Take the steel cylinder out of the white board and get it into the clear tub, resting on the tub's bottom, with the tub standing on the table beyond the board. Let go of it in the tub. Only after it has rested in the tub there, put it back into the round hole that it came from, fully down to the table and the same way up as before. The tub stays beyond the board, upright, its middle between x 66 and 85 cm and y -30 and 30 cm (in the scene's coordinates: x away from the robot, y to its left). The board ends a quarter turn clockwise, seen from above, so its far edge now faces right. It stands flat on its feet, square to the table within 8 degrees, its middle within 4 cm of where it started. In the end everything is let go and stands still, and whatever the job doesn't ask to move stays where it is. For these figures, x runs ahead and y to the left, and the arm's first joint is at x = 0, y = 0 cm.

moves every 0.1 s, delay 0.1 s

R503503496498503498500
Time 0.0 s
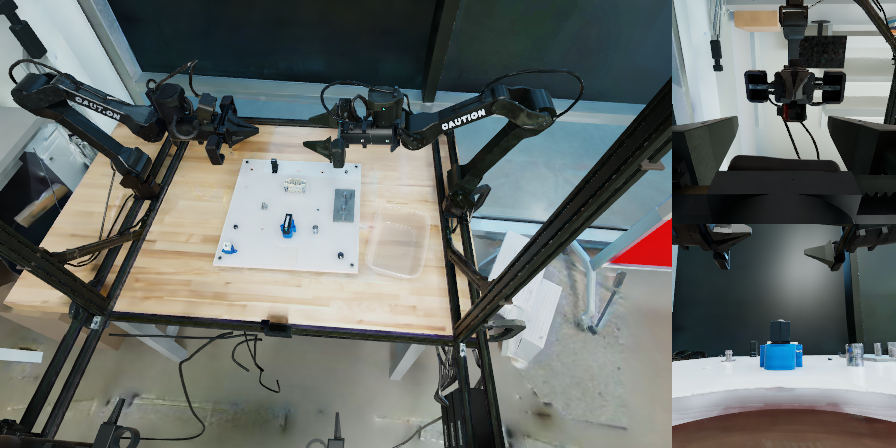C555 R481641414401509510490500401080

R505507492496506497500
R509513486494511494493
R512517484492514492493
R513518482491515492491
R513516484491516492494
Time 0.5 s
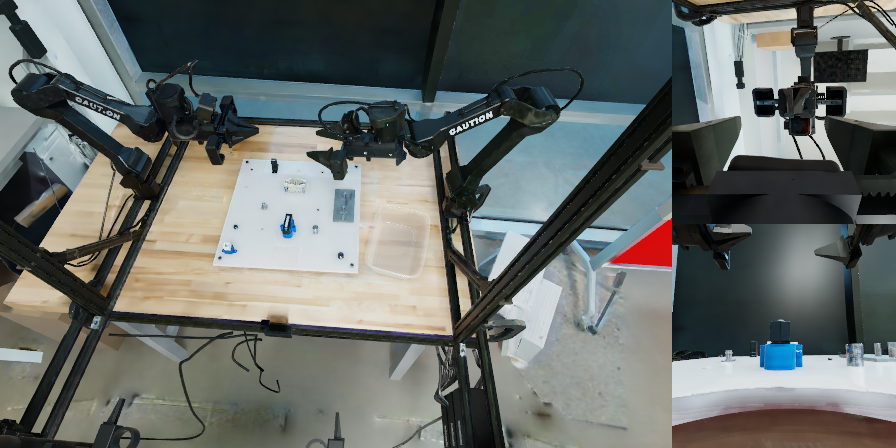C555 R486647407406521526472493404072

R512515483491515492492
R513516483491515492495
R513517483491515492493
R512516482491515492495
R512515483491516492492
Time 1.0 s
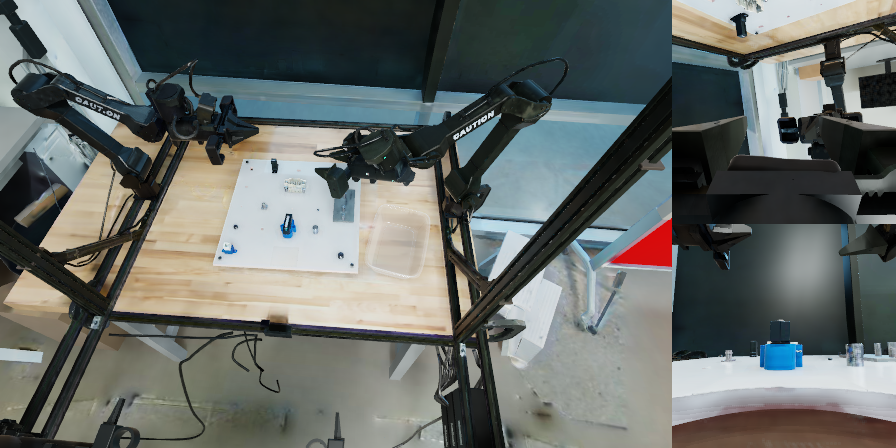C555 R492654398419538545447486417061

R512516482491515492495
R513516483491515492493
R513516483491515492495
R513515483491515492493
R512516483491515493495
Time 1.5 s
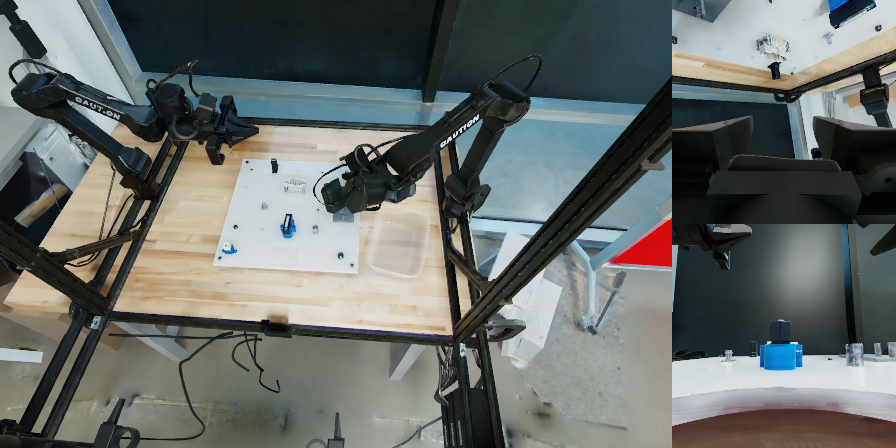C555 R499662390441556558424484437051

R513517483491516492493
R513517483491516492495
R513517484491515492494
R512518485491515492500
R513518485491515492494
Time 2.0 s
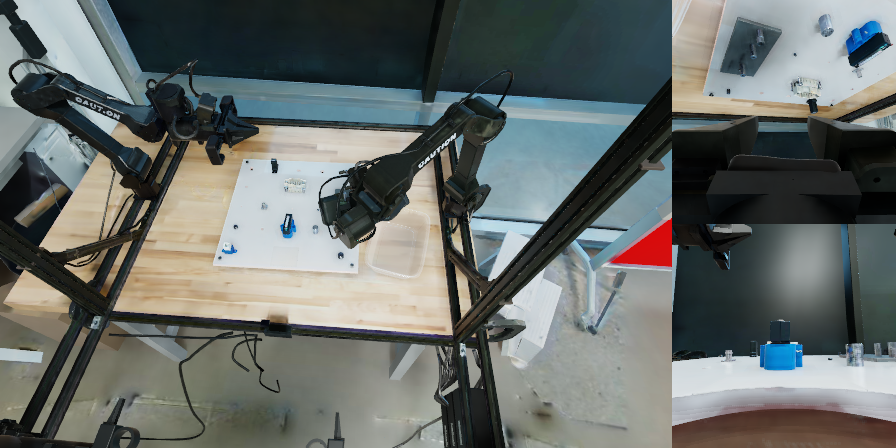C555 R505670382466571562408489462042

R513517486491515492500
R513518487491515492495
R512518487491515492500
R512519489491515492500
R512519490491516491500
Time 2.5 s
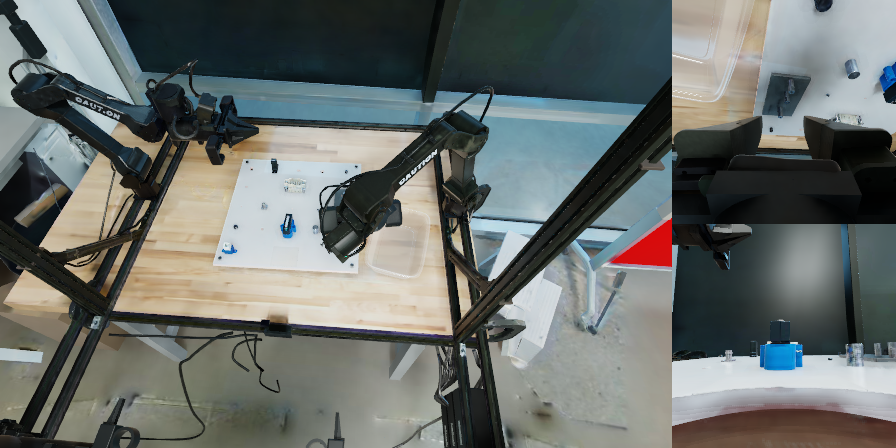C555 R512679376492583556401498489036

R512519493491515491500
R512519494491515492500
R511518495492514493500
R509515496493512494500
R507513497494510495500
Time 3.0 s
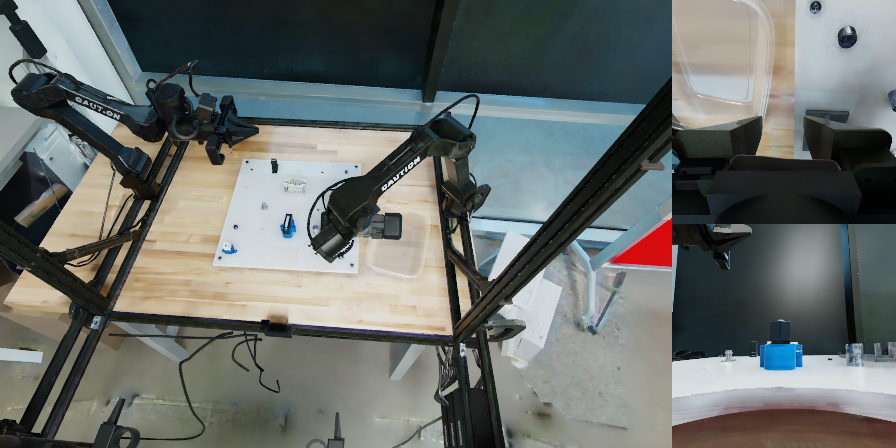C555 R517687373516589542402511513036

R504508498497505497500
R504506499498504497500
R504506499498505497500
R504506498497505497500
R503506499497505497500
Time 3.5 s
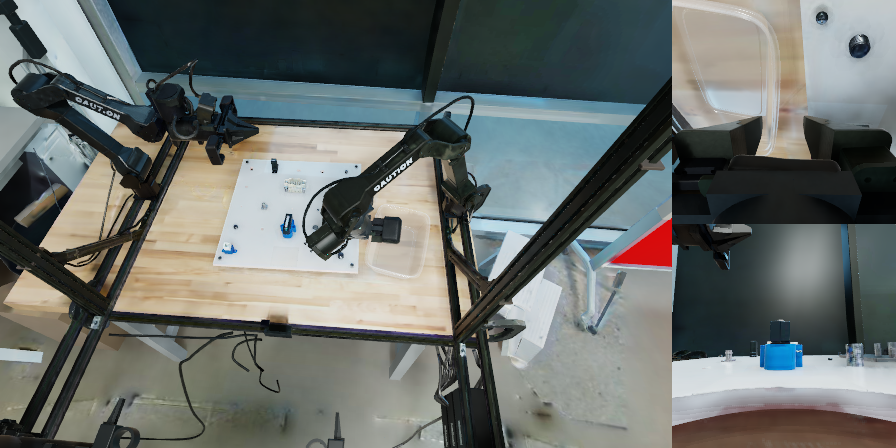C555 R519690372524590536404517522036

R503506499497504497500
R504506499498505497500
R503505499498504499500
R502503499
hold
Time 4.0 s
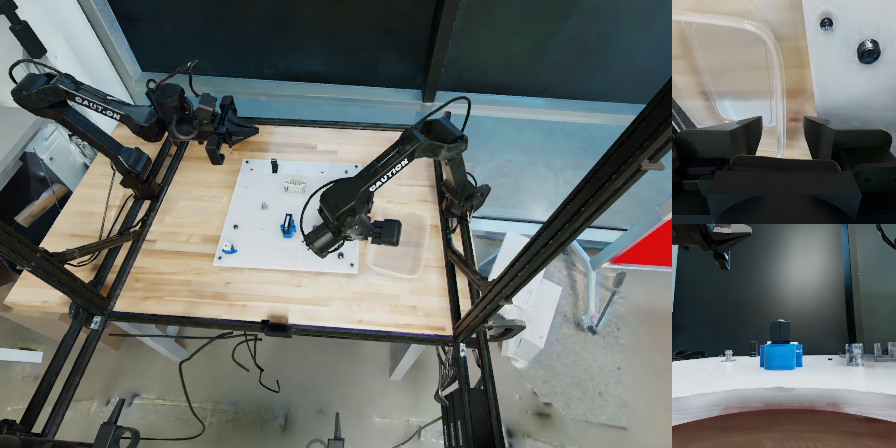C555 R520693372529591531406521527036

hold
hold
R504509501503499496500
R508517502507498493500
R509521502507498492500
R508520502506498493500
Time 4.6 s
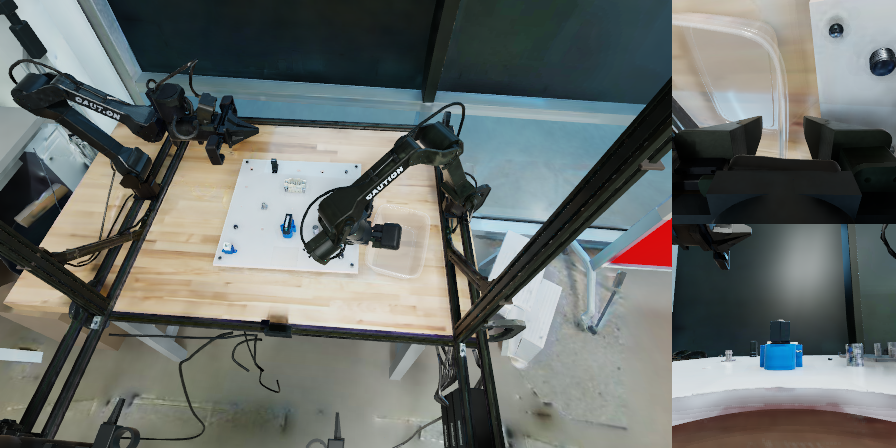C555 R523698372535586537407526527036

R506514501504499496500
R504509501
R502504500500500500464
R500502500500500500464
R500501500500500500477
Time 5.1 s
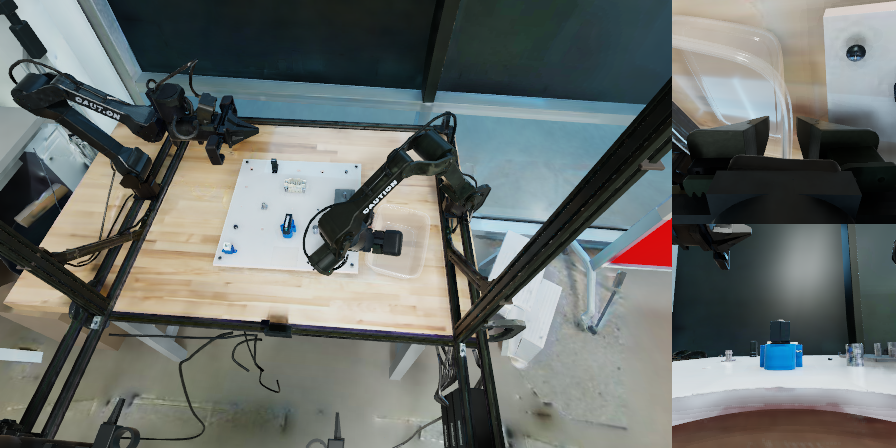C555 R525702373537584540408528527005

hold
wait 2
R500496501
R500492502
R501488508500498499496
R501485515499496498496
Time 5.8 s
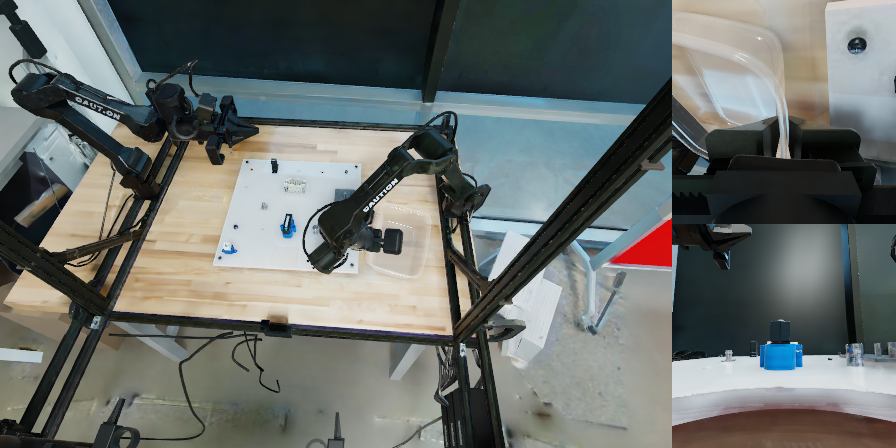C555 R525699374537584540408528527004

R502487521499493496497
R503492522499493496497
R503495520500494496497
R502497511500497498497
R501497508500497498498
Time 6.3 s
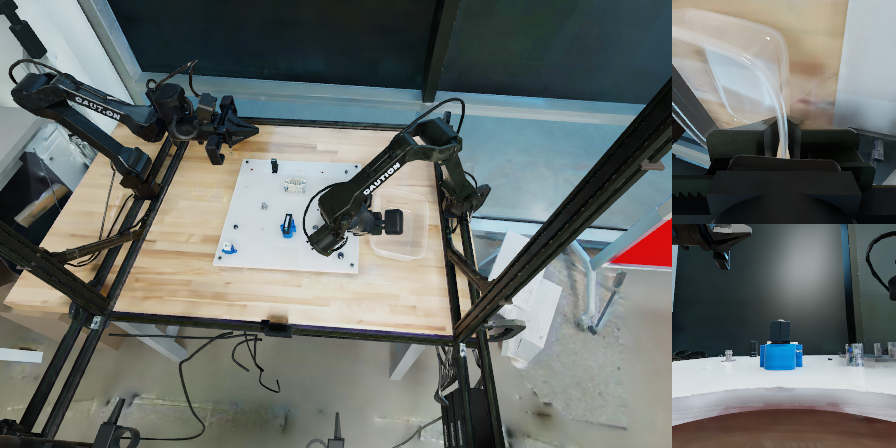C555 R525695383538582542408534518004

R501498509499497498498
R501498510499497498498
R502498508
R501498506500498499498
R501498506
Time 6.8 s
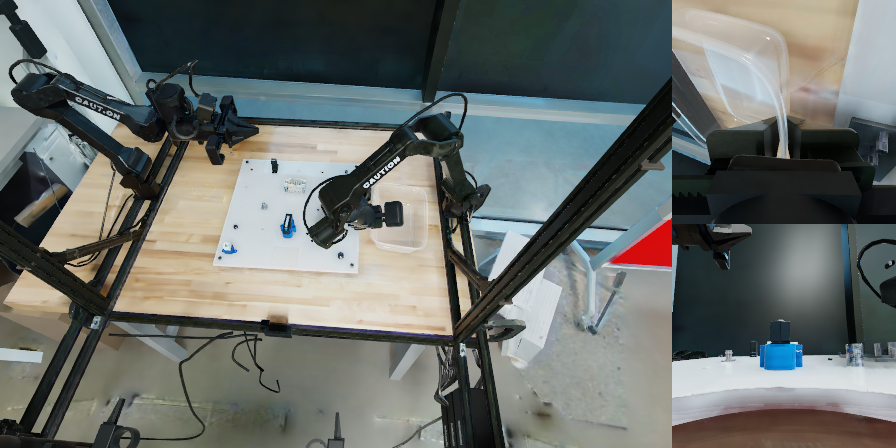C555 R526694386539582543408536514004

R501498507500498499498
R501498507500497499498
R500499504
hold
hold
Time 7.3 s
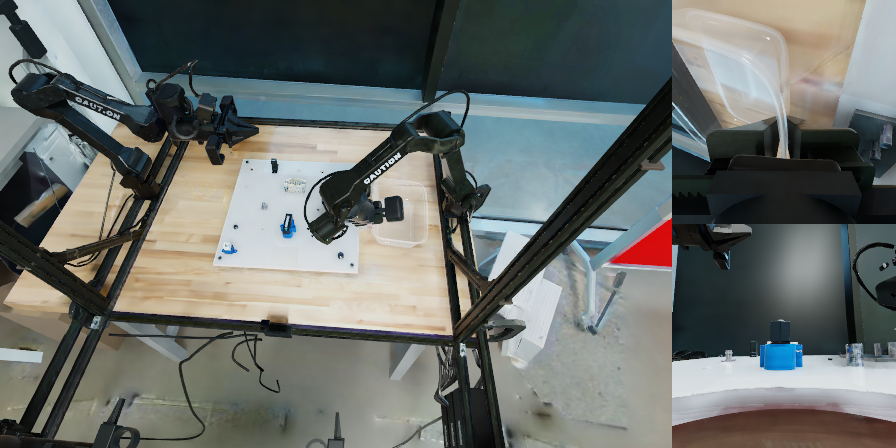C555 R526694389539581544408538511004

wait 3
R501497511500496499498
R501494522500492499498
R501492532501489499498
R501490535501487499498
R501490536501486499498
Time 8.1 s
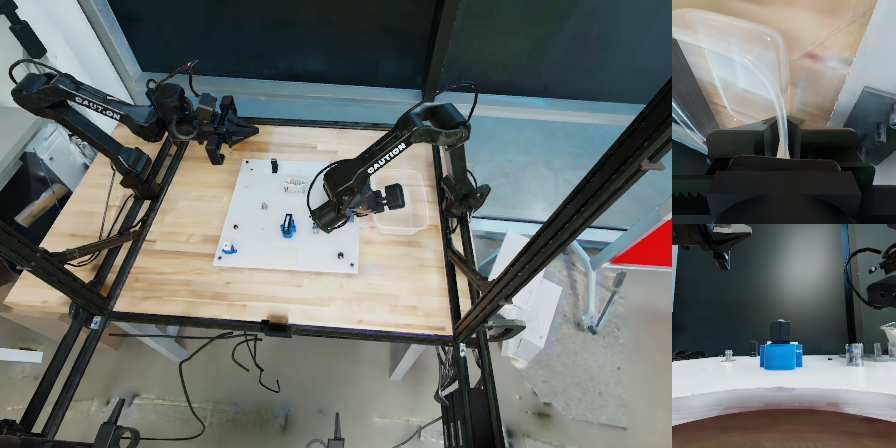C555 R526691400533581548408538499004

R500490537501486499498
R499491537500486499498
R497491533500487499498
R492492532501485500498
R487493532501484500498
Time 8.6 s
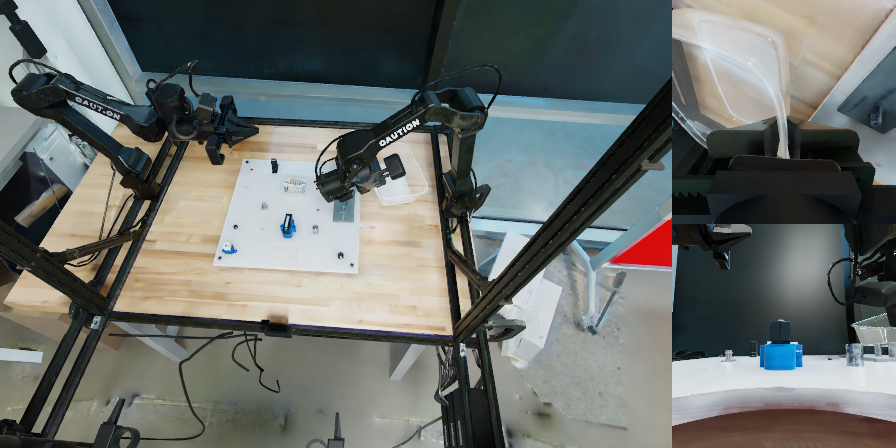C555 R525686417522581555411540477004

R490495525501488499498
R486496523501487500498
R481496526501484501498
R484497521501487500498
R482498519501487500498
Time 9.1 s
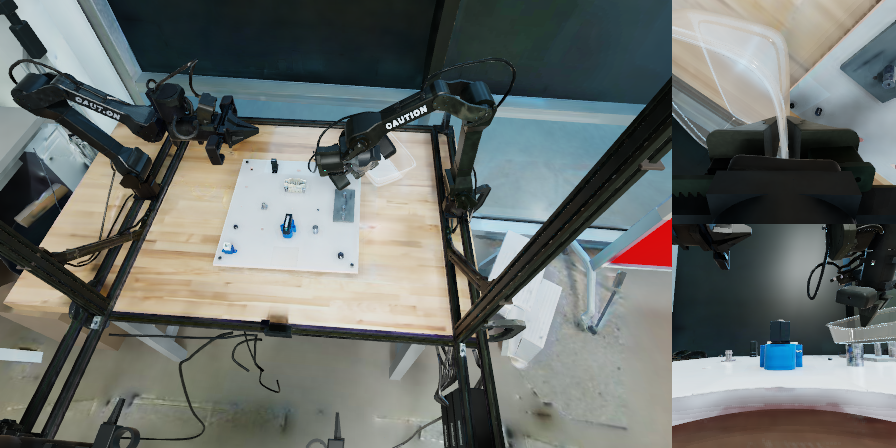C555 R516685430506580559420539455004

R477498521501485501498
R481498518501487501498
R480498517501487500498
R475499518501485500498
R479499516501488501498
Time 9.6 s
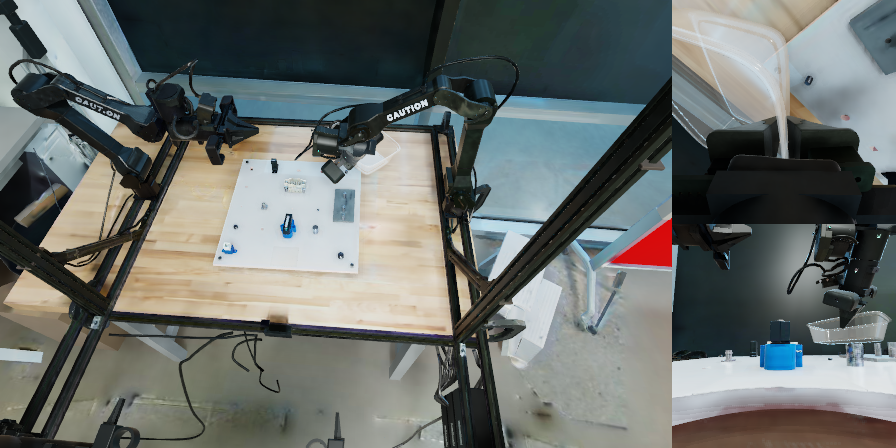C555 R506684439492580559432539438004

R478500515501488501498
R473501517500485501498
R477500514500487500498
R476500514501487501498
R471500515501485502498
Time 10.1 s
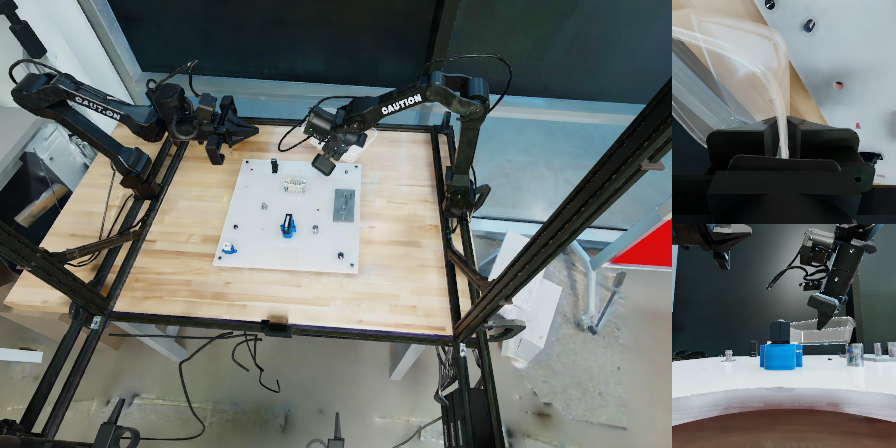C555 R495685445478580556446538425004

R476500515501487501498
R475500512500487501498
R471500515501486501498
R474500514501487501498
R473501512500488501498
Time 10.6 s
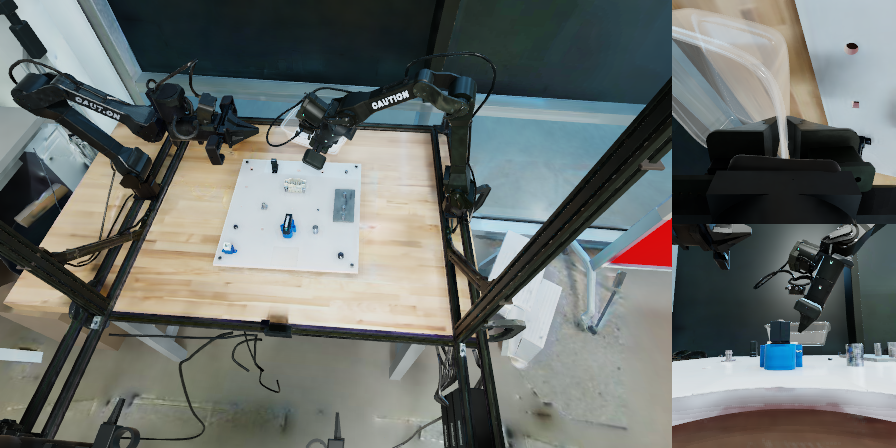C555 R481685453463579549466538414004

R469501512500487502498
R469500513500487502498
R468502510499487501498
R466503509499488501498
R463502508499488502498
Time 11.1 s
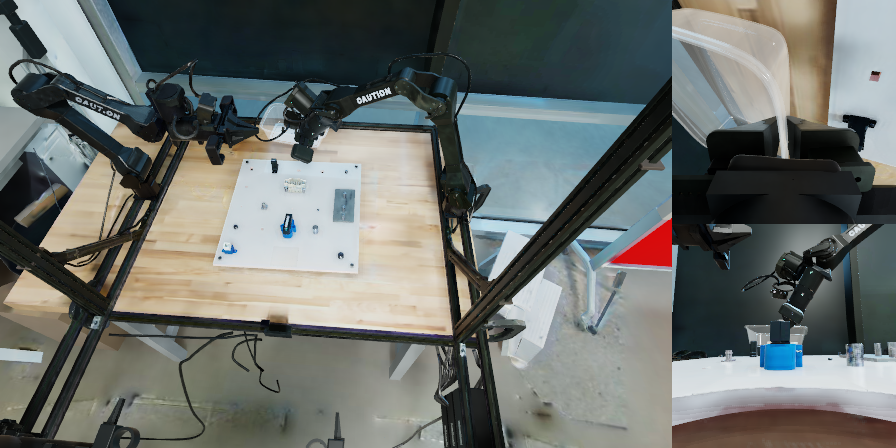C555 R465687458452578539483535408004

R476502504499492502498
R476502502499494502498
R470505501498493501498
R462504501498492502498
R475503500498494501498
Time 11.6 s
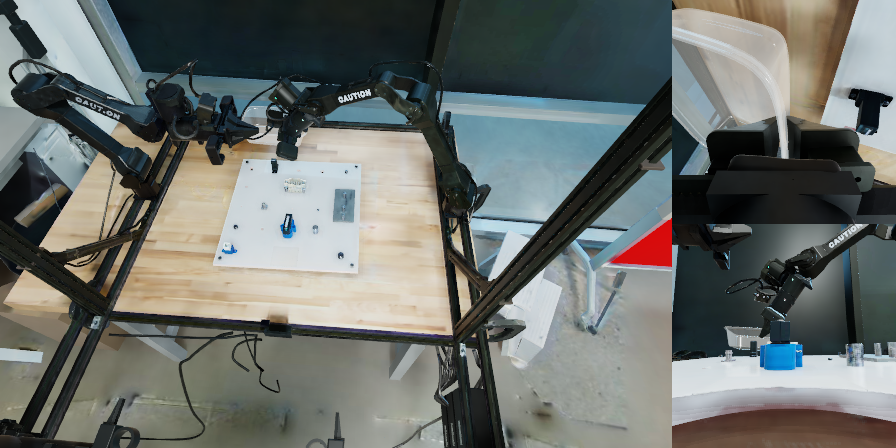C555 R450689459444578529495532405004

R476506500499496501498
R471509499499496501498
R467510499499496501498
R471511498
R476511498
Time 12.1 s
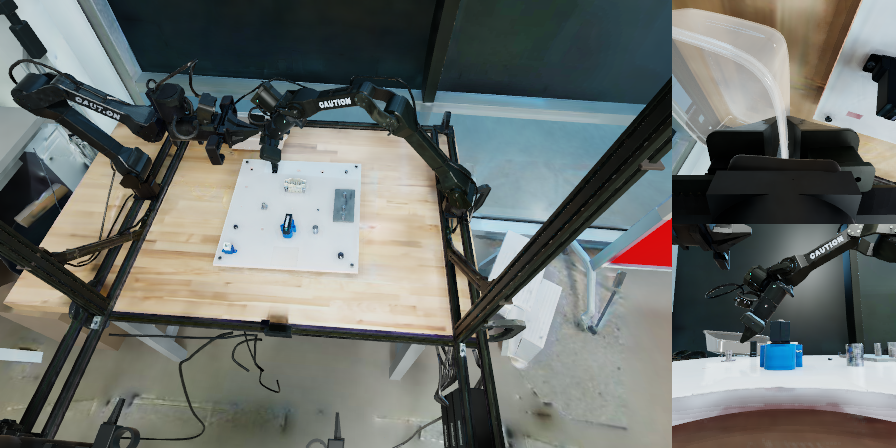C555 R436693459442578524501530405004

R481511499
R484509499
R489506499
R494506499
R496508500
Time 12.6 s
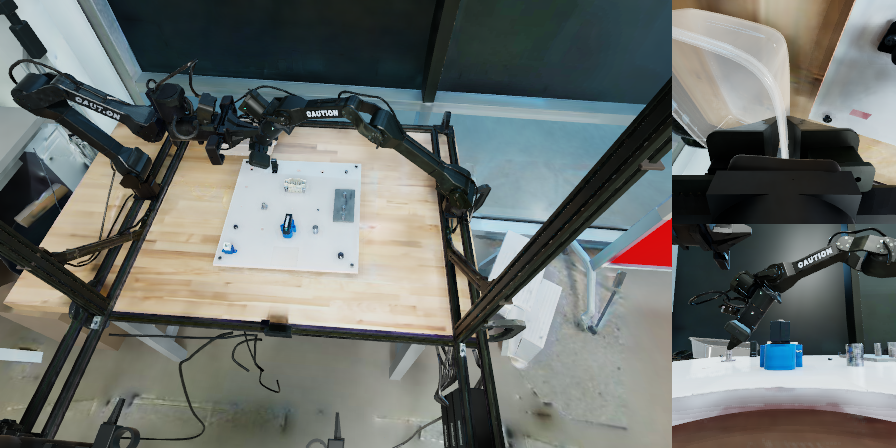C555 R429698458442577524501531405004

R497508500
R498509500
R498509500
R498510500
R498510500
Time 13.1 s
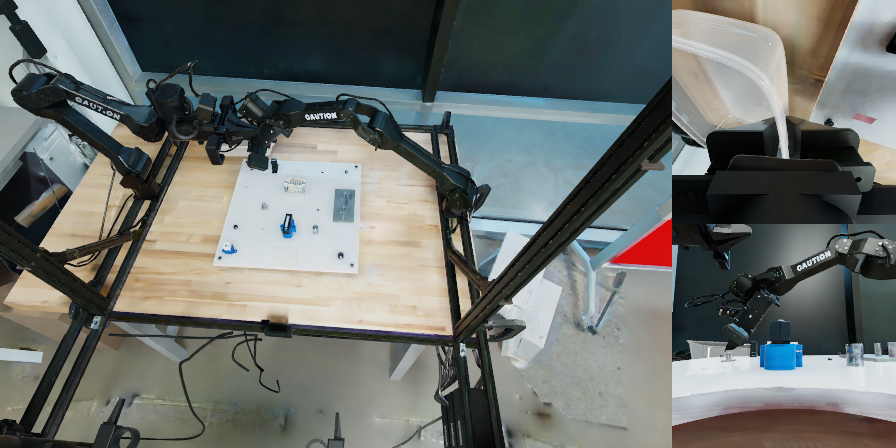C555 R428700458441576525501532405004

R499507500
R500506500
R501506500
R501506500
R500505500
R500504500
R500504500
R500504500
R501504500
R501505500500500499519
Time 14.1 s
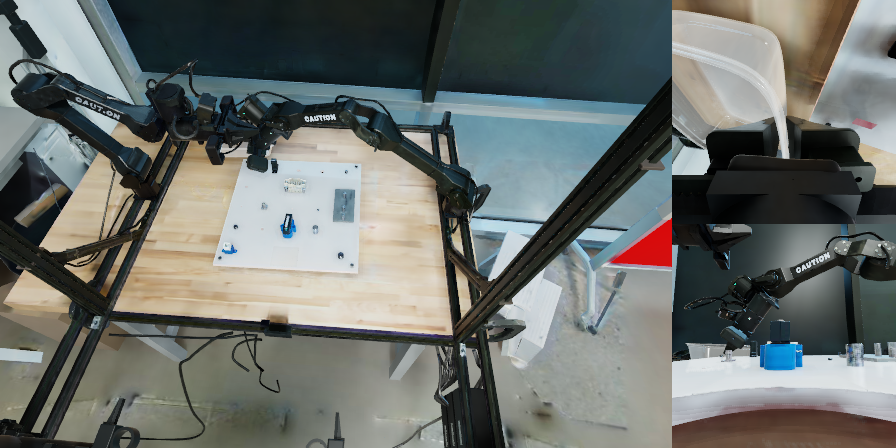C555 R428701458440576525501532405004

R501504500499500499519
R501504499499500499515
R500498499
R499498500
R499498500
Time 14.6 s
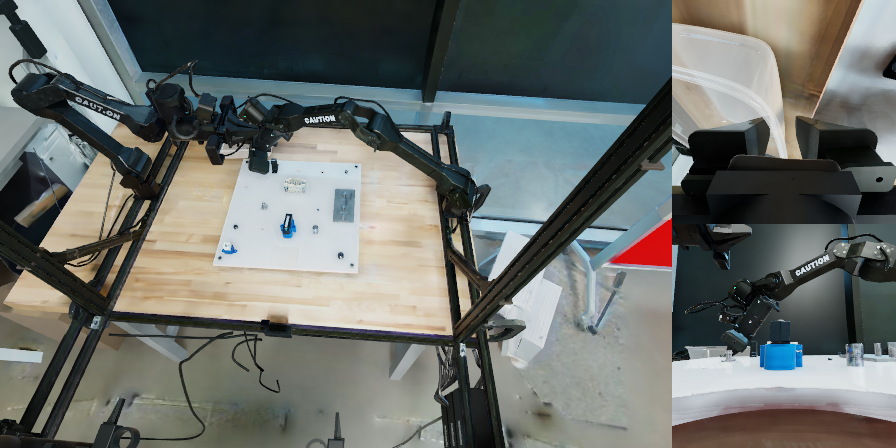C555 R428704459442578524501531405022

R499498500
R503489497
R507481495
R513471491
R517462487
R524471483497501502500
R529483482495502503500
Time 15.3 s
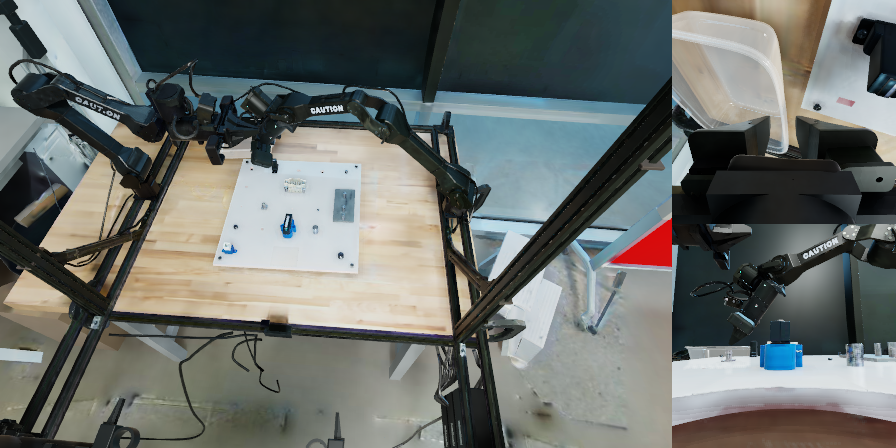C555 R435690453441577524500530405022

R528492483494503503500
R528493482493502505509
R530493481492503506509
R531497480492503505506
R530496479492502504506
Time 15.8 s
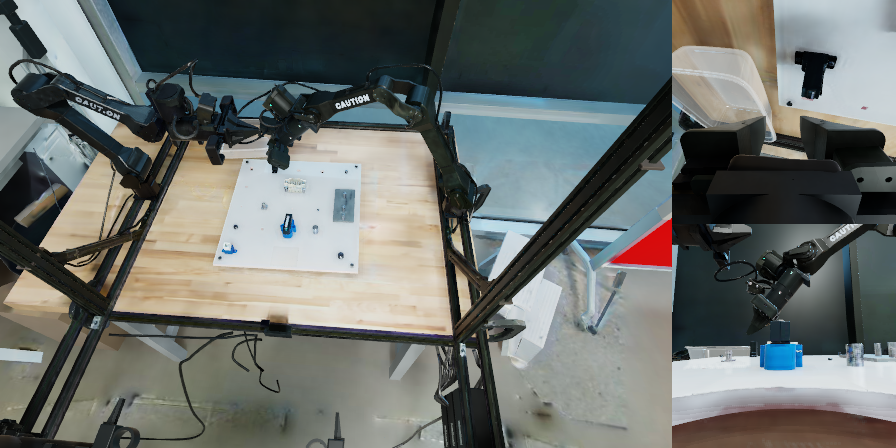C555 R450687445437575518493517402030

R530496478493502504505
R529497477493501504500
R527498476494500503500
R525498473495499503500
R525499472495498503500
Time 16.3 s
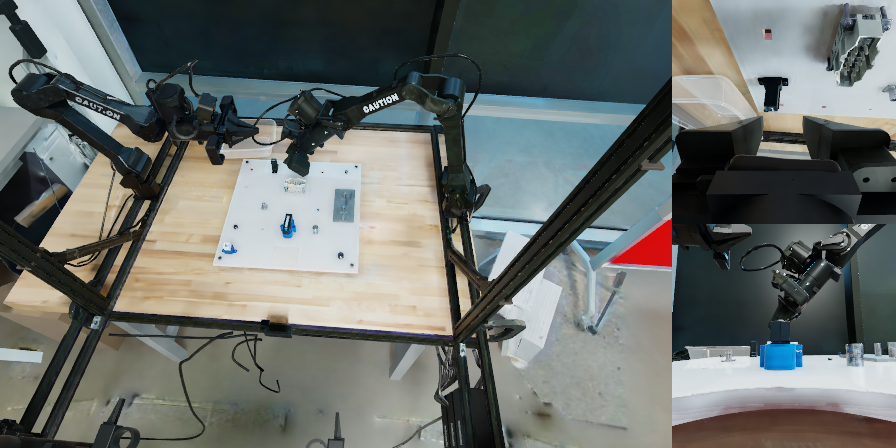C555 R464685433433573511491506401034

R522499470496497503505
R520499468496496502505
R519500468497496501500
R517501467498494501500
R514501466499493501500
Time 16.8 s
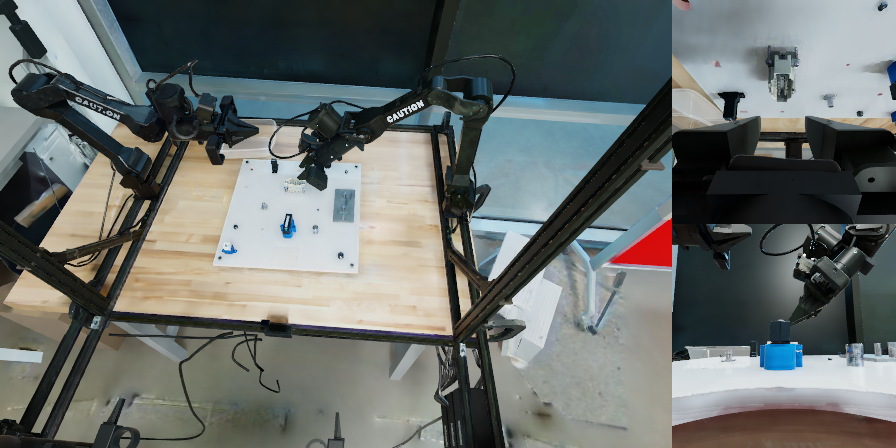C555 R475685418430571502497500400039

R513502465500493500500
R512502465500493500500
R512502465500493501500
R512502465500493501500
R511505465500493500500
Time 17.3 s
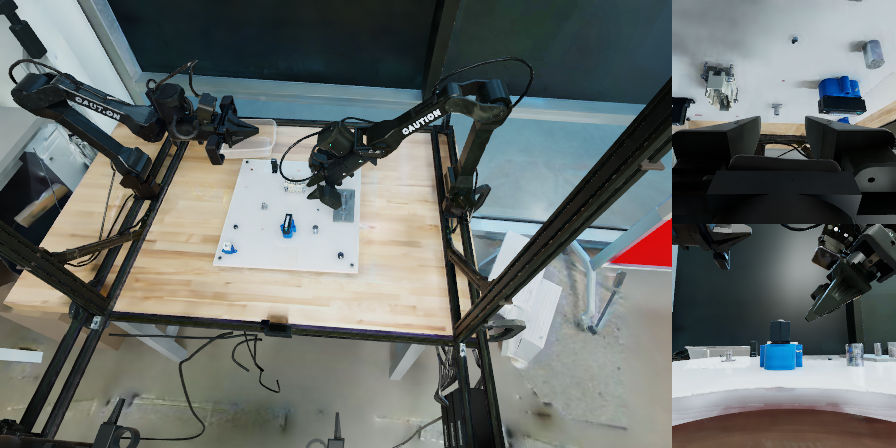C555 R481686400430571492510499401039

R510508468500494500500
R509508473500495500500
R505505482500497500500
R502508489
R500511491
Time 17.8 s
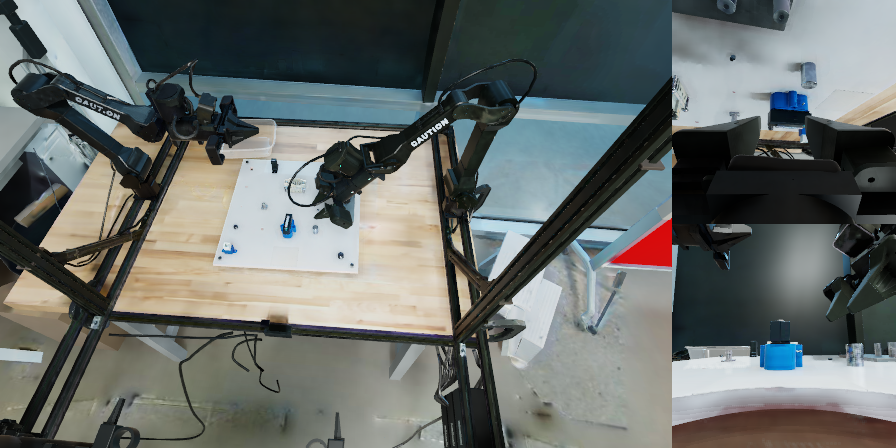C555 R484689388431571487518499402039

R501512493
R500510494
R500508496500499500500
R500506496
R501505496
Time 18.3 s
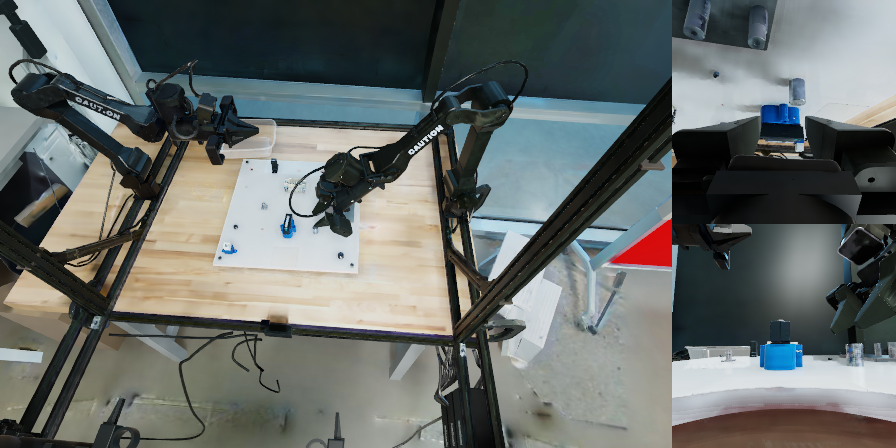C555 R484694386431571487518499402039

R500506497
R500506497
R500505497
R501503498
hold
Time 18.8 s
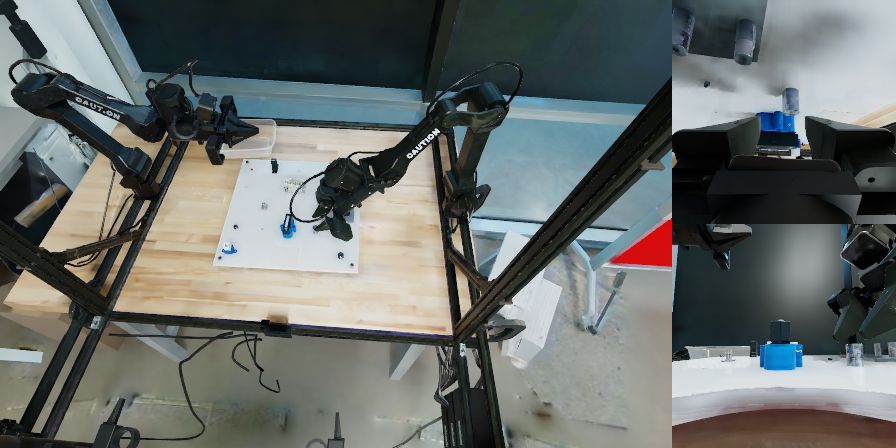C555 R485696384431571486519499402039

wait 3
R500501500
R500503499
R499505499
R499507498
R500506498
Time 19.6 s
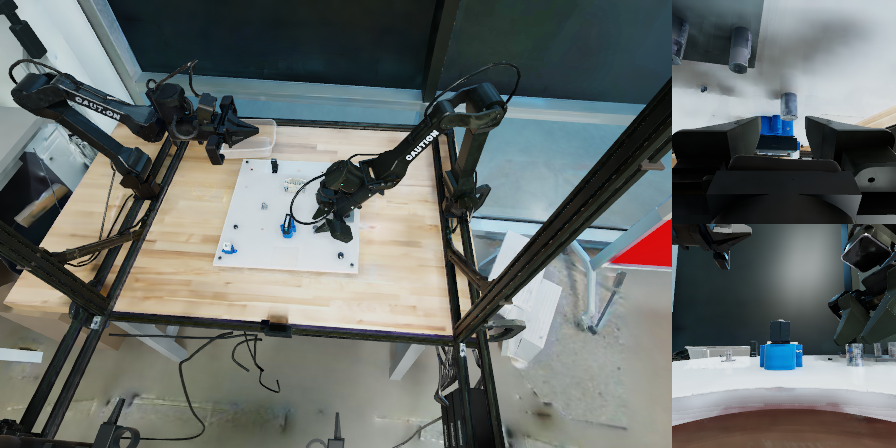C555 R484698384431571487519500402039

R500506499
R500507499
R500507499
R500506500
R500506500
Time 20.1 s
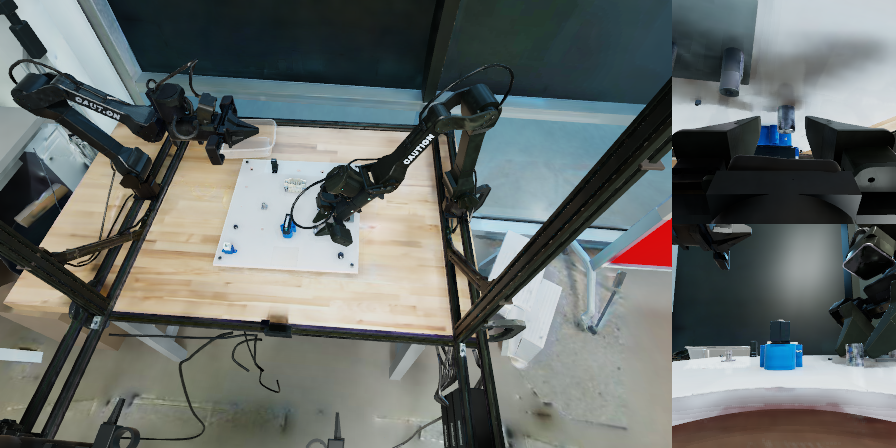C555 R485701383431571487519500402039

R500507500
R500507500
R500507500
R500507500
R500500500
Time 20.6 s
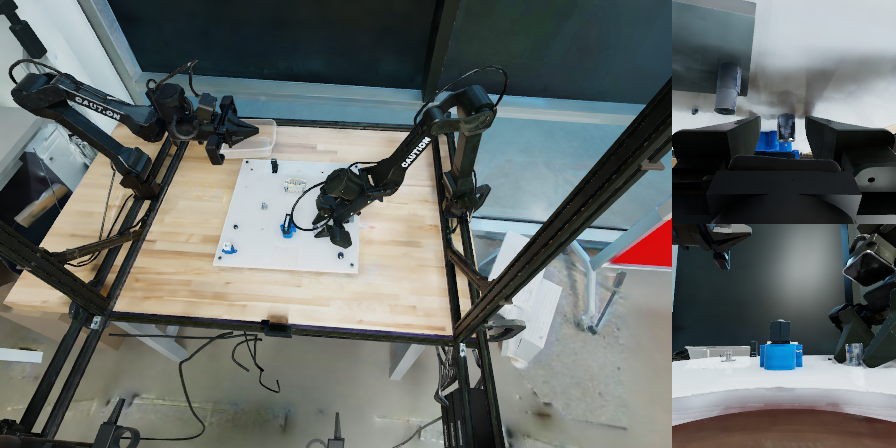C555 R484702383429569486519500402039

R500500500500500500500
hold
R501502500
R501500500
hold
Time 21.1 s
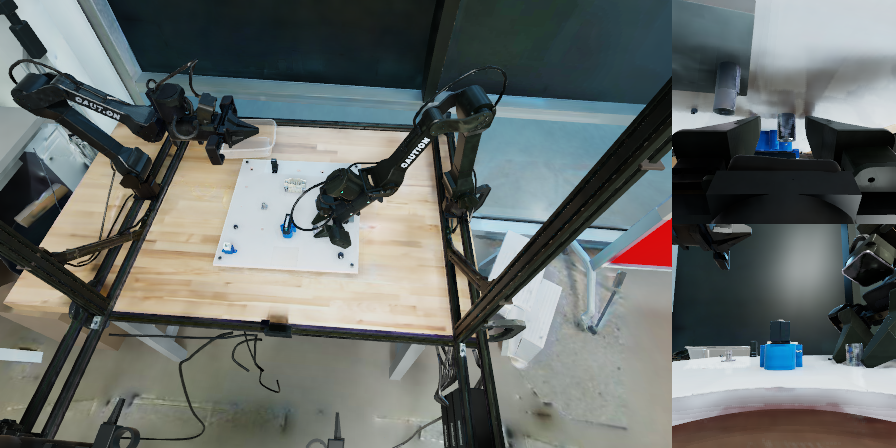C555 R484702383429570487519500402039

R502497500500500498491
R503494499500500497491
R502495499500500498464
R500497500500500500469
R500499500500500501482
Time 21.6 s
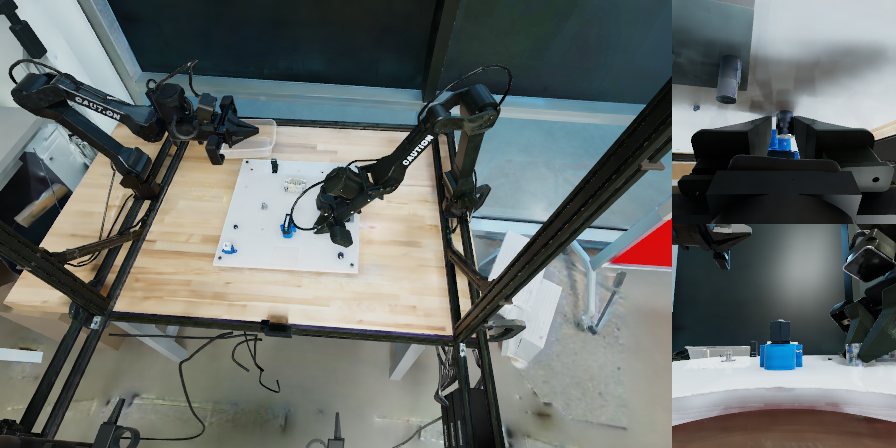C555 R485701383432572487519499402015

R500500499500500500486
R500500500500500500486
R499499500500500500486
R499495500
R499491500
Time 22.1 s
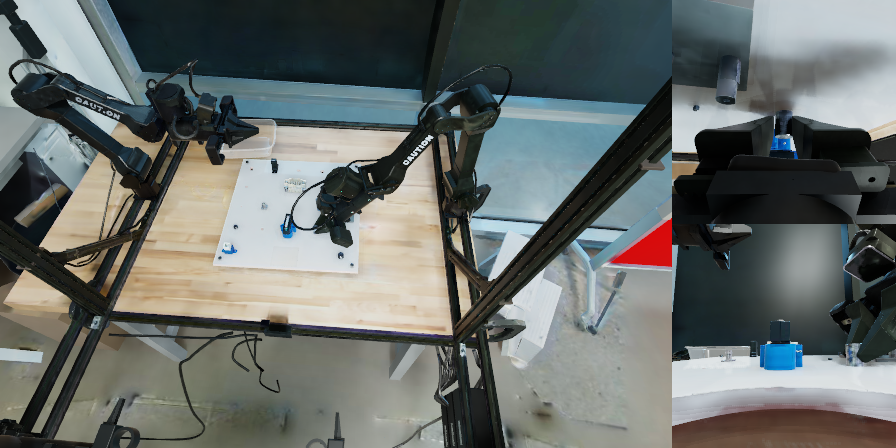C555 R485701383432572487518499402015

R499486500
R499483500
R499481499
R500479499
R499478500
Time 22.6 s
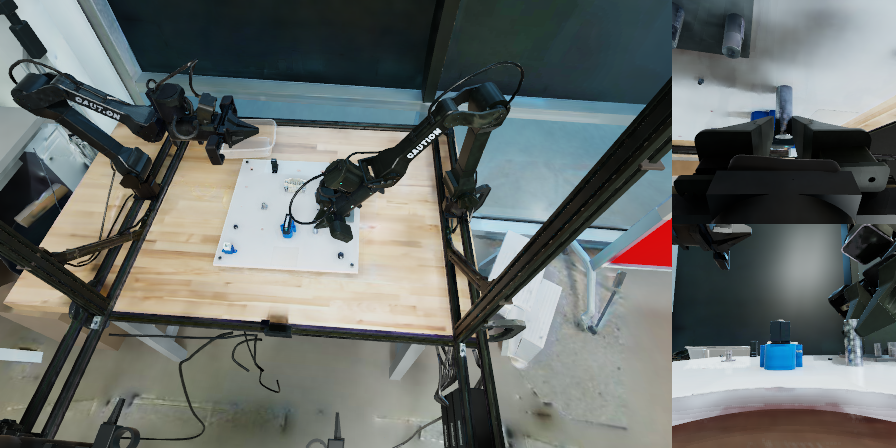C555 R485693383432572487518499402015

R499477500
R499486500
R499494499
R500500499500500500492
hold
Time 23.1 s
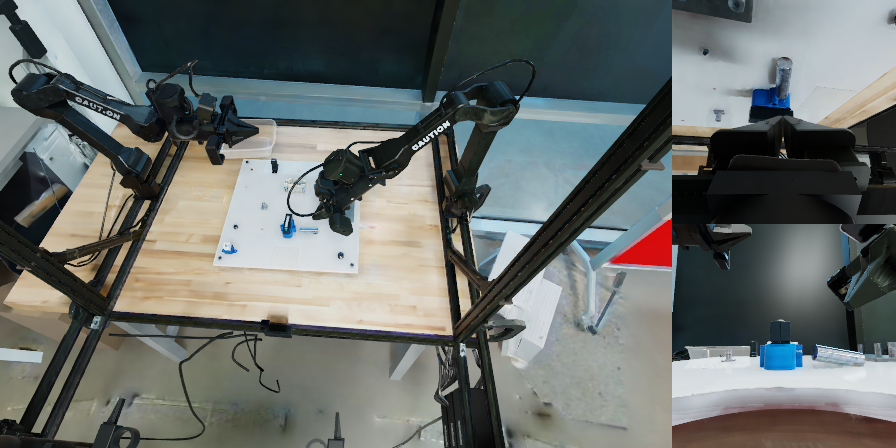C555 R484688383432572487518499402000

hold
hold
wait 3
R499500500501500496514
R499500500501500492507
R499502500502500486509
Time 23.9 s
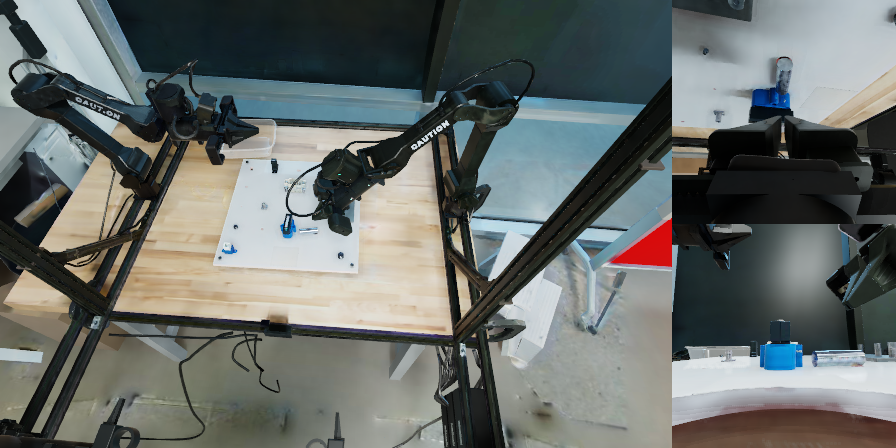C555 R484688383435575488518499402009

R498502500503501482500
R499503500504501479512
R499502501503501479509
R498503500503501480512
R497503500503501480507
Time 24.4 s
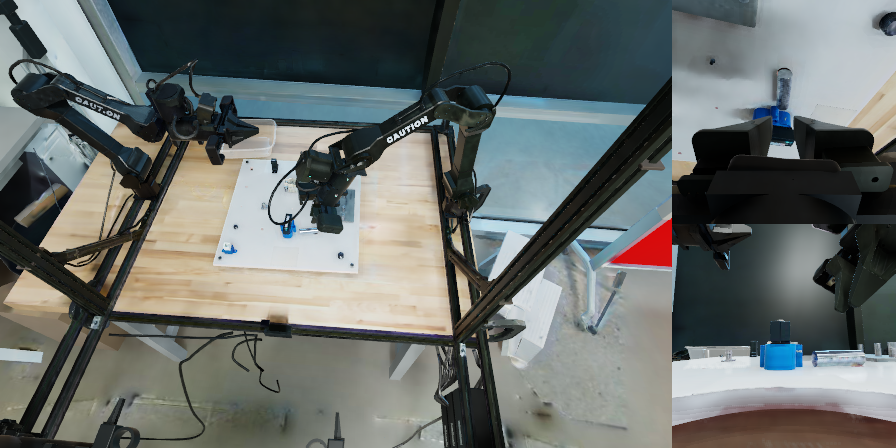C555 R483689383464593493516499401021

R495505500503501480509
R495507500503500479506
R493511500503501480506
R492512499502501483500
R493509499501500488500
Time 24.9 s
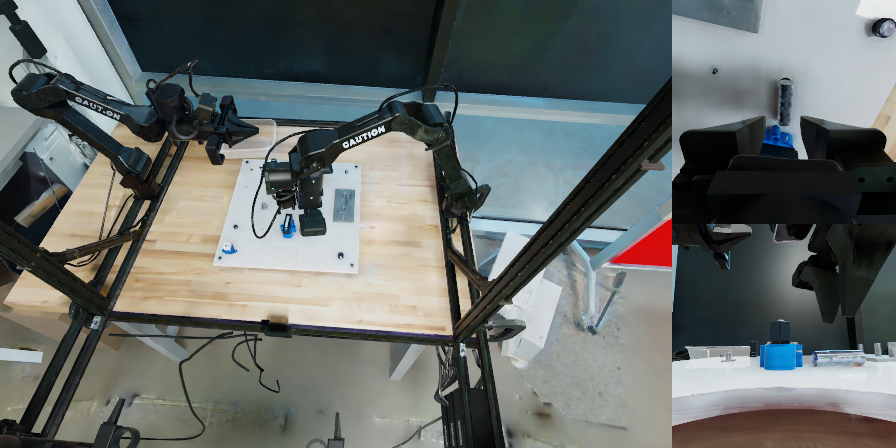C555 R480693383497600499515499401032

R495508500501500490500
R495506500501500493500
R496506500501501494500
R496506499501501494500
R496505500501500494500
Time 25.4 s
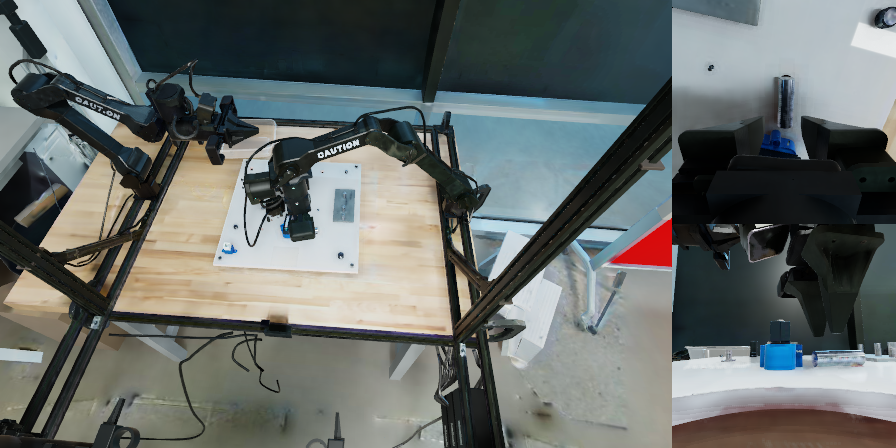C555 R477696382509600501514499401032

R498505500501500494500
R497504500501500495500
R498503500
hold
hold
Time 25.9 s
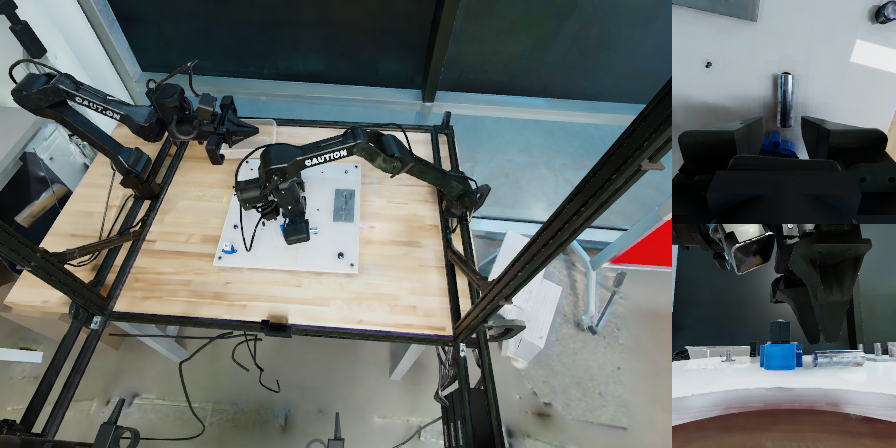C555 R476698382516599502514500401032

hold
hold
R500502500
R500504500
R500505500
R500506500
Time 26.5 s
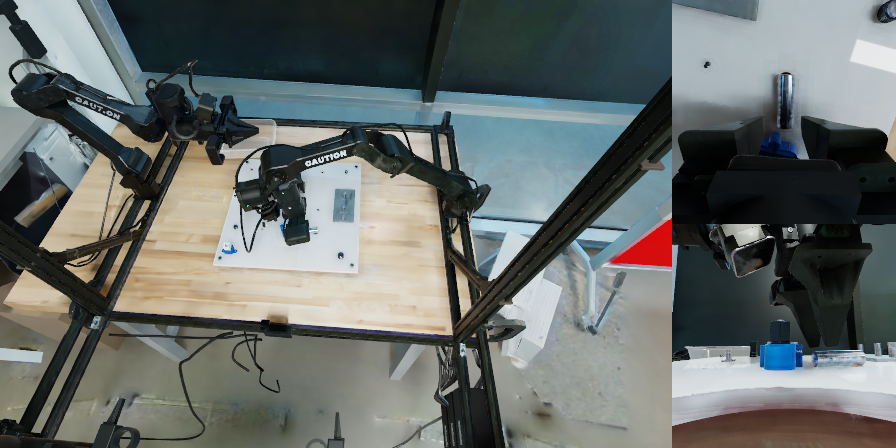C555 R477699382516599502514500401032

R500506500
R500503500
R500503500
R500505500
R500506500
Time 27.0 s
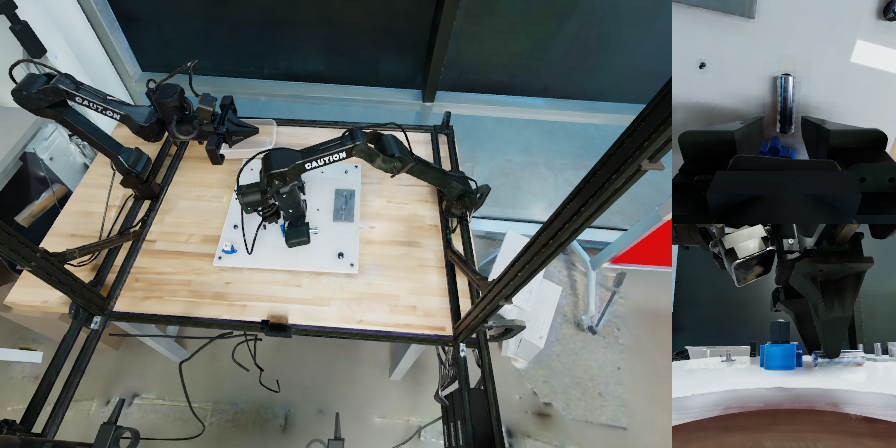C555 R477701382516599502514500401032

R500504500
R500504500
R500505500
R500506500
R500504500
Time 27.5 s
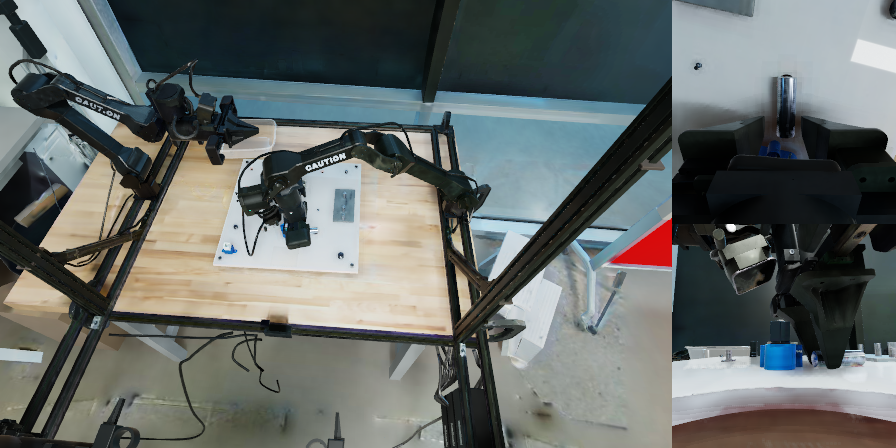C555 R477703382516599502514500401032

R500500500
hold
R500500500
hold
hold
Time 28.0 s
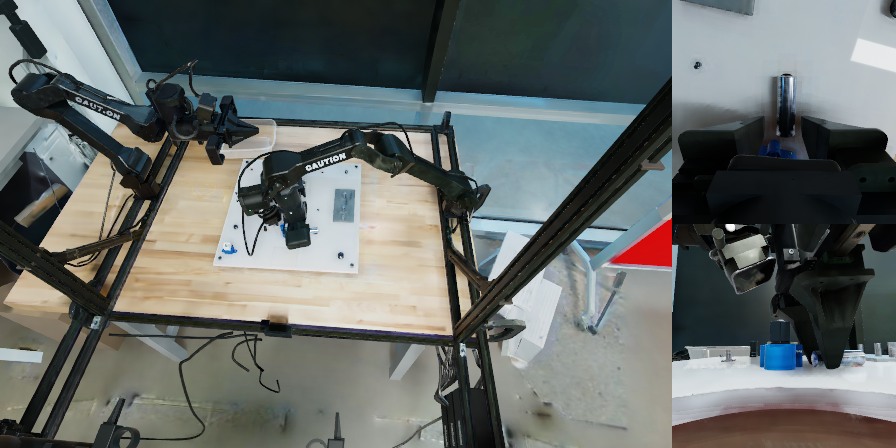C555 R477703382516599502514500401032

R500500500500500500490
R500500500499500500490
R500499500499500500471
R500500500500500500477
R500500500500500500486
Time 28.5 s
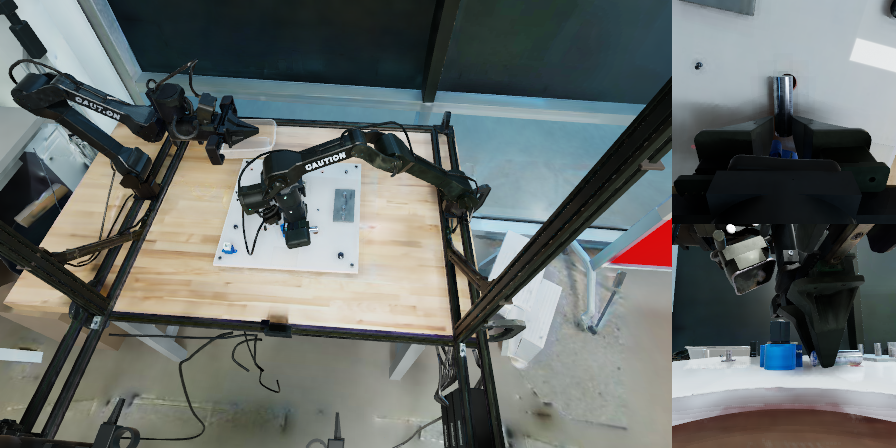C555 R477703383516599501513499401015

R500500500500500500486
R500500499500500500486
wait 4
R500495500
R501491500
R502485498499500507490
R503480496498500514490
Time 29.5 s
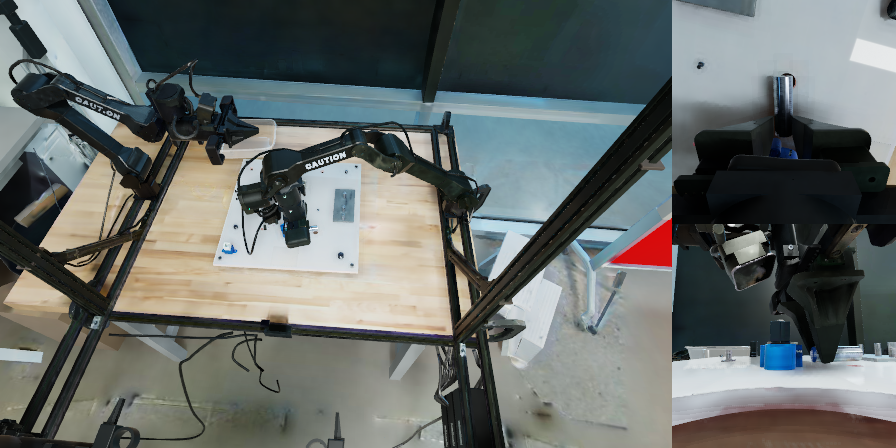C555 R478700383515599501514499401015

R503482495498500519490
R503484496498500520490
R505487496497500519490
R504486495497500520490
R503491497498501512490
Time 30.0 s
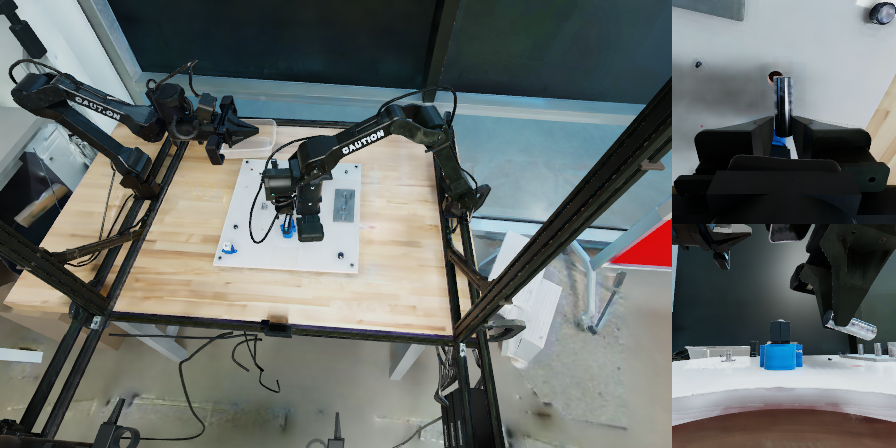C555 R479693380481598496514499401015

R501496499500501504490
hold
hold
hold
hold
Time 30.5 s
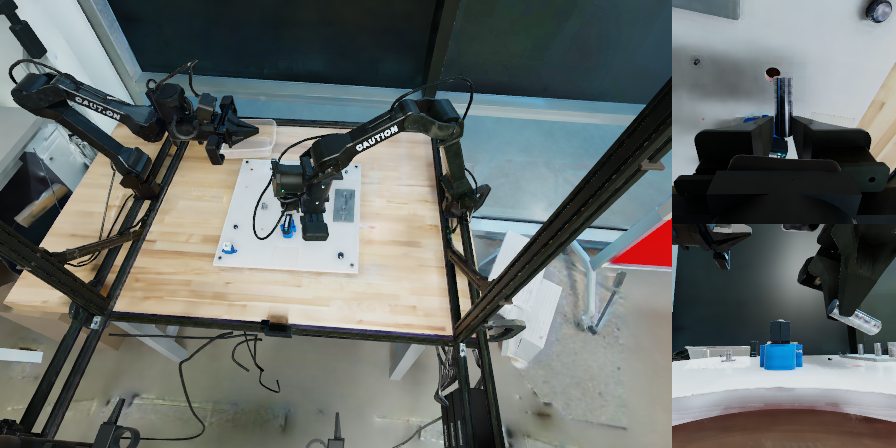C555 R480692379478597496514499401015

hold
R500500498499500504490
R499499496499500508490
R499499492499500514490
R499498489498500518490
R498496489498501520490
R499497489498501519490
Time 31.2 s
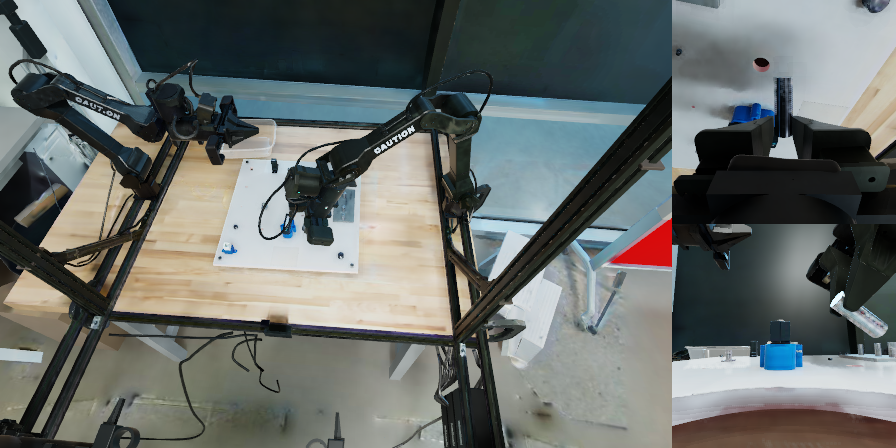C555 R479691375455589493514500401015

R499497489498501519490
R498497489498501519490
R498496489498501519490
R499497489498500519490
R500497489498500520490
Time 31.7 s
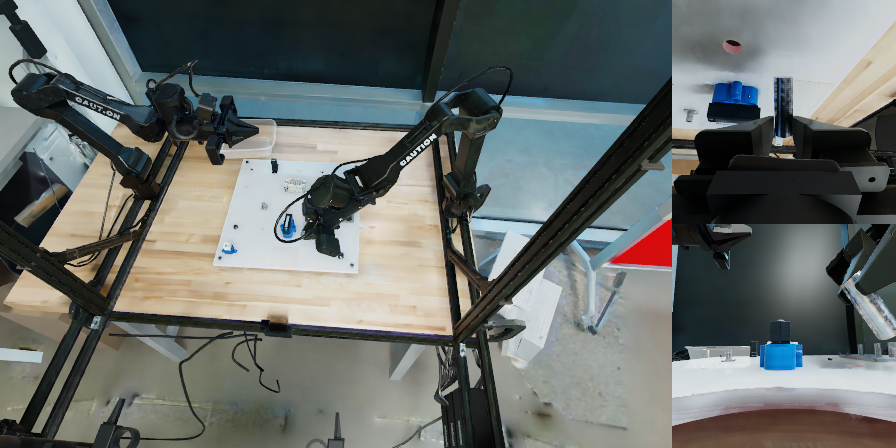C555 R478689370428569491513501401015

R500497489498500520490
R499498490498501519490
R499499490498501519490
R500503491498500518490
R499503494498500517490
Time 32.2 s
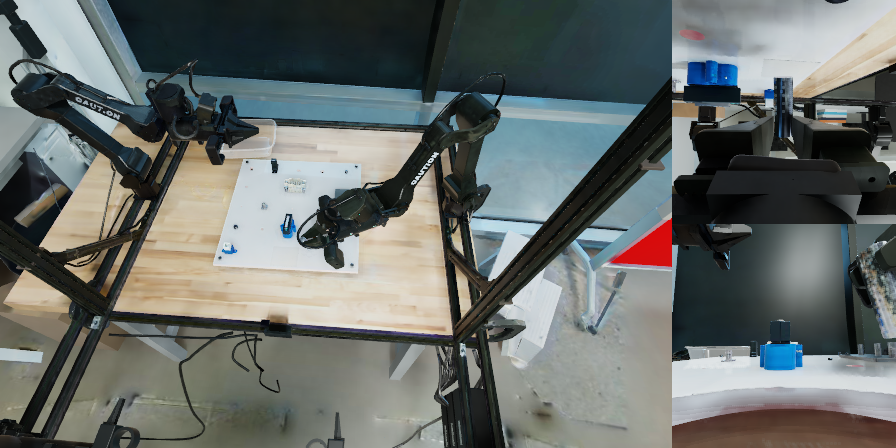C555 R477688364409540489512501401015

R499503496499500512490
R500504497499501509490
R500505497499500509490
R500506497499500509490
R500505498500500509490
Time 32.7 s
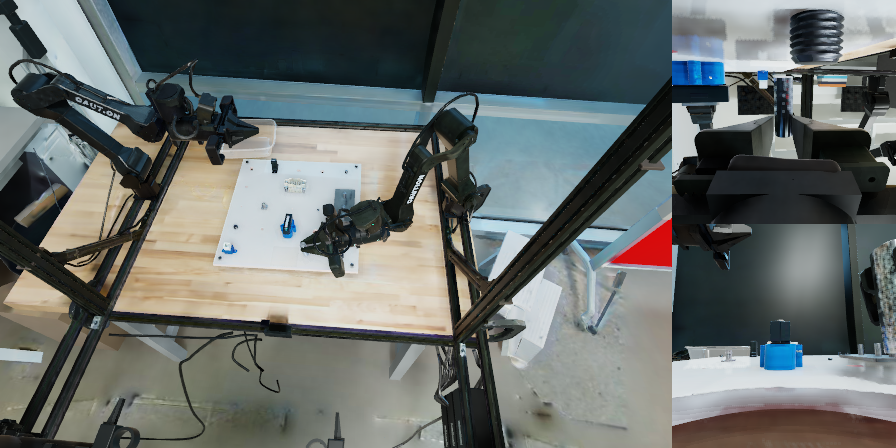C555 R477690363403522489512501401015

R500504498500500506490
R500502500
hold
hold
hold
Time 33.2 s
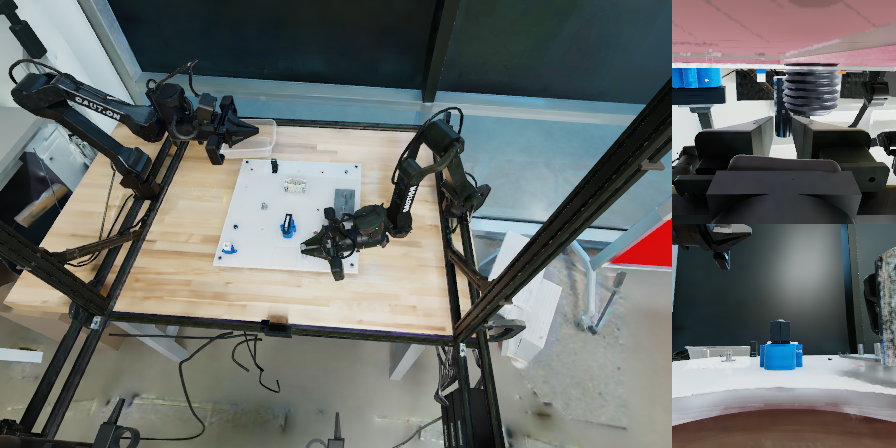C555 R477691362402517489512502401015

R500502500
R500503500
R500504500
R501505500
R500505500
R500505500
R500505500
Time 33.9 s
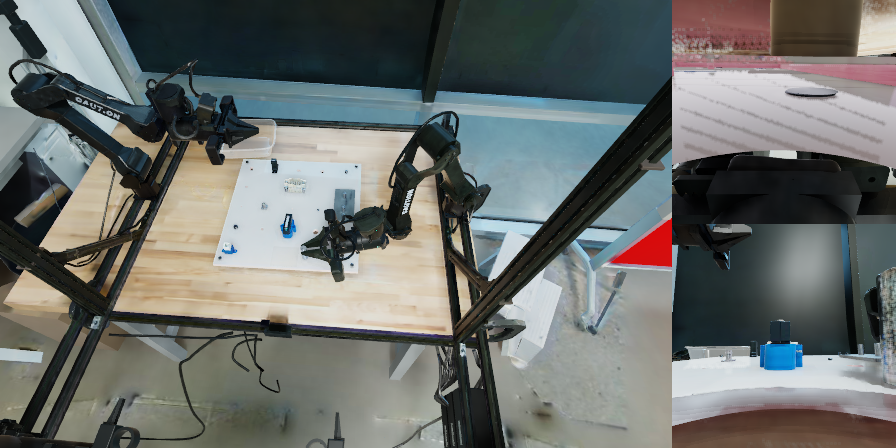C555 R477693362402517489512502401015

R500505500
R500506501
R500500500
R500500500500500500490
hold
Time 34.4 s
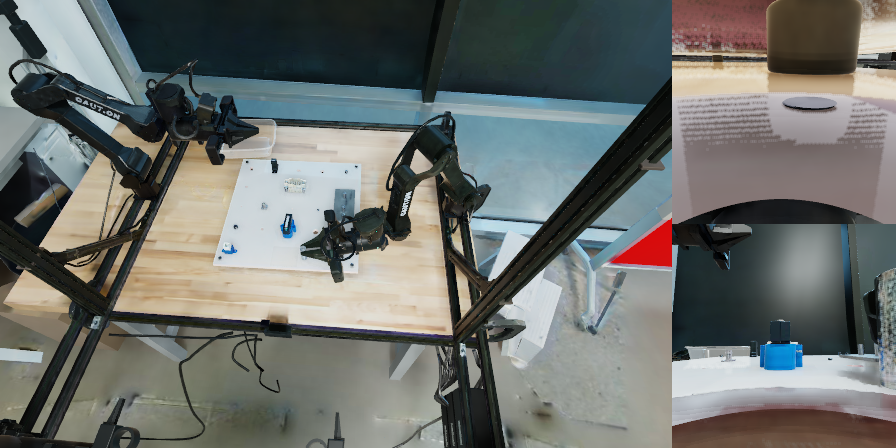C555 R477693362402516489512502401015

R501502500
R501502500
hold
R500502501500500500528
R500502501500500500528
R500502500500500499523
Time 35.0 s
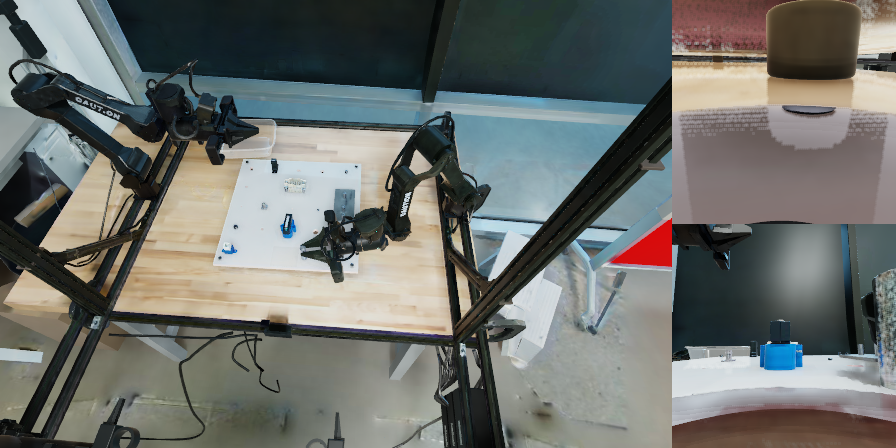C555 R477694362402516489512502401037

R500500500500500500505
hold
hold
hold
R500500500501500496500
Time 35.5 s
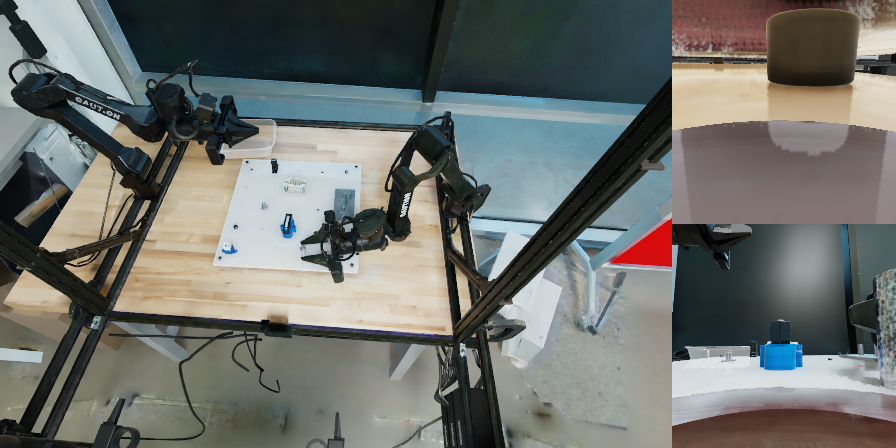C555 R477694362402516489512501401041

R500500500501500492500
R500499499501500486500
R500500499502500481500
R500500500502500480500
R500500500502500480500
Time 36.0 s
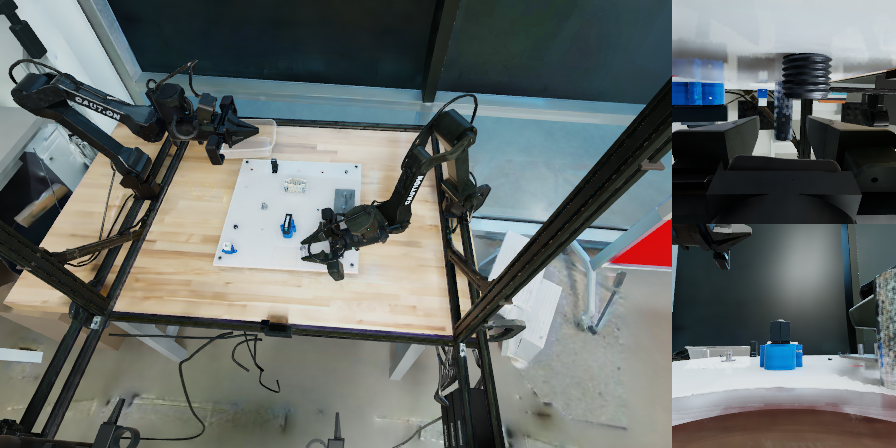C555 R477695362409540490511502401041

R500500500502500480500
R500500500502500480500
R500500500501500480500
R500500500501500480500
R500499500501500488500
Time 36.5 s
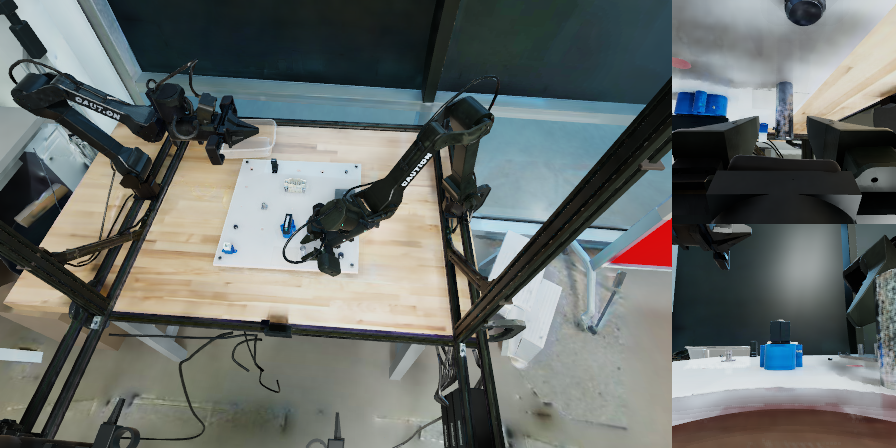C555 R477695363428569493511501401041

R501500500501500496500
hold
hold
hold
hold
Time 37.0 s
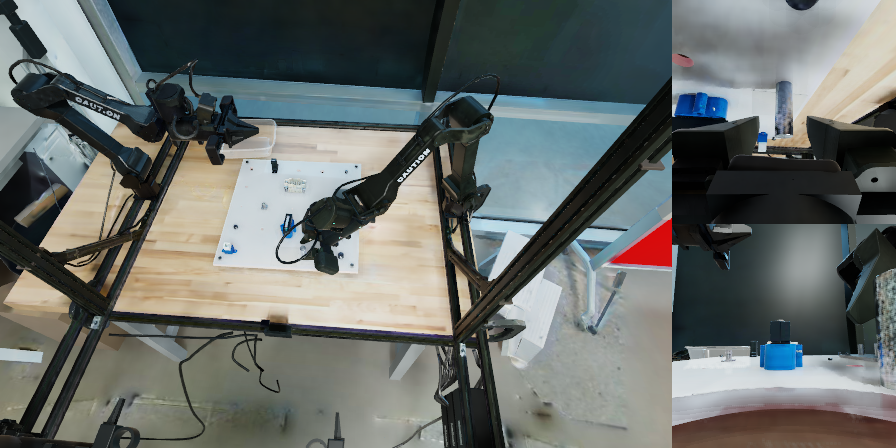C555 R477695362431572493511501401041

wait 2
R498499500500500500488
R497500500500500500488
R497498499500500500485
R498499499500500500491
R499499499499500500495
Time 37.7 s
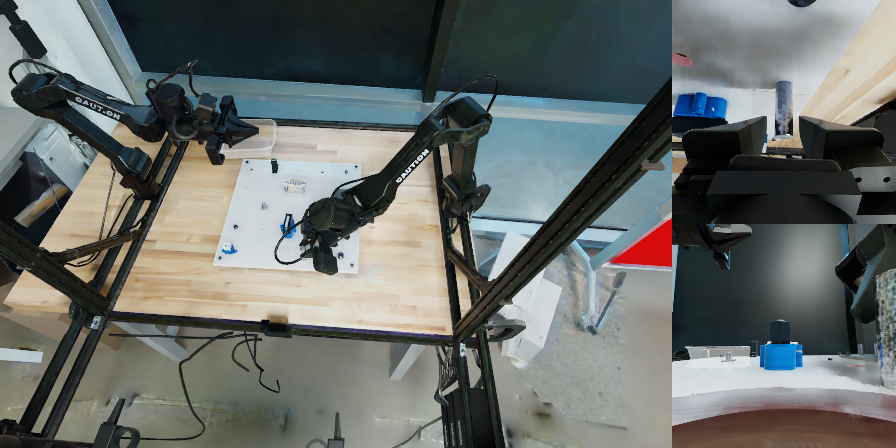C555 R477695362431572493511501401024

hold
hold
hold
R499499500500500500477
R499499500500500500477
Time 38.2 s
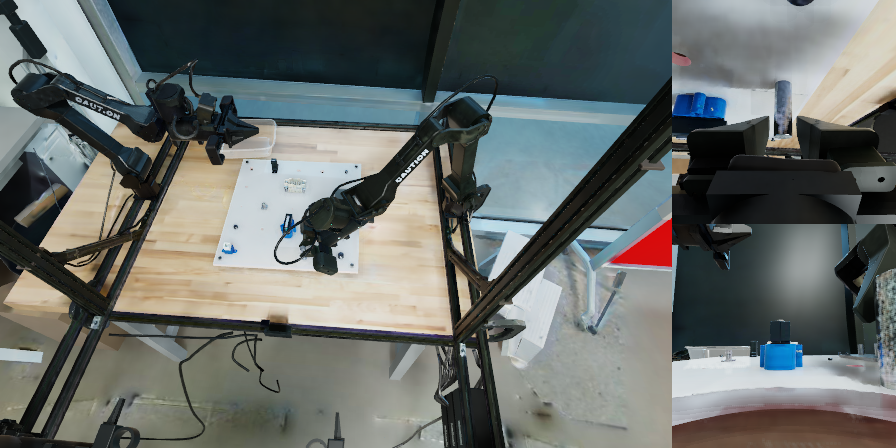C555 R476695362431572492512501401015

R500500500500500500486
R500499500500500501486
R500500500500500500486
hold
hold
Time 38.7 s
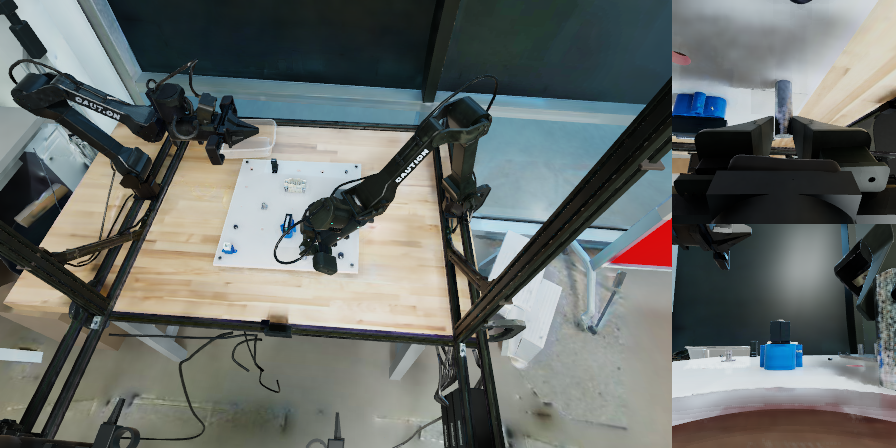C555 R476695362431572493511501401015

hold
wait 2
R500491503
R500482505
R500473509
R501470512
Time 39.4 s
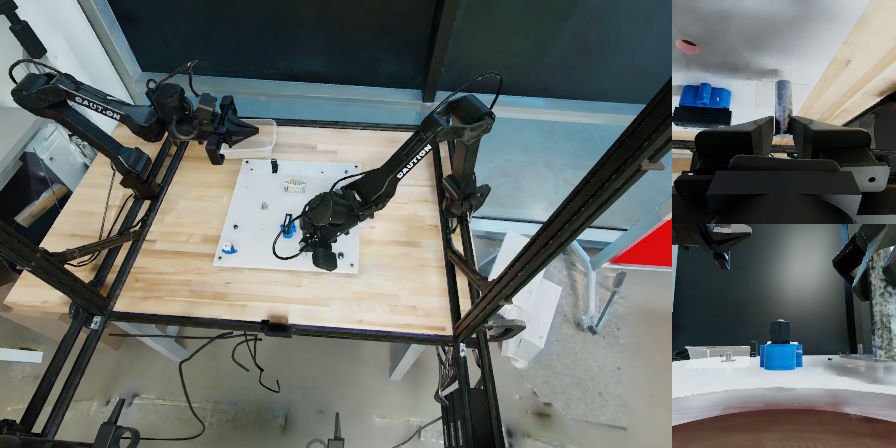C555 R476689364431572493511500401015

R501481507
R499493503
hold
hold
hold
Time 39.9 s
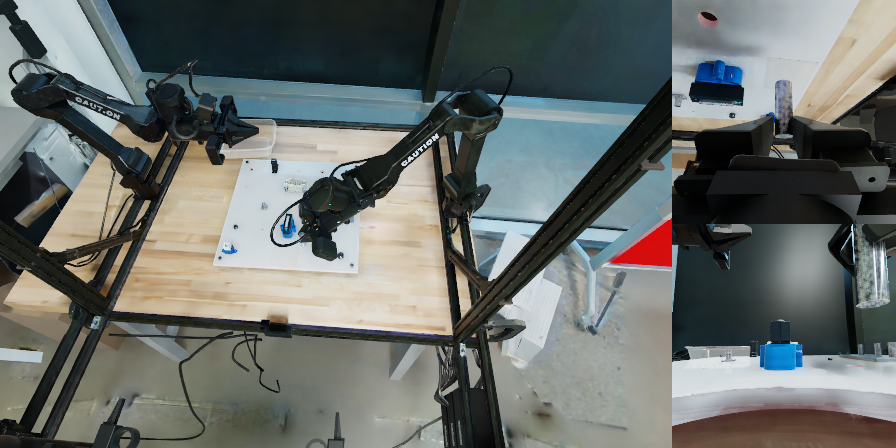C555 R476684366431572492511500401015

hold
R501496510
R501493520
R500494531500503500490
R498496535500504500490
R498498537500505500490
R497498537500505500490
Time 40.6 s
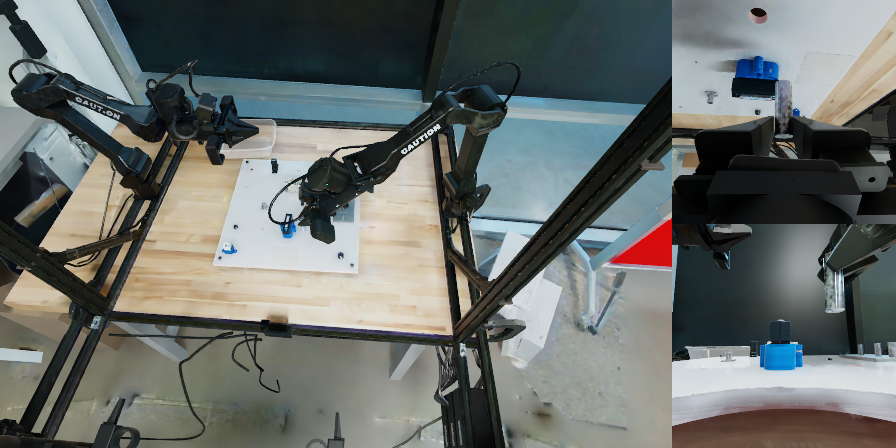C555 R476682381431572496506500400015

R497498537500505500490
R497498537500505500490
R497499537500505500490
R497498537500505501490
R497498537500505501490
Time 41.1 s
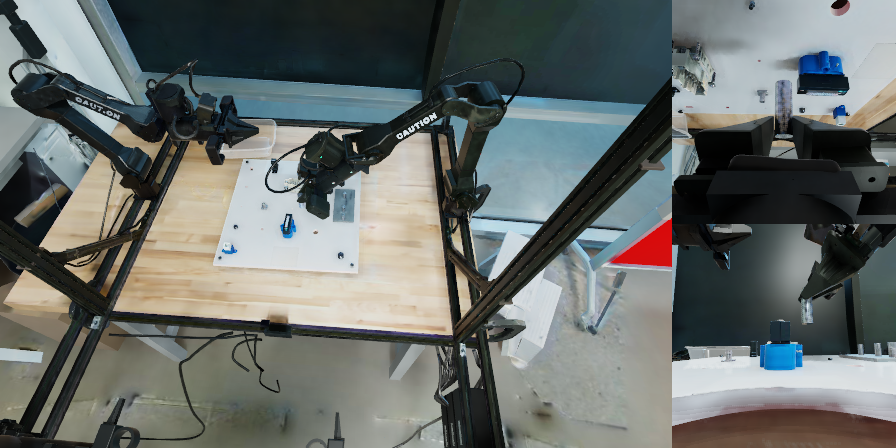C555 R474681399431572502497500400015

R497499536500505500490
R496498536500505500490
R495498536500505500490
R494499537500504500490
R493499537500504500490
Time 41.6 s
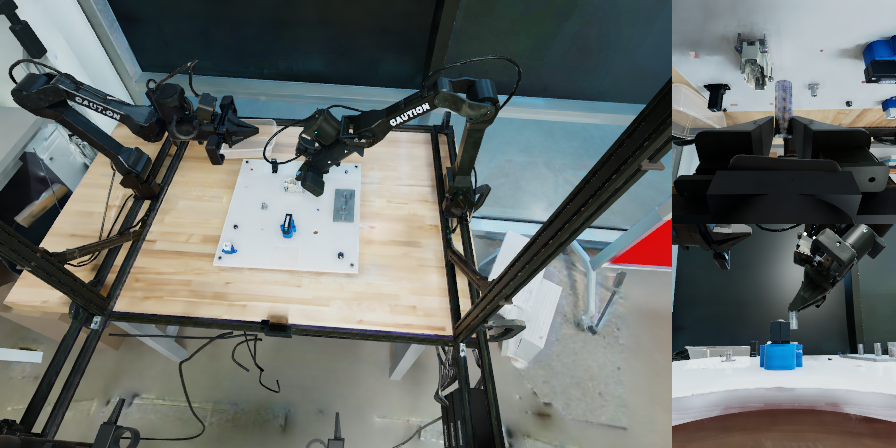C555 R471681417431572508489500401015

R493499536500504500490
R491499535500504500490
R489499535500504500490
R488499535500504500490
R486499534500504500490
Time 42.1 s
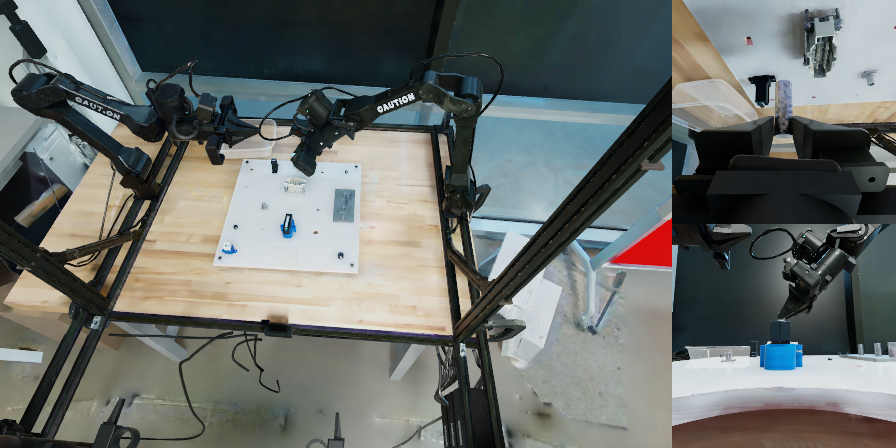C555 R466680435431572513481499402015

R484499533500503500490
R483500533500503500490
R481500531
R479500530500502500490
R478499529
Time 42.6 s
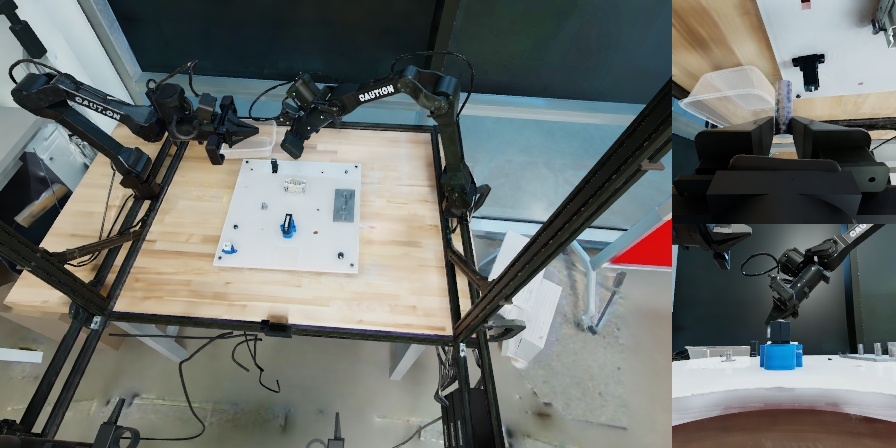C555 R457681451432572515477499403015

R477499529500502500490
R477500529
R477501528500502500490
R476503527
R475507526
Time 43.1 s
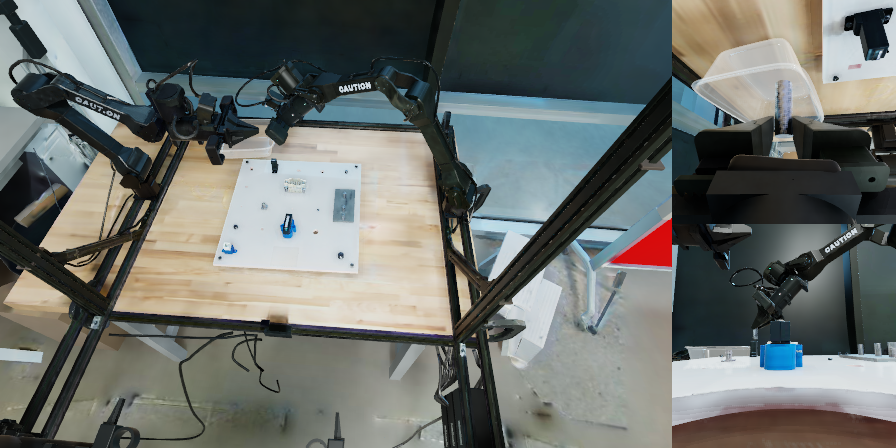C555 R445682465433572518474499403015

R477507523500501500490
R480515515
R482521509
R484521505
R490513504
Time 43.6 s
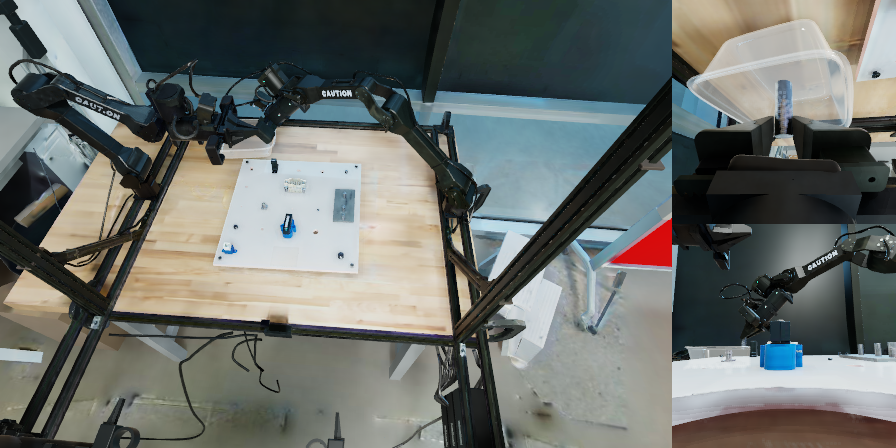C555 R435691472433572518474499404015

R492510503
R493511502
R494510502
R495508501
R496507502
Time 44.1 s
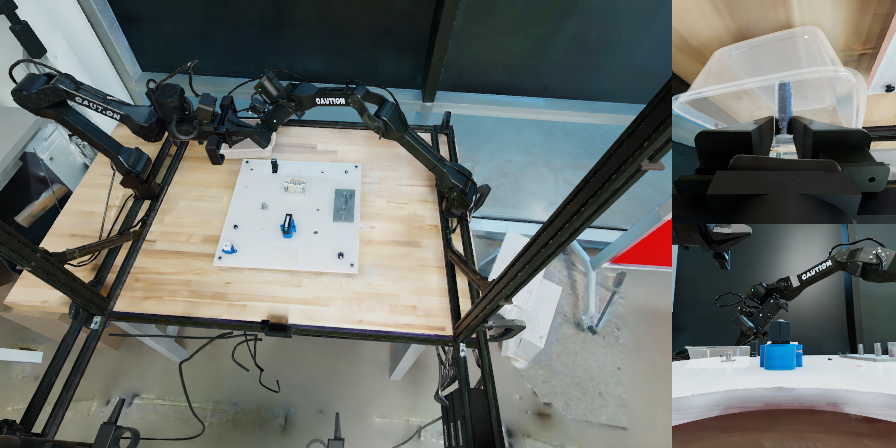C555 R432696473433572518474499403015

R496505501
R496505501
R497504501
R496504501
R498502500500500501490
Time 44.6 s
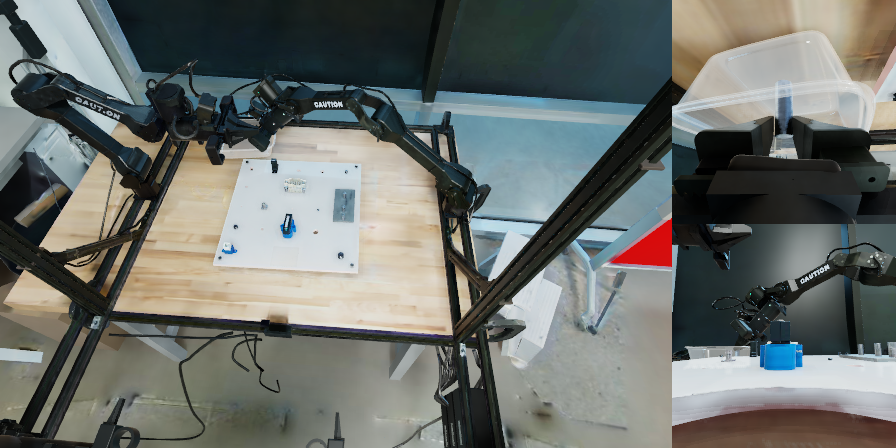C555 R431698473433572518474499404015

hold
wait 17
R500501500
R500503501
R499504500
R499504500
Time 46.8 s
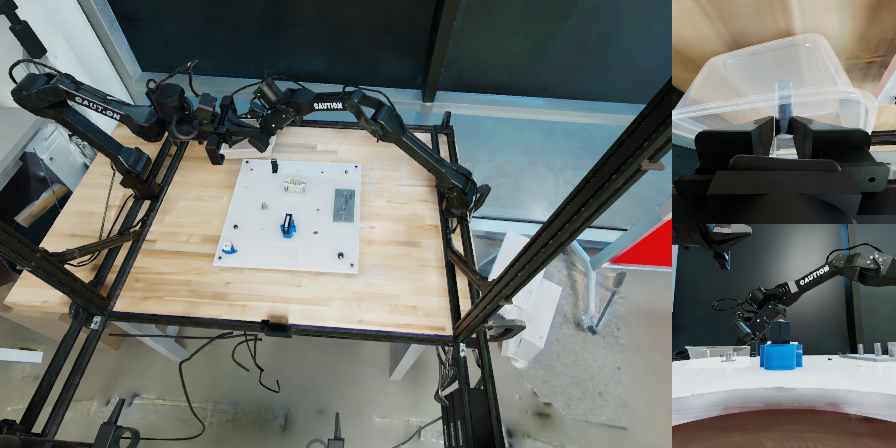C555 R431699473432571518473499404015

R500506500
R500507500499500499490
R500507500
R500500500
R500500500
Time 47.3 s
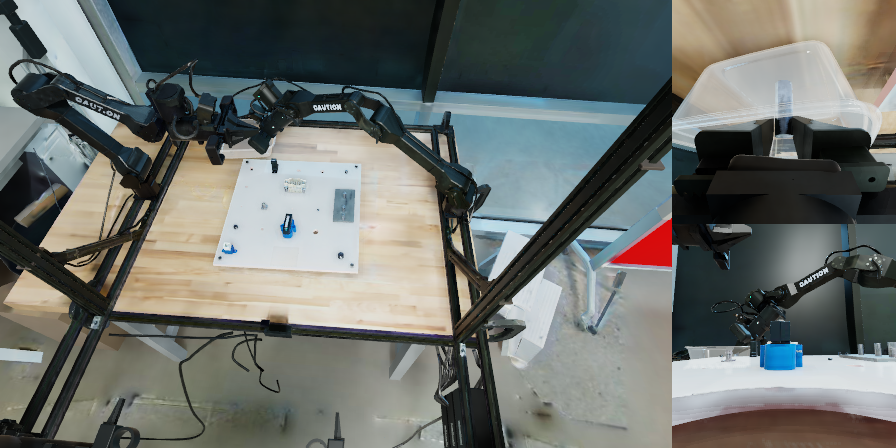C555 R430701474432571518473499404015

hold
hold
R500500500500500500519
R500498500500500500519
R500498500500500500516
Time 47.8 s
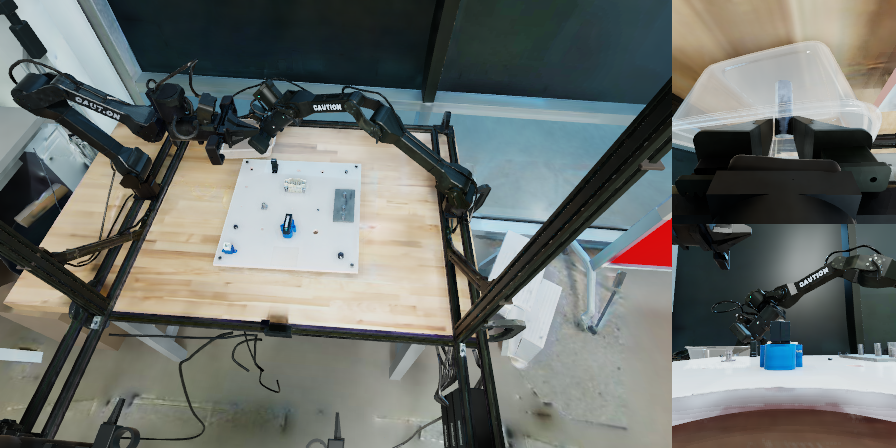C555 R431701473432572518473499404030

hold
hold
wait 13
R500503500500500500493
R500505500500500500493
R500504500500500500470
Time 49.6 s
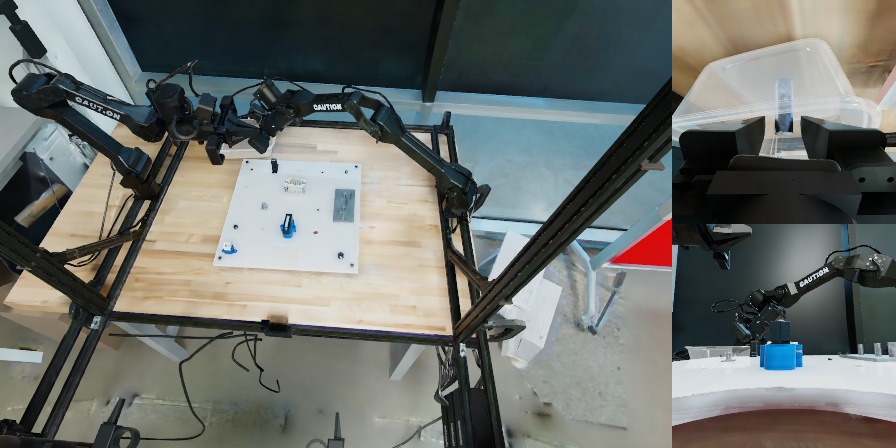C555 R430701474432571518473499404027

R500502500500500500473
R500501500500500500485
R501501500500500499486
R500501500500500499486
hold
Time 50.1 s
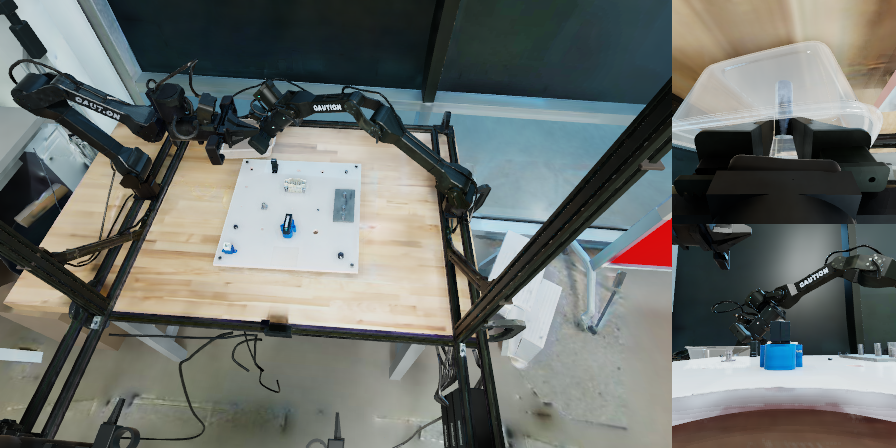C555 R430701474432571518473499404015

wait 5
R502497500
R502494499
R504486499
R505479498
R508473497
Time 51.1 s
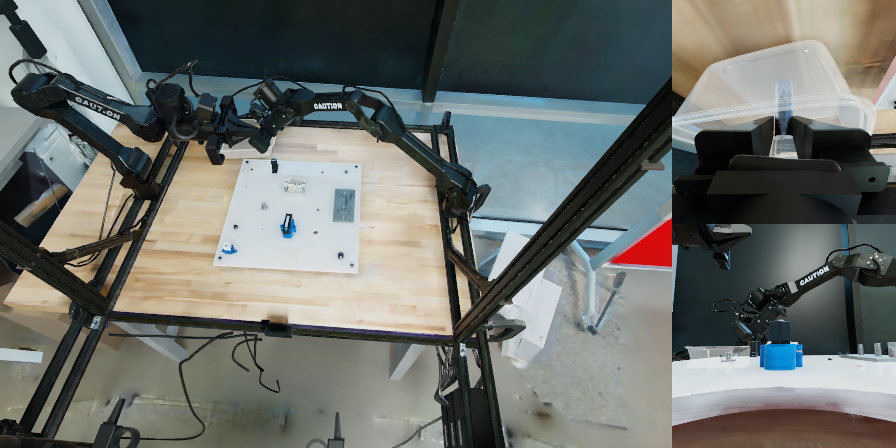C555 R432697473433572518473499404015

R512470496
R514470495
R514469496
R508480498
R503491499
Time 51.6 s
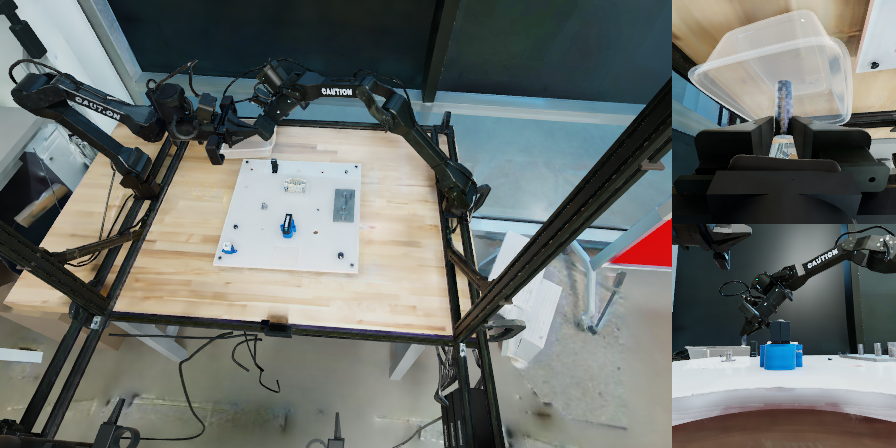C555 R437684472433572518473499404015

hold
hold
hold
hold
R507499492
R514499483
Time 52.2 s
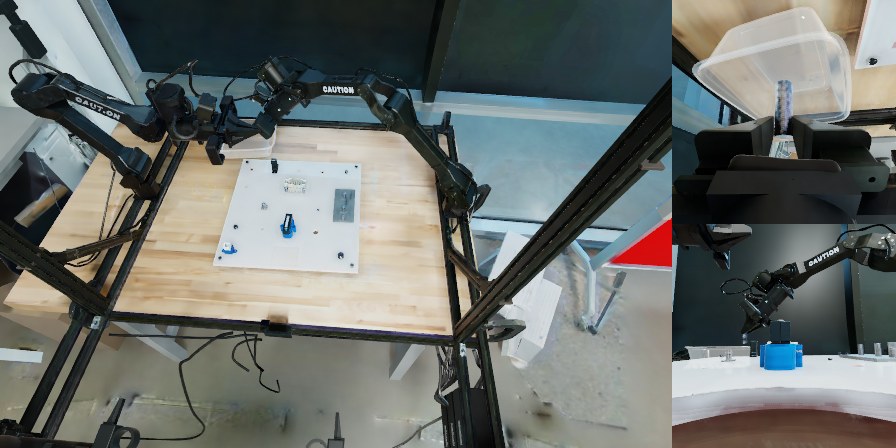C555 R439684471433572518473499404015

R520500476500499500490
R523500473500498500490
R525500473
R524500472500498500490
R524498471
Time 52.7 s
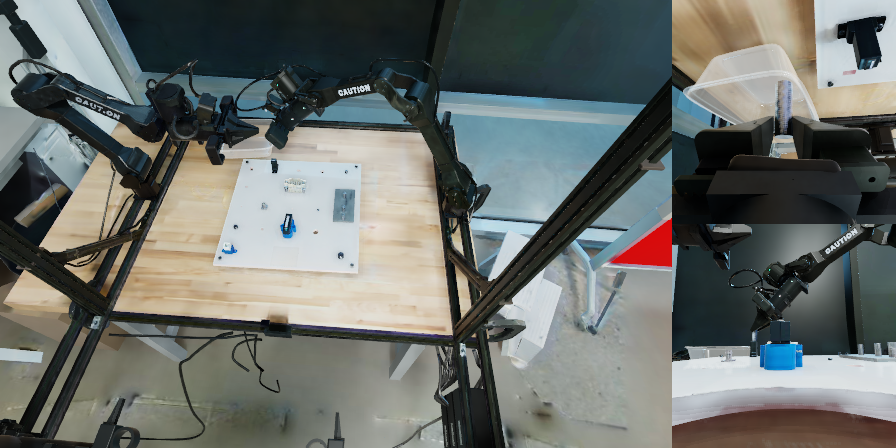C555 R450683458432572516476499403015

R524499471499498500490
R523499471
R522499471499497500490
R523501471499497500490
R521501468498496500490
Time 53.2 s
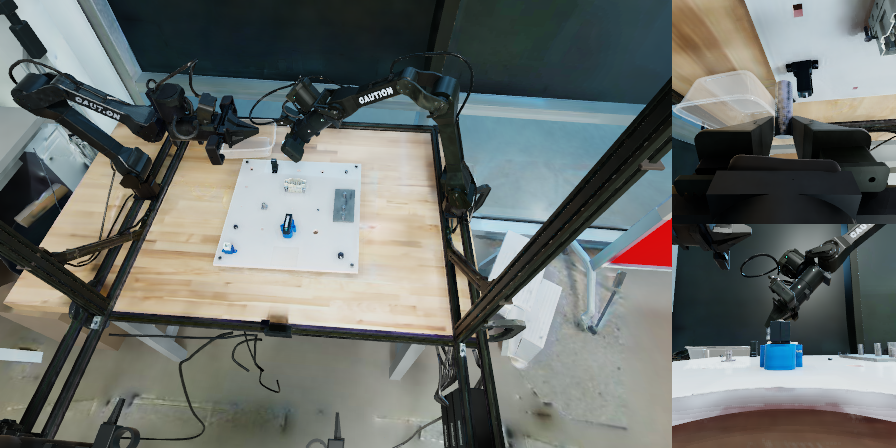C555 R462683443432572513480498402015

R519500467497496500490
R518500467497496501490
R517501467497495501490
R516501466497494500490
R515500465496493500490
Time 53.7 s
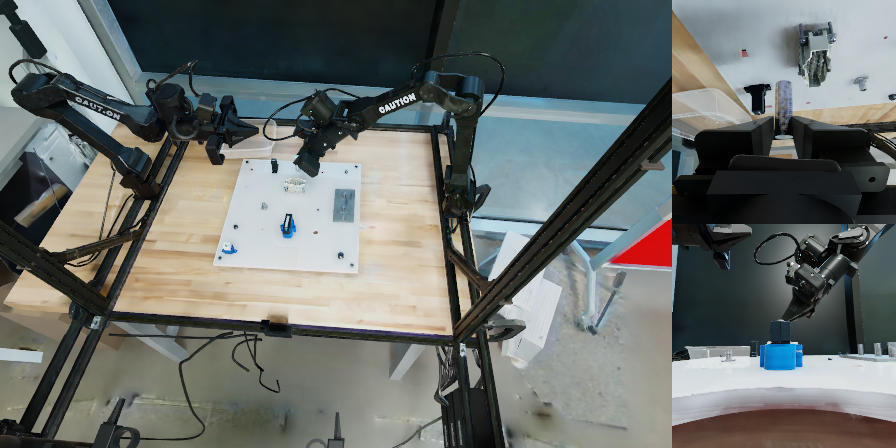C555 R471682427431572504488494401015

R514500464495493500490
R513502464494493500490
R511501464494492500490
R511501464494492500490
R510501464494492501490
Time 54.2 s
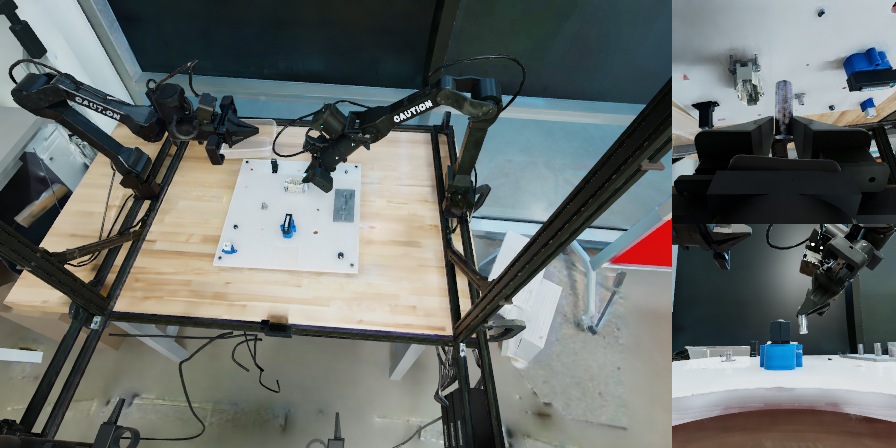C555 R477683409431572488500484401015

R511502464494492500490
R510503463495491500490
R509504465495492501490
R508505470495494501490
R505503480497496500490
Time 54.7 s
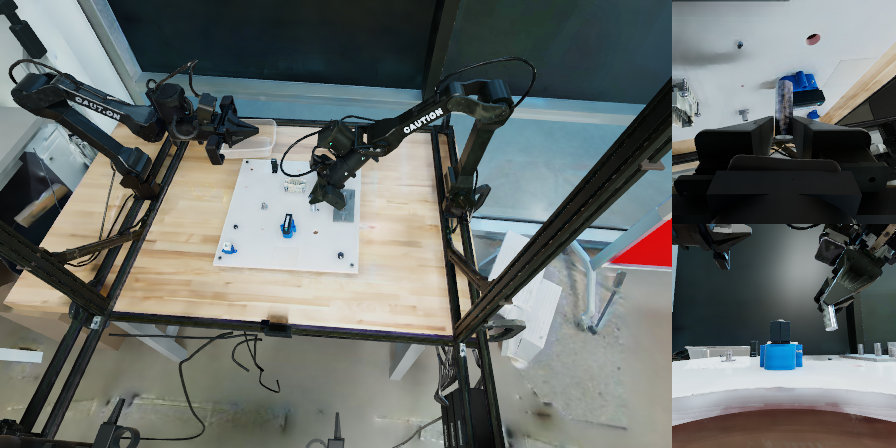C555 R482684392433569473513475404015

R502507488
R501510491
R500512493499499500490
R500510493
R500509495
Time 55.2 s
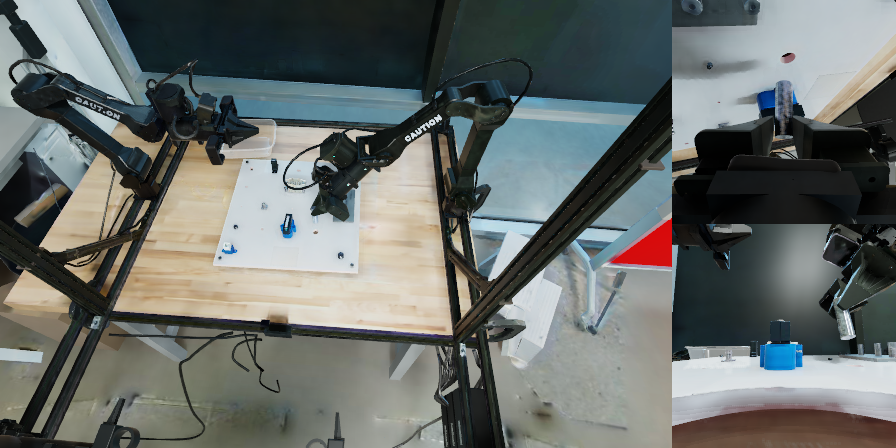C555 R483689387434569470516474405015

R500506496
R500505497
R500505496
R501506497
R500506497
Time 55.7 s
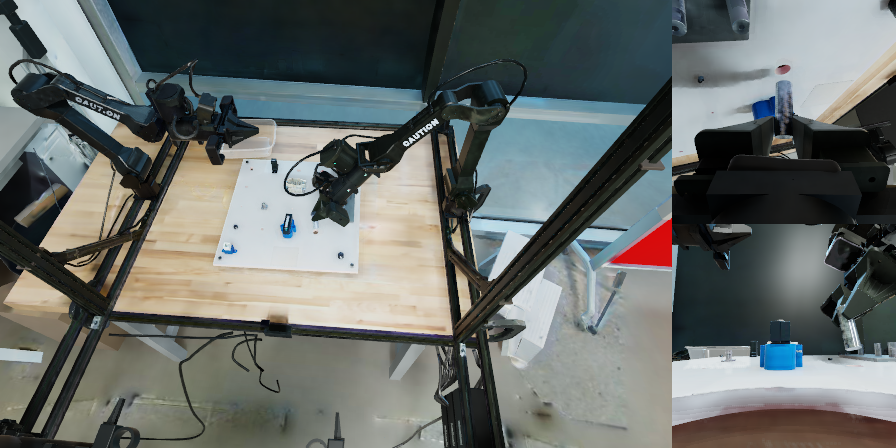C555 R483691385434569470516474405015

R500504498
hold
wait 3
R501500498
R502502495
R502503495
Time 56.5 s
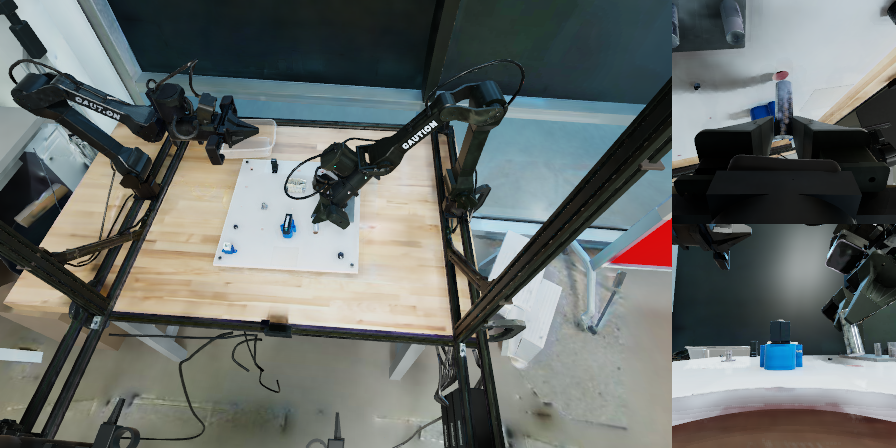C555 R484693384434569470516474405015

R501502496
hold
hold
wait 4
R499501503
R498502504
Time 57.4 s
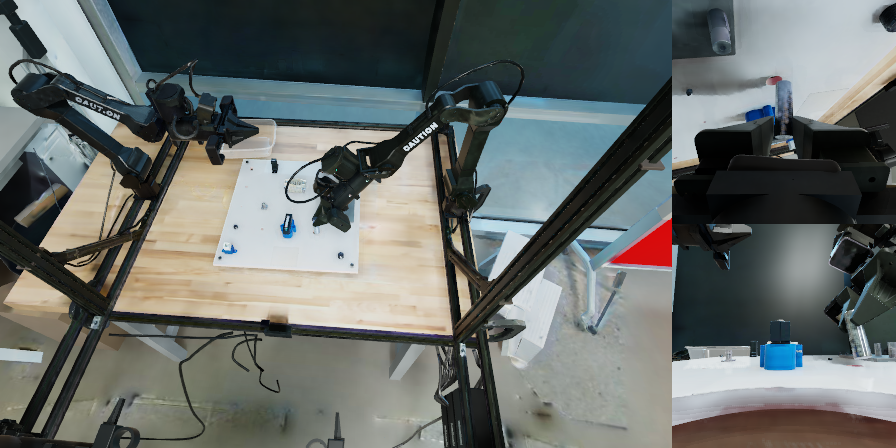C555 R484693383434569470516474405015

R498503505
R498501503
R499502501
R500505500
R500505500
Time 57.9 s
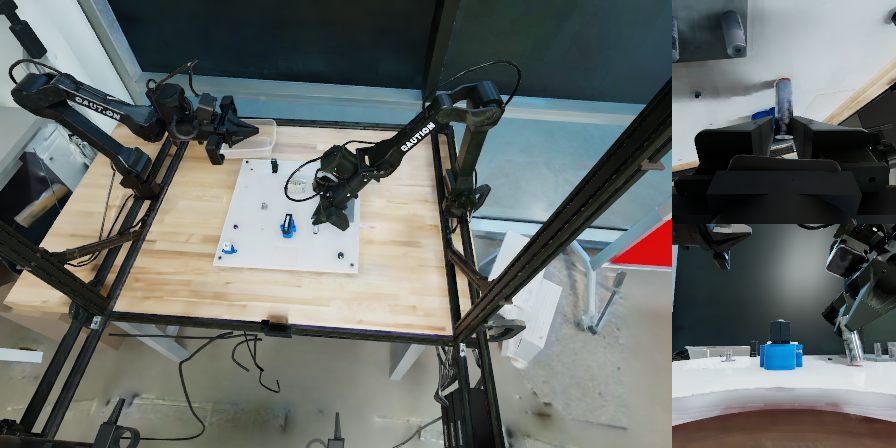C555 R483695385434569470516474405015

R499505500
R500506500
R501506500
R501506500
R500500500
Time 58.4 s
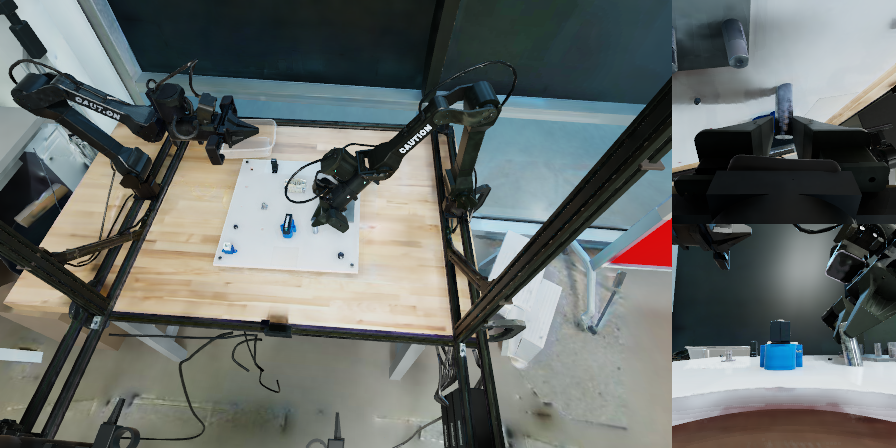C555 R483696385433568470516474405015

R500500500
hold
hold
R500502503
R500503505
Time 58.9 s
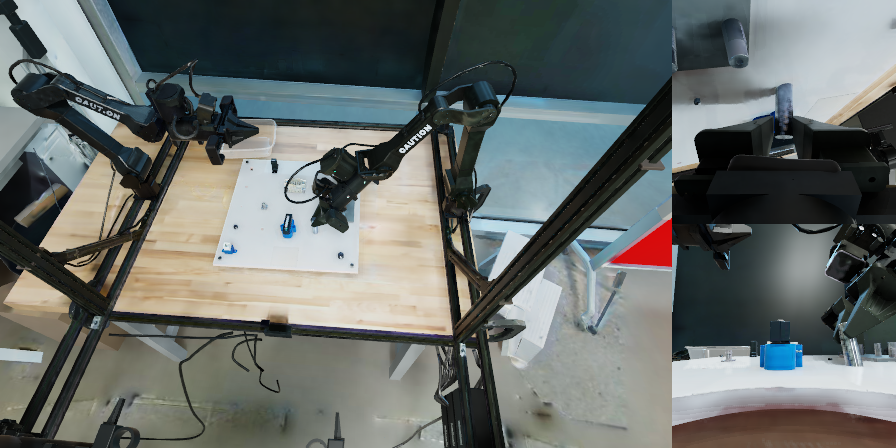C555 R483696385434568470516473405015

R499504506
R499504507
R500503505505501501490
R501503501510501502490
R502503500514501502490
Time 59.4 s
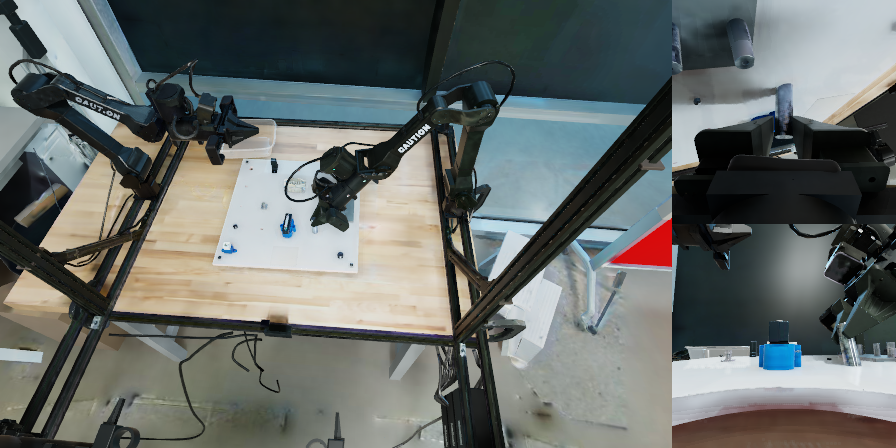C555 R483696385433568471519477404015

R502503499514501501490
R501504499512501501490
R501505499511501501490
R501504498509501501490
R500504499505501500490
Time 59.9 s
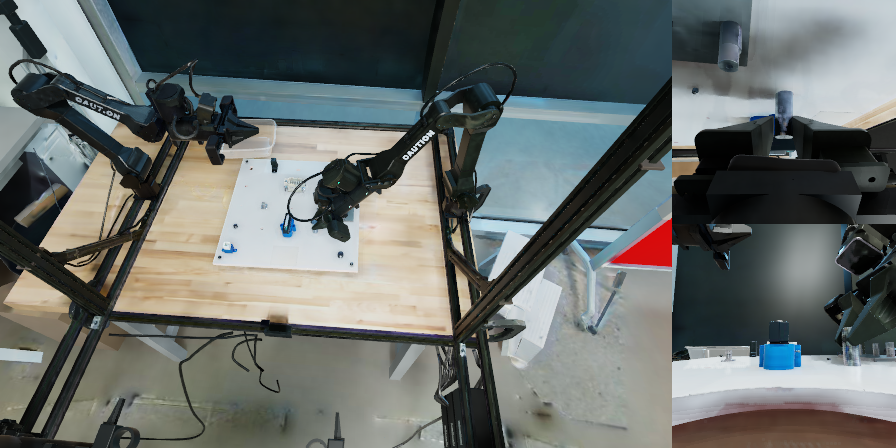C555 R483698384430570486519498402015

R499505499
R499503499
hold
hold
hold
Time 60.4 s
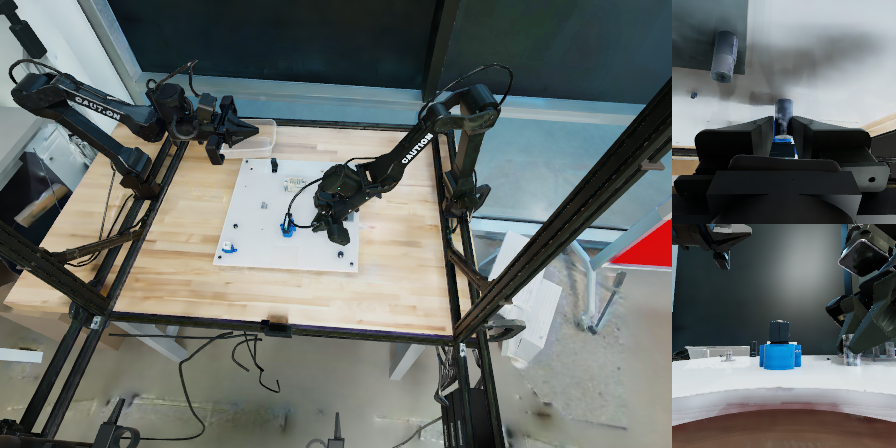C555 R483700383431571487518500402015

R500501500
R500503500
R500506500
R500506500
R500506500
R500505500
R500504500
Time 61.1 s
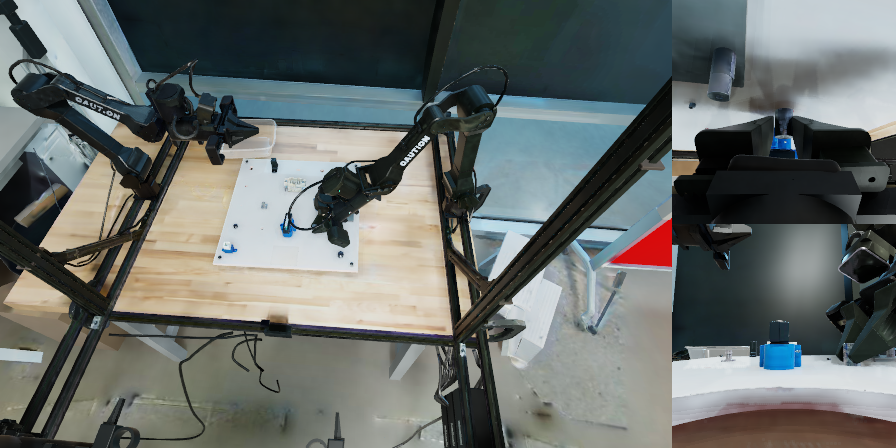C555 R483702383431571487518500402015

R500506500
R500500500
R500500500
hold
hold
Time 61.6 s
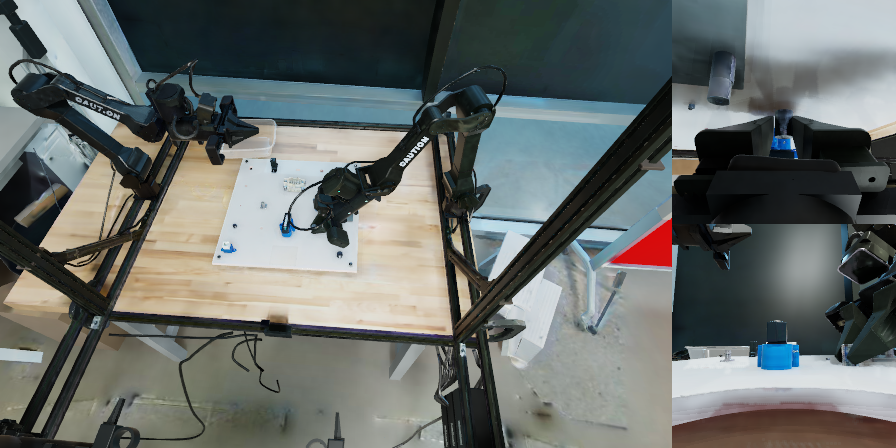C555 R483702383430570487518500402015

hold
R501502500500500500526
R500501500500500500526
R501502500500500500521
hold
hold
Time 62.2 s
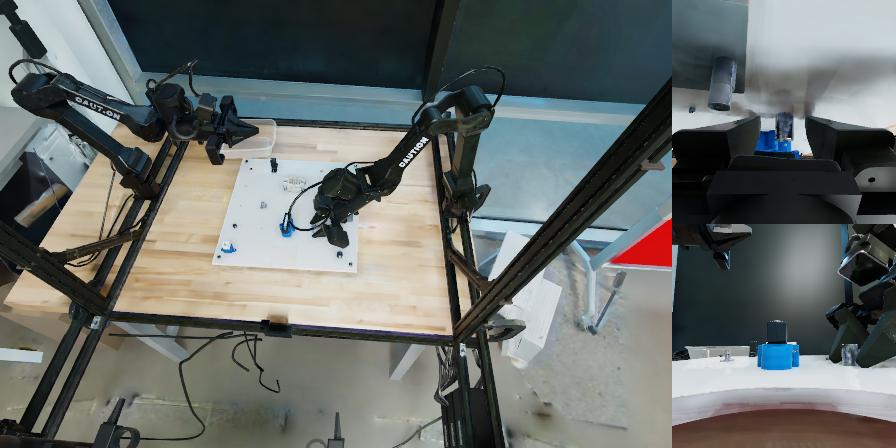C555 R483703384430570487518500402039

hold
hold
R501489500
R501478500
R498469507501494498505
R497469514503489496505
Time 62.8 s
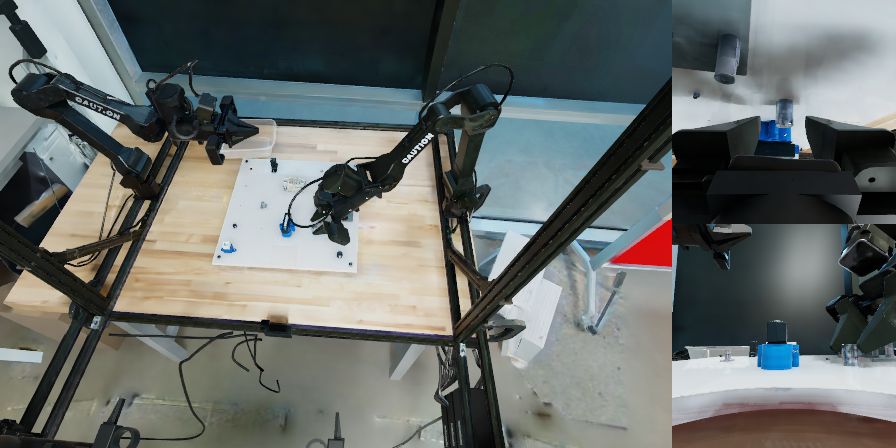C555 R483696385431572487519500402041

R497480518504484495509
R497490519504483495507
R497497520504483494510
R497498520504482494506
R498499519504482494509
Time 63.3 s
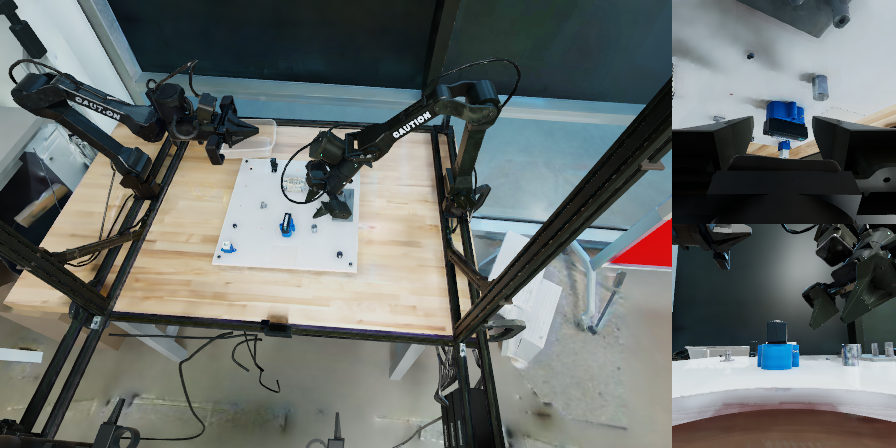C555 R481691394445579473546502411054

R498499520504483494506
R497498520504483494509
R497499520504483494506
R497498520504482495509
R497499521504482495507
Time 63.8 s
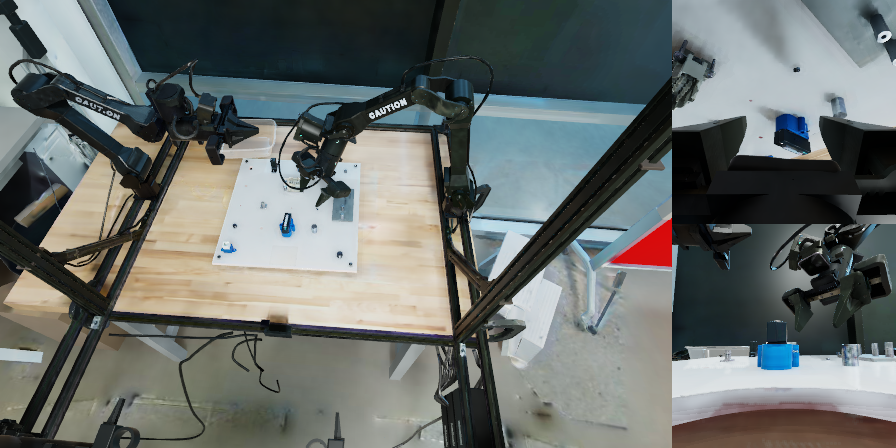C555 R480691404464586464571500429067

R496499520505482496508
R495500519505482496505
R493500518505482497506
R492501518505482498500
R489502517505481500500
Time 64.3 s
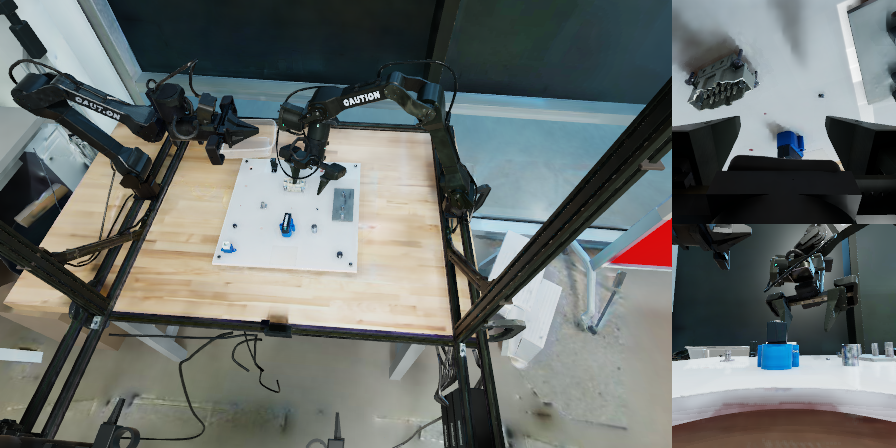C555 R477691413481590461589499454077

R488503515505481501500
R487503513505483502500
R489503510505486502500
R490502507504489502500
R494501504502494502500
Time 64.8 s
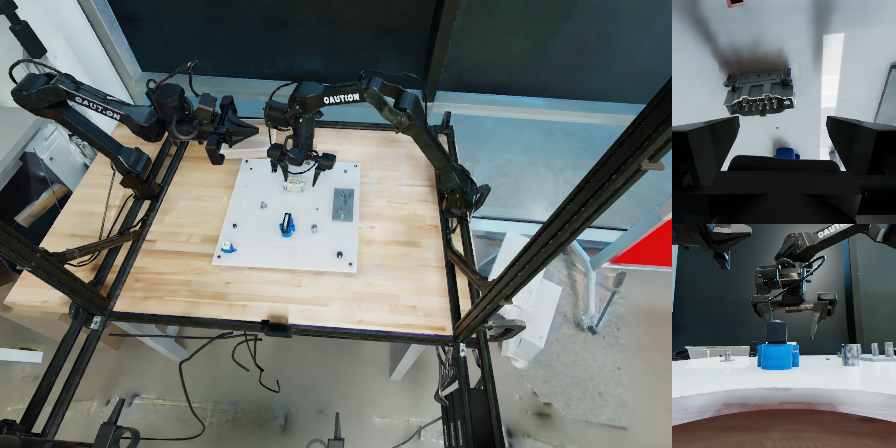C555 R472693419490593464598503480078

R496501503501495501500
R496501504501495501500
R495500504502494501500
R495500504502494501500
R494500504502494501500
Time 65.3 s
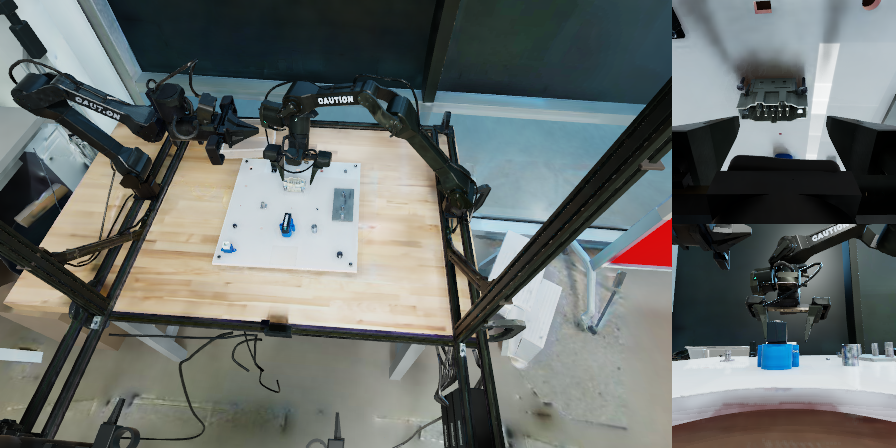C555 R470694421491593465599505489078

R495500504502494502500
R496500502501496502500
R498500501
hold
hold
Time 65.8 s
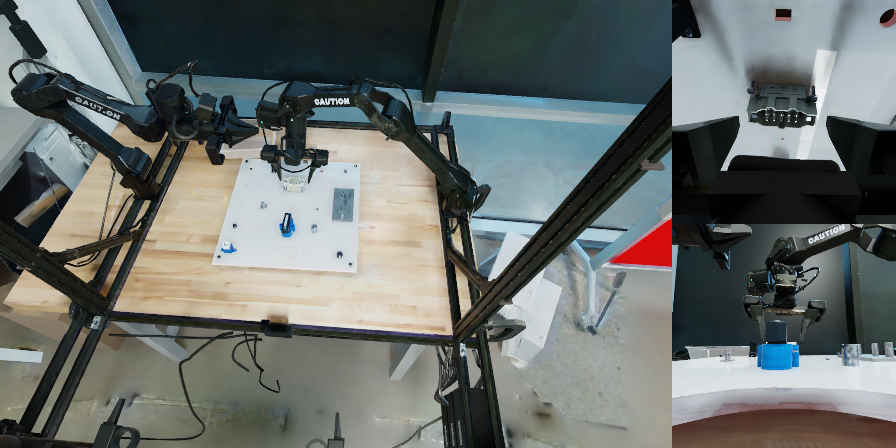C555 R469695422492594466600507495078

hold
R500506499500500498500
R500514497500500496500
R500517496500500495500
R499515496500500496500
R500511498500500497500
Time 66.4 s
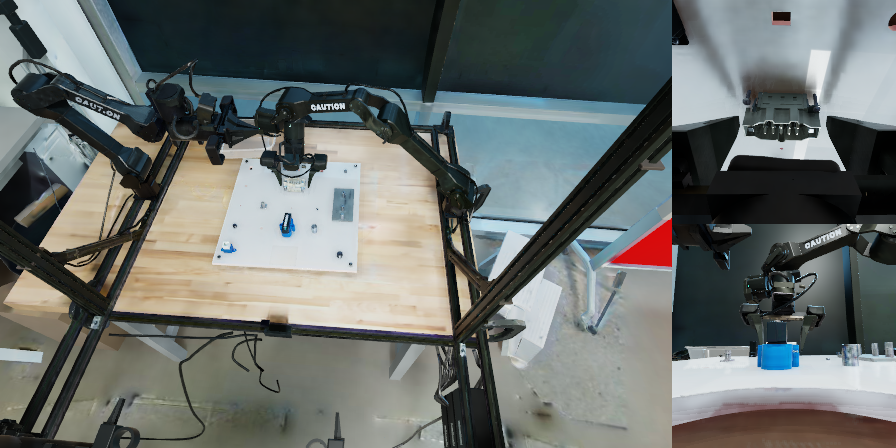C555 R468700420497594466600502495078

R500508499
R500506500
R500503500
hold
R500500500500500500460
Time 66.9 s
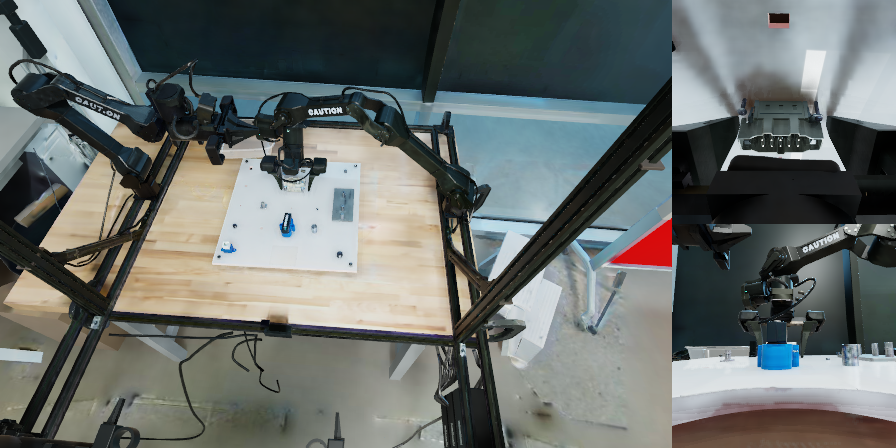C555 R469703420498594465600500495078

R500500500500500500460
R501501500500500500460
R500500500500500500460
R501501500500500499460
R501501500500500499460
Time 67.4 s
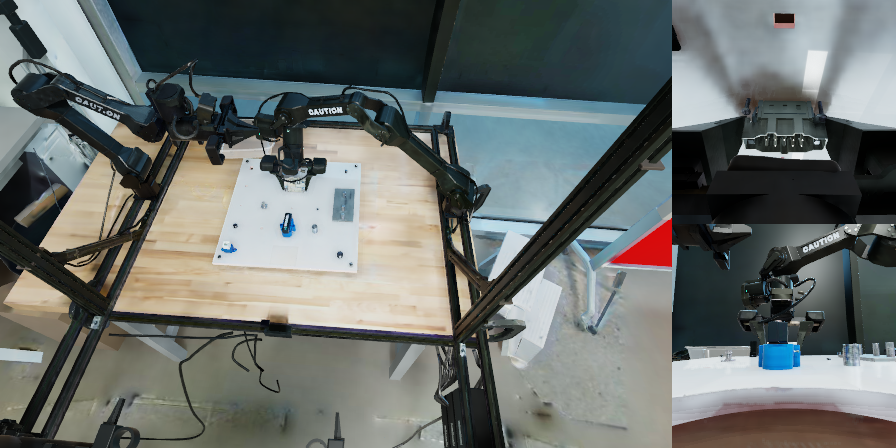C555 R468703420498594465600500495063

R500498500
R500494500
R500492500
R500491501
R500492501
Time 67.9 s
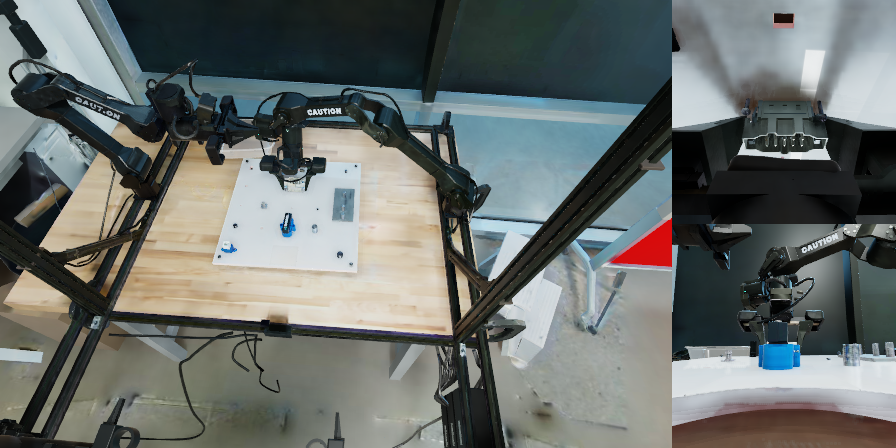C555 R468702420500594466600499495063

R499493501
R499494500
R499494500
R499495500
R499494500
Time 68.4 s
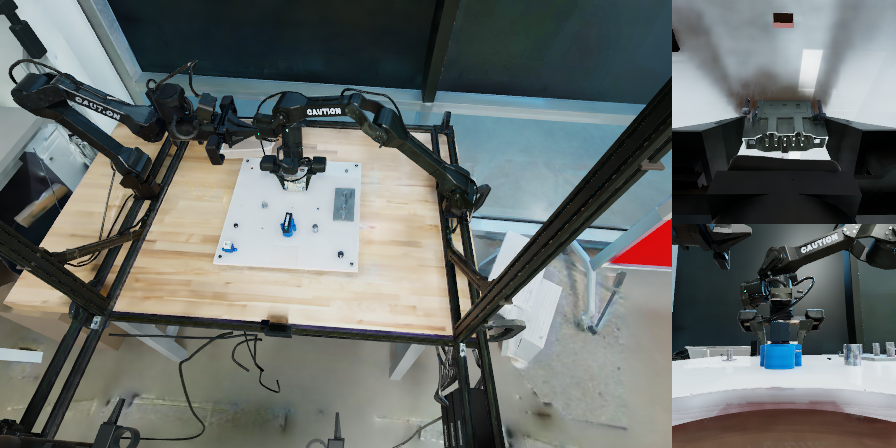C555 R469702420500594466600498495063

R498494500
R499495500
R498494500
R499495500
R500494499500503502490
R500494497500507502490
R505495491500510501490
R509494484500512501490
R511494482500512502490
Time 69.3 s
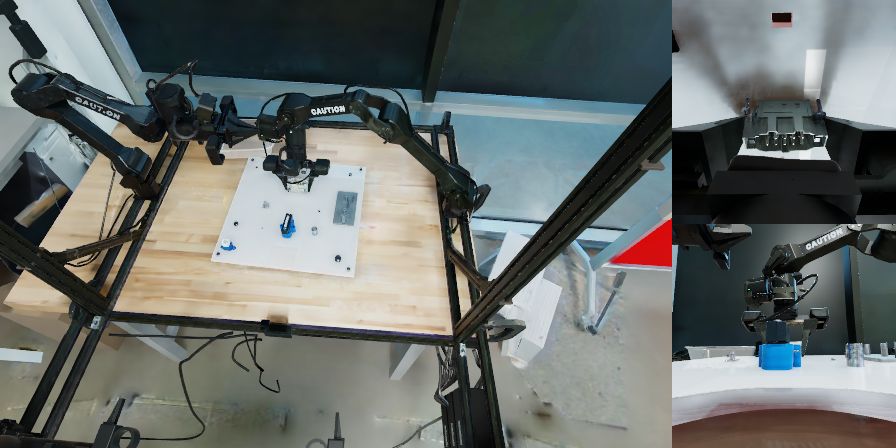C555 R472702418497594467599497483063

R510493484500513502490
R510494486500514502490
R510493488500515502490
R509493490500516502490
R508493492500517502490
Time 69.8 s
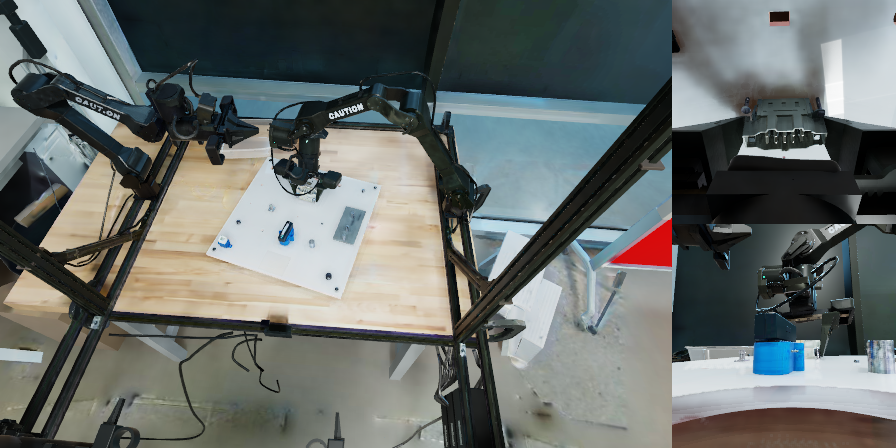C555 R479702410490595470592497460063

R508493494500518502490
R507493496500519502490
R505492497500518502490
R503493498500517502490
R502493500500517502490
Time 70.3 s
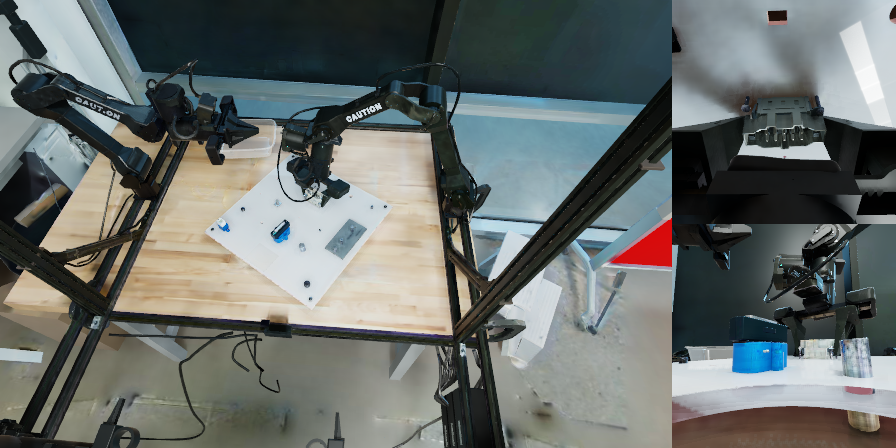C555 R483701408483596476576498435063

R502493499500517502490
R501492500500518503490
R501492500500517503490
R500493499500517502490
R499493499500517502490
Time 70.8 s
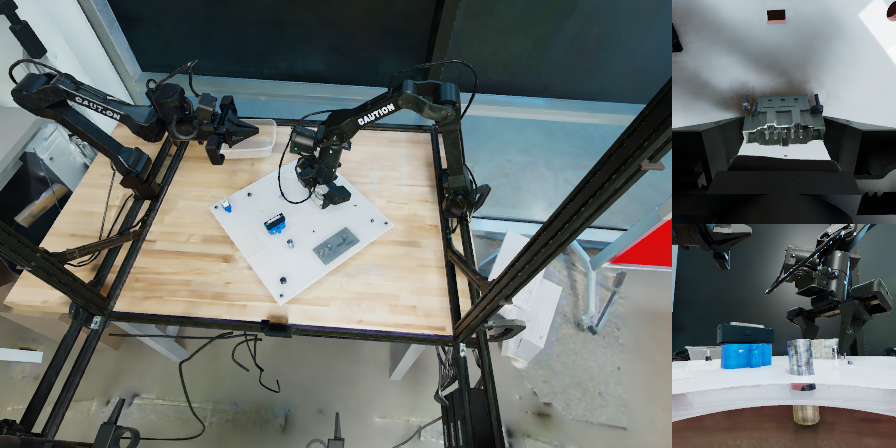C555 R486701408477596484554499416063

R499493498500518502490
R499493497500518502490
R499492496501518502490
R498492496501518503490
R498492495501519503490
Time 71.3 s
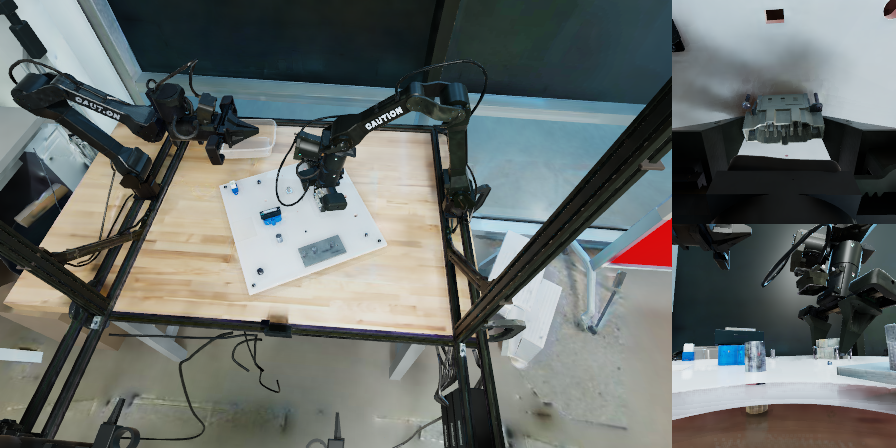C555 R487700406474596493526500404063

R497492495500518503490
R497492498500512503490
R497493498500511502490
R496493496500514502490
R495492496500512503490
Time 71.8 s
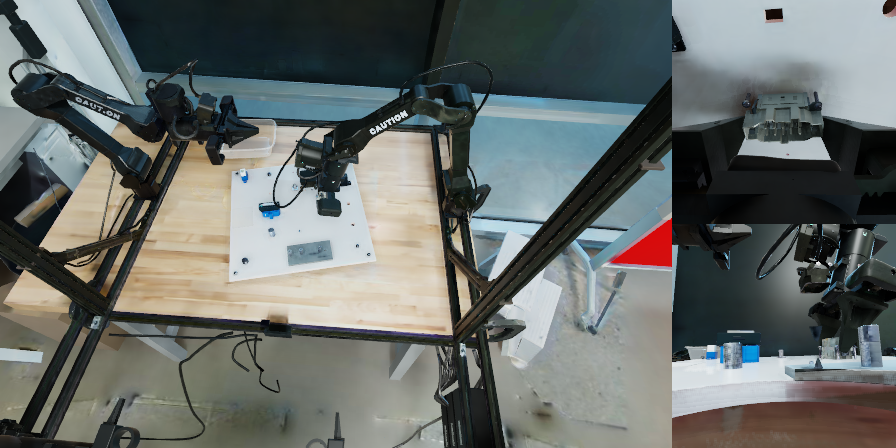C555 R488699403473596501503502400063

R495493498501513503490
R495493499501515502490
R496493499500510502490
R496493502500504502490
R496494502
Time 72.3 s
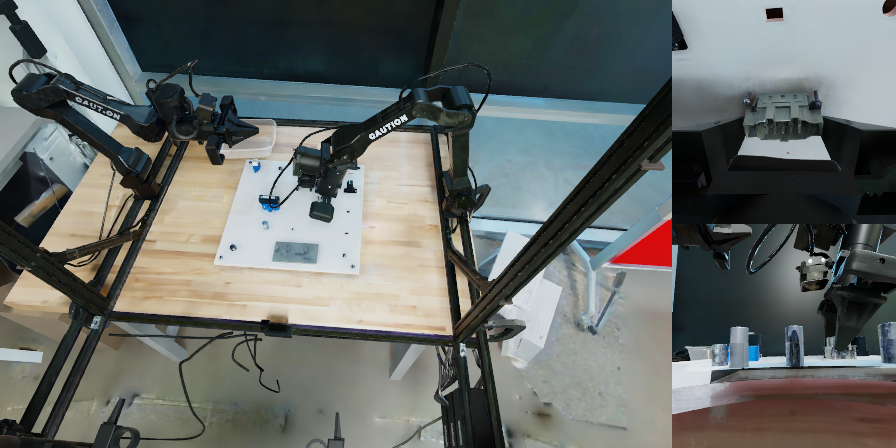C555 R487699402474596506485502401063

R496494500
R496494501
R496494501
R496494501
R497495500
R496496500
R497499500
R498498501501501502517
R498496501501500502517
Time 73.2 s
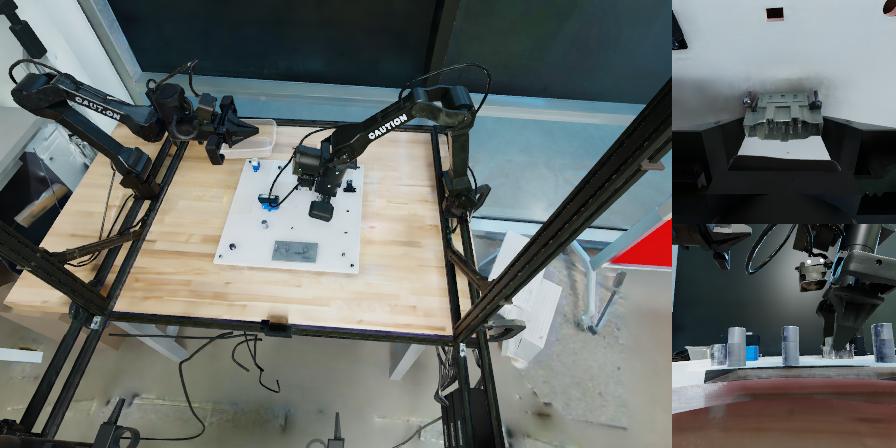C555 R487699402473596507485503401064

R498495500500500501515
R501499499
R502491500
R501481500
R510466499
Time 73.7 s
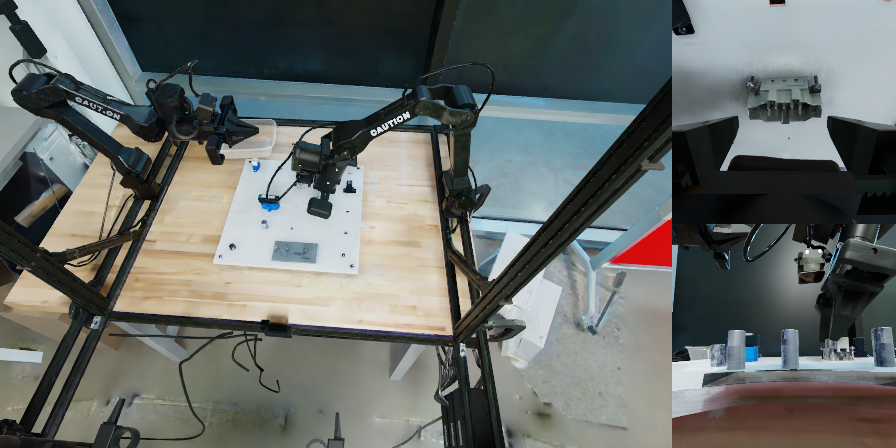C555 R485693403471595508485503401079

R521457498
R531453498
R537455497
R524475497
R509493499
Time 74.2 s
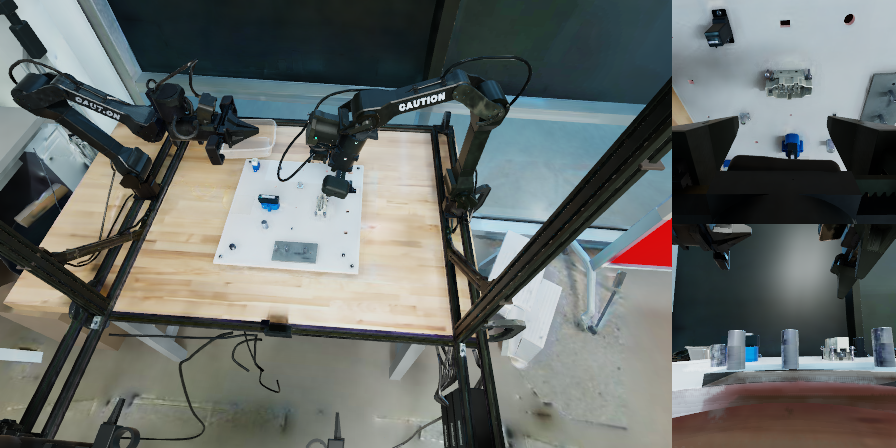C555 R498672402470595507485503401079

R501502500
R501503500
R501502500
R501503500
R501502500
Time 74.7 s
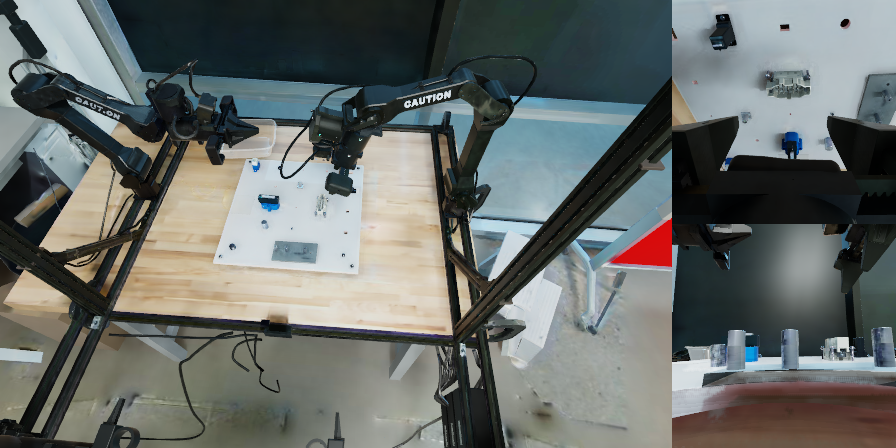C555 R497672402470595507485503401079

R501502500
R501502500
R501503500
R501502500
R501503500
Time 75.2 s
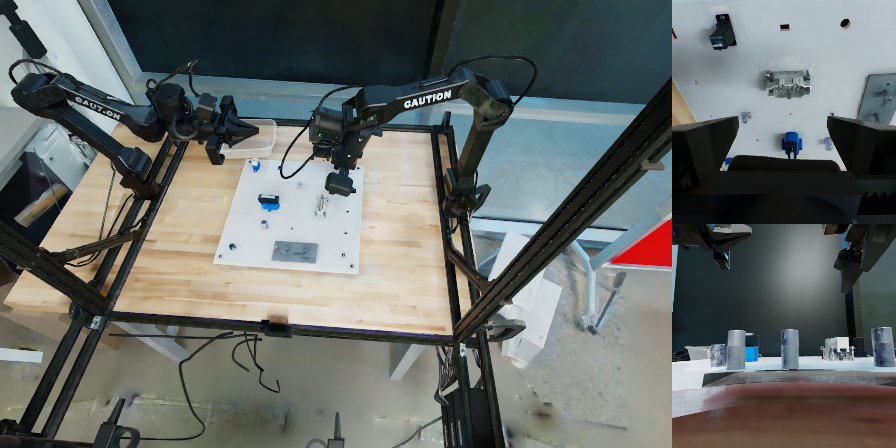C555 R497672402470595507485503401079

R501502500
R501503500
R501502500
R501502500
R501502500
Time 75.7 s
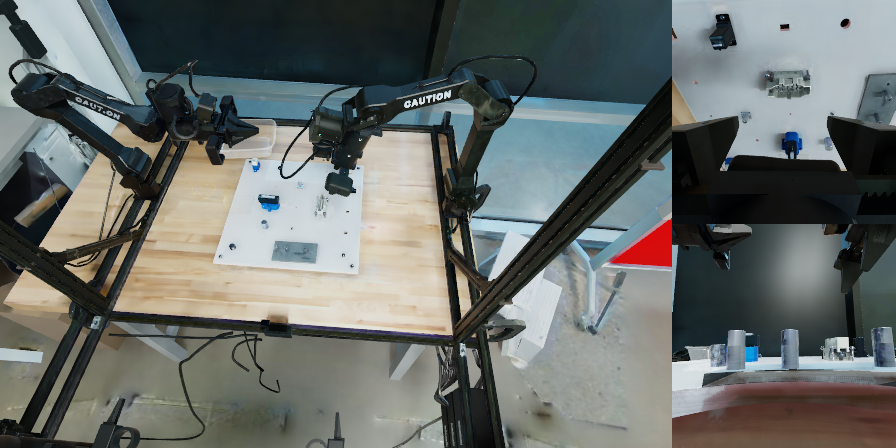C555 R497672402470595507485503401079

R501503500
R501502500
R501502500
R501502500
R501503500
R501502500
R501503500
R501503500
R501502500
R501502500
R501503500
R501503500
R502503500
R502503500
R501502500
hold
R501502500
R501503500
done
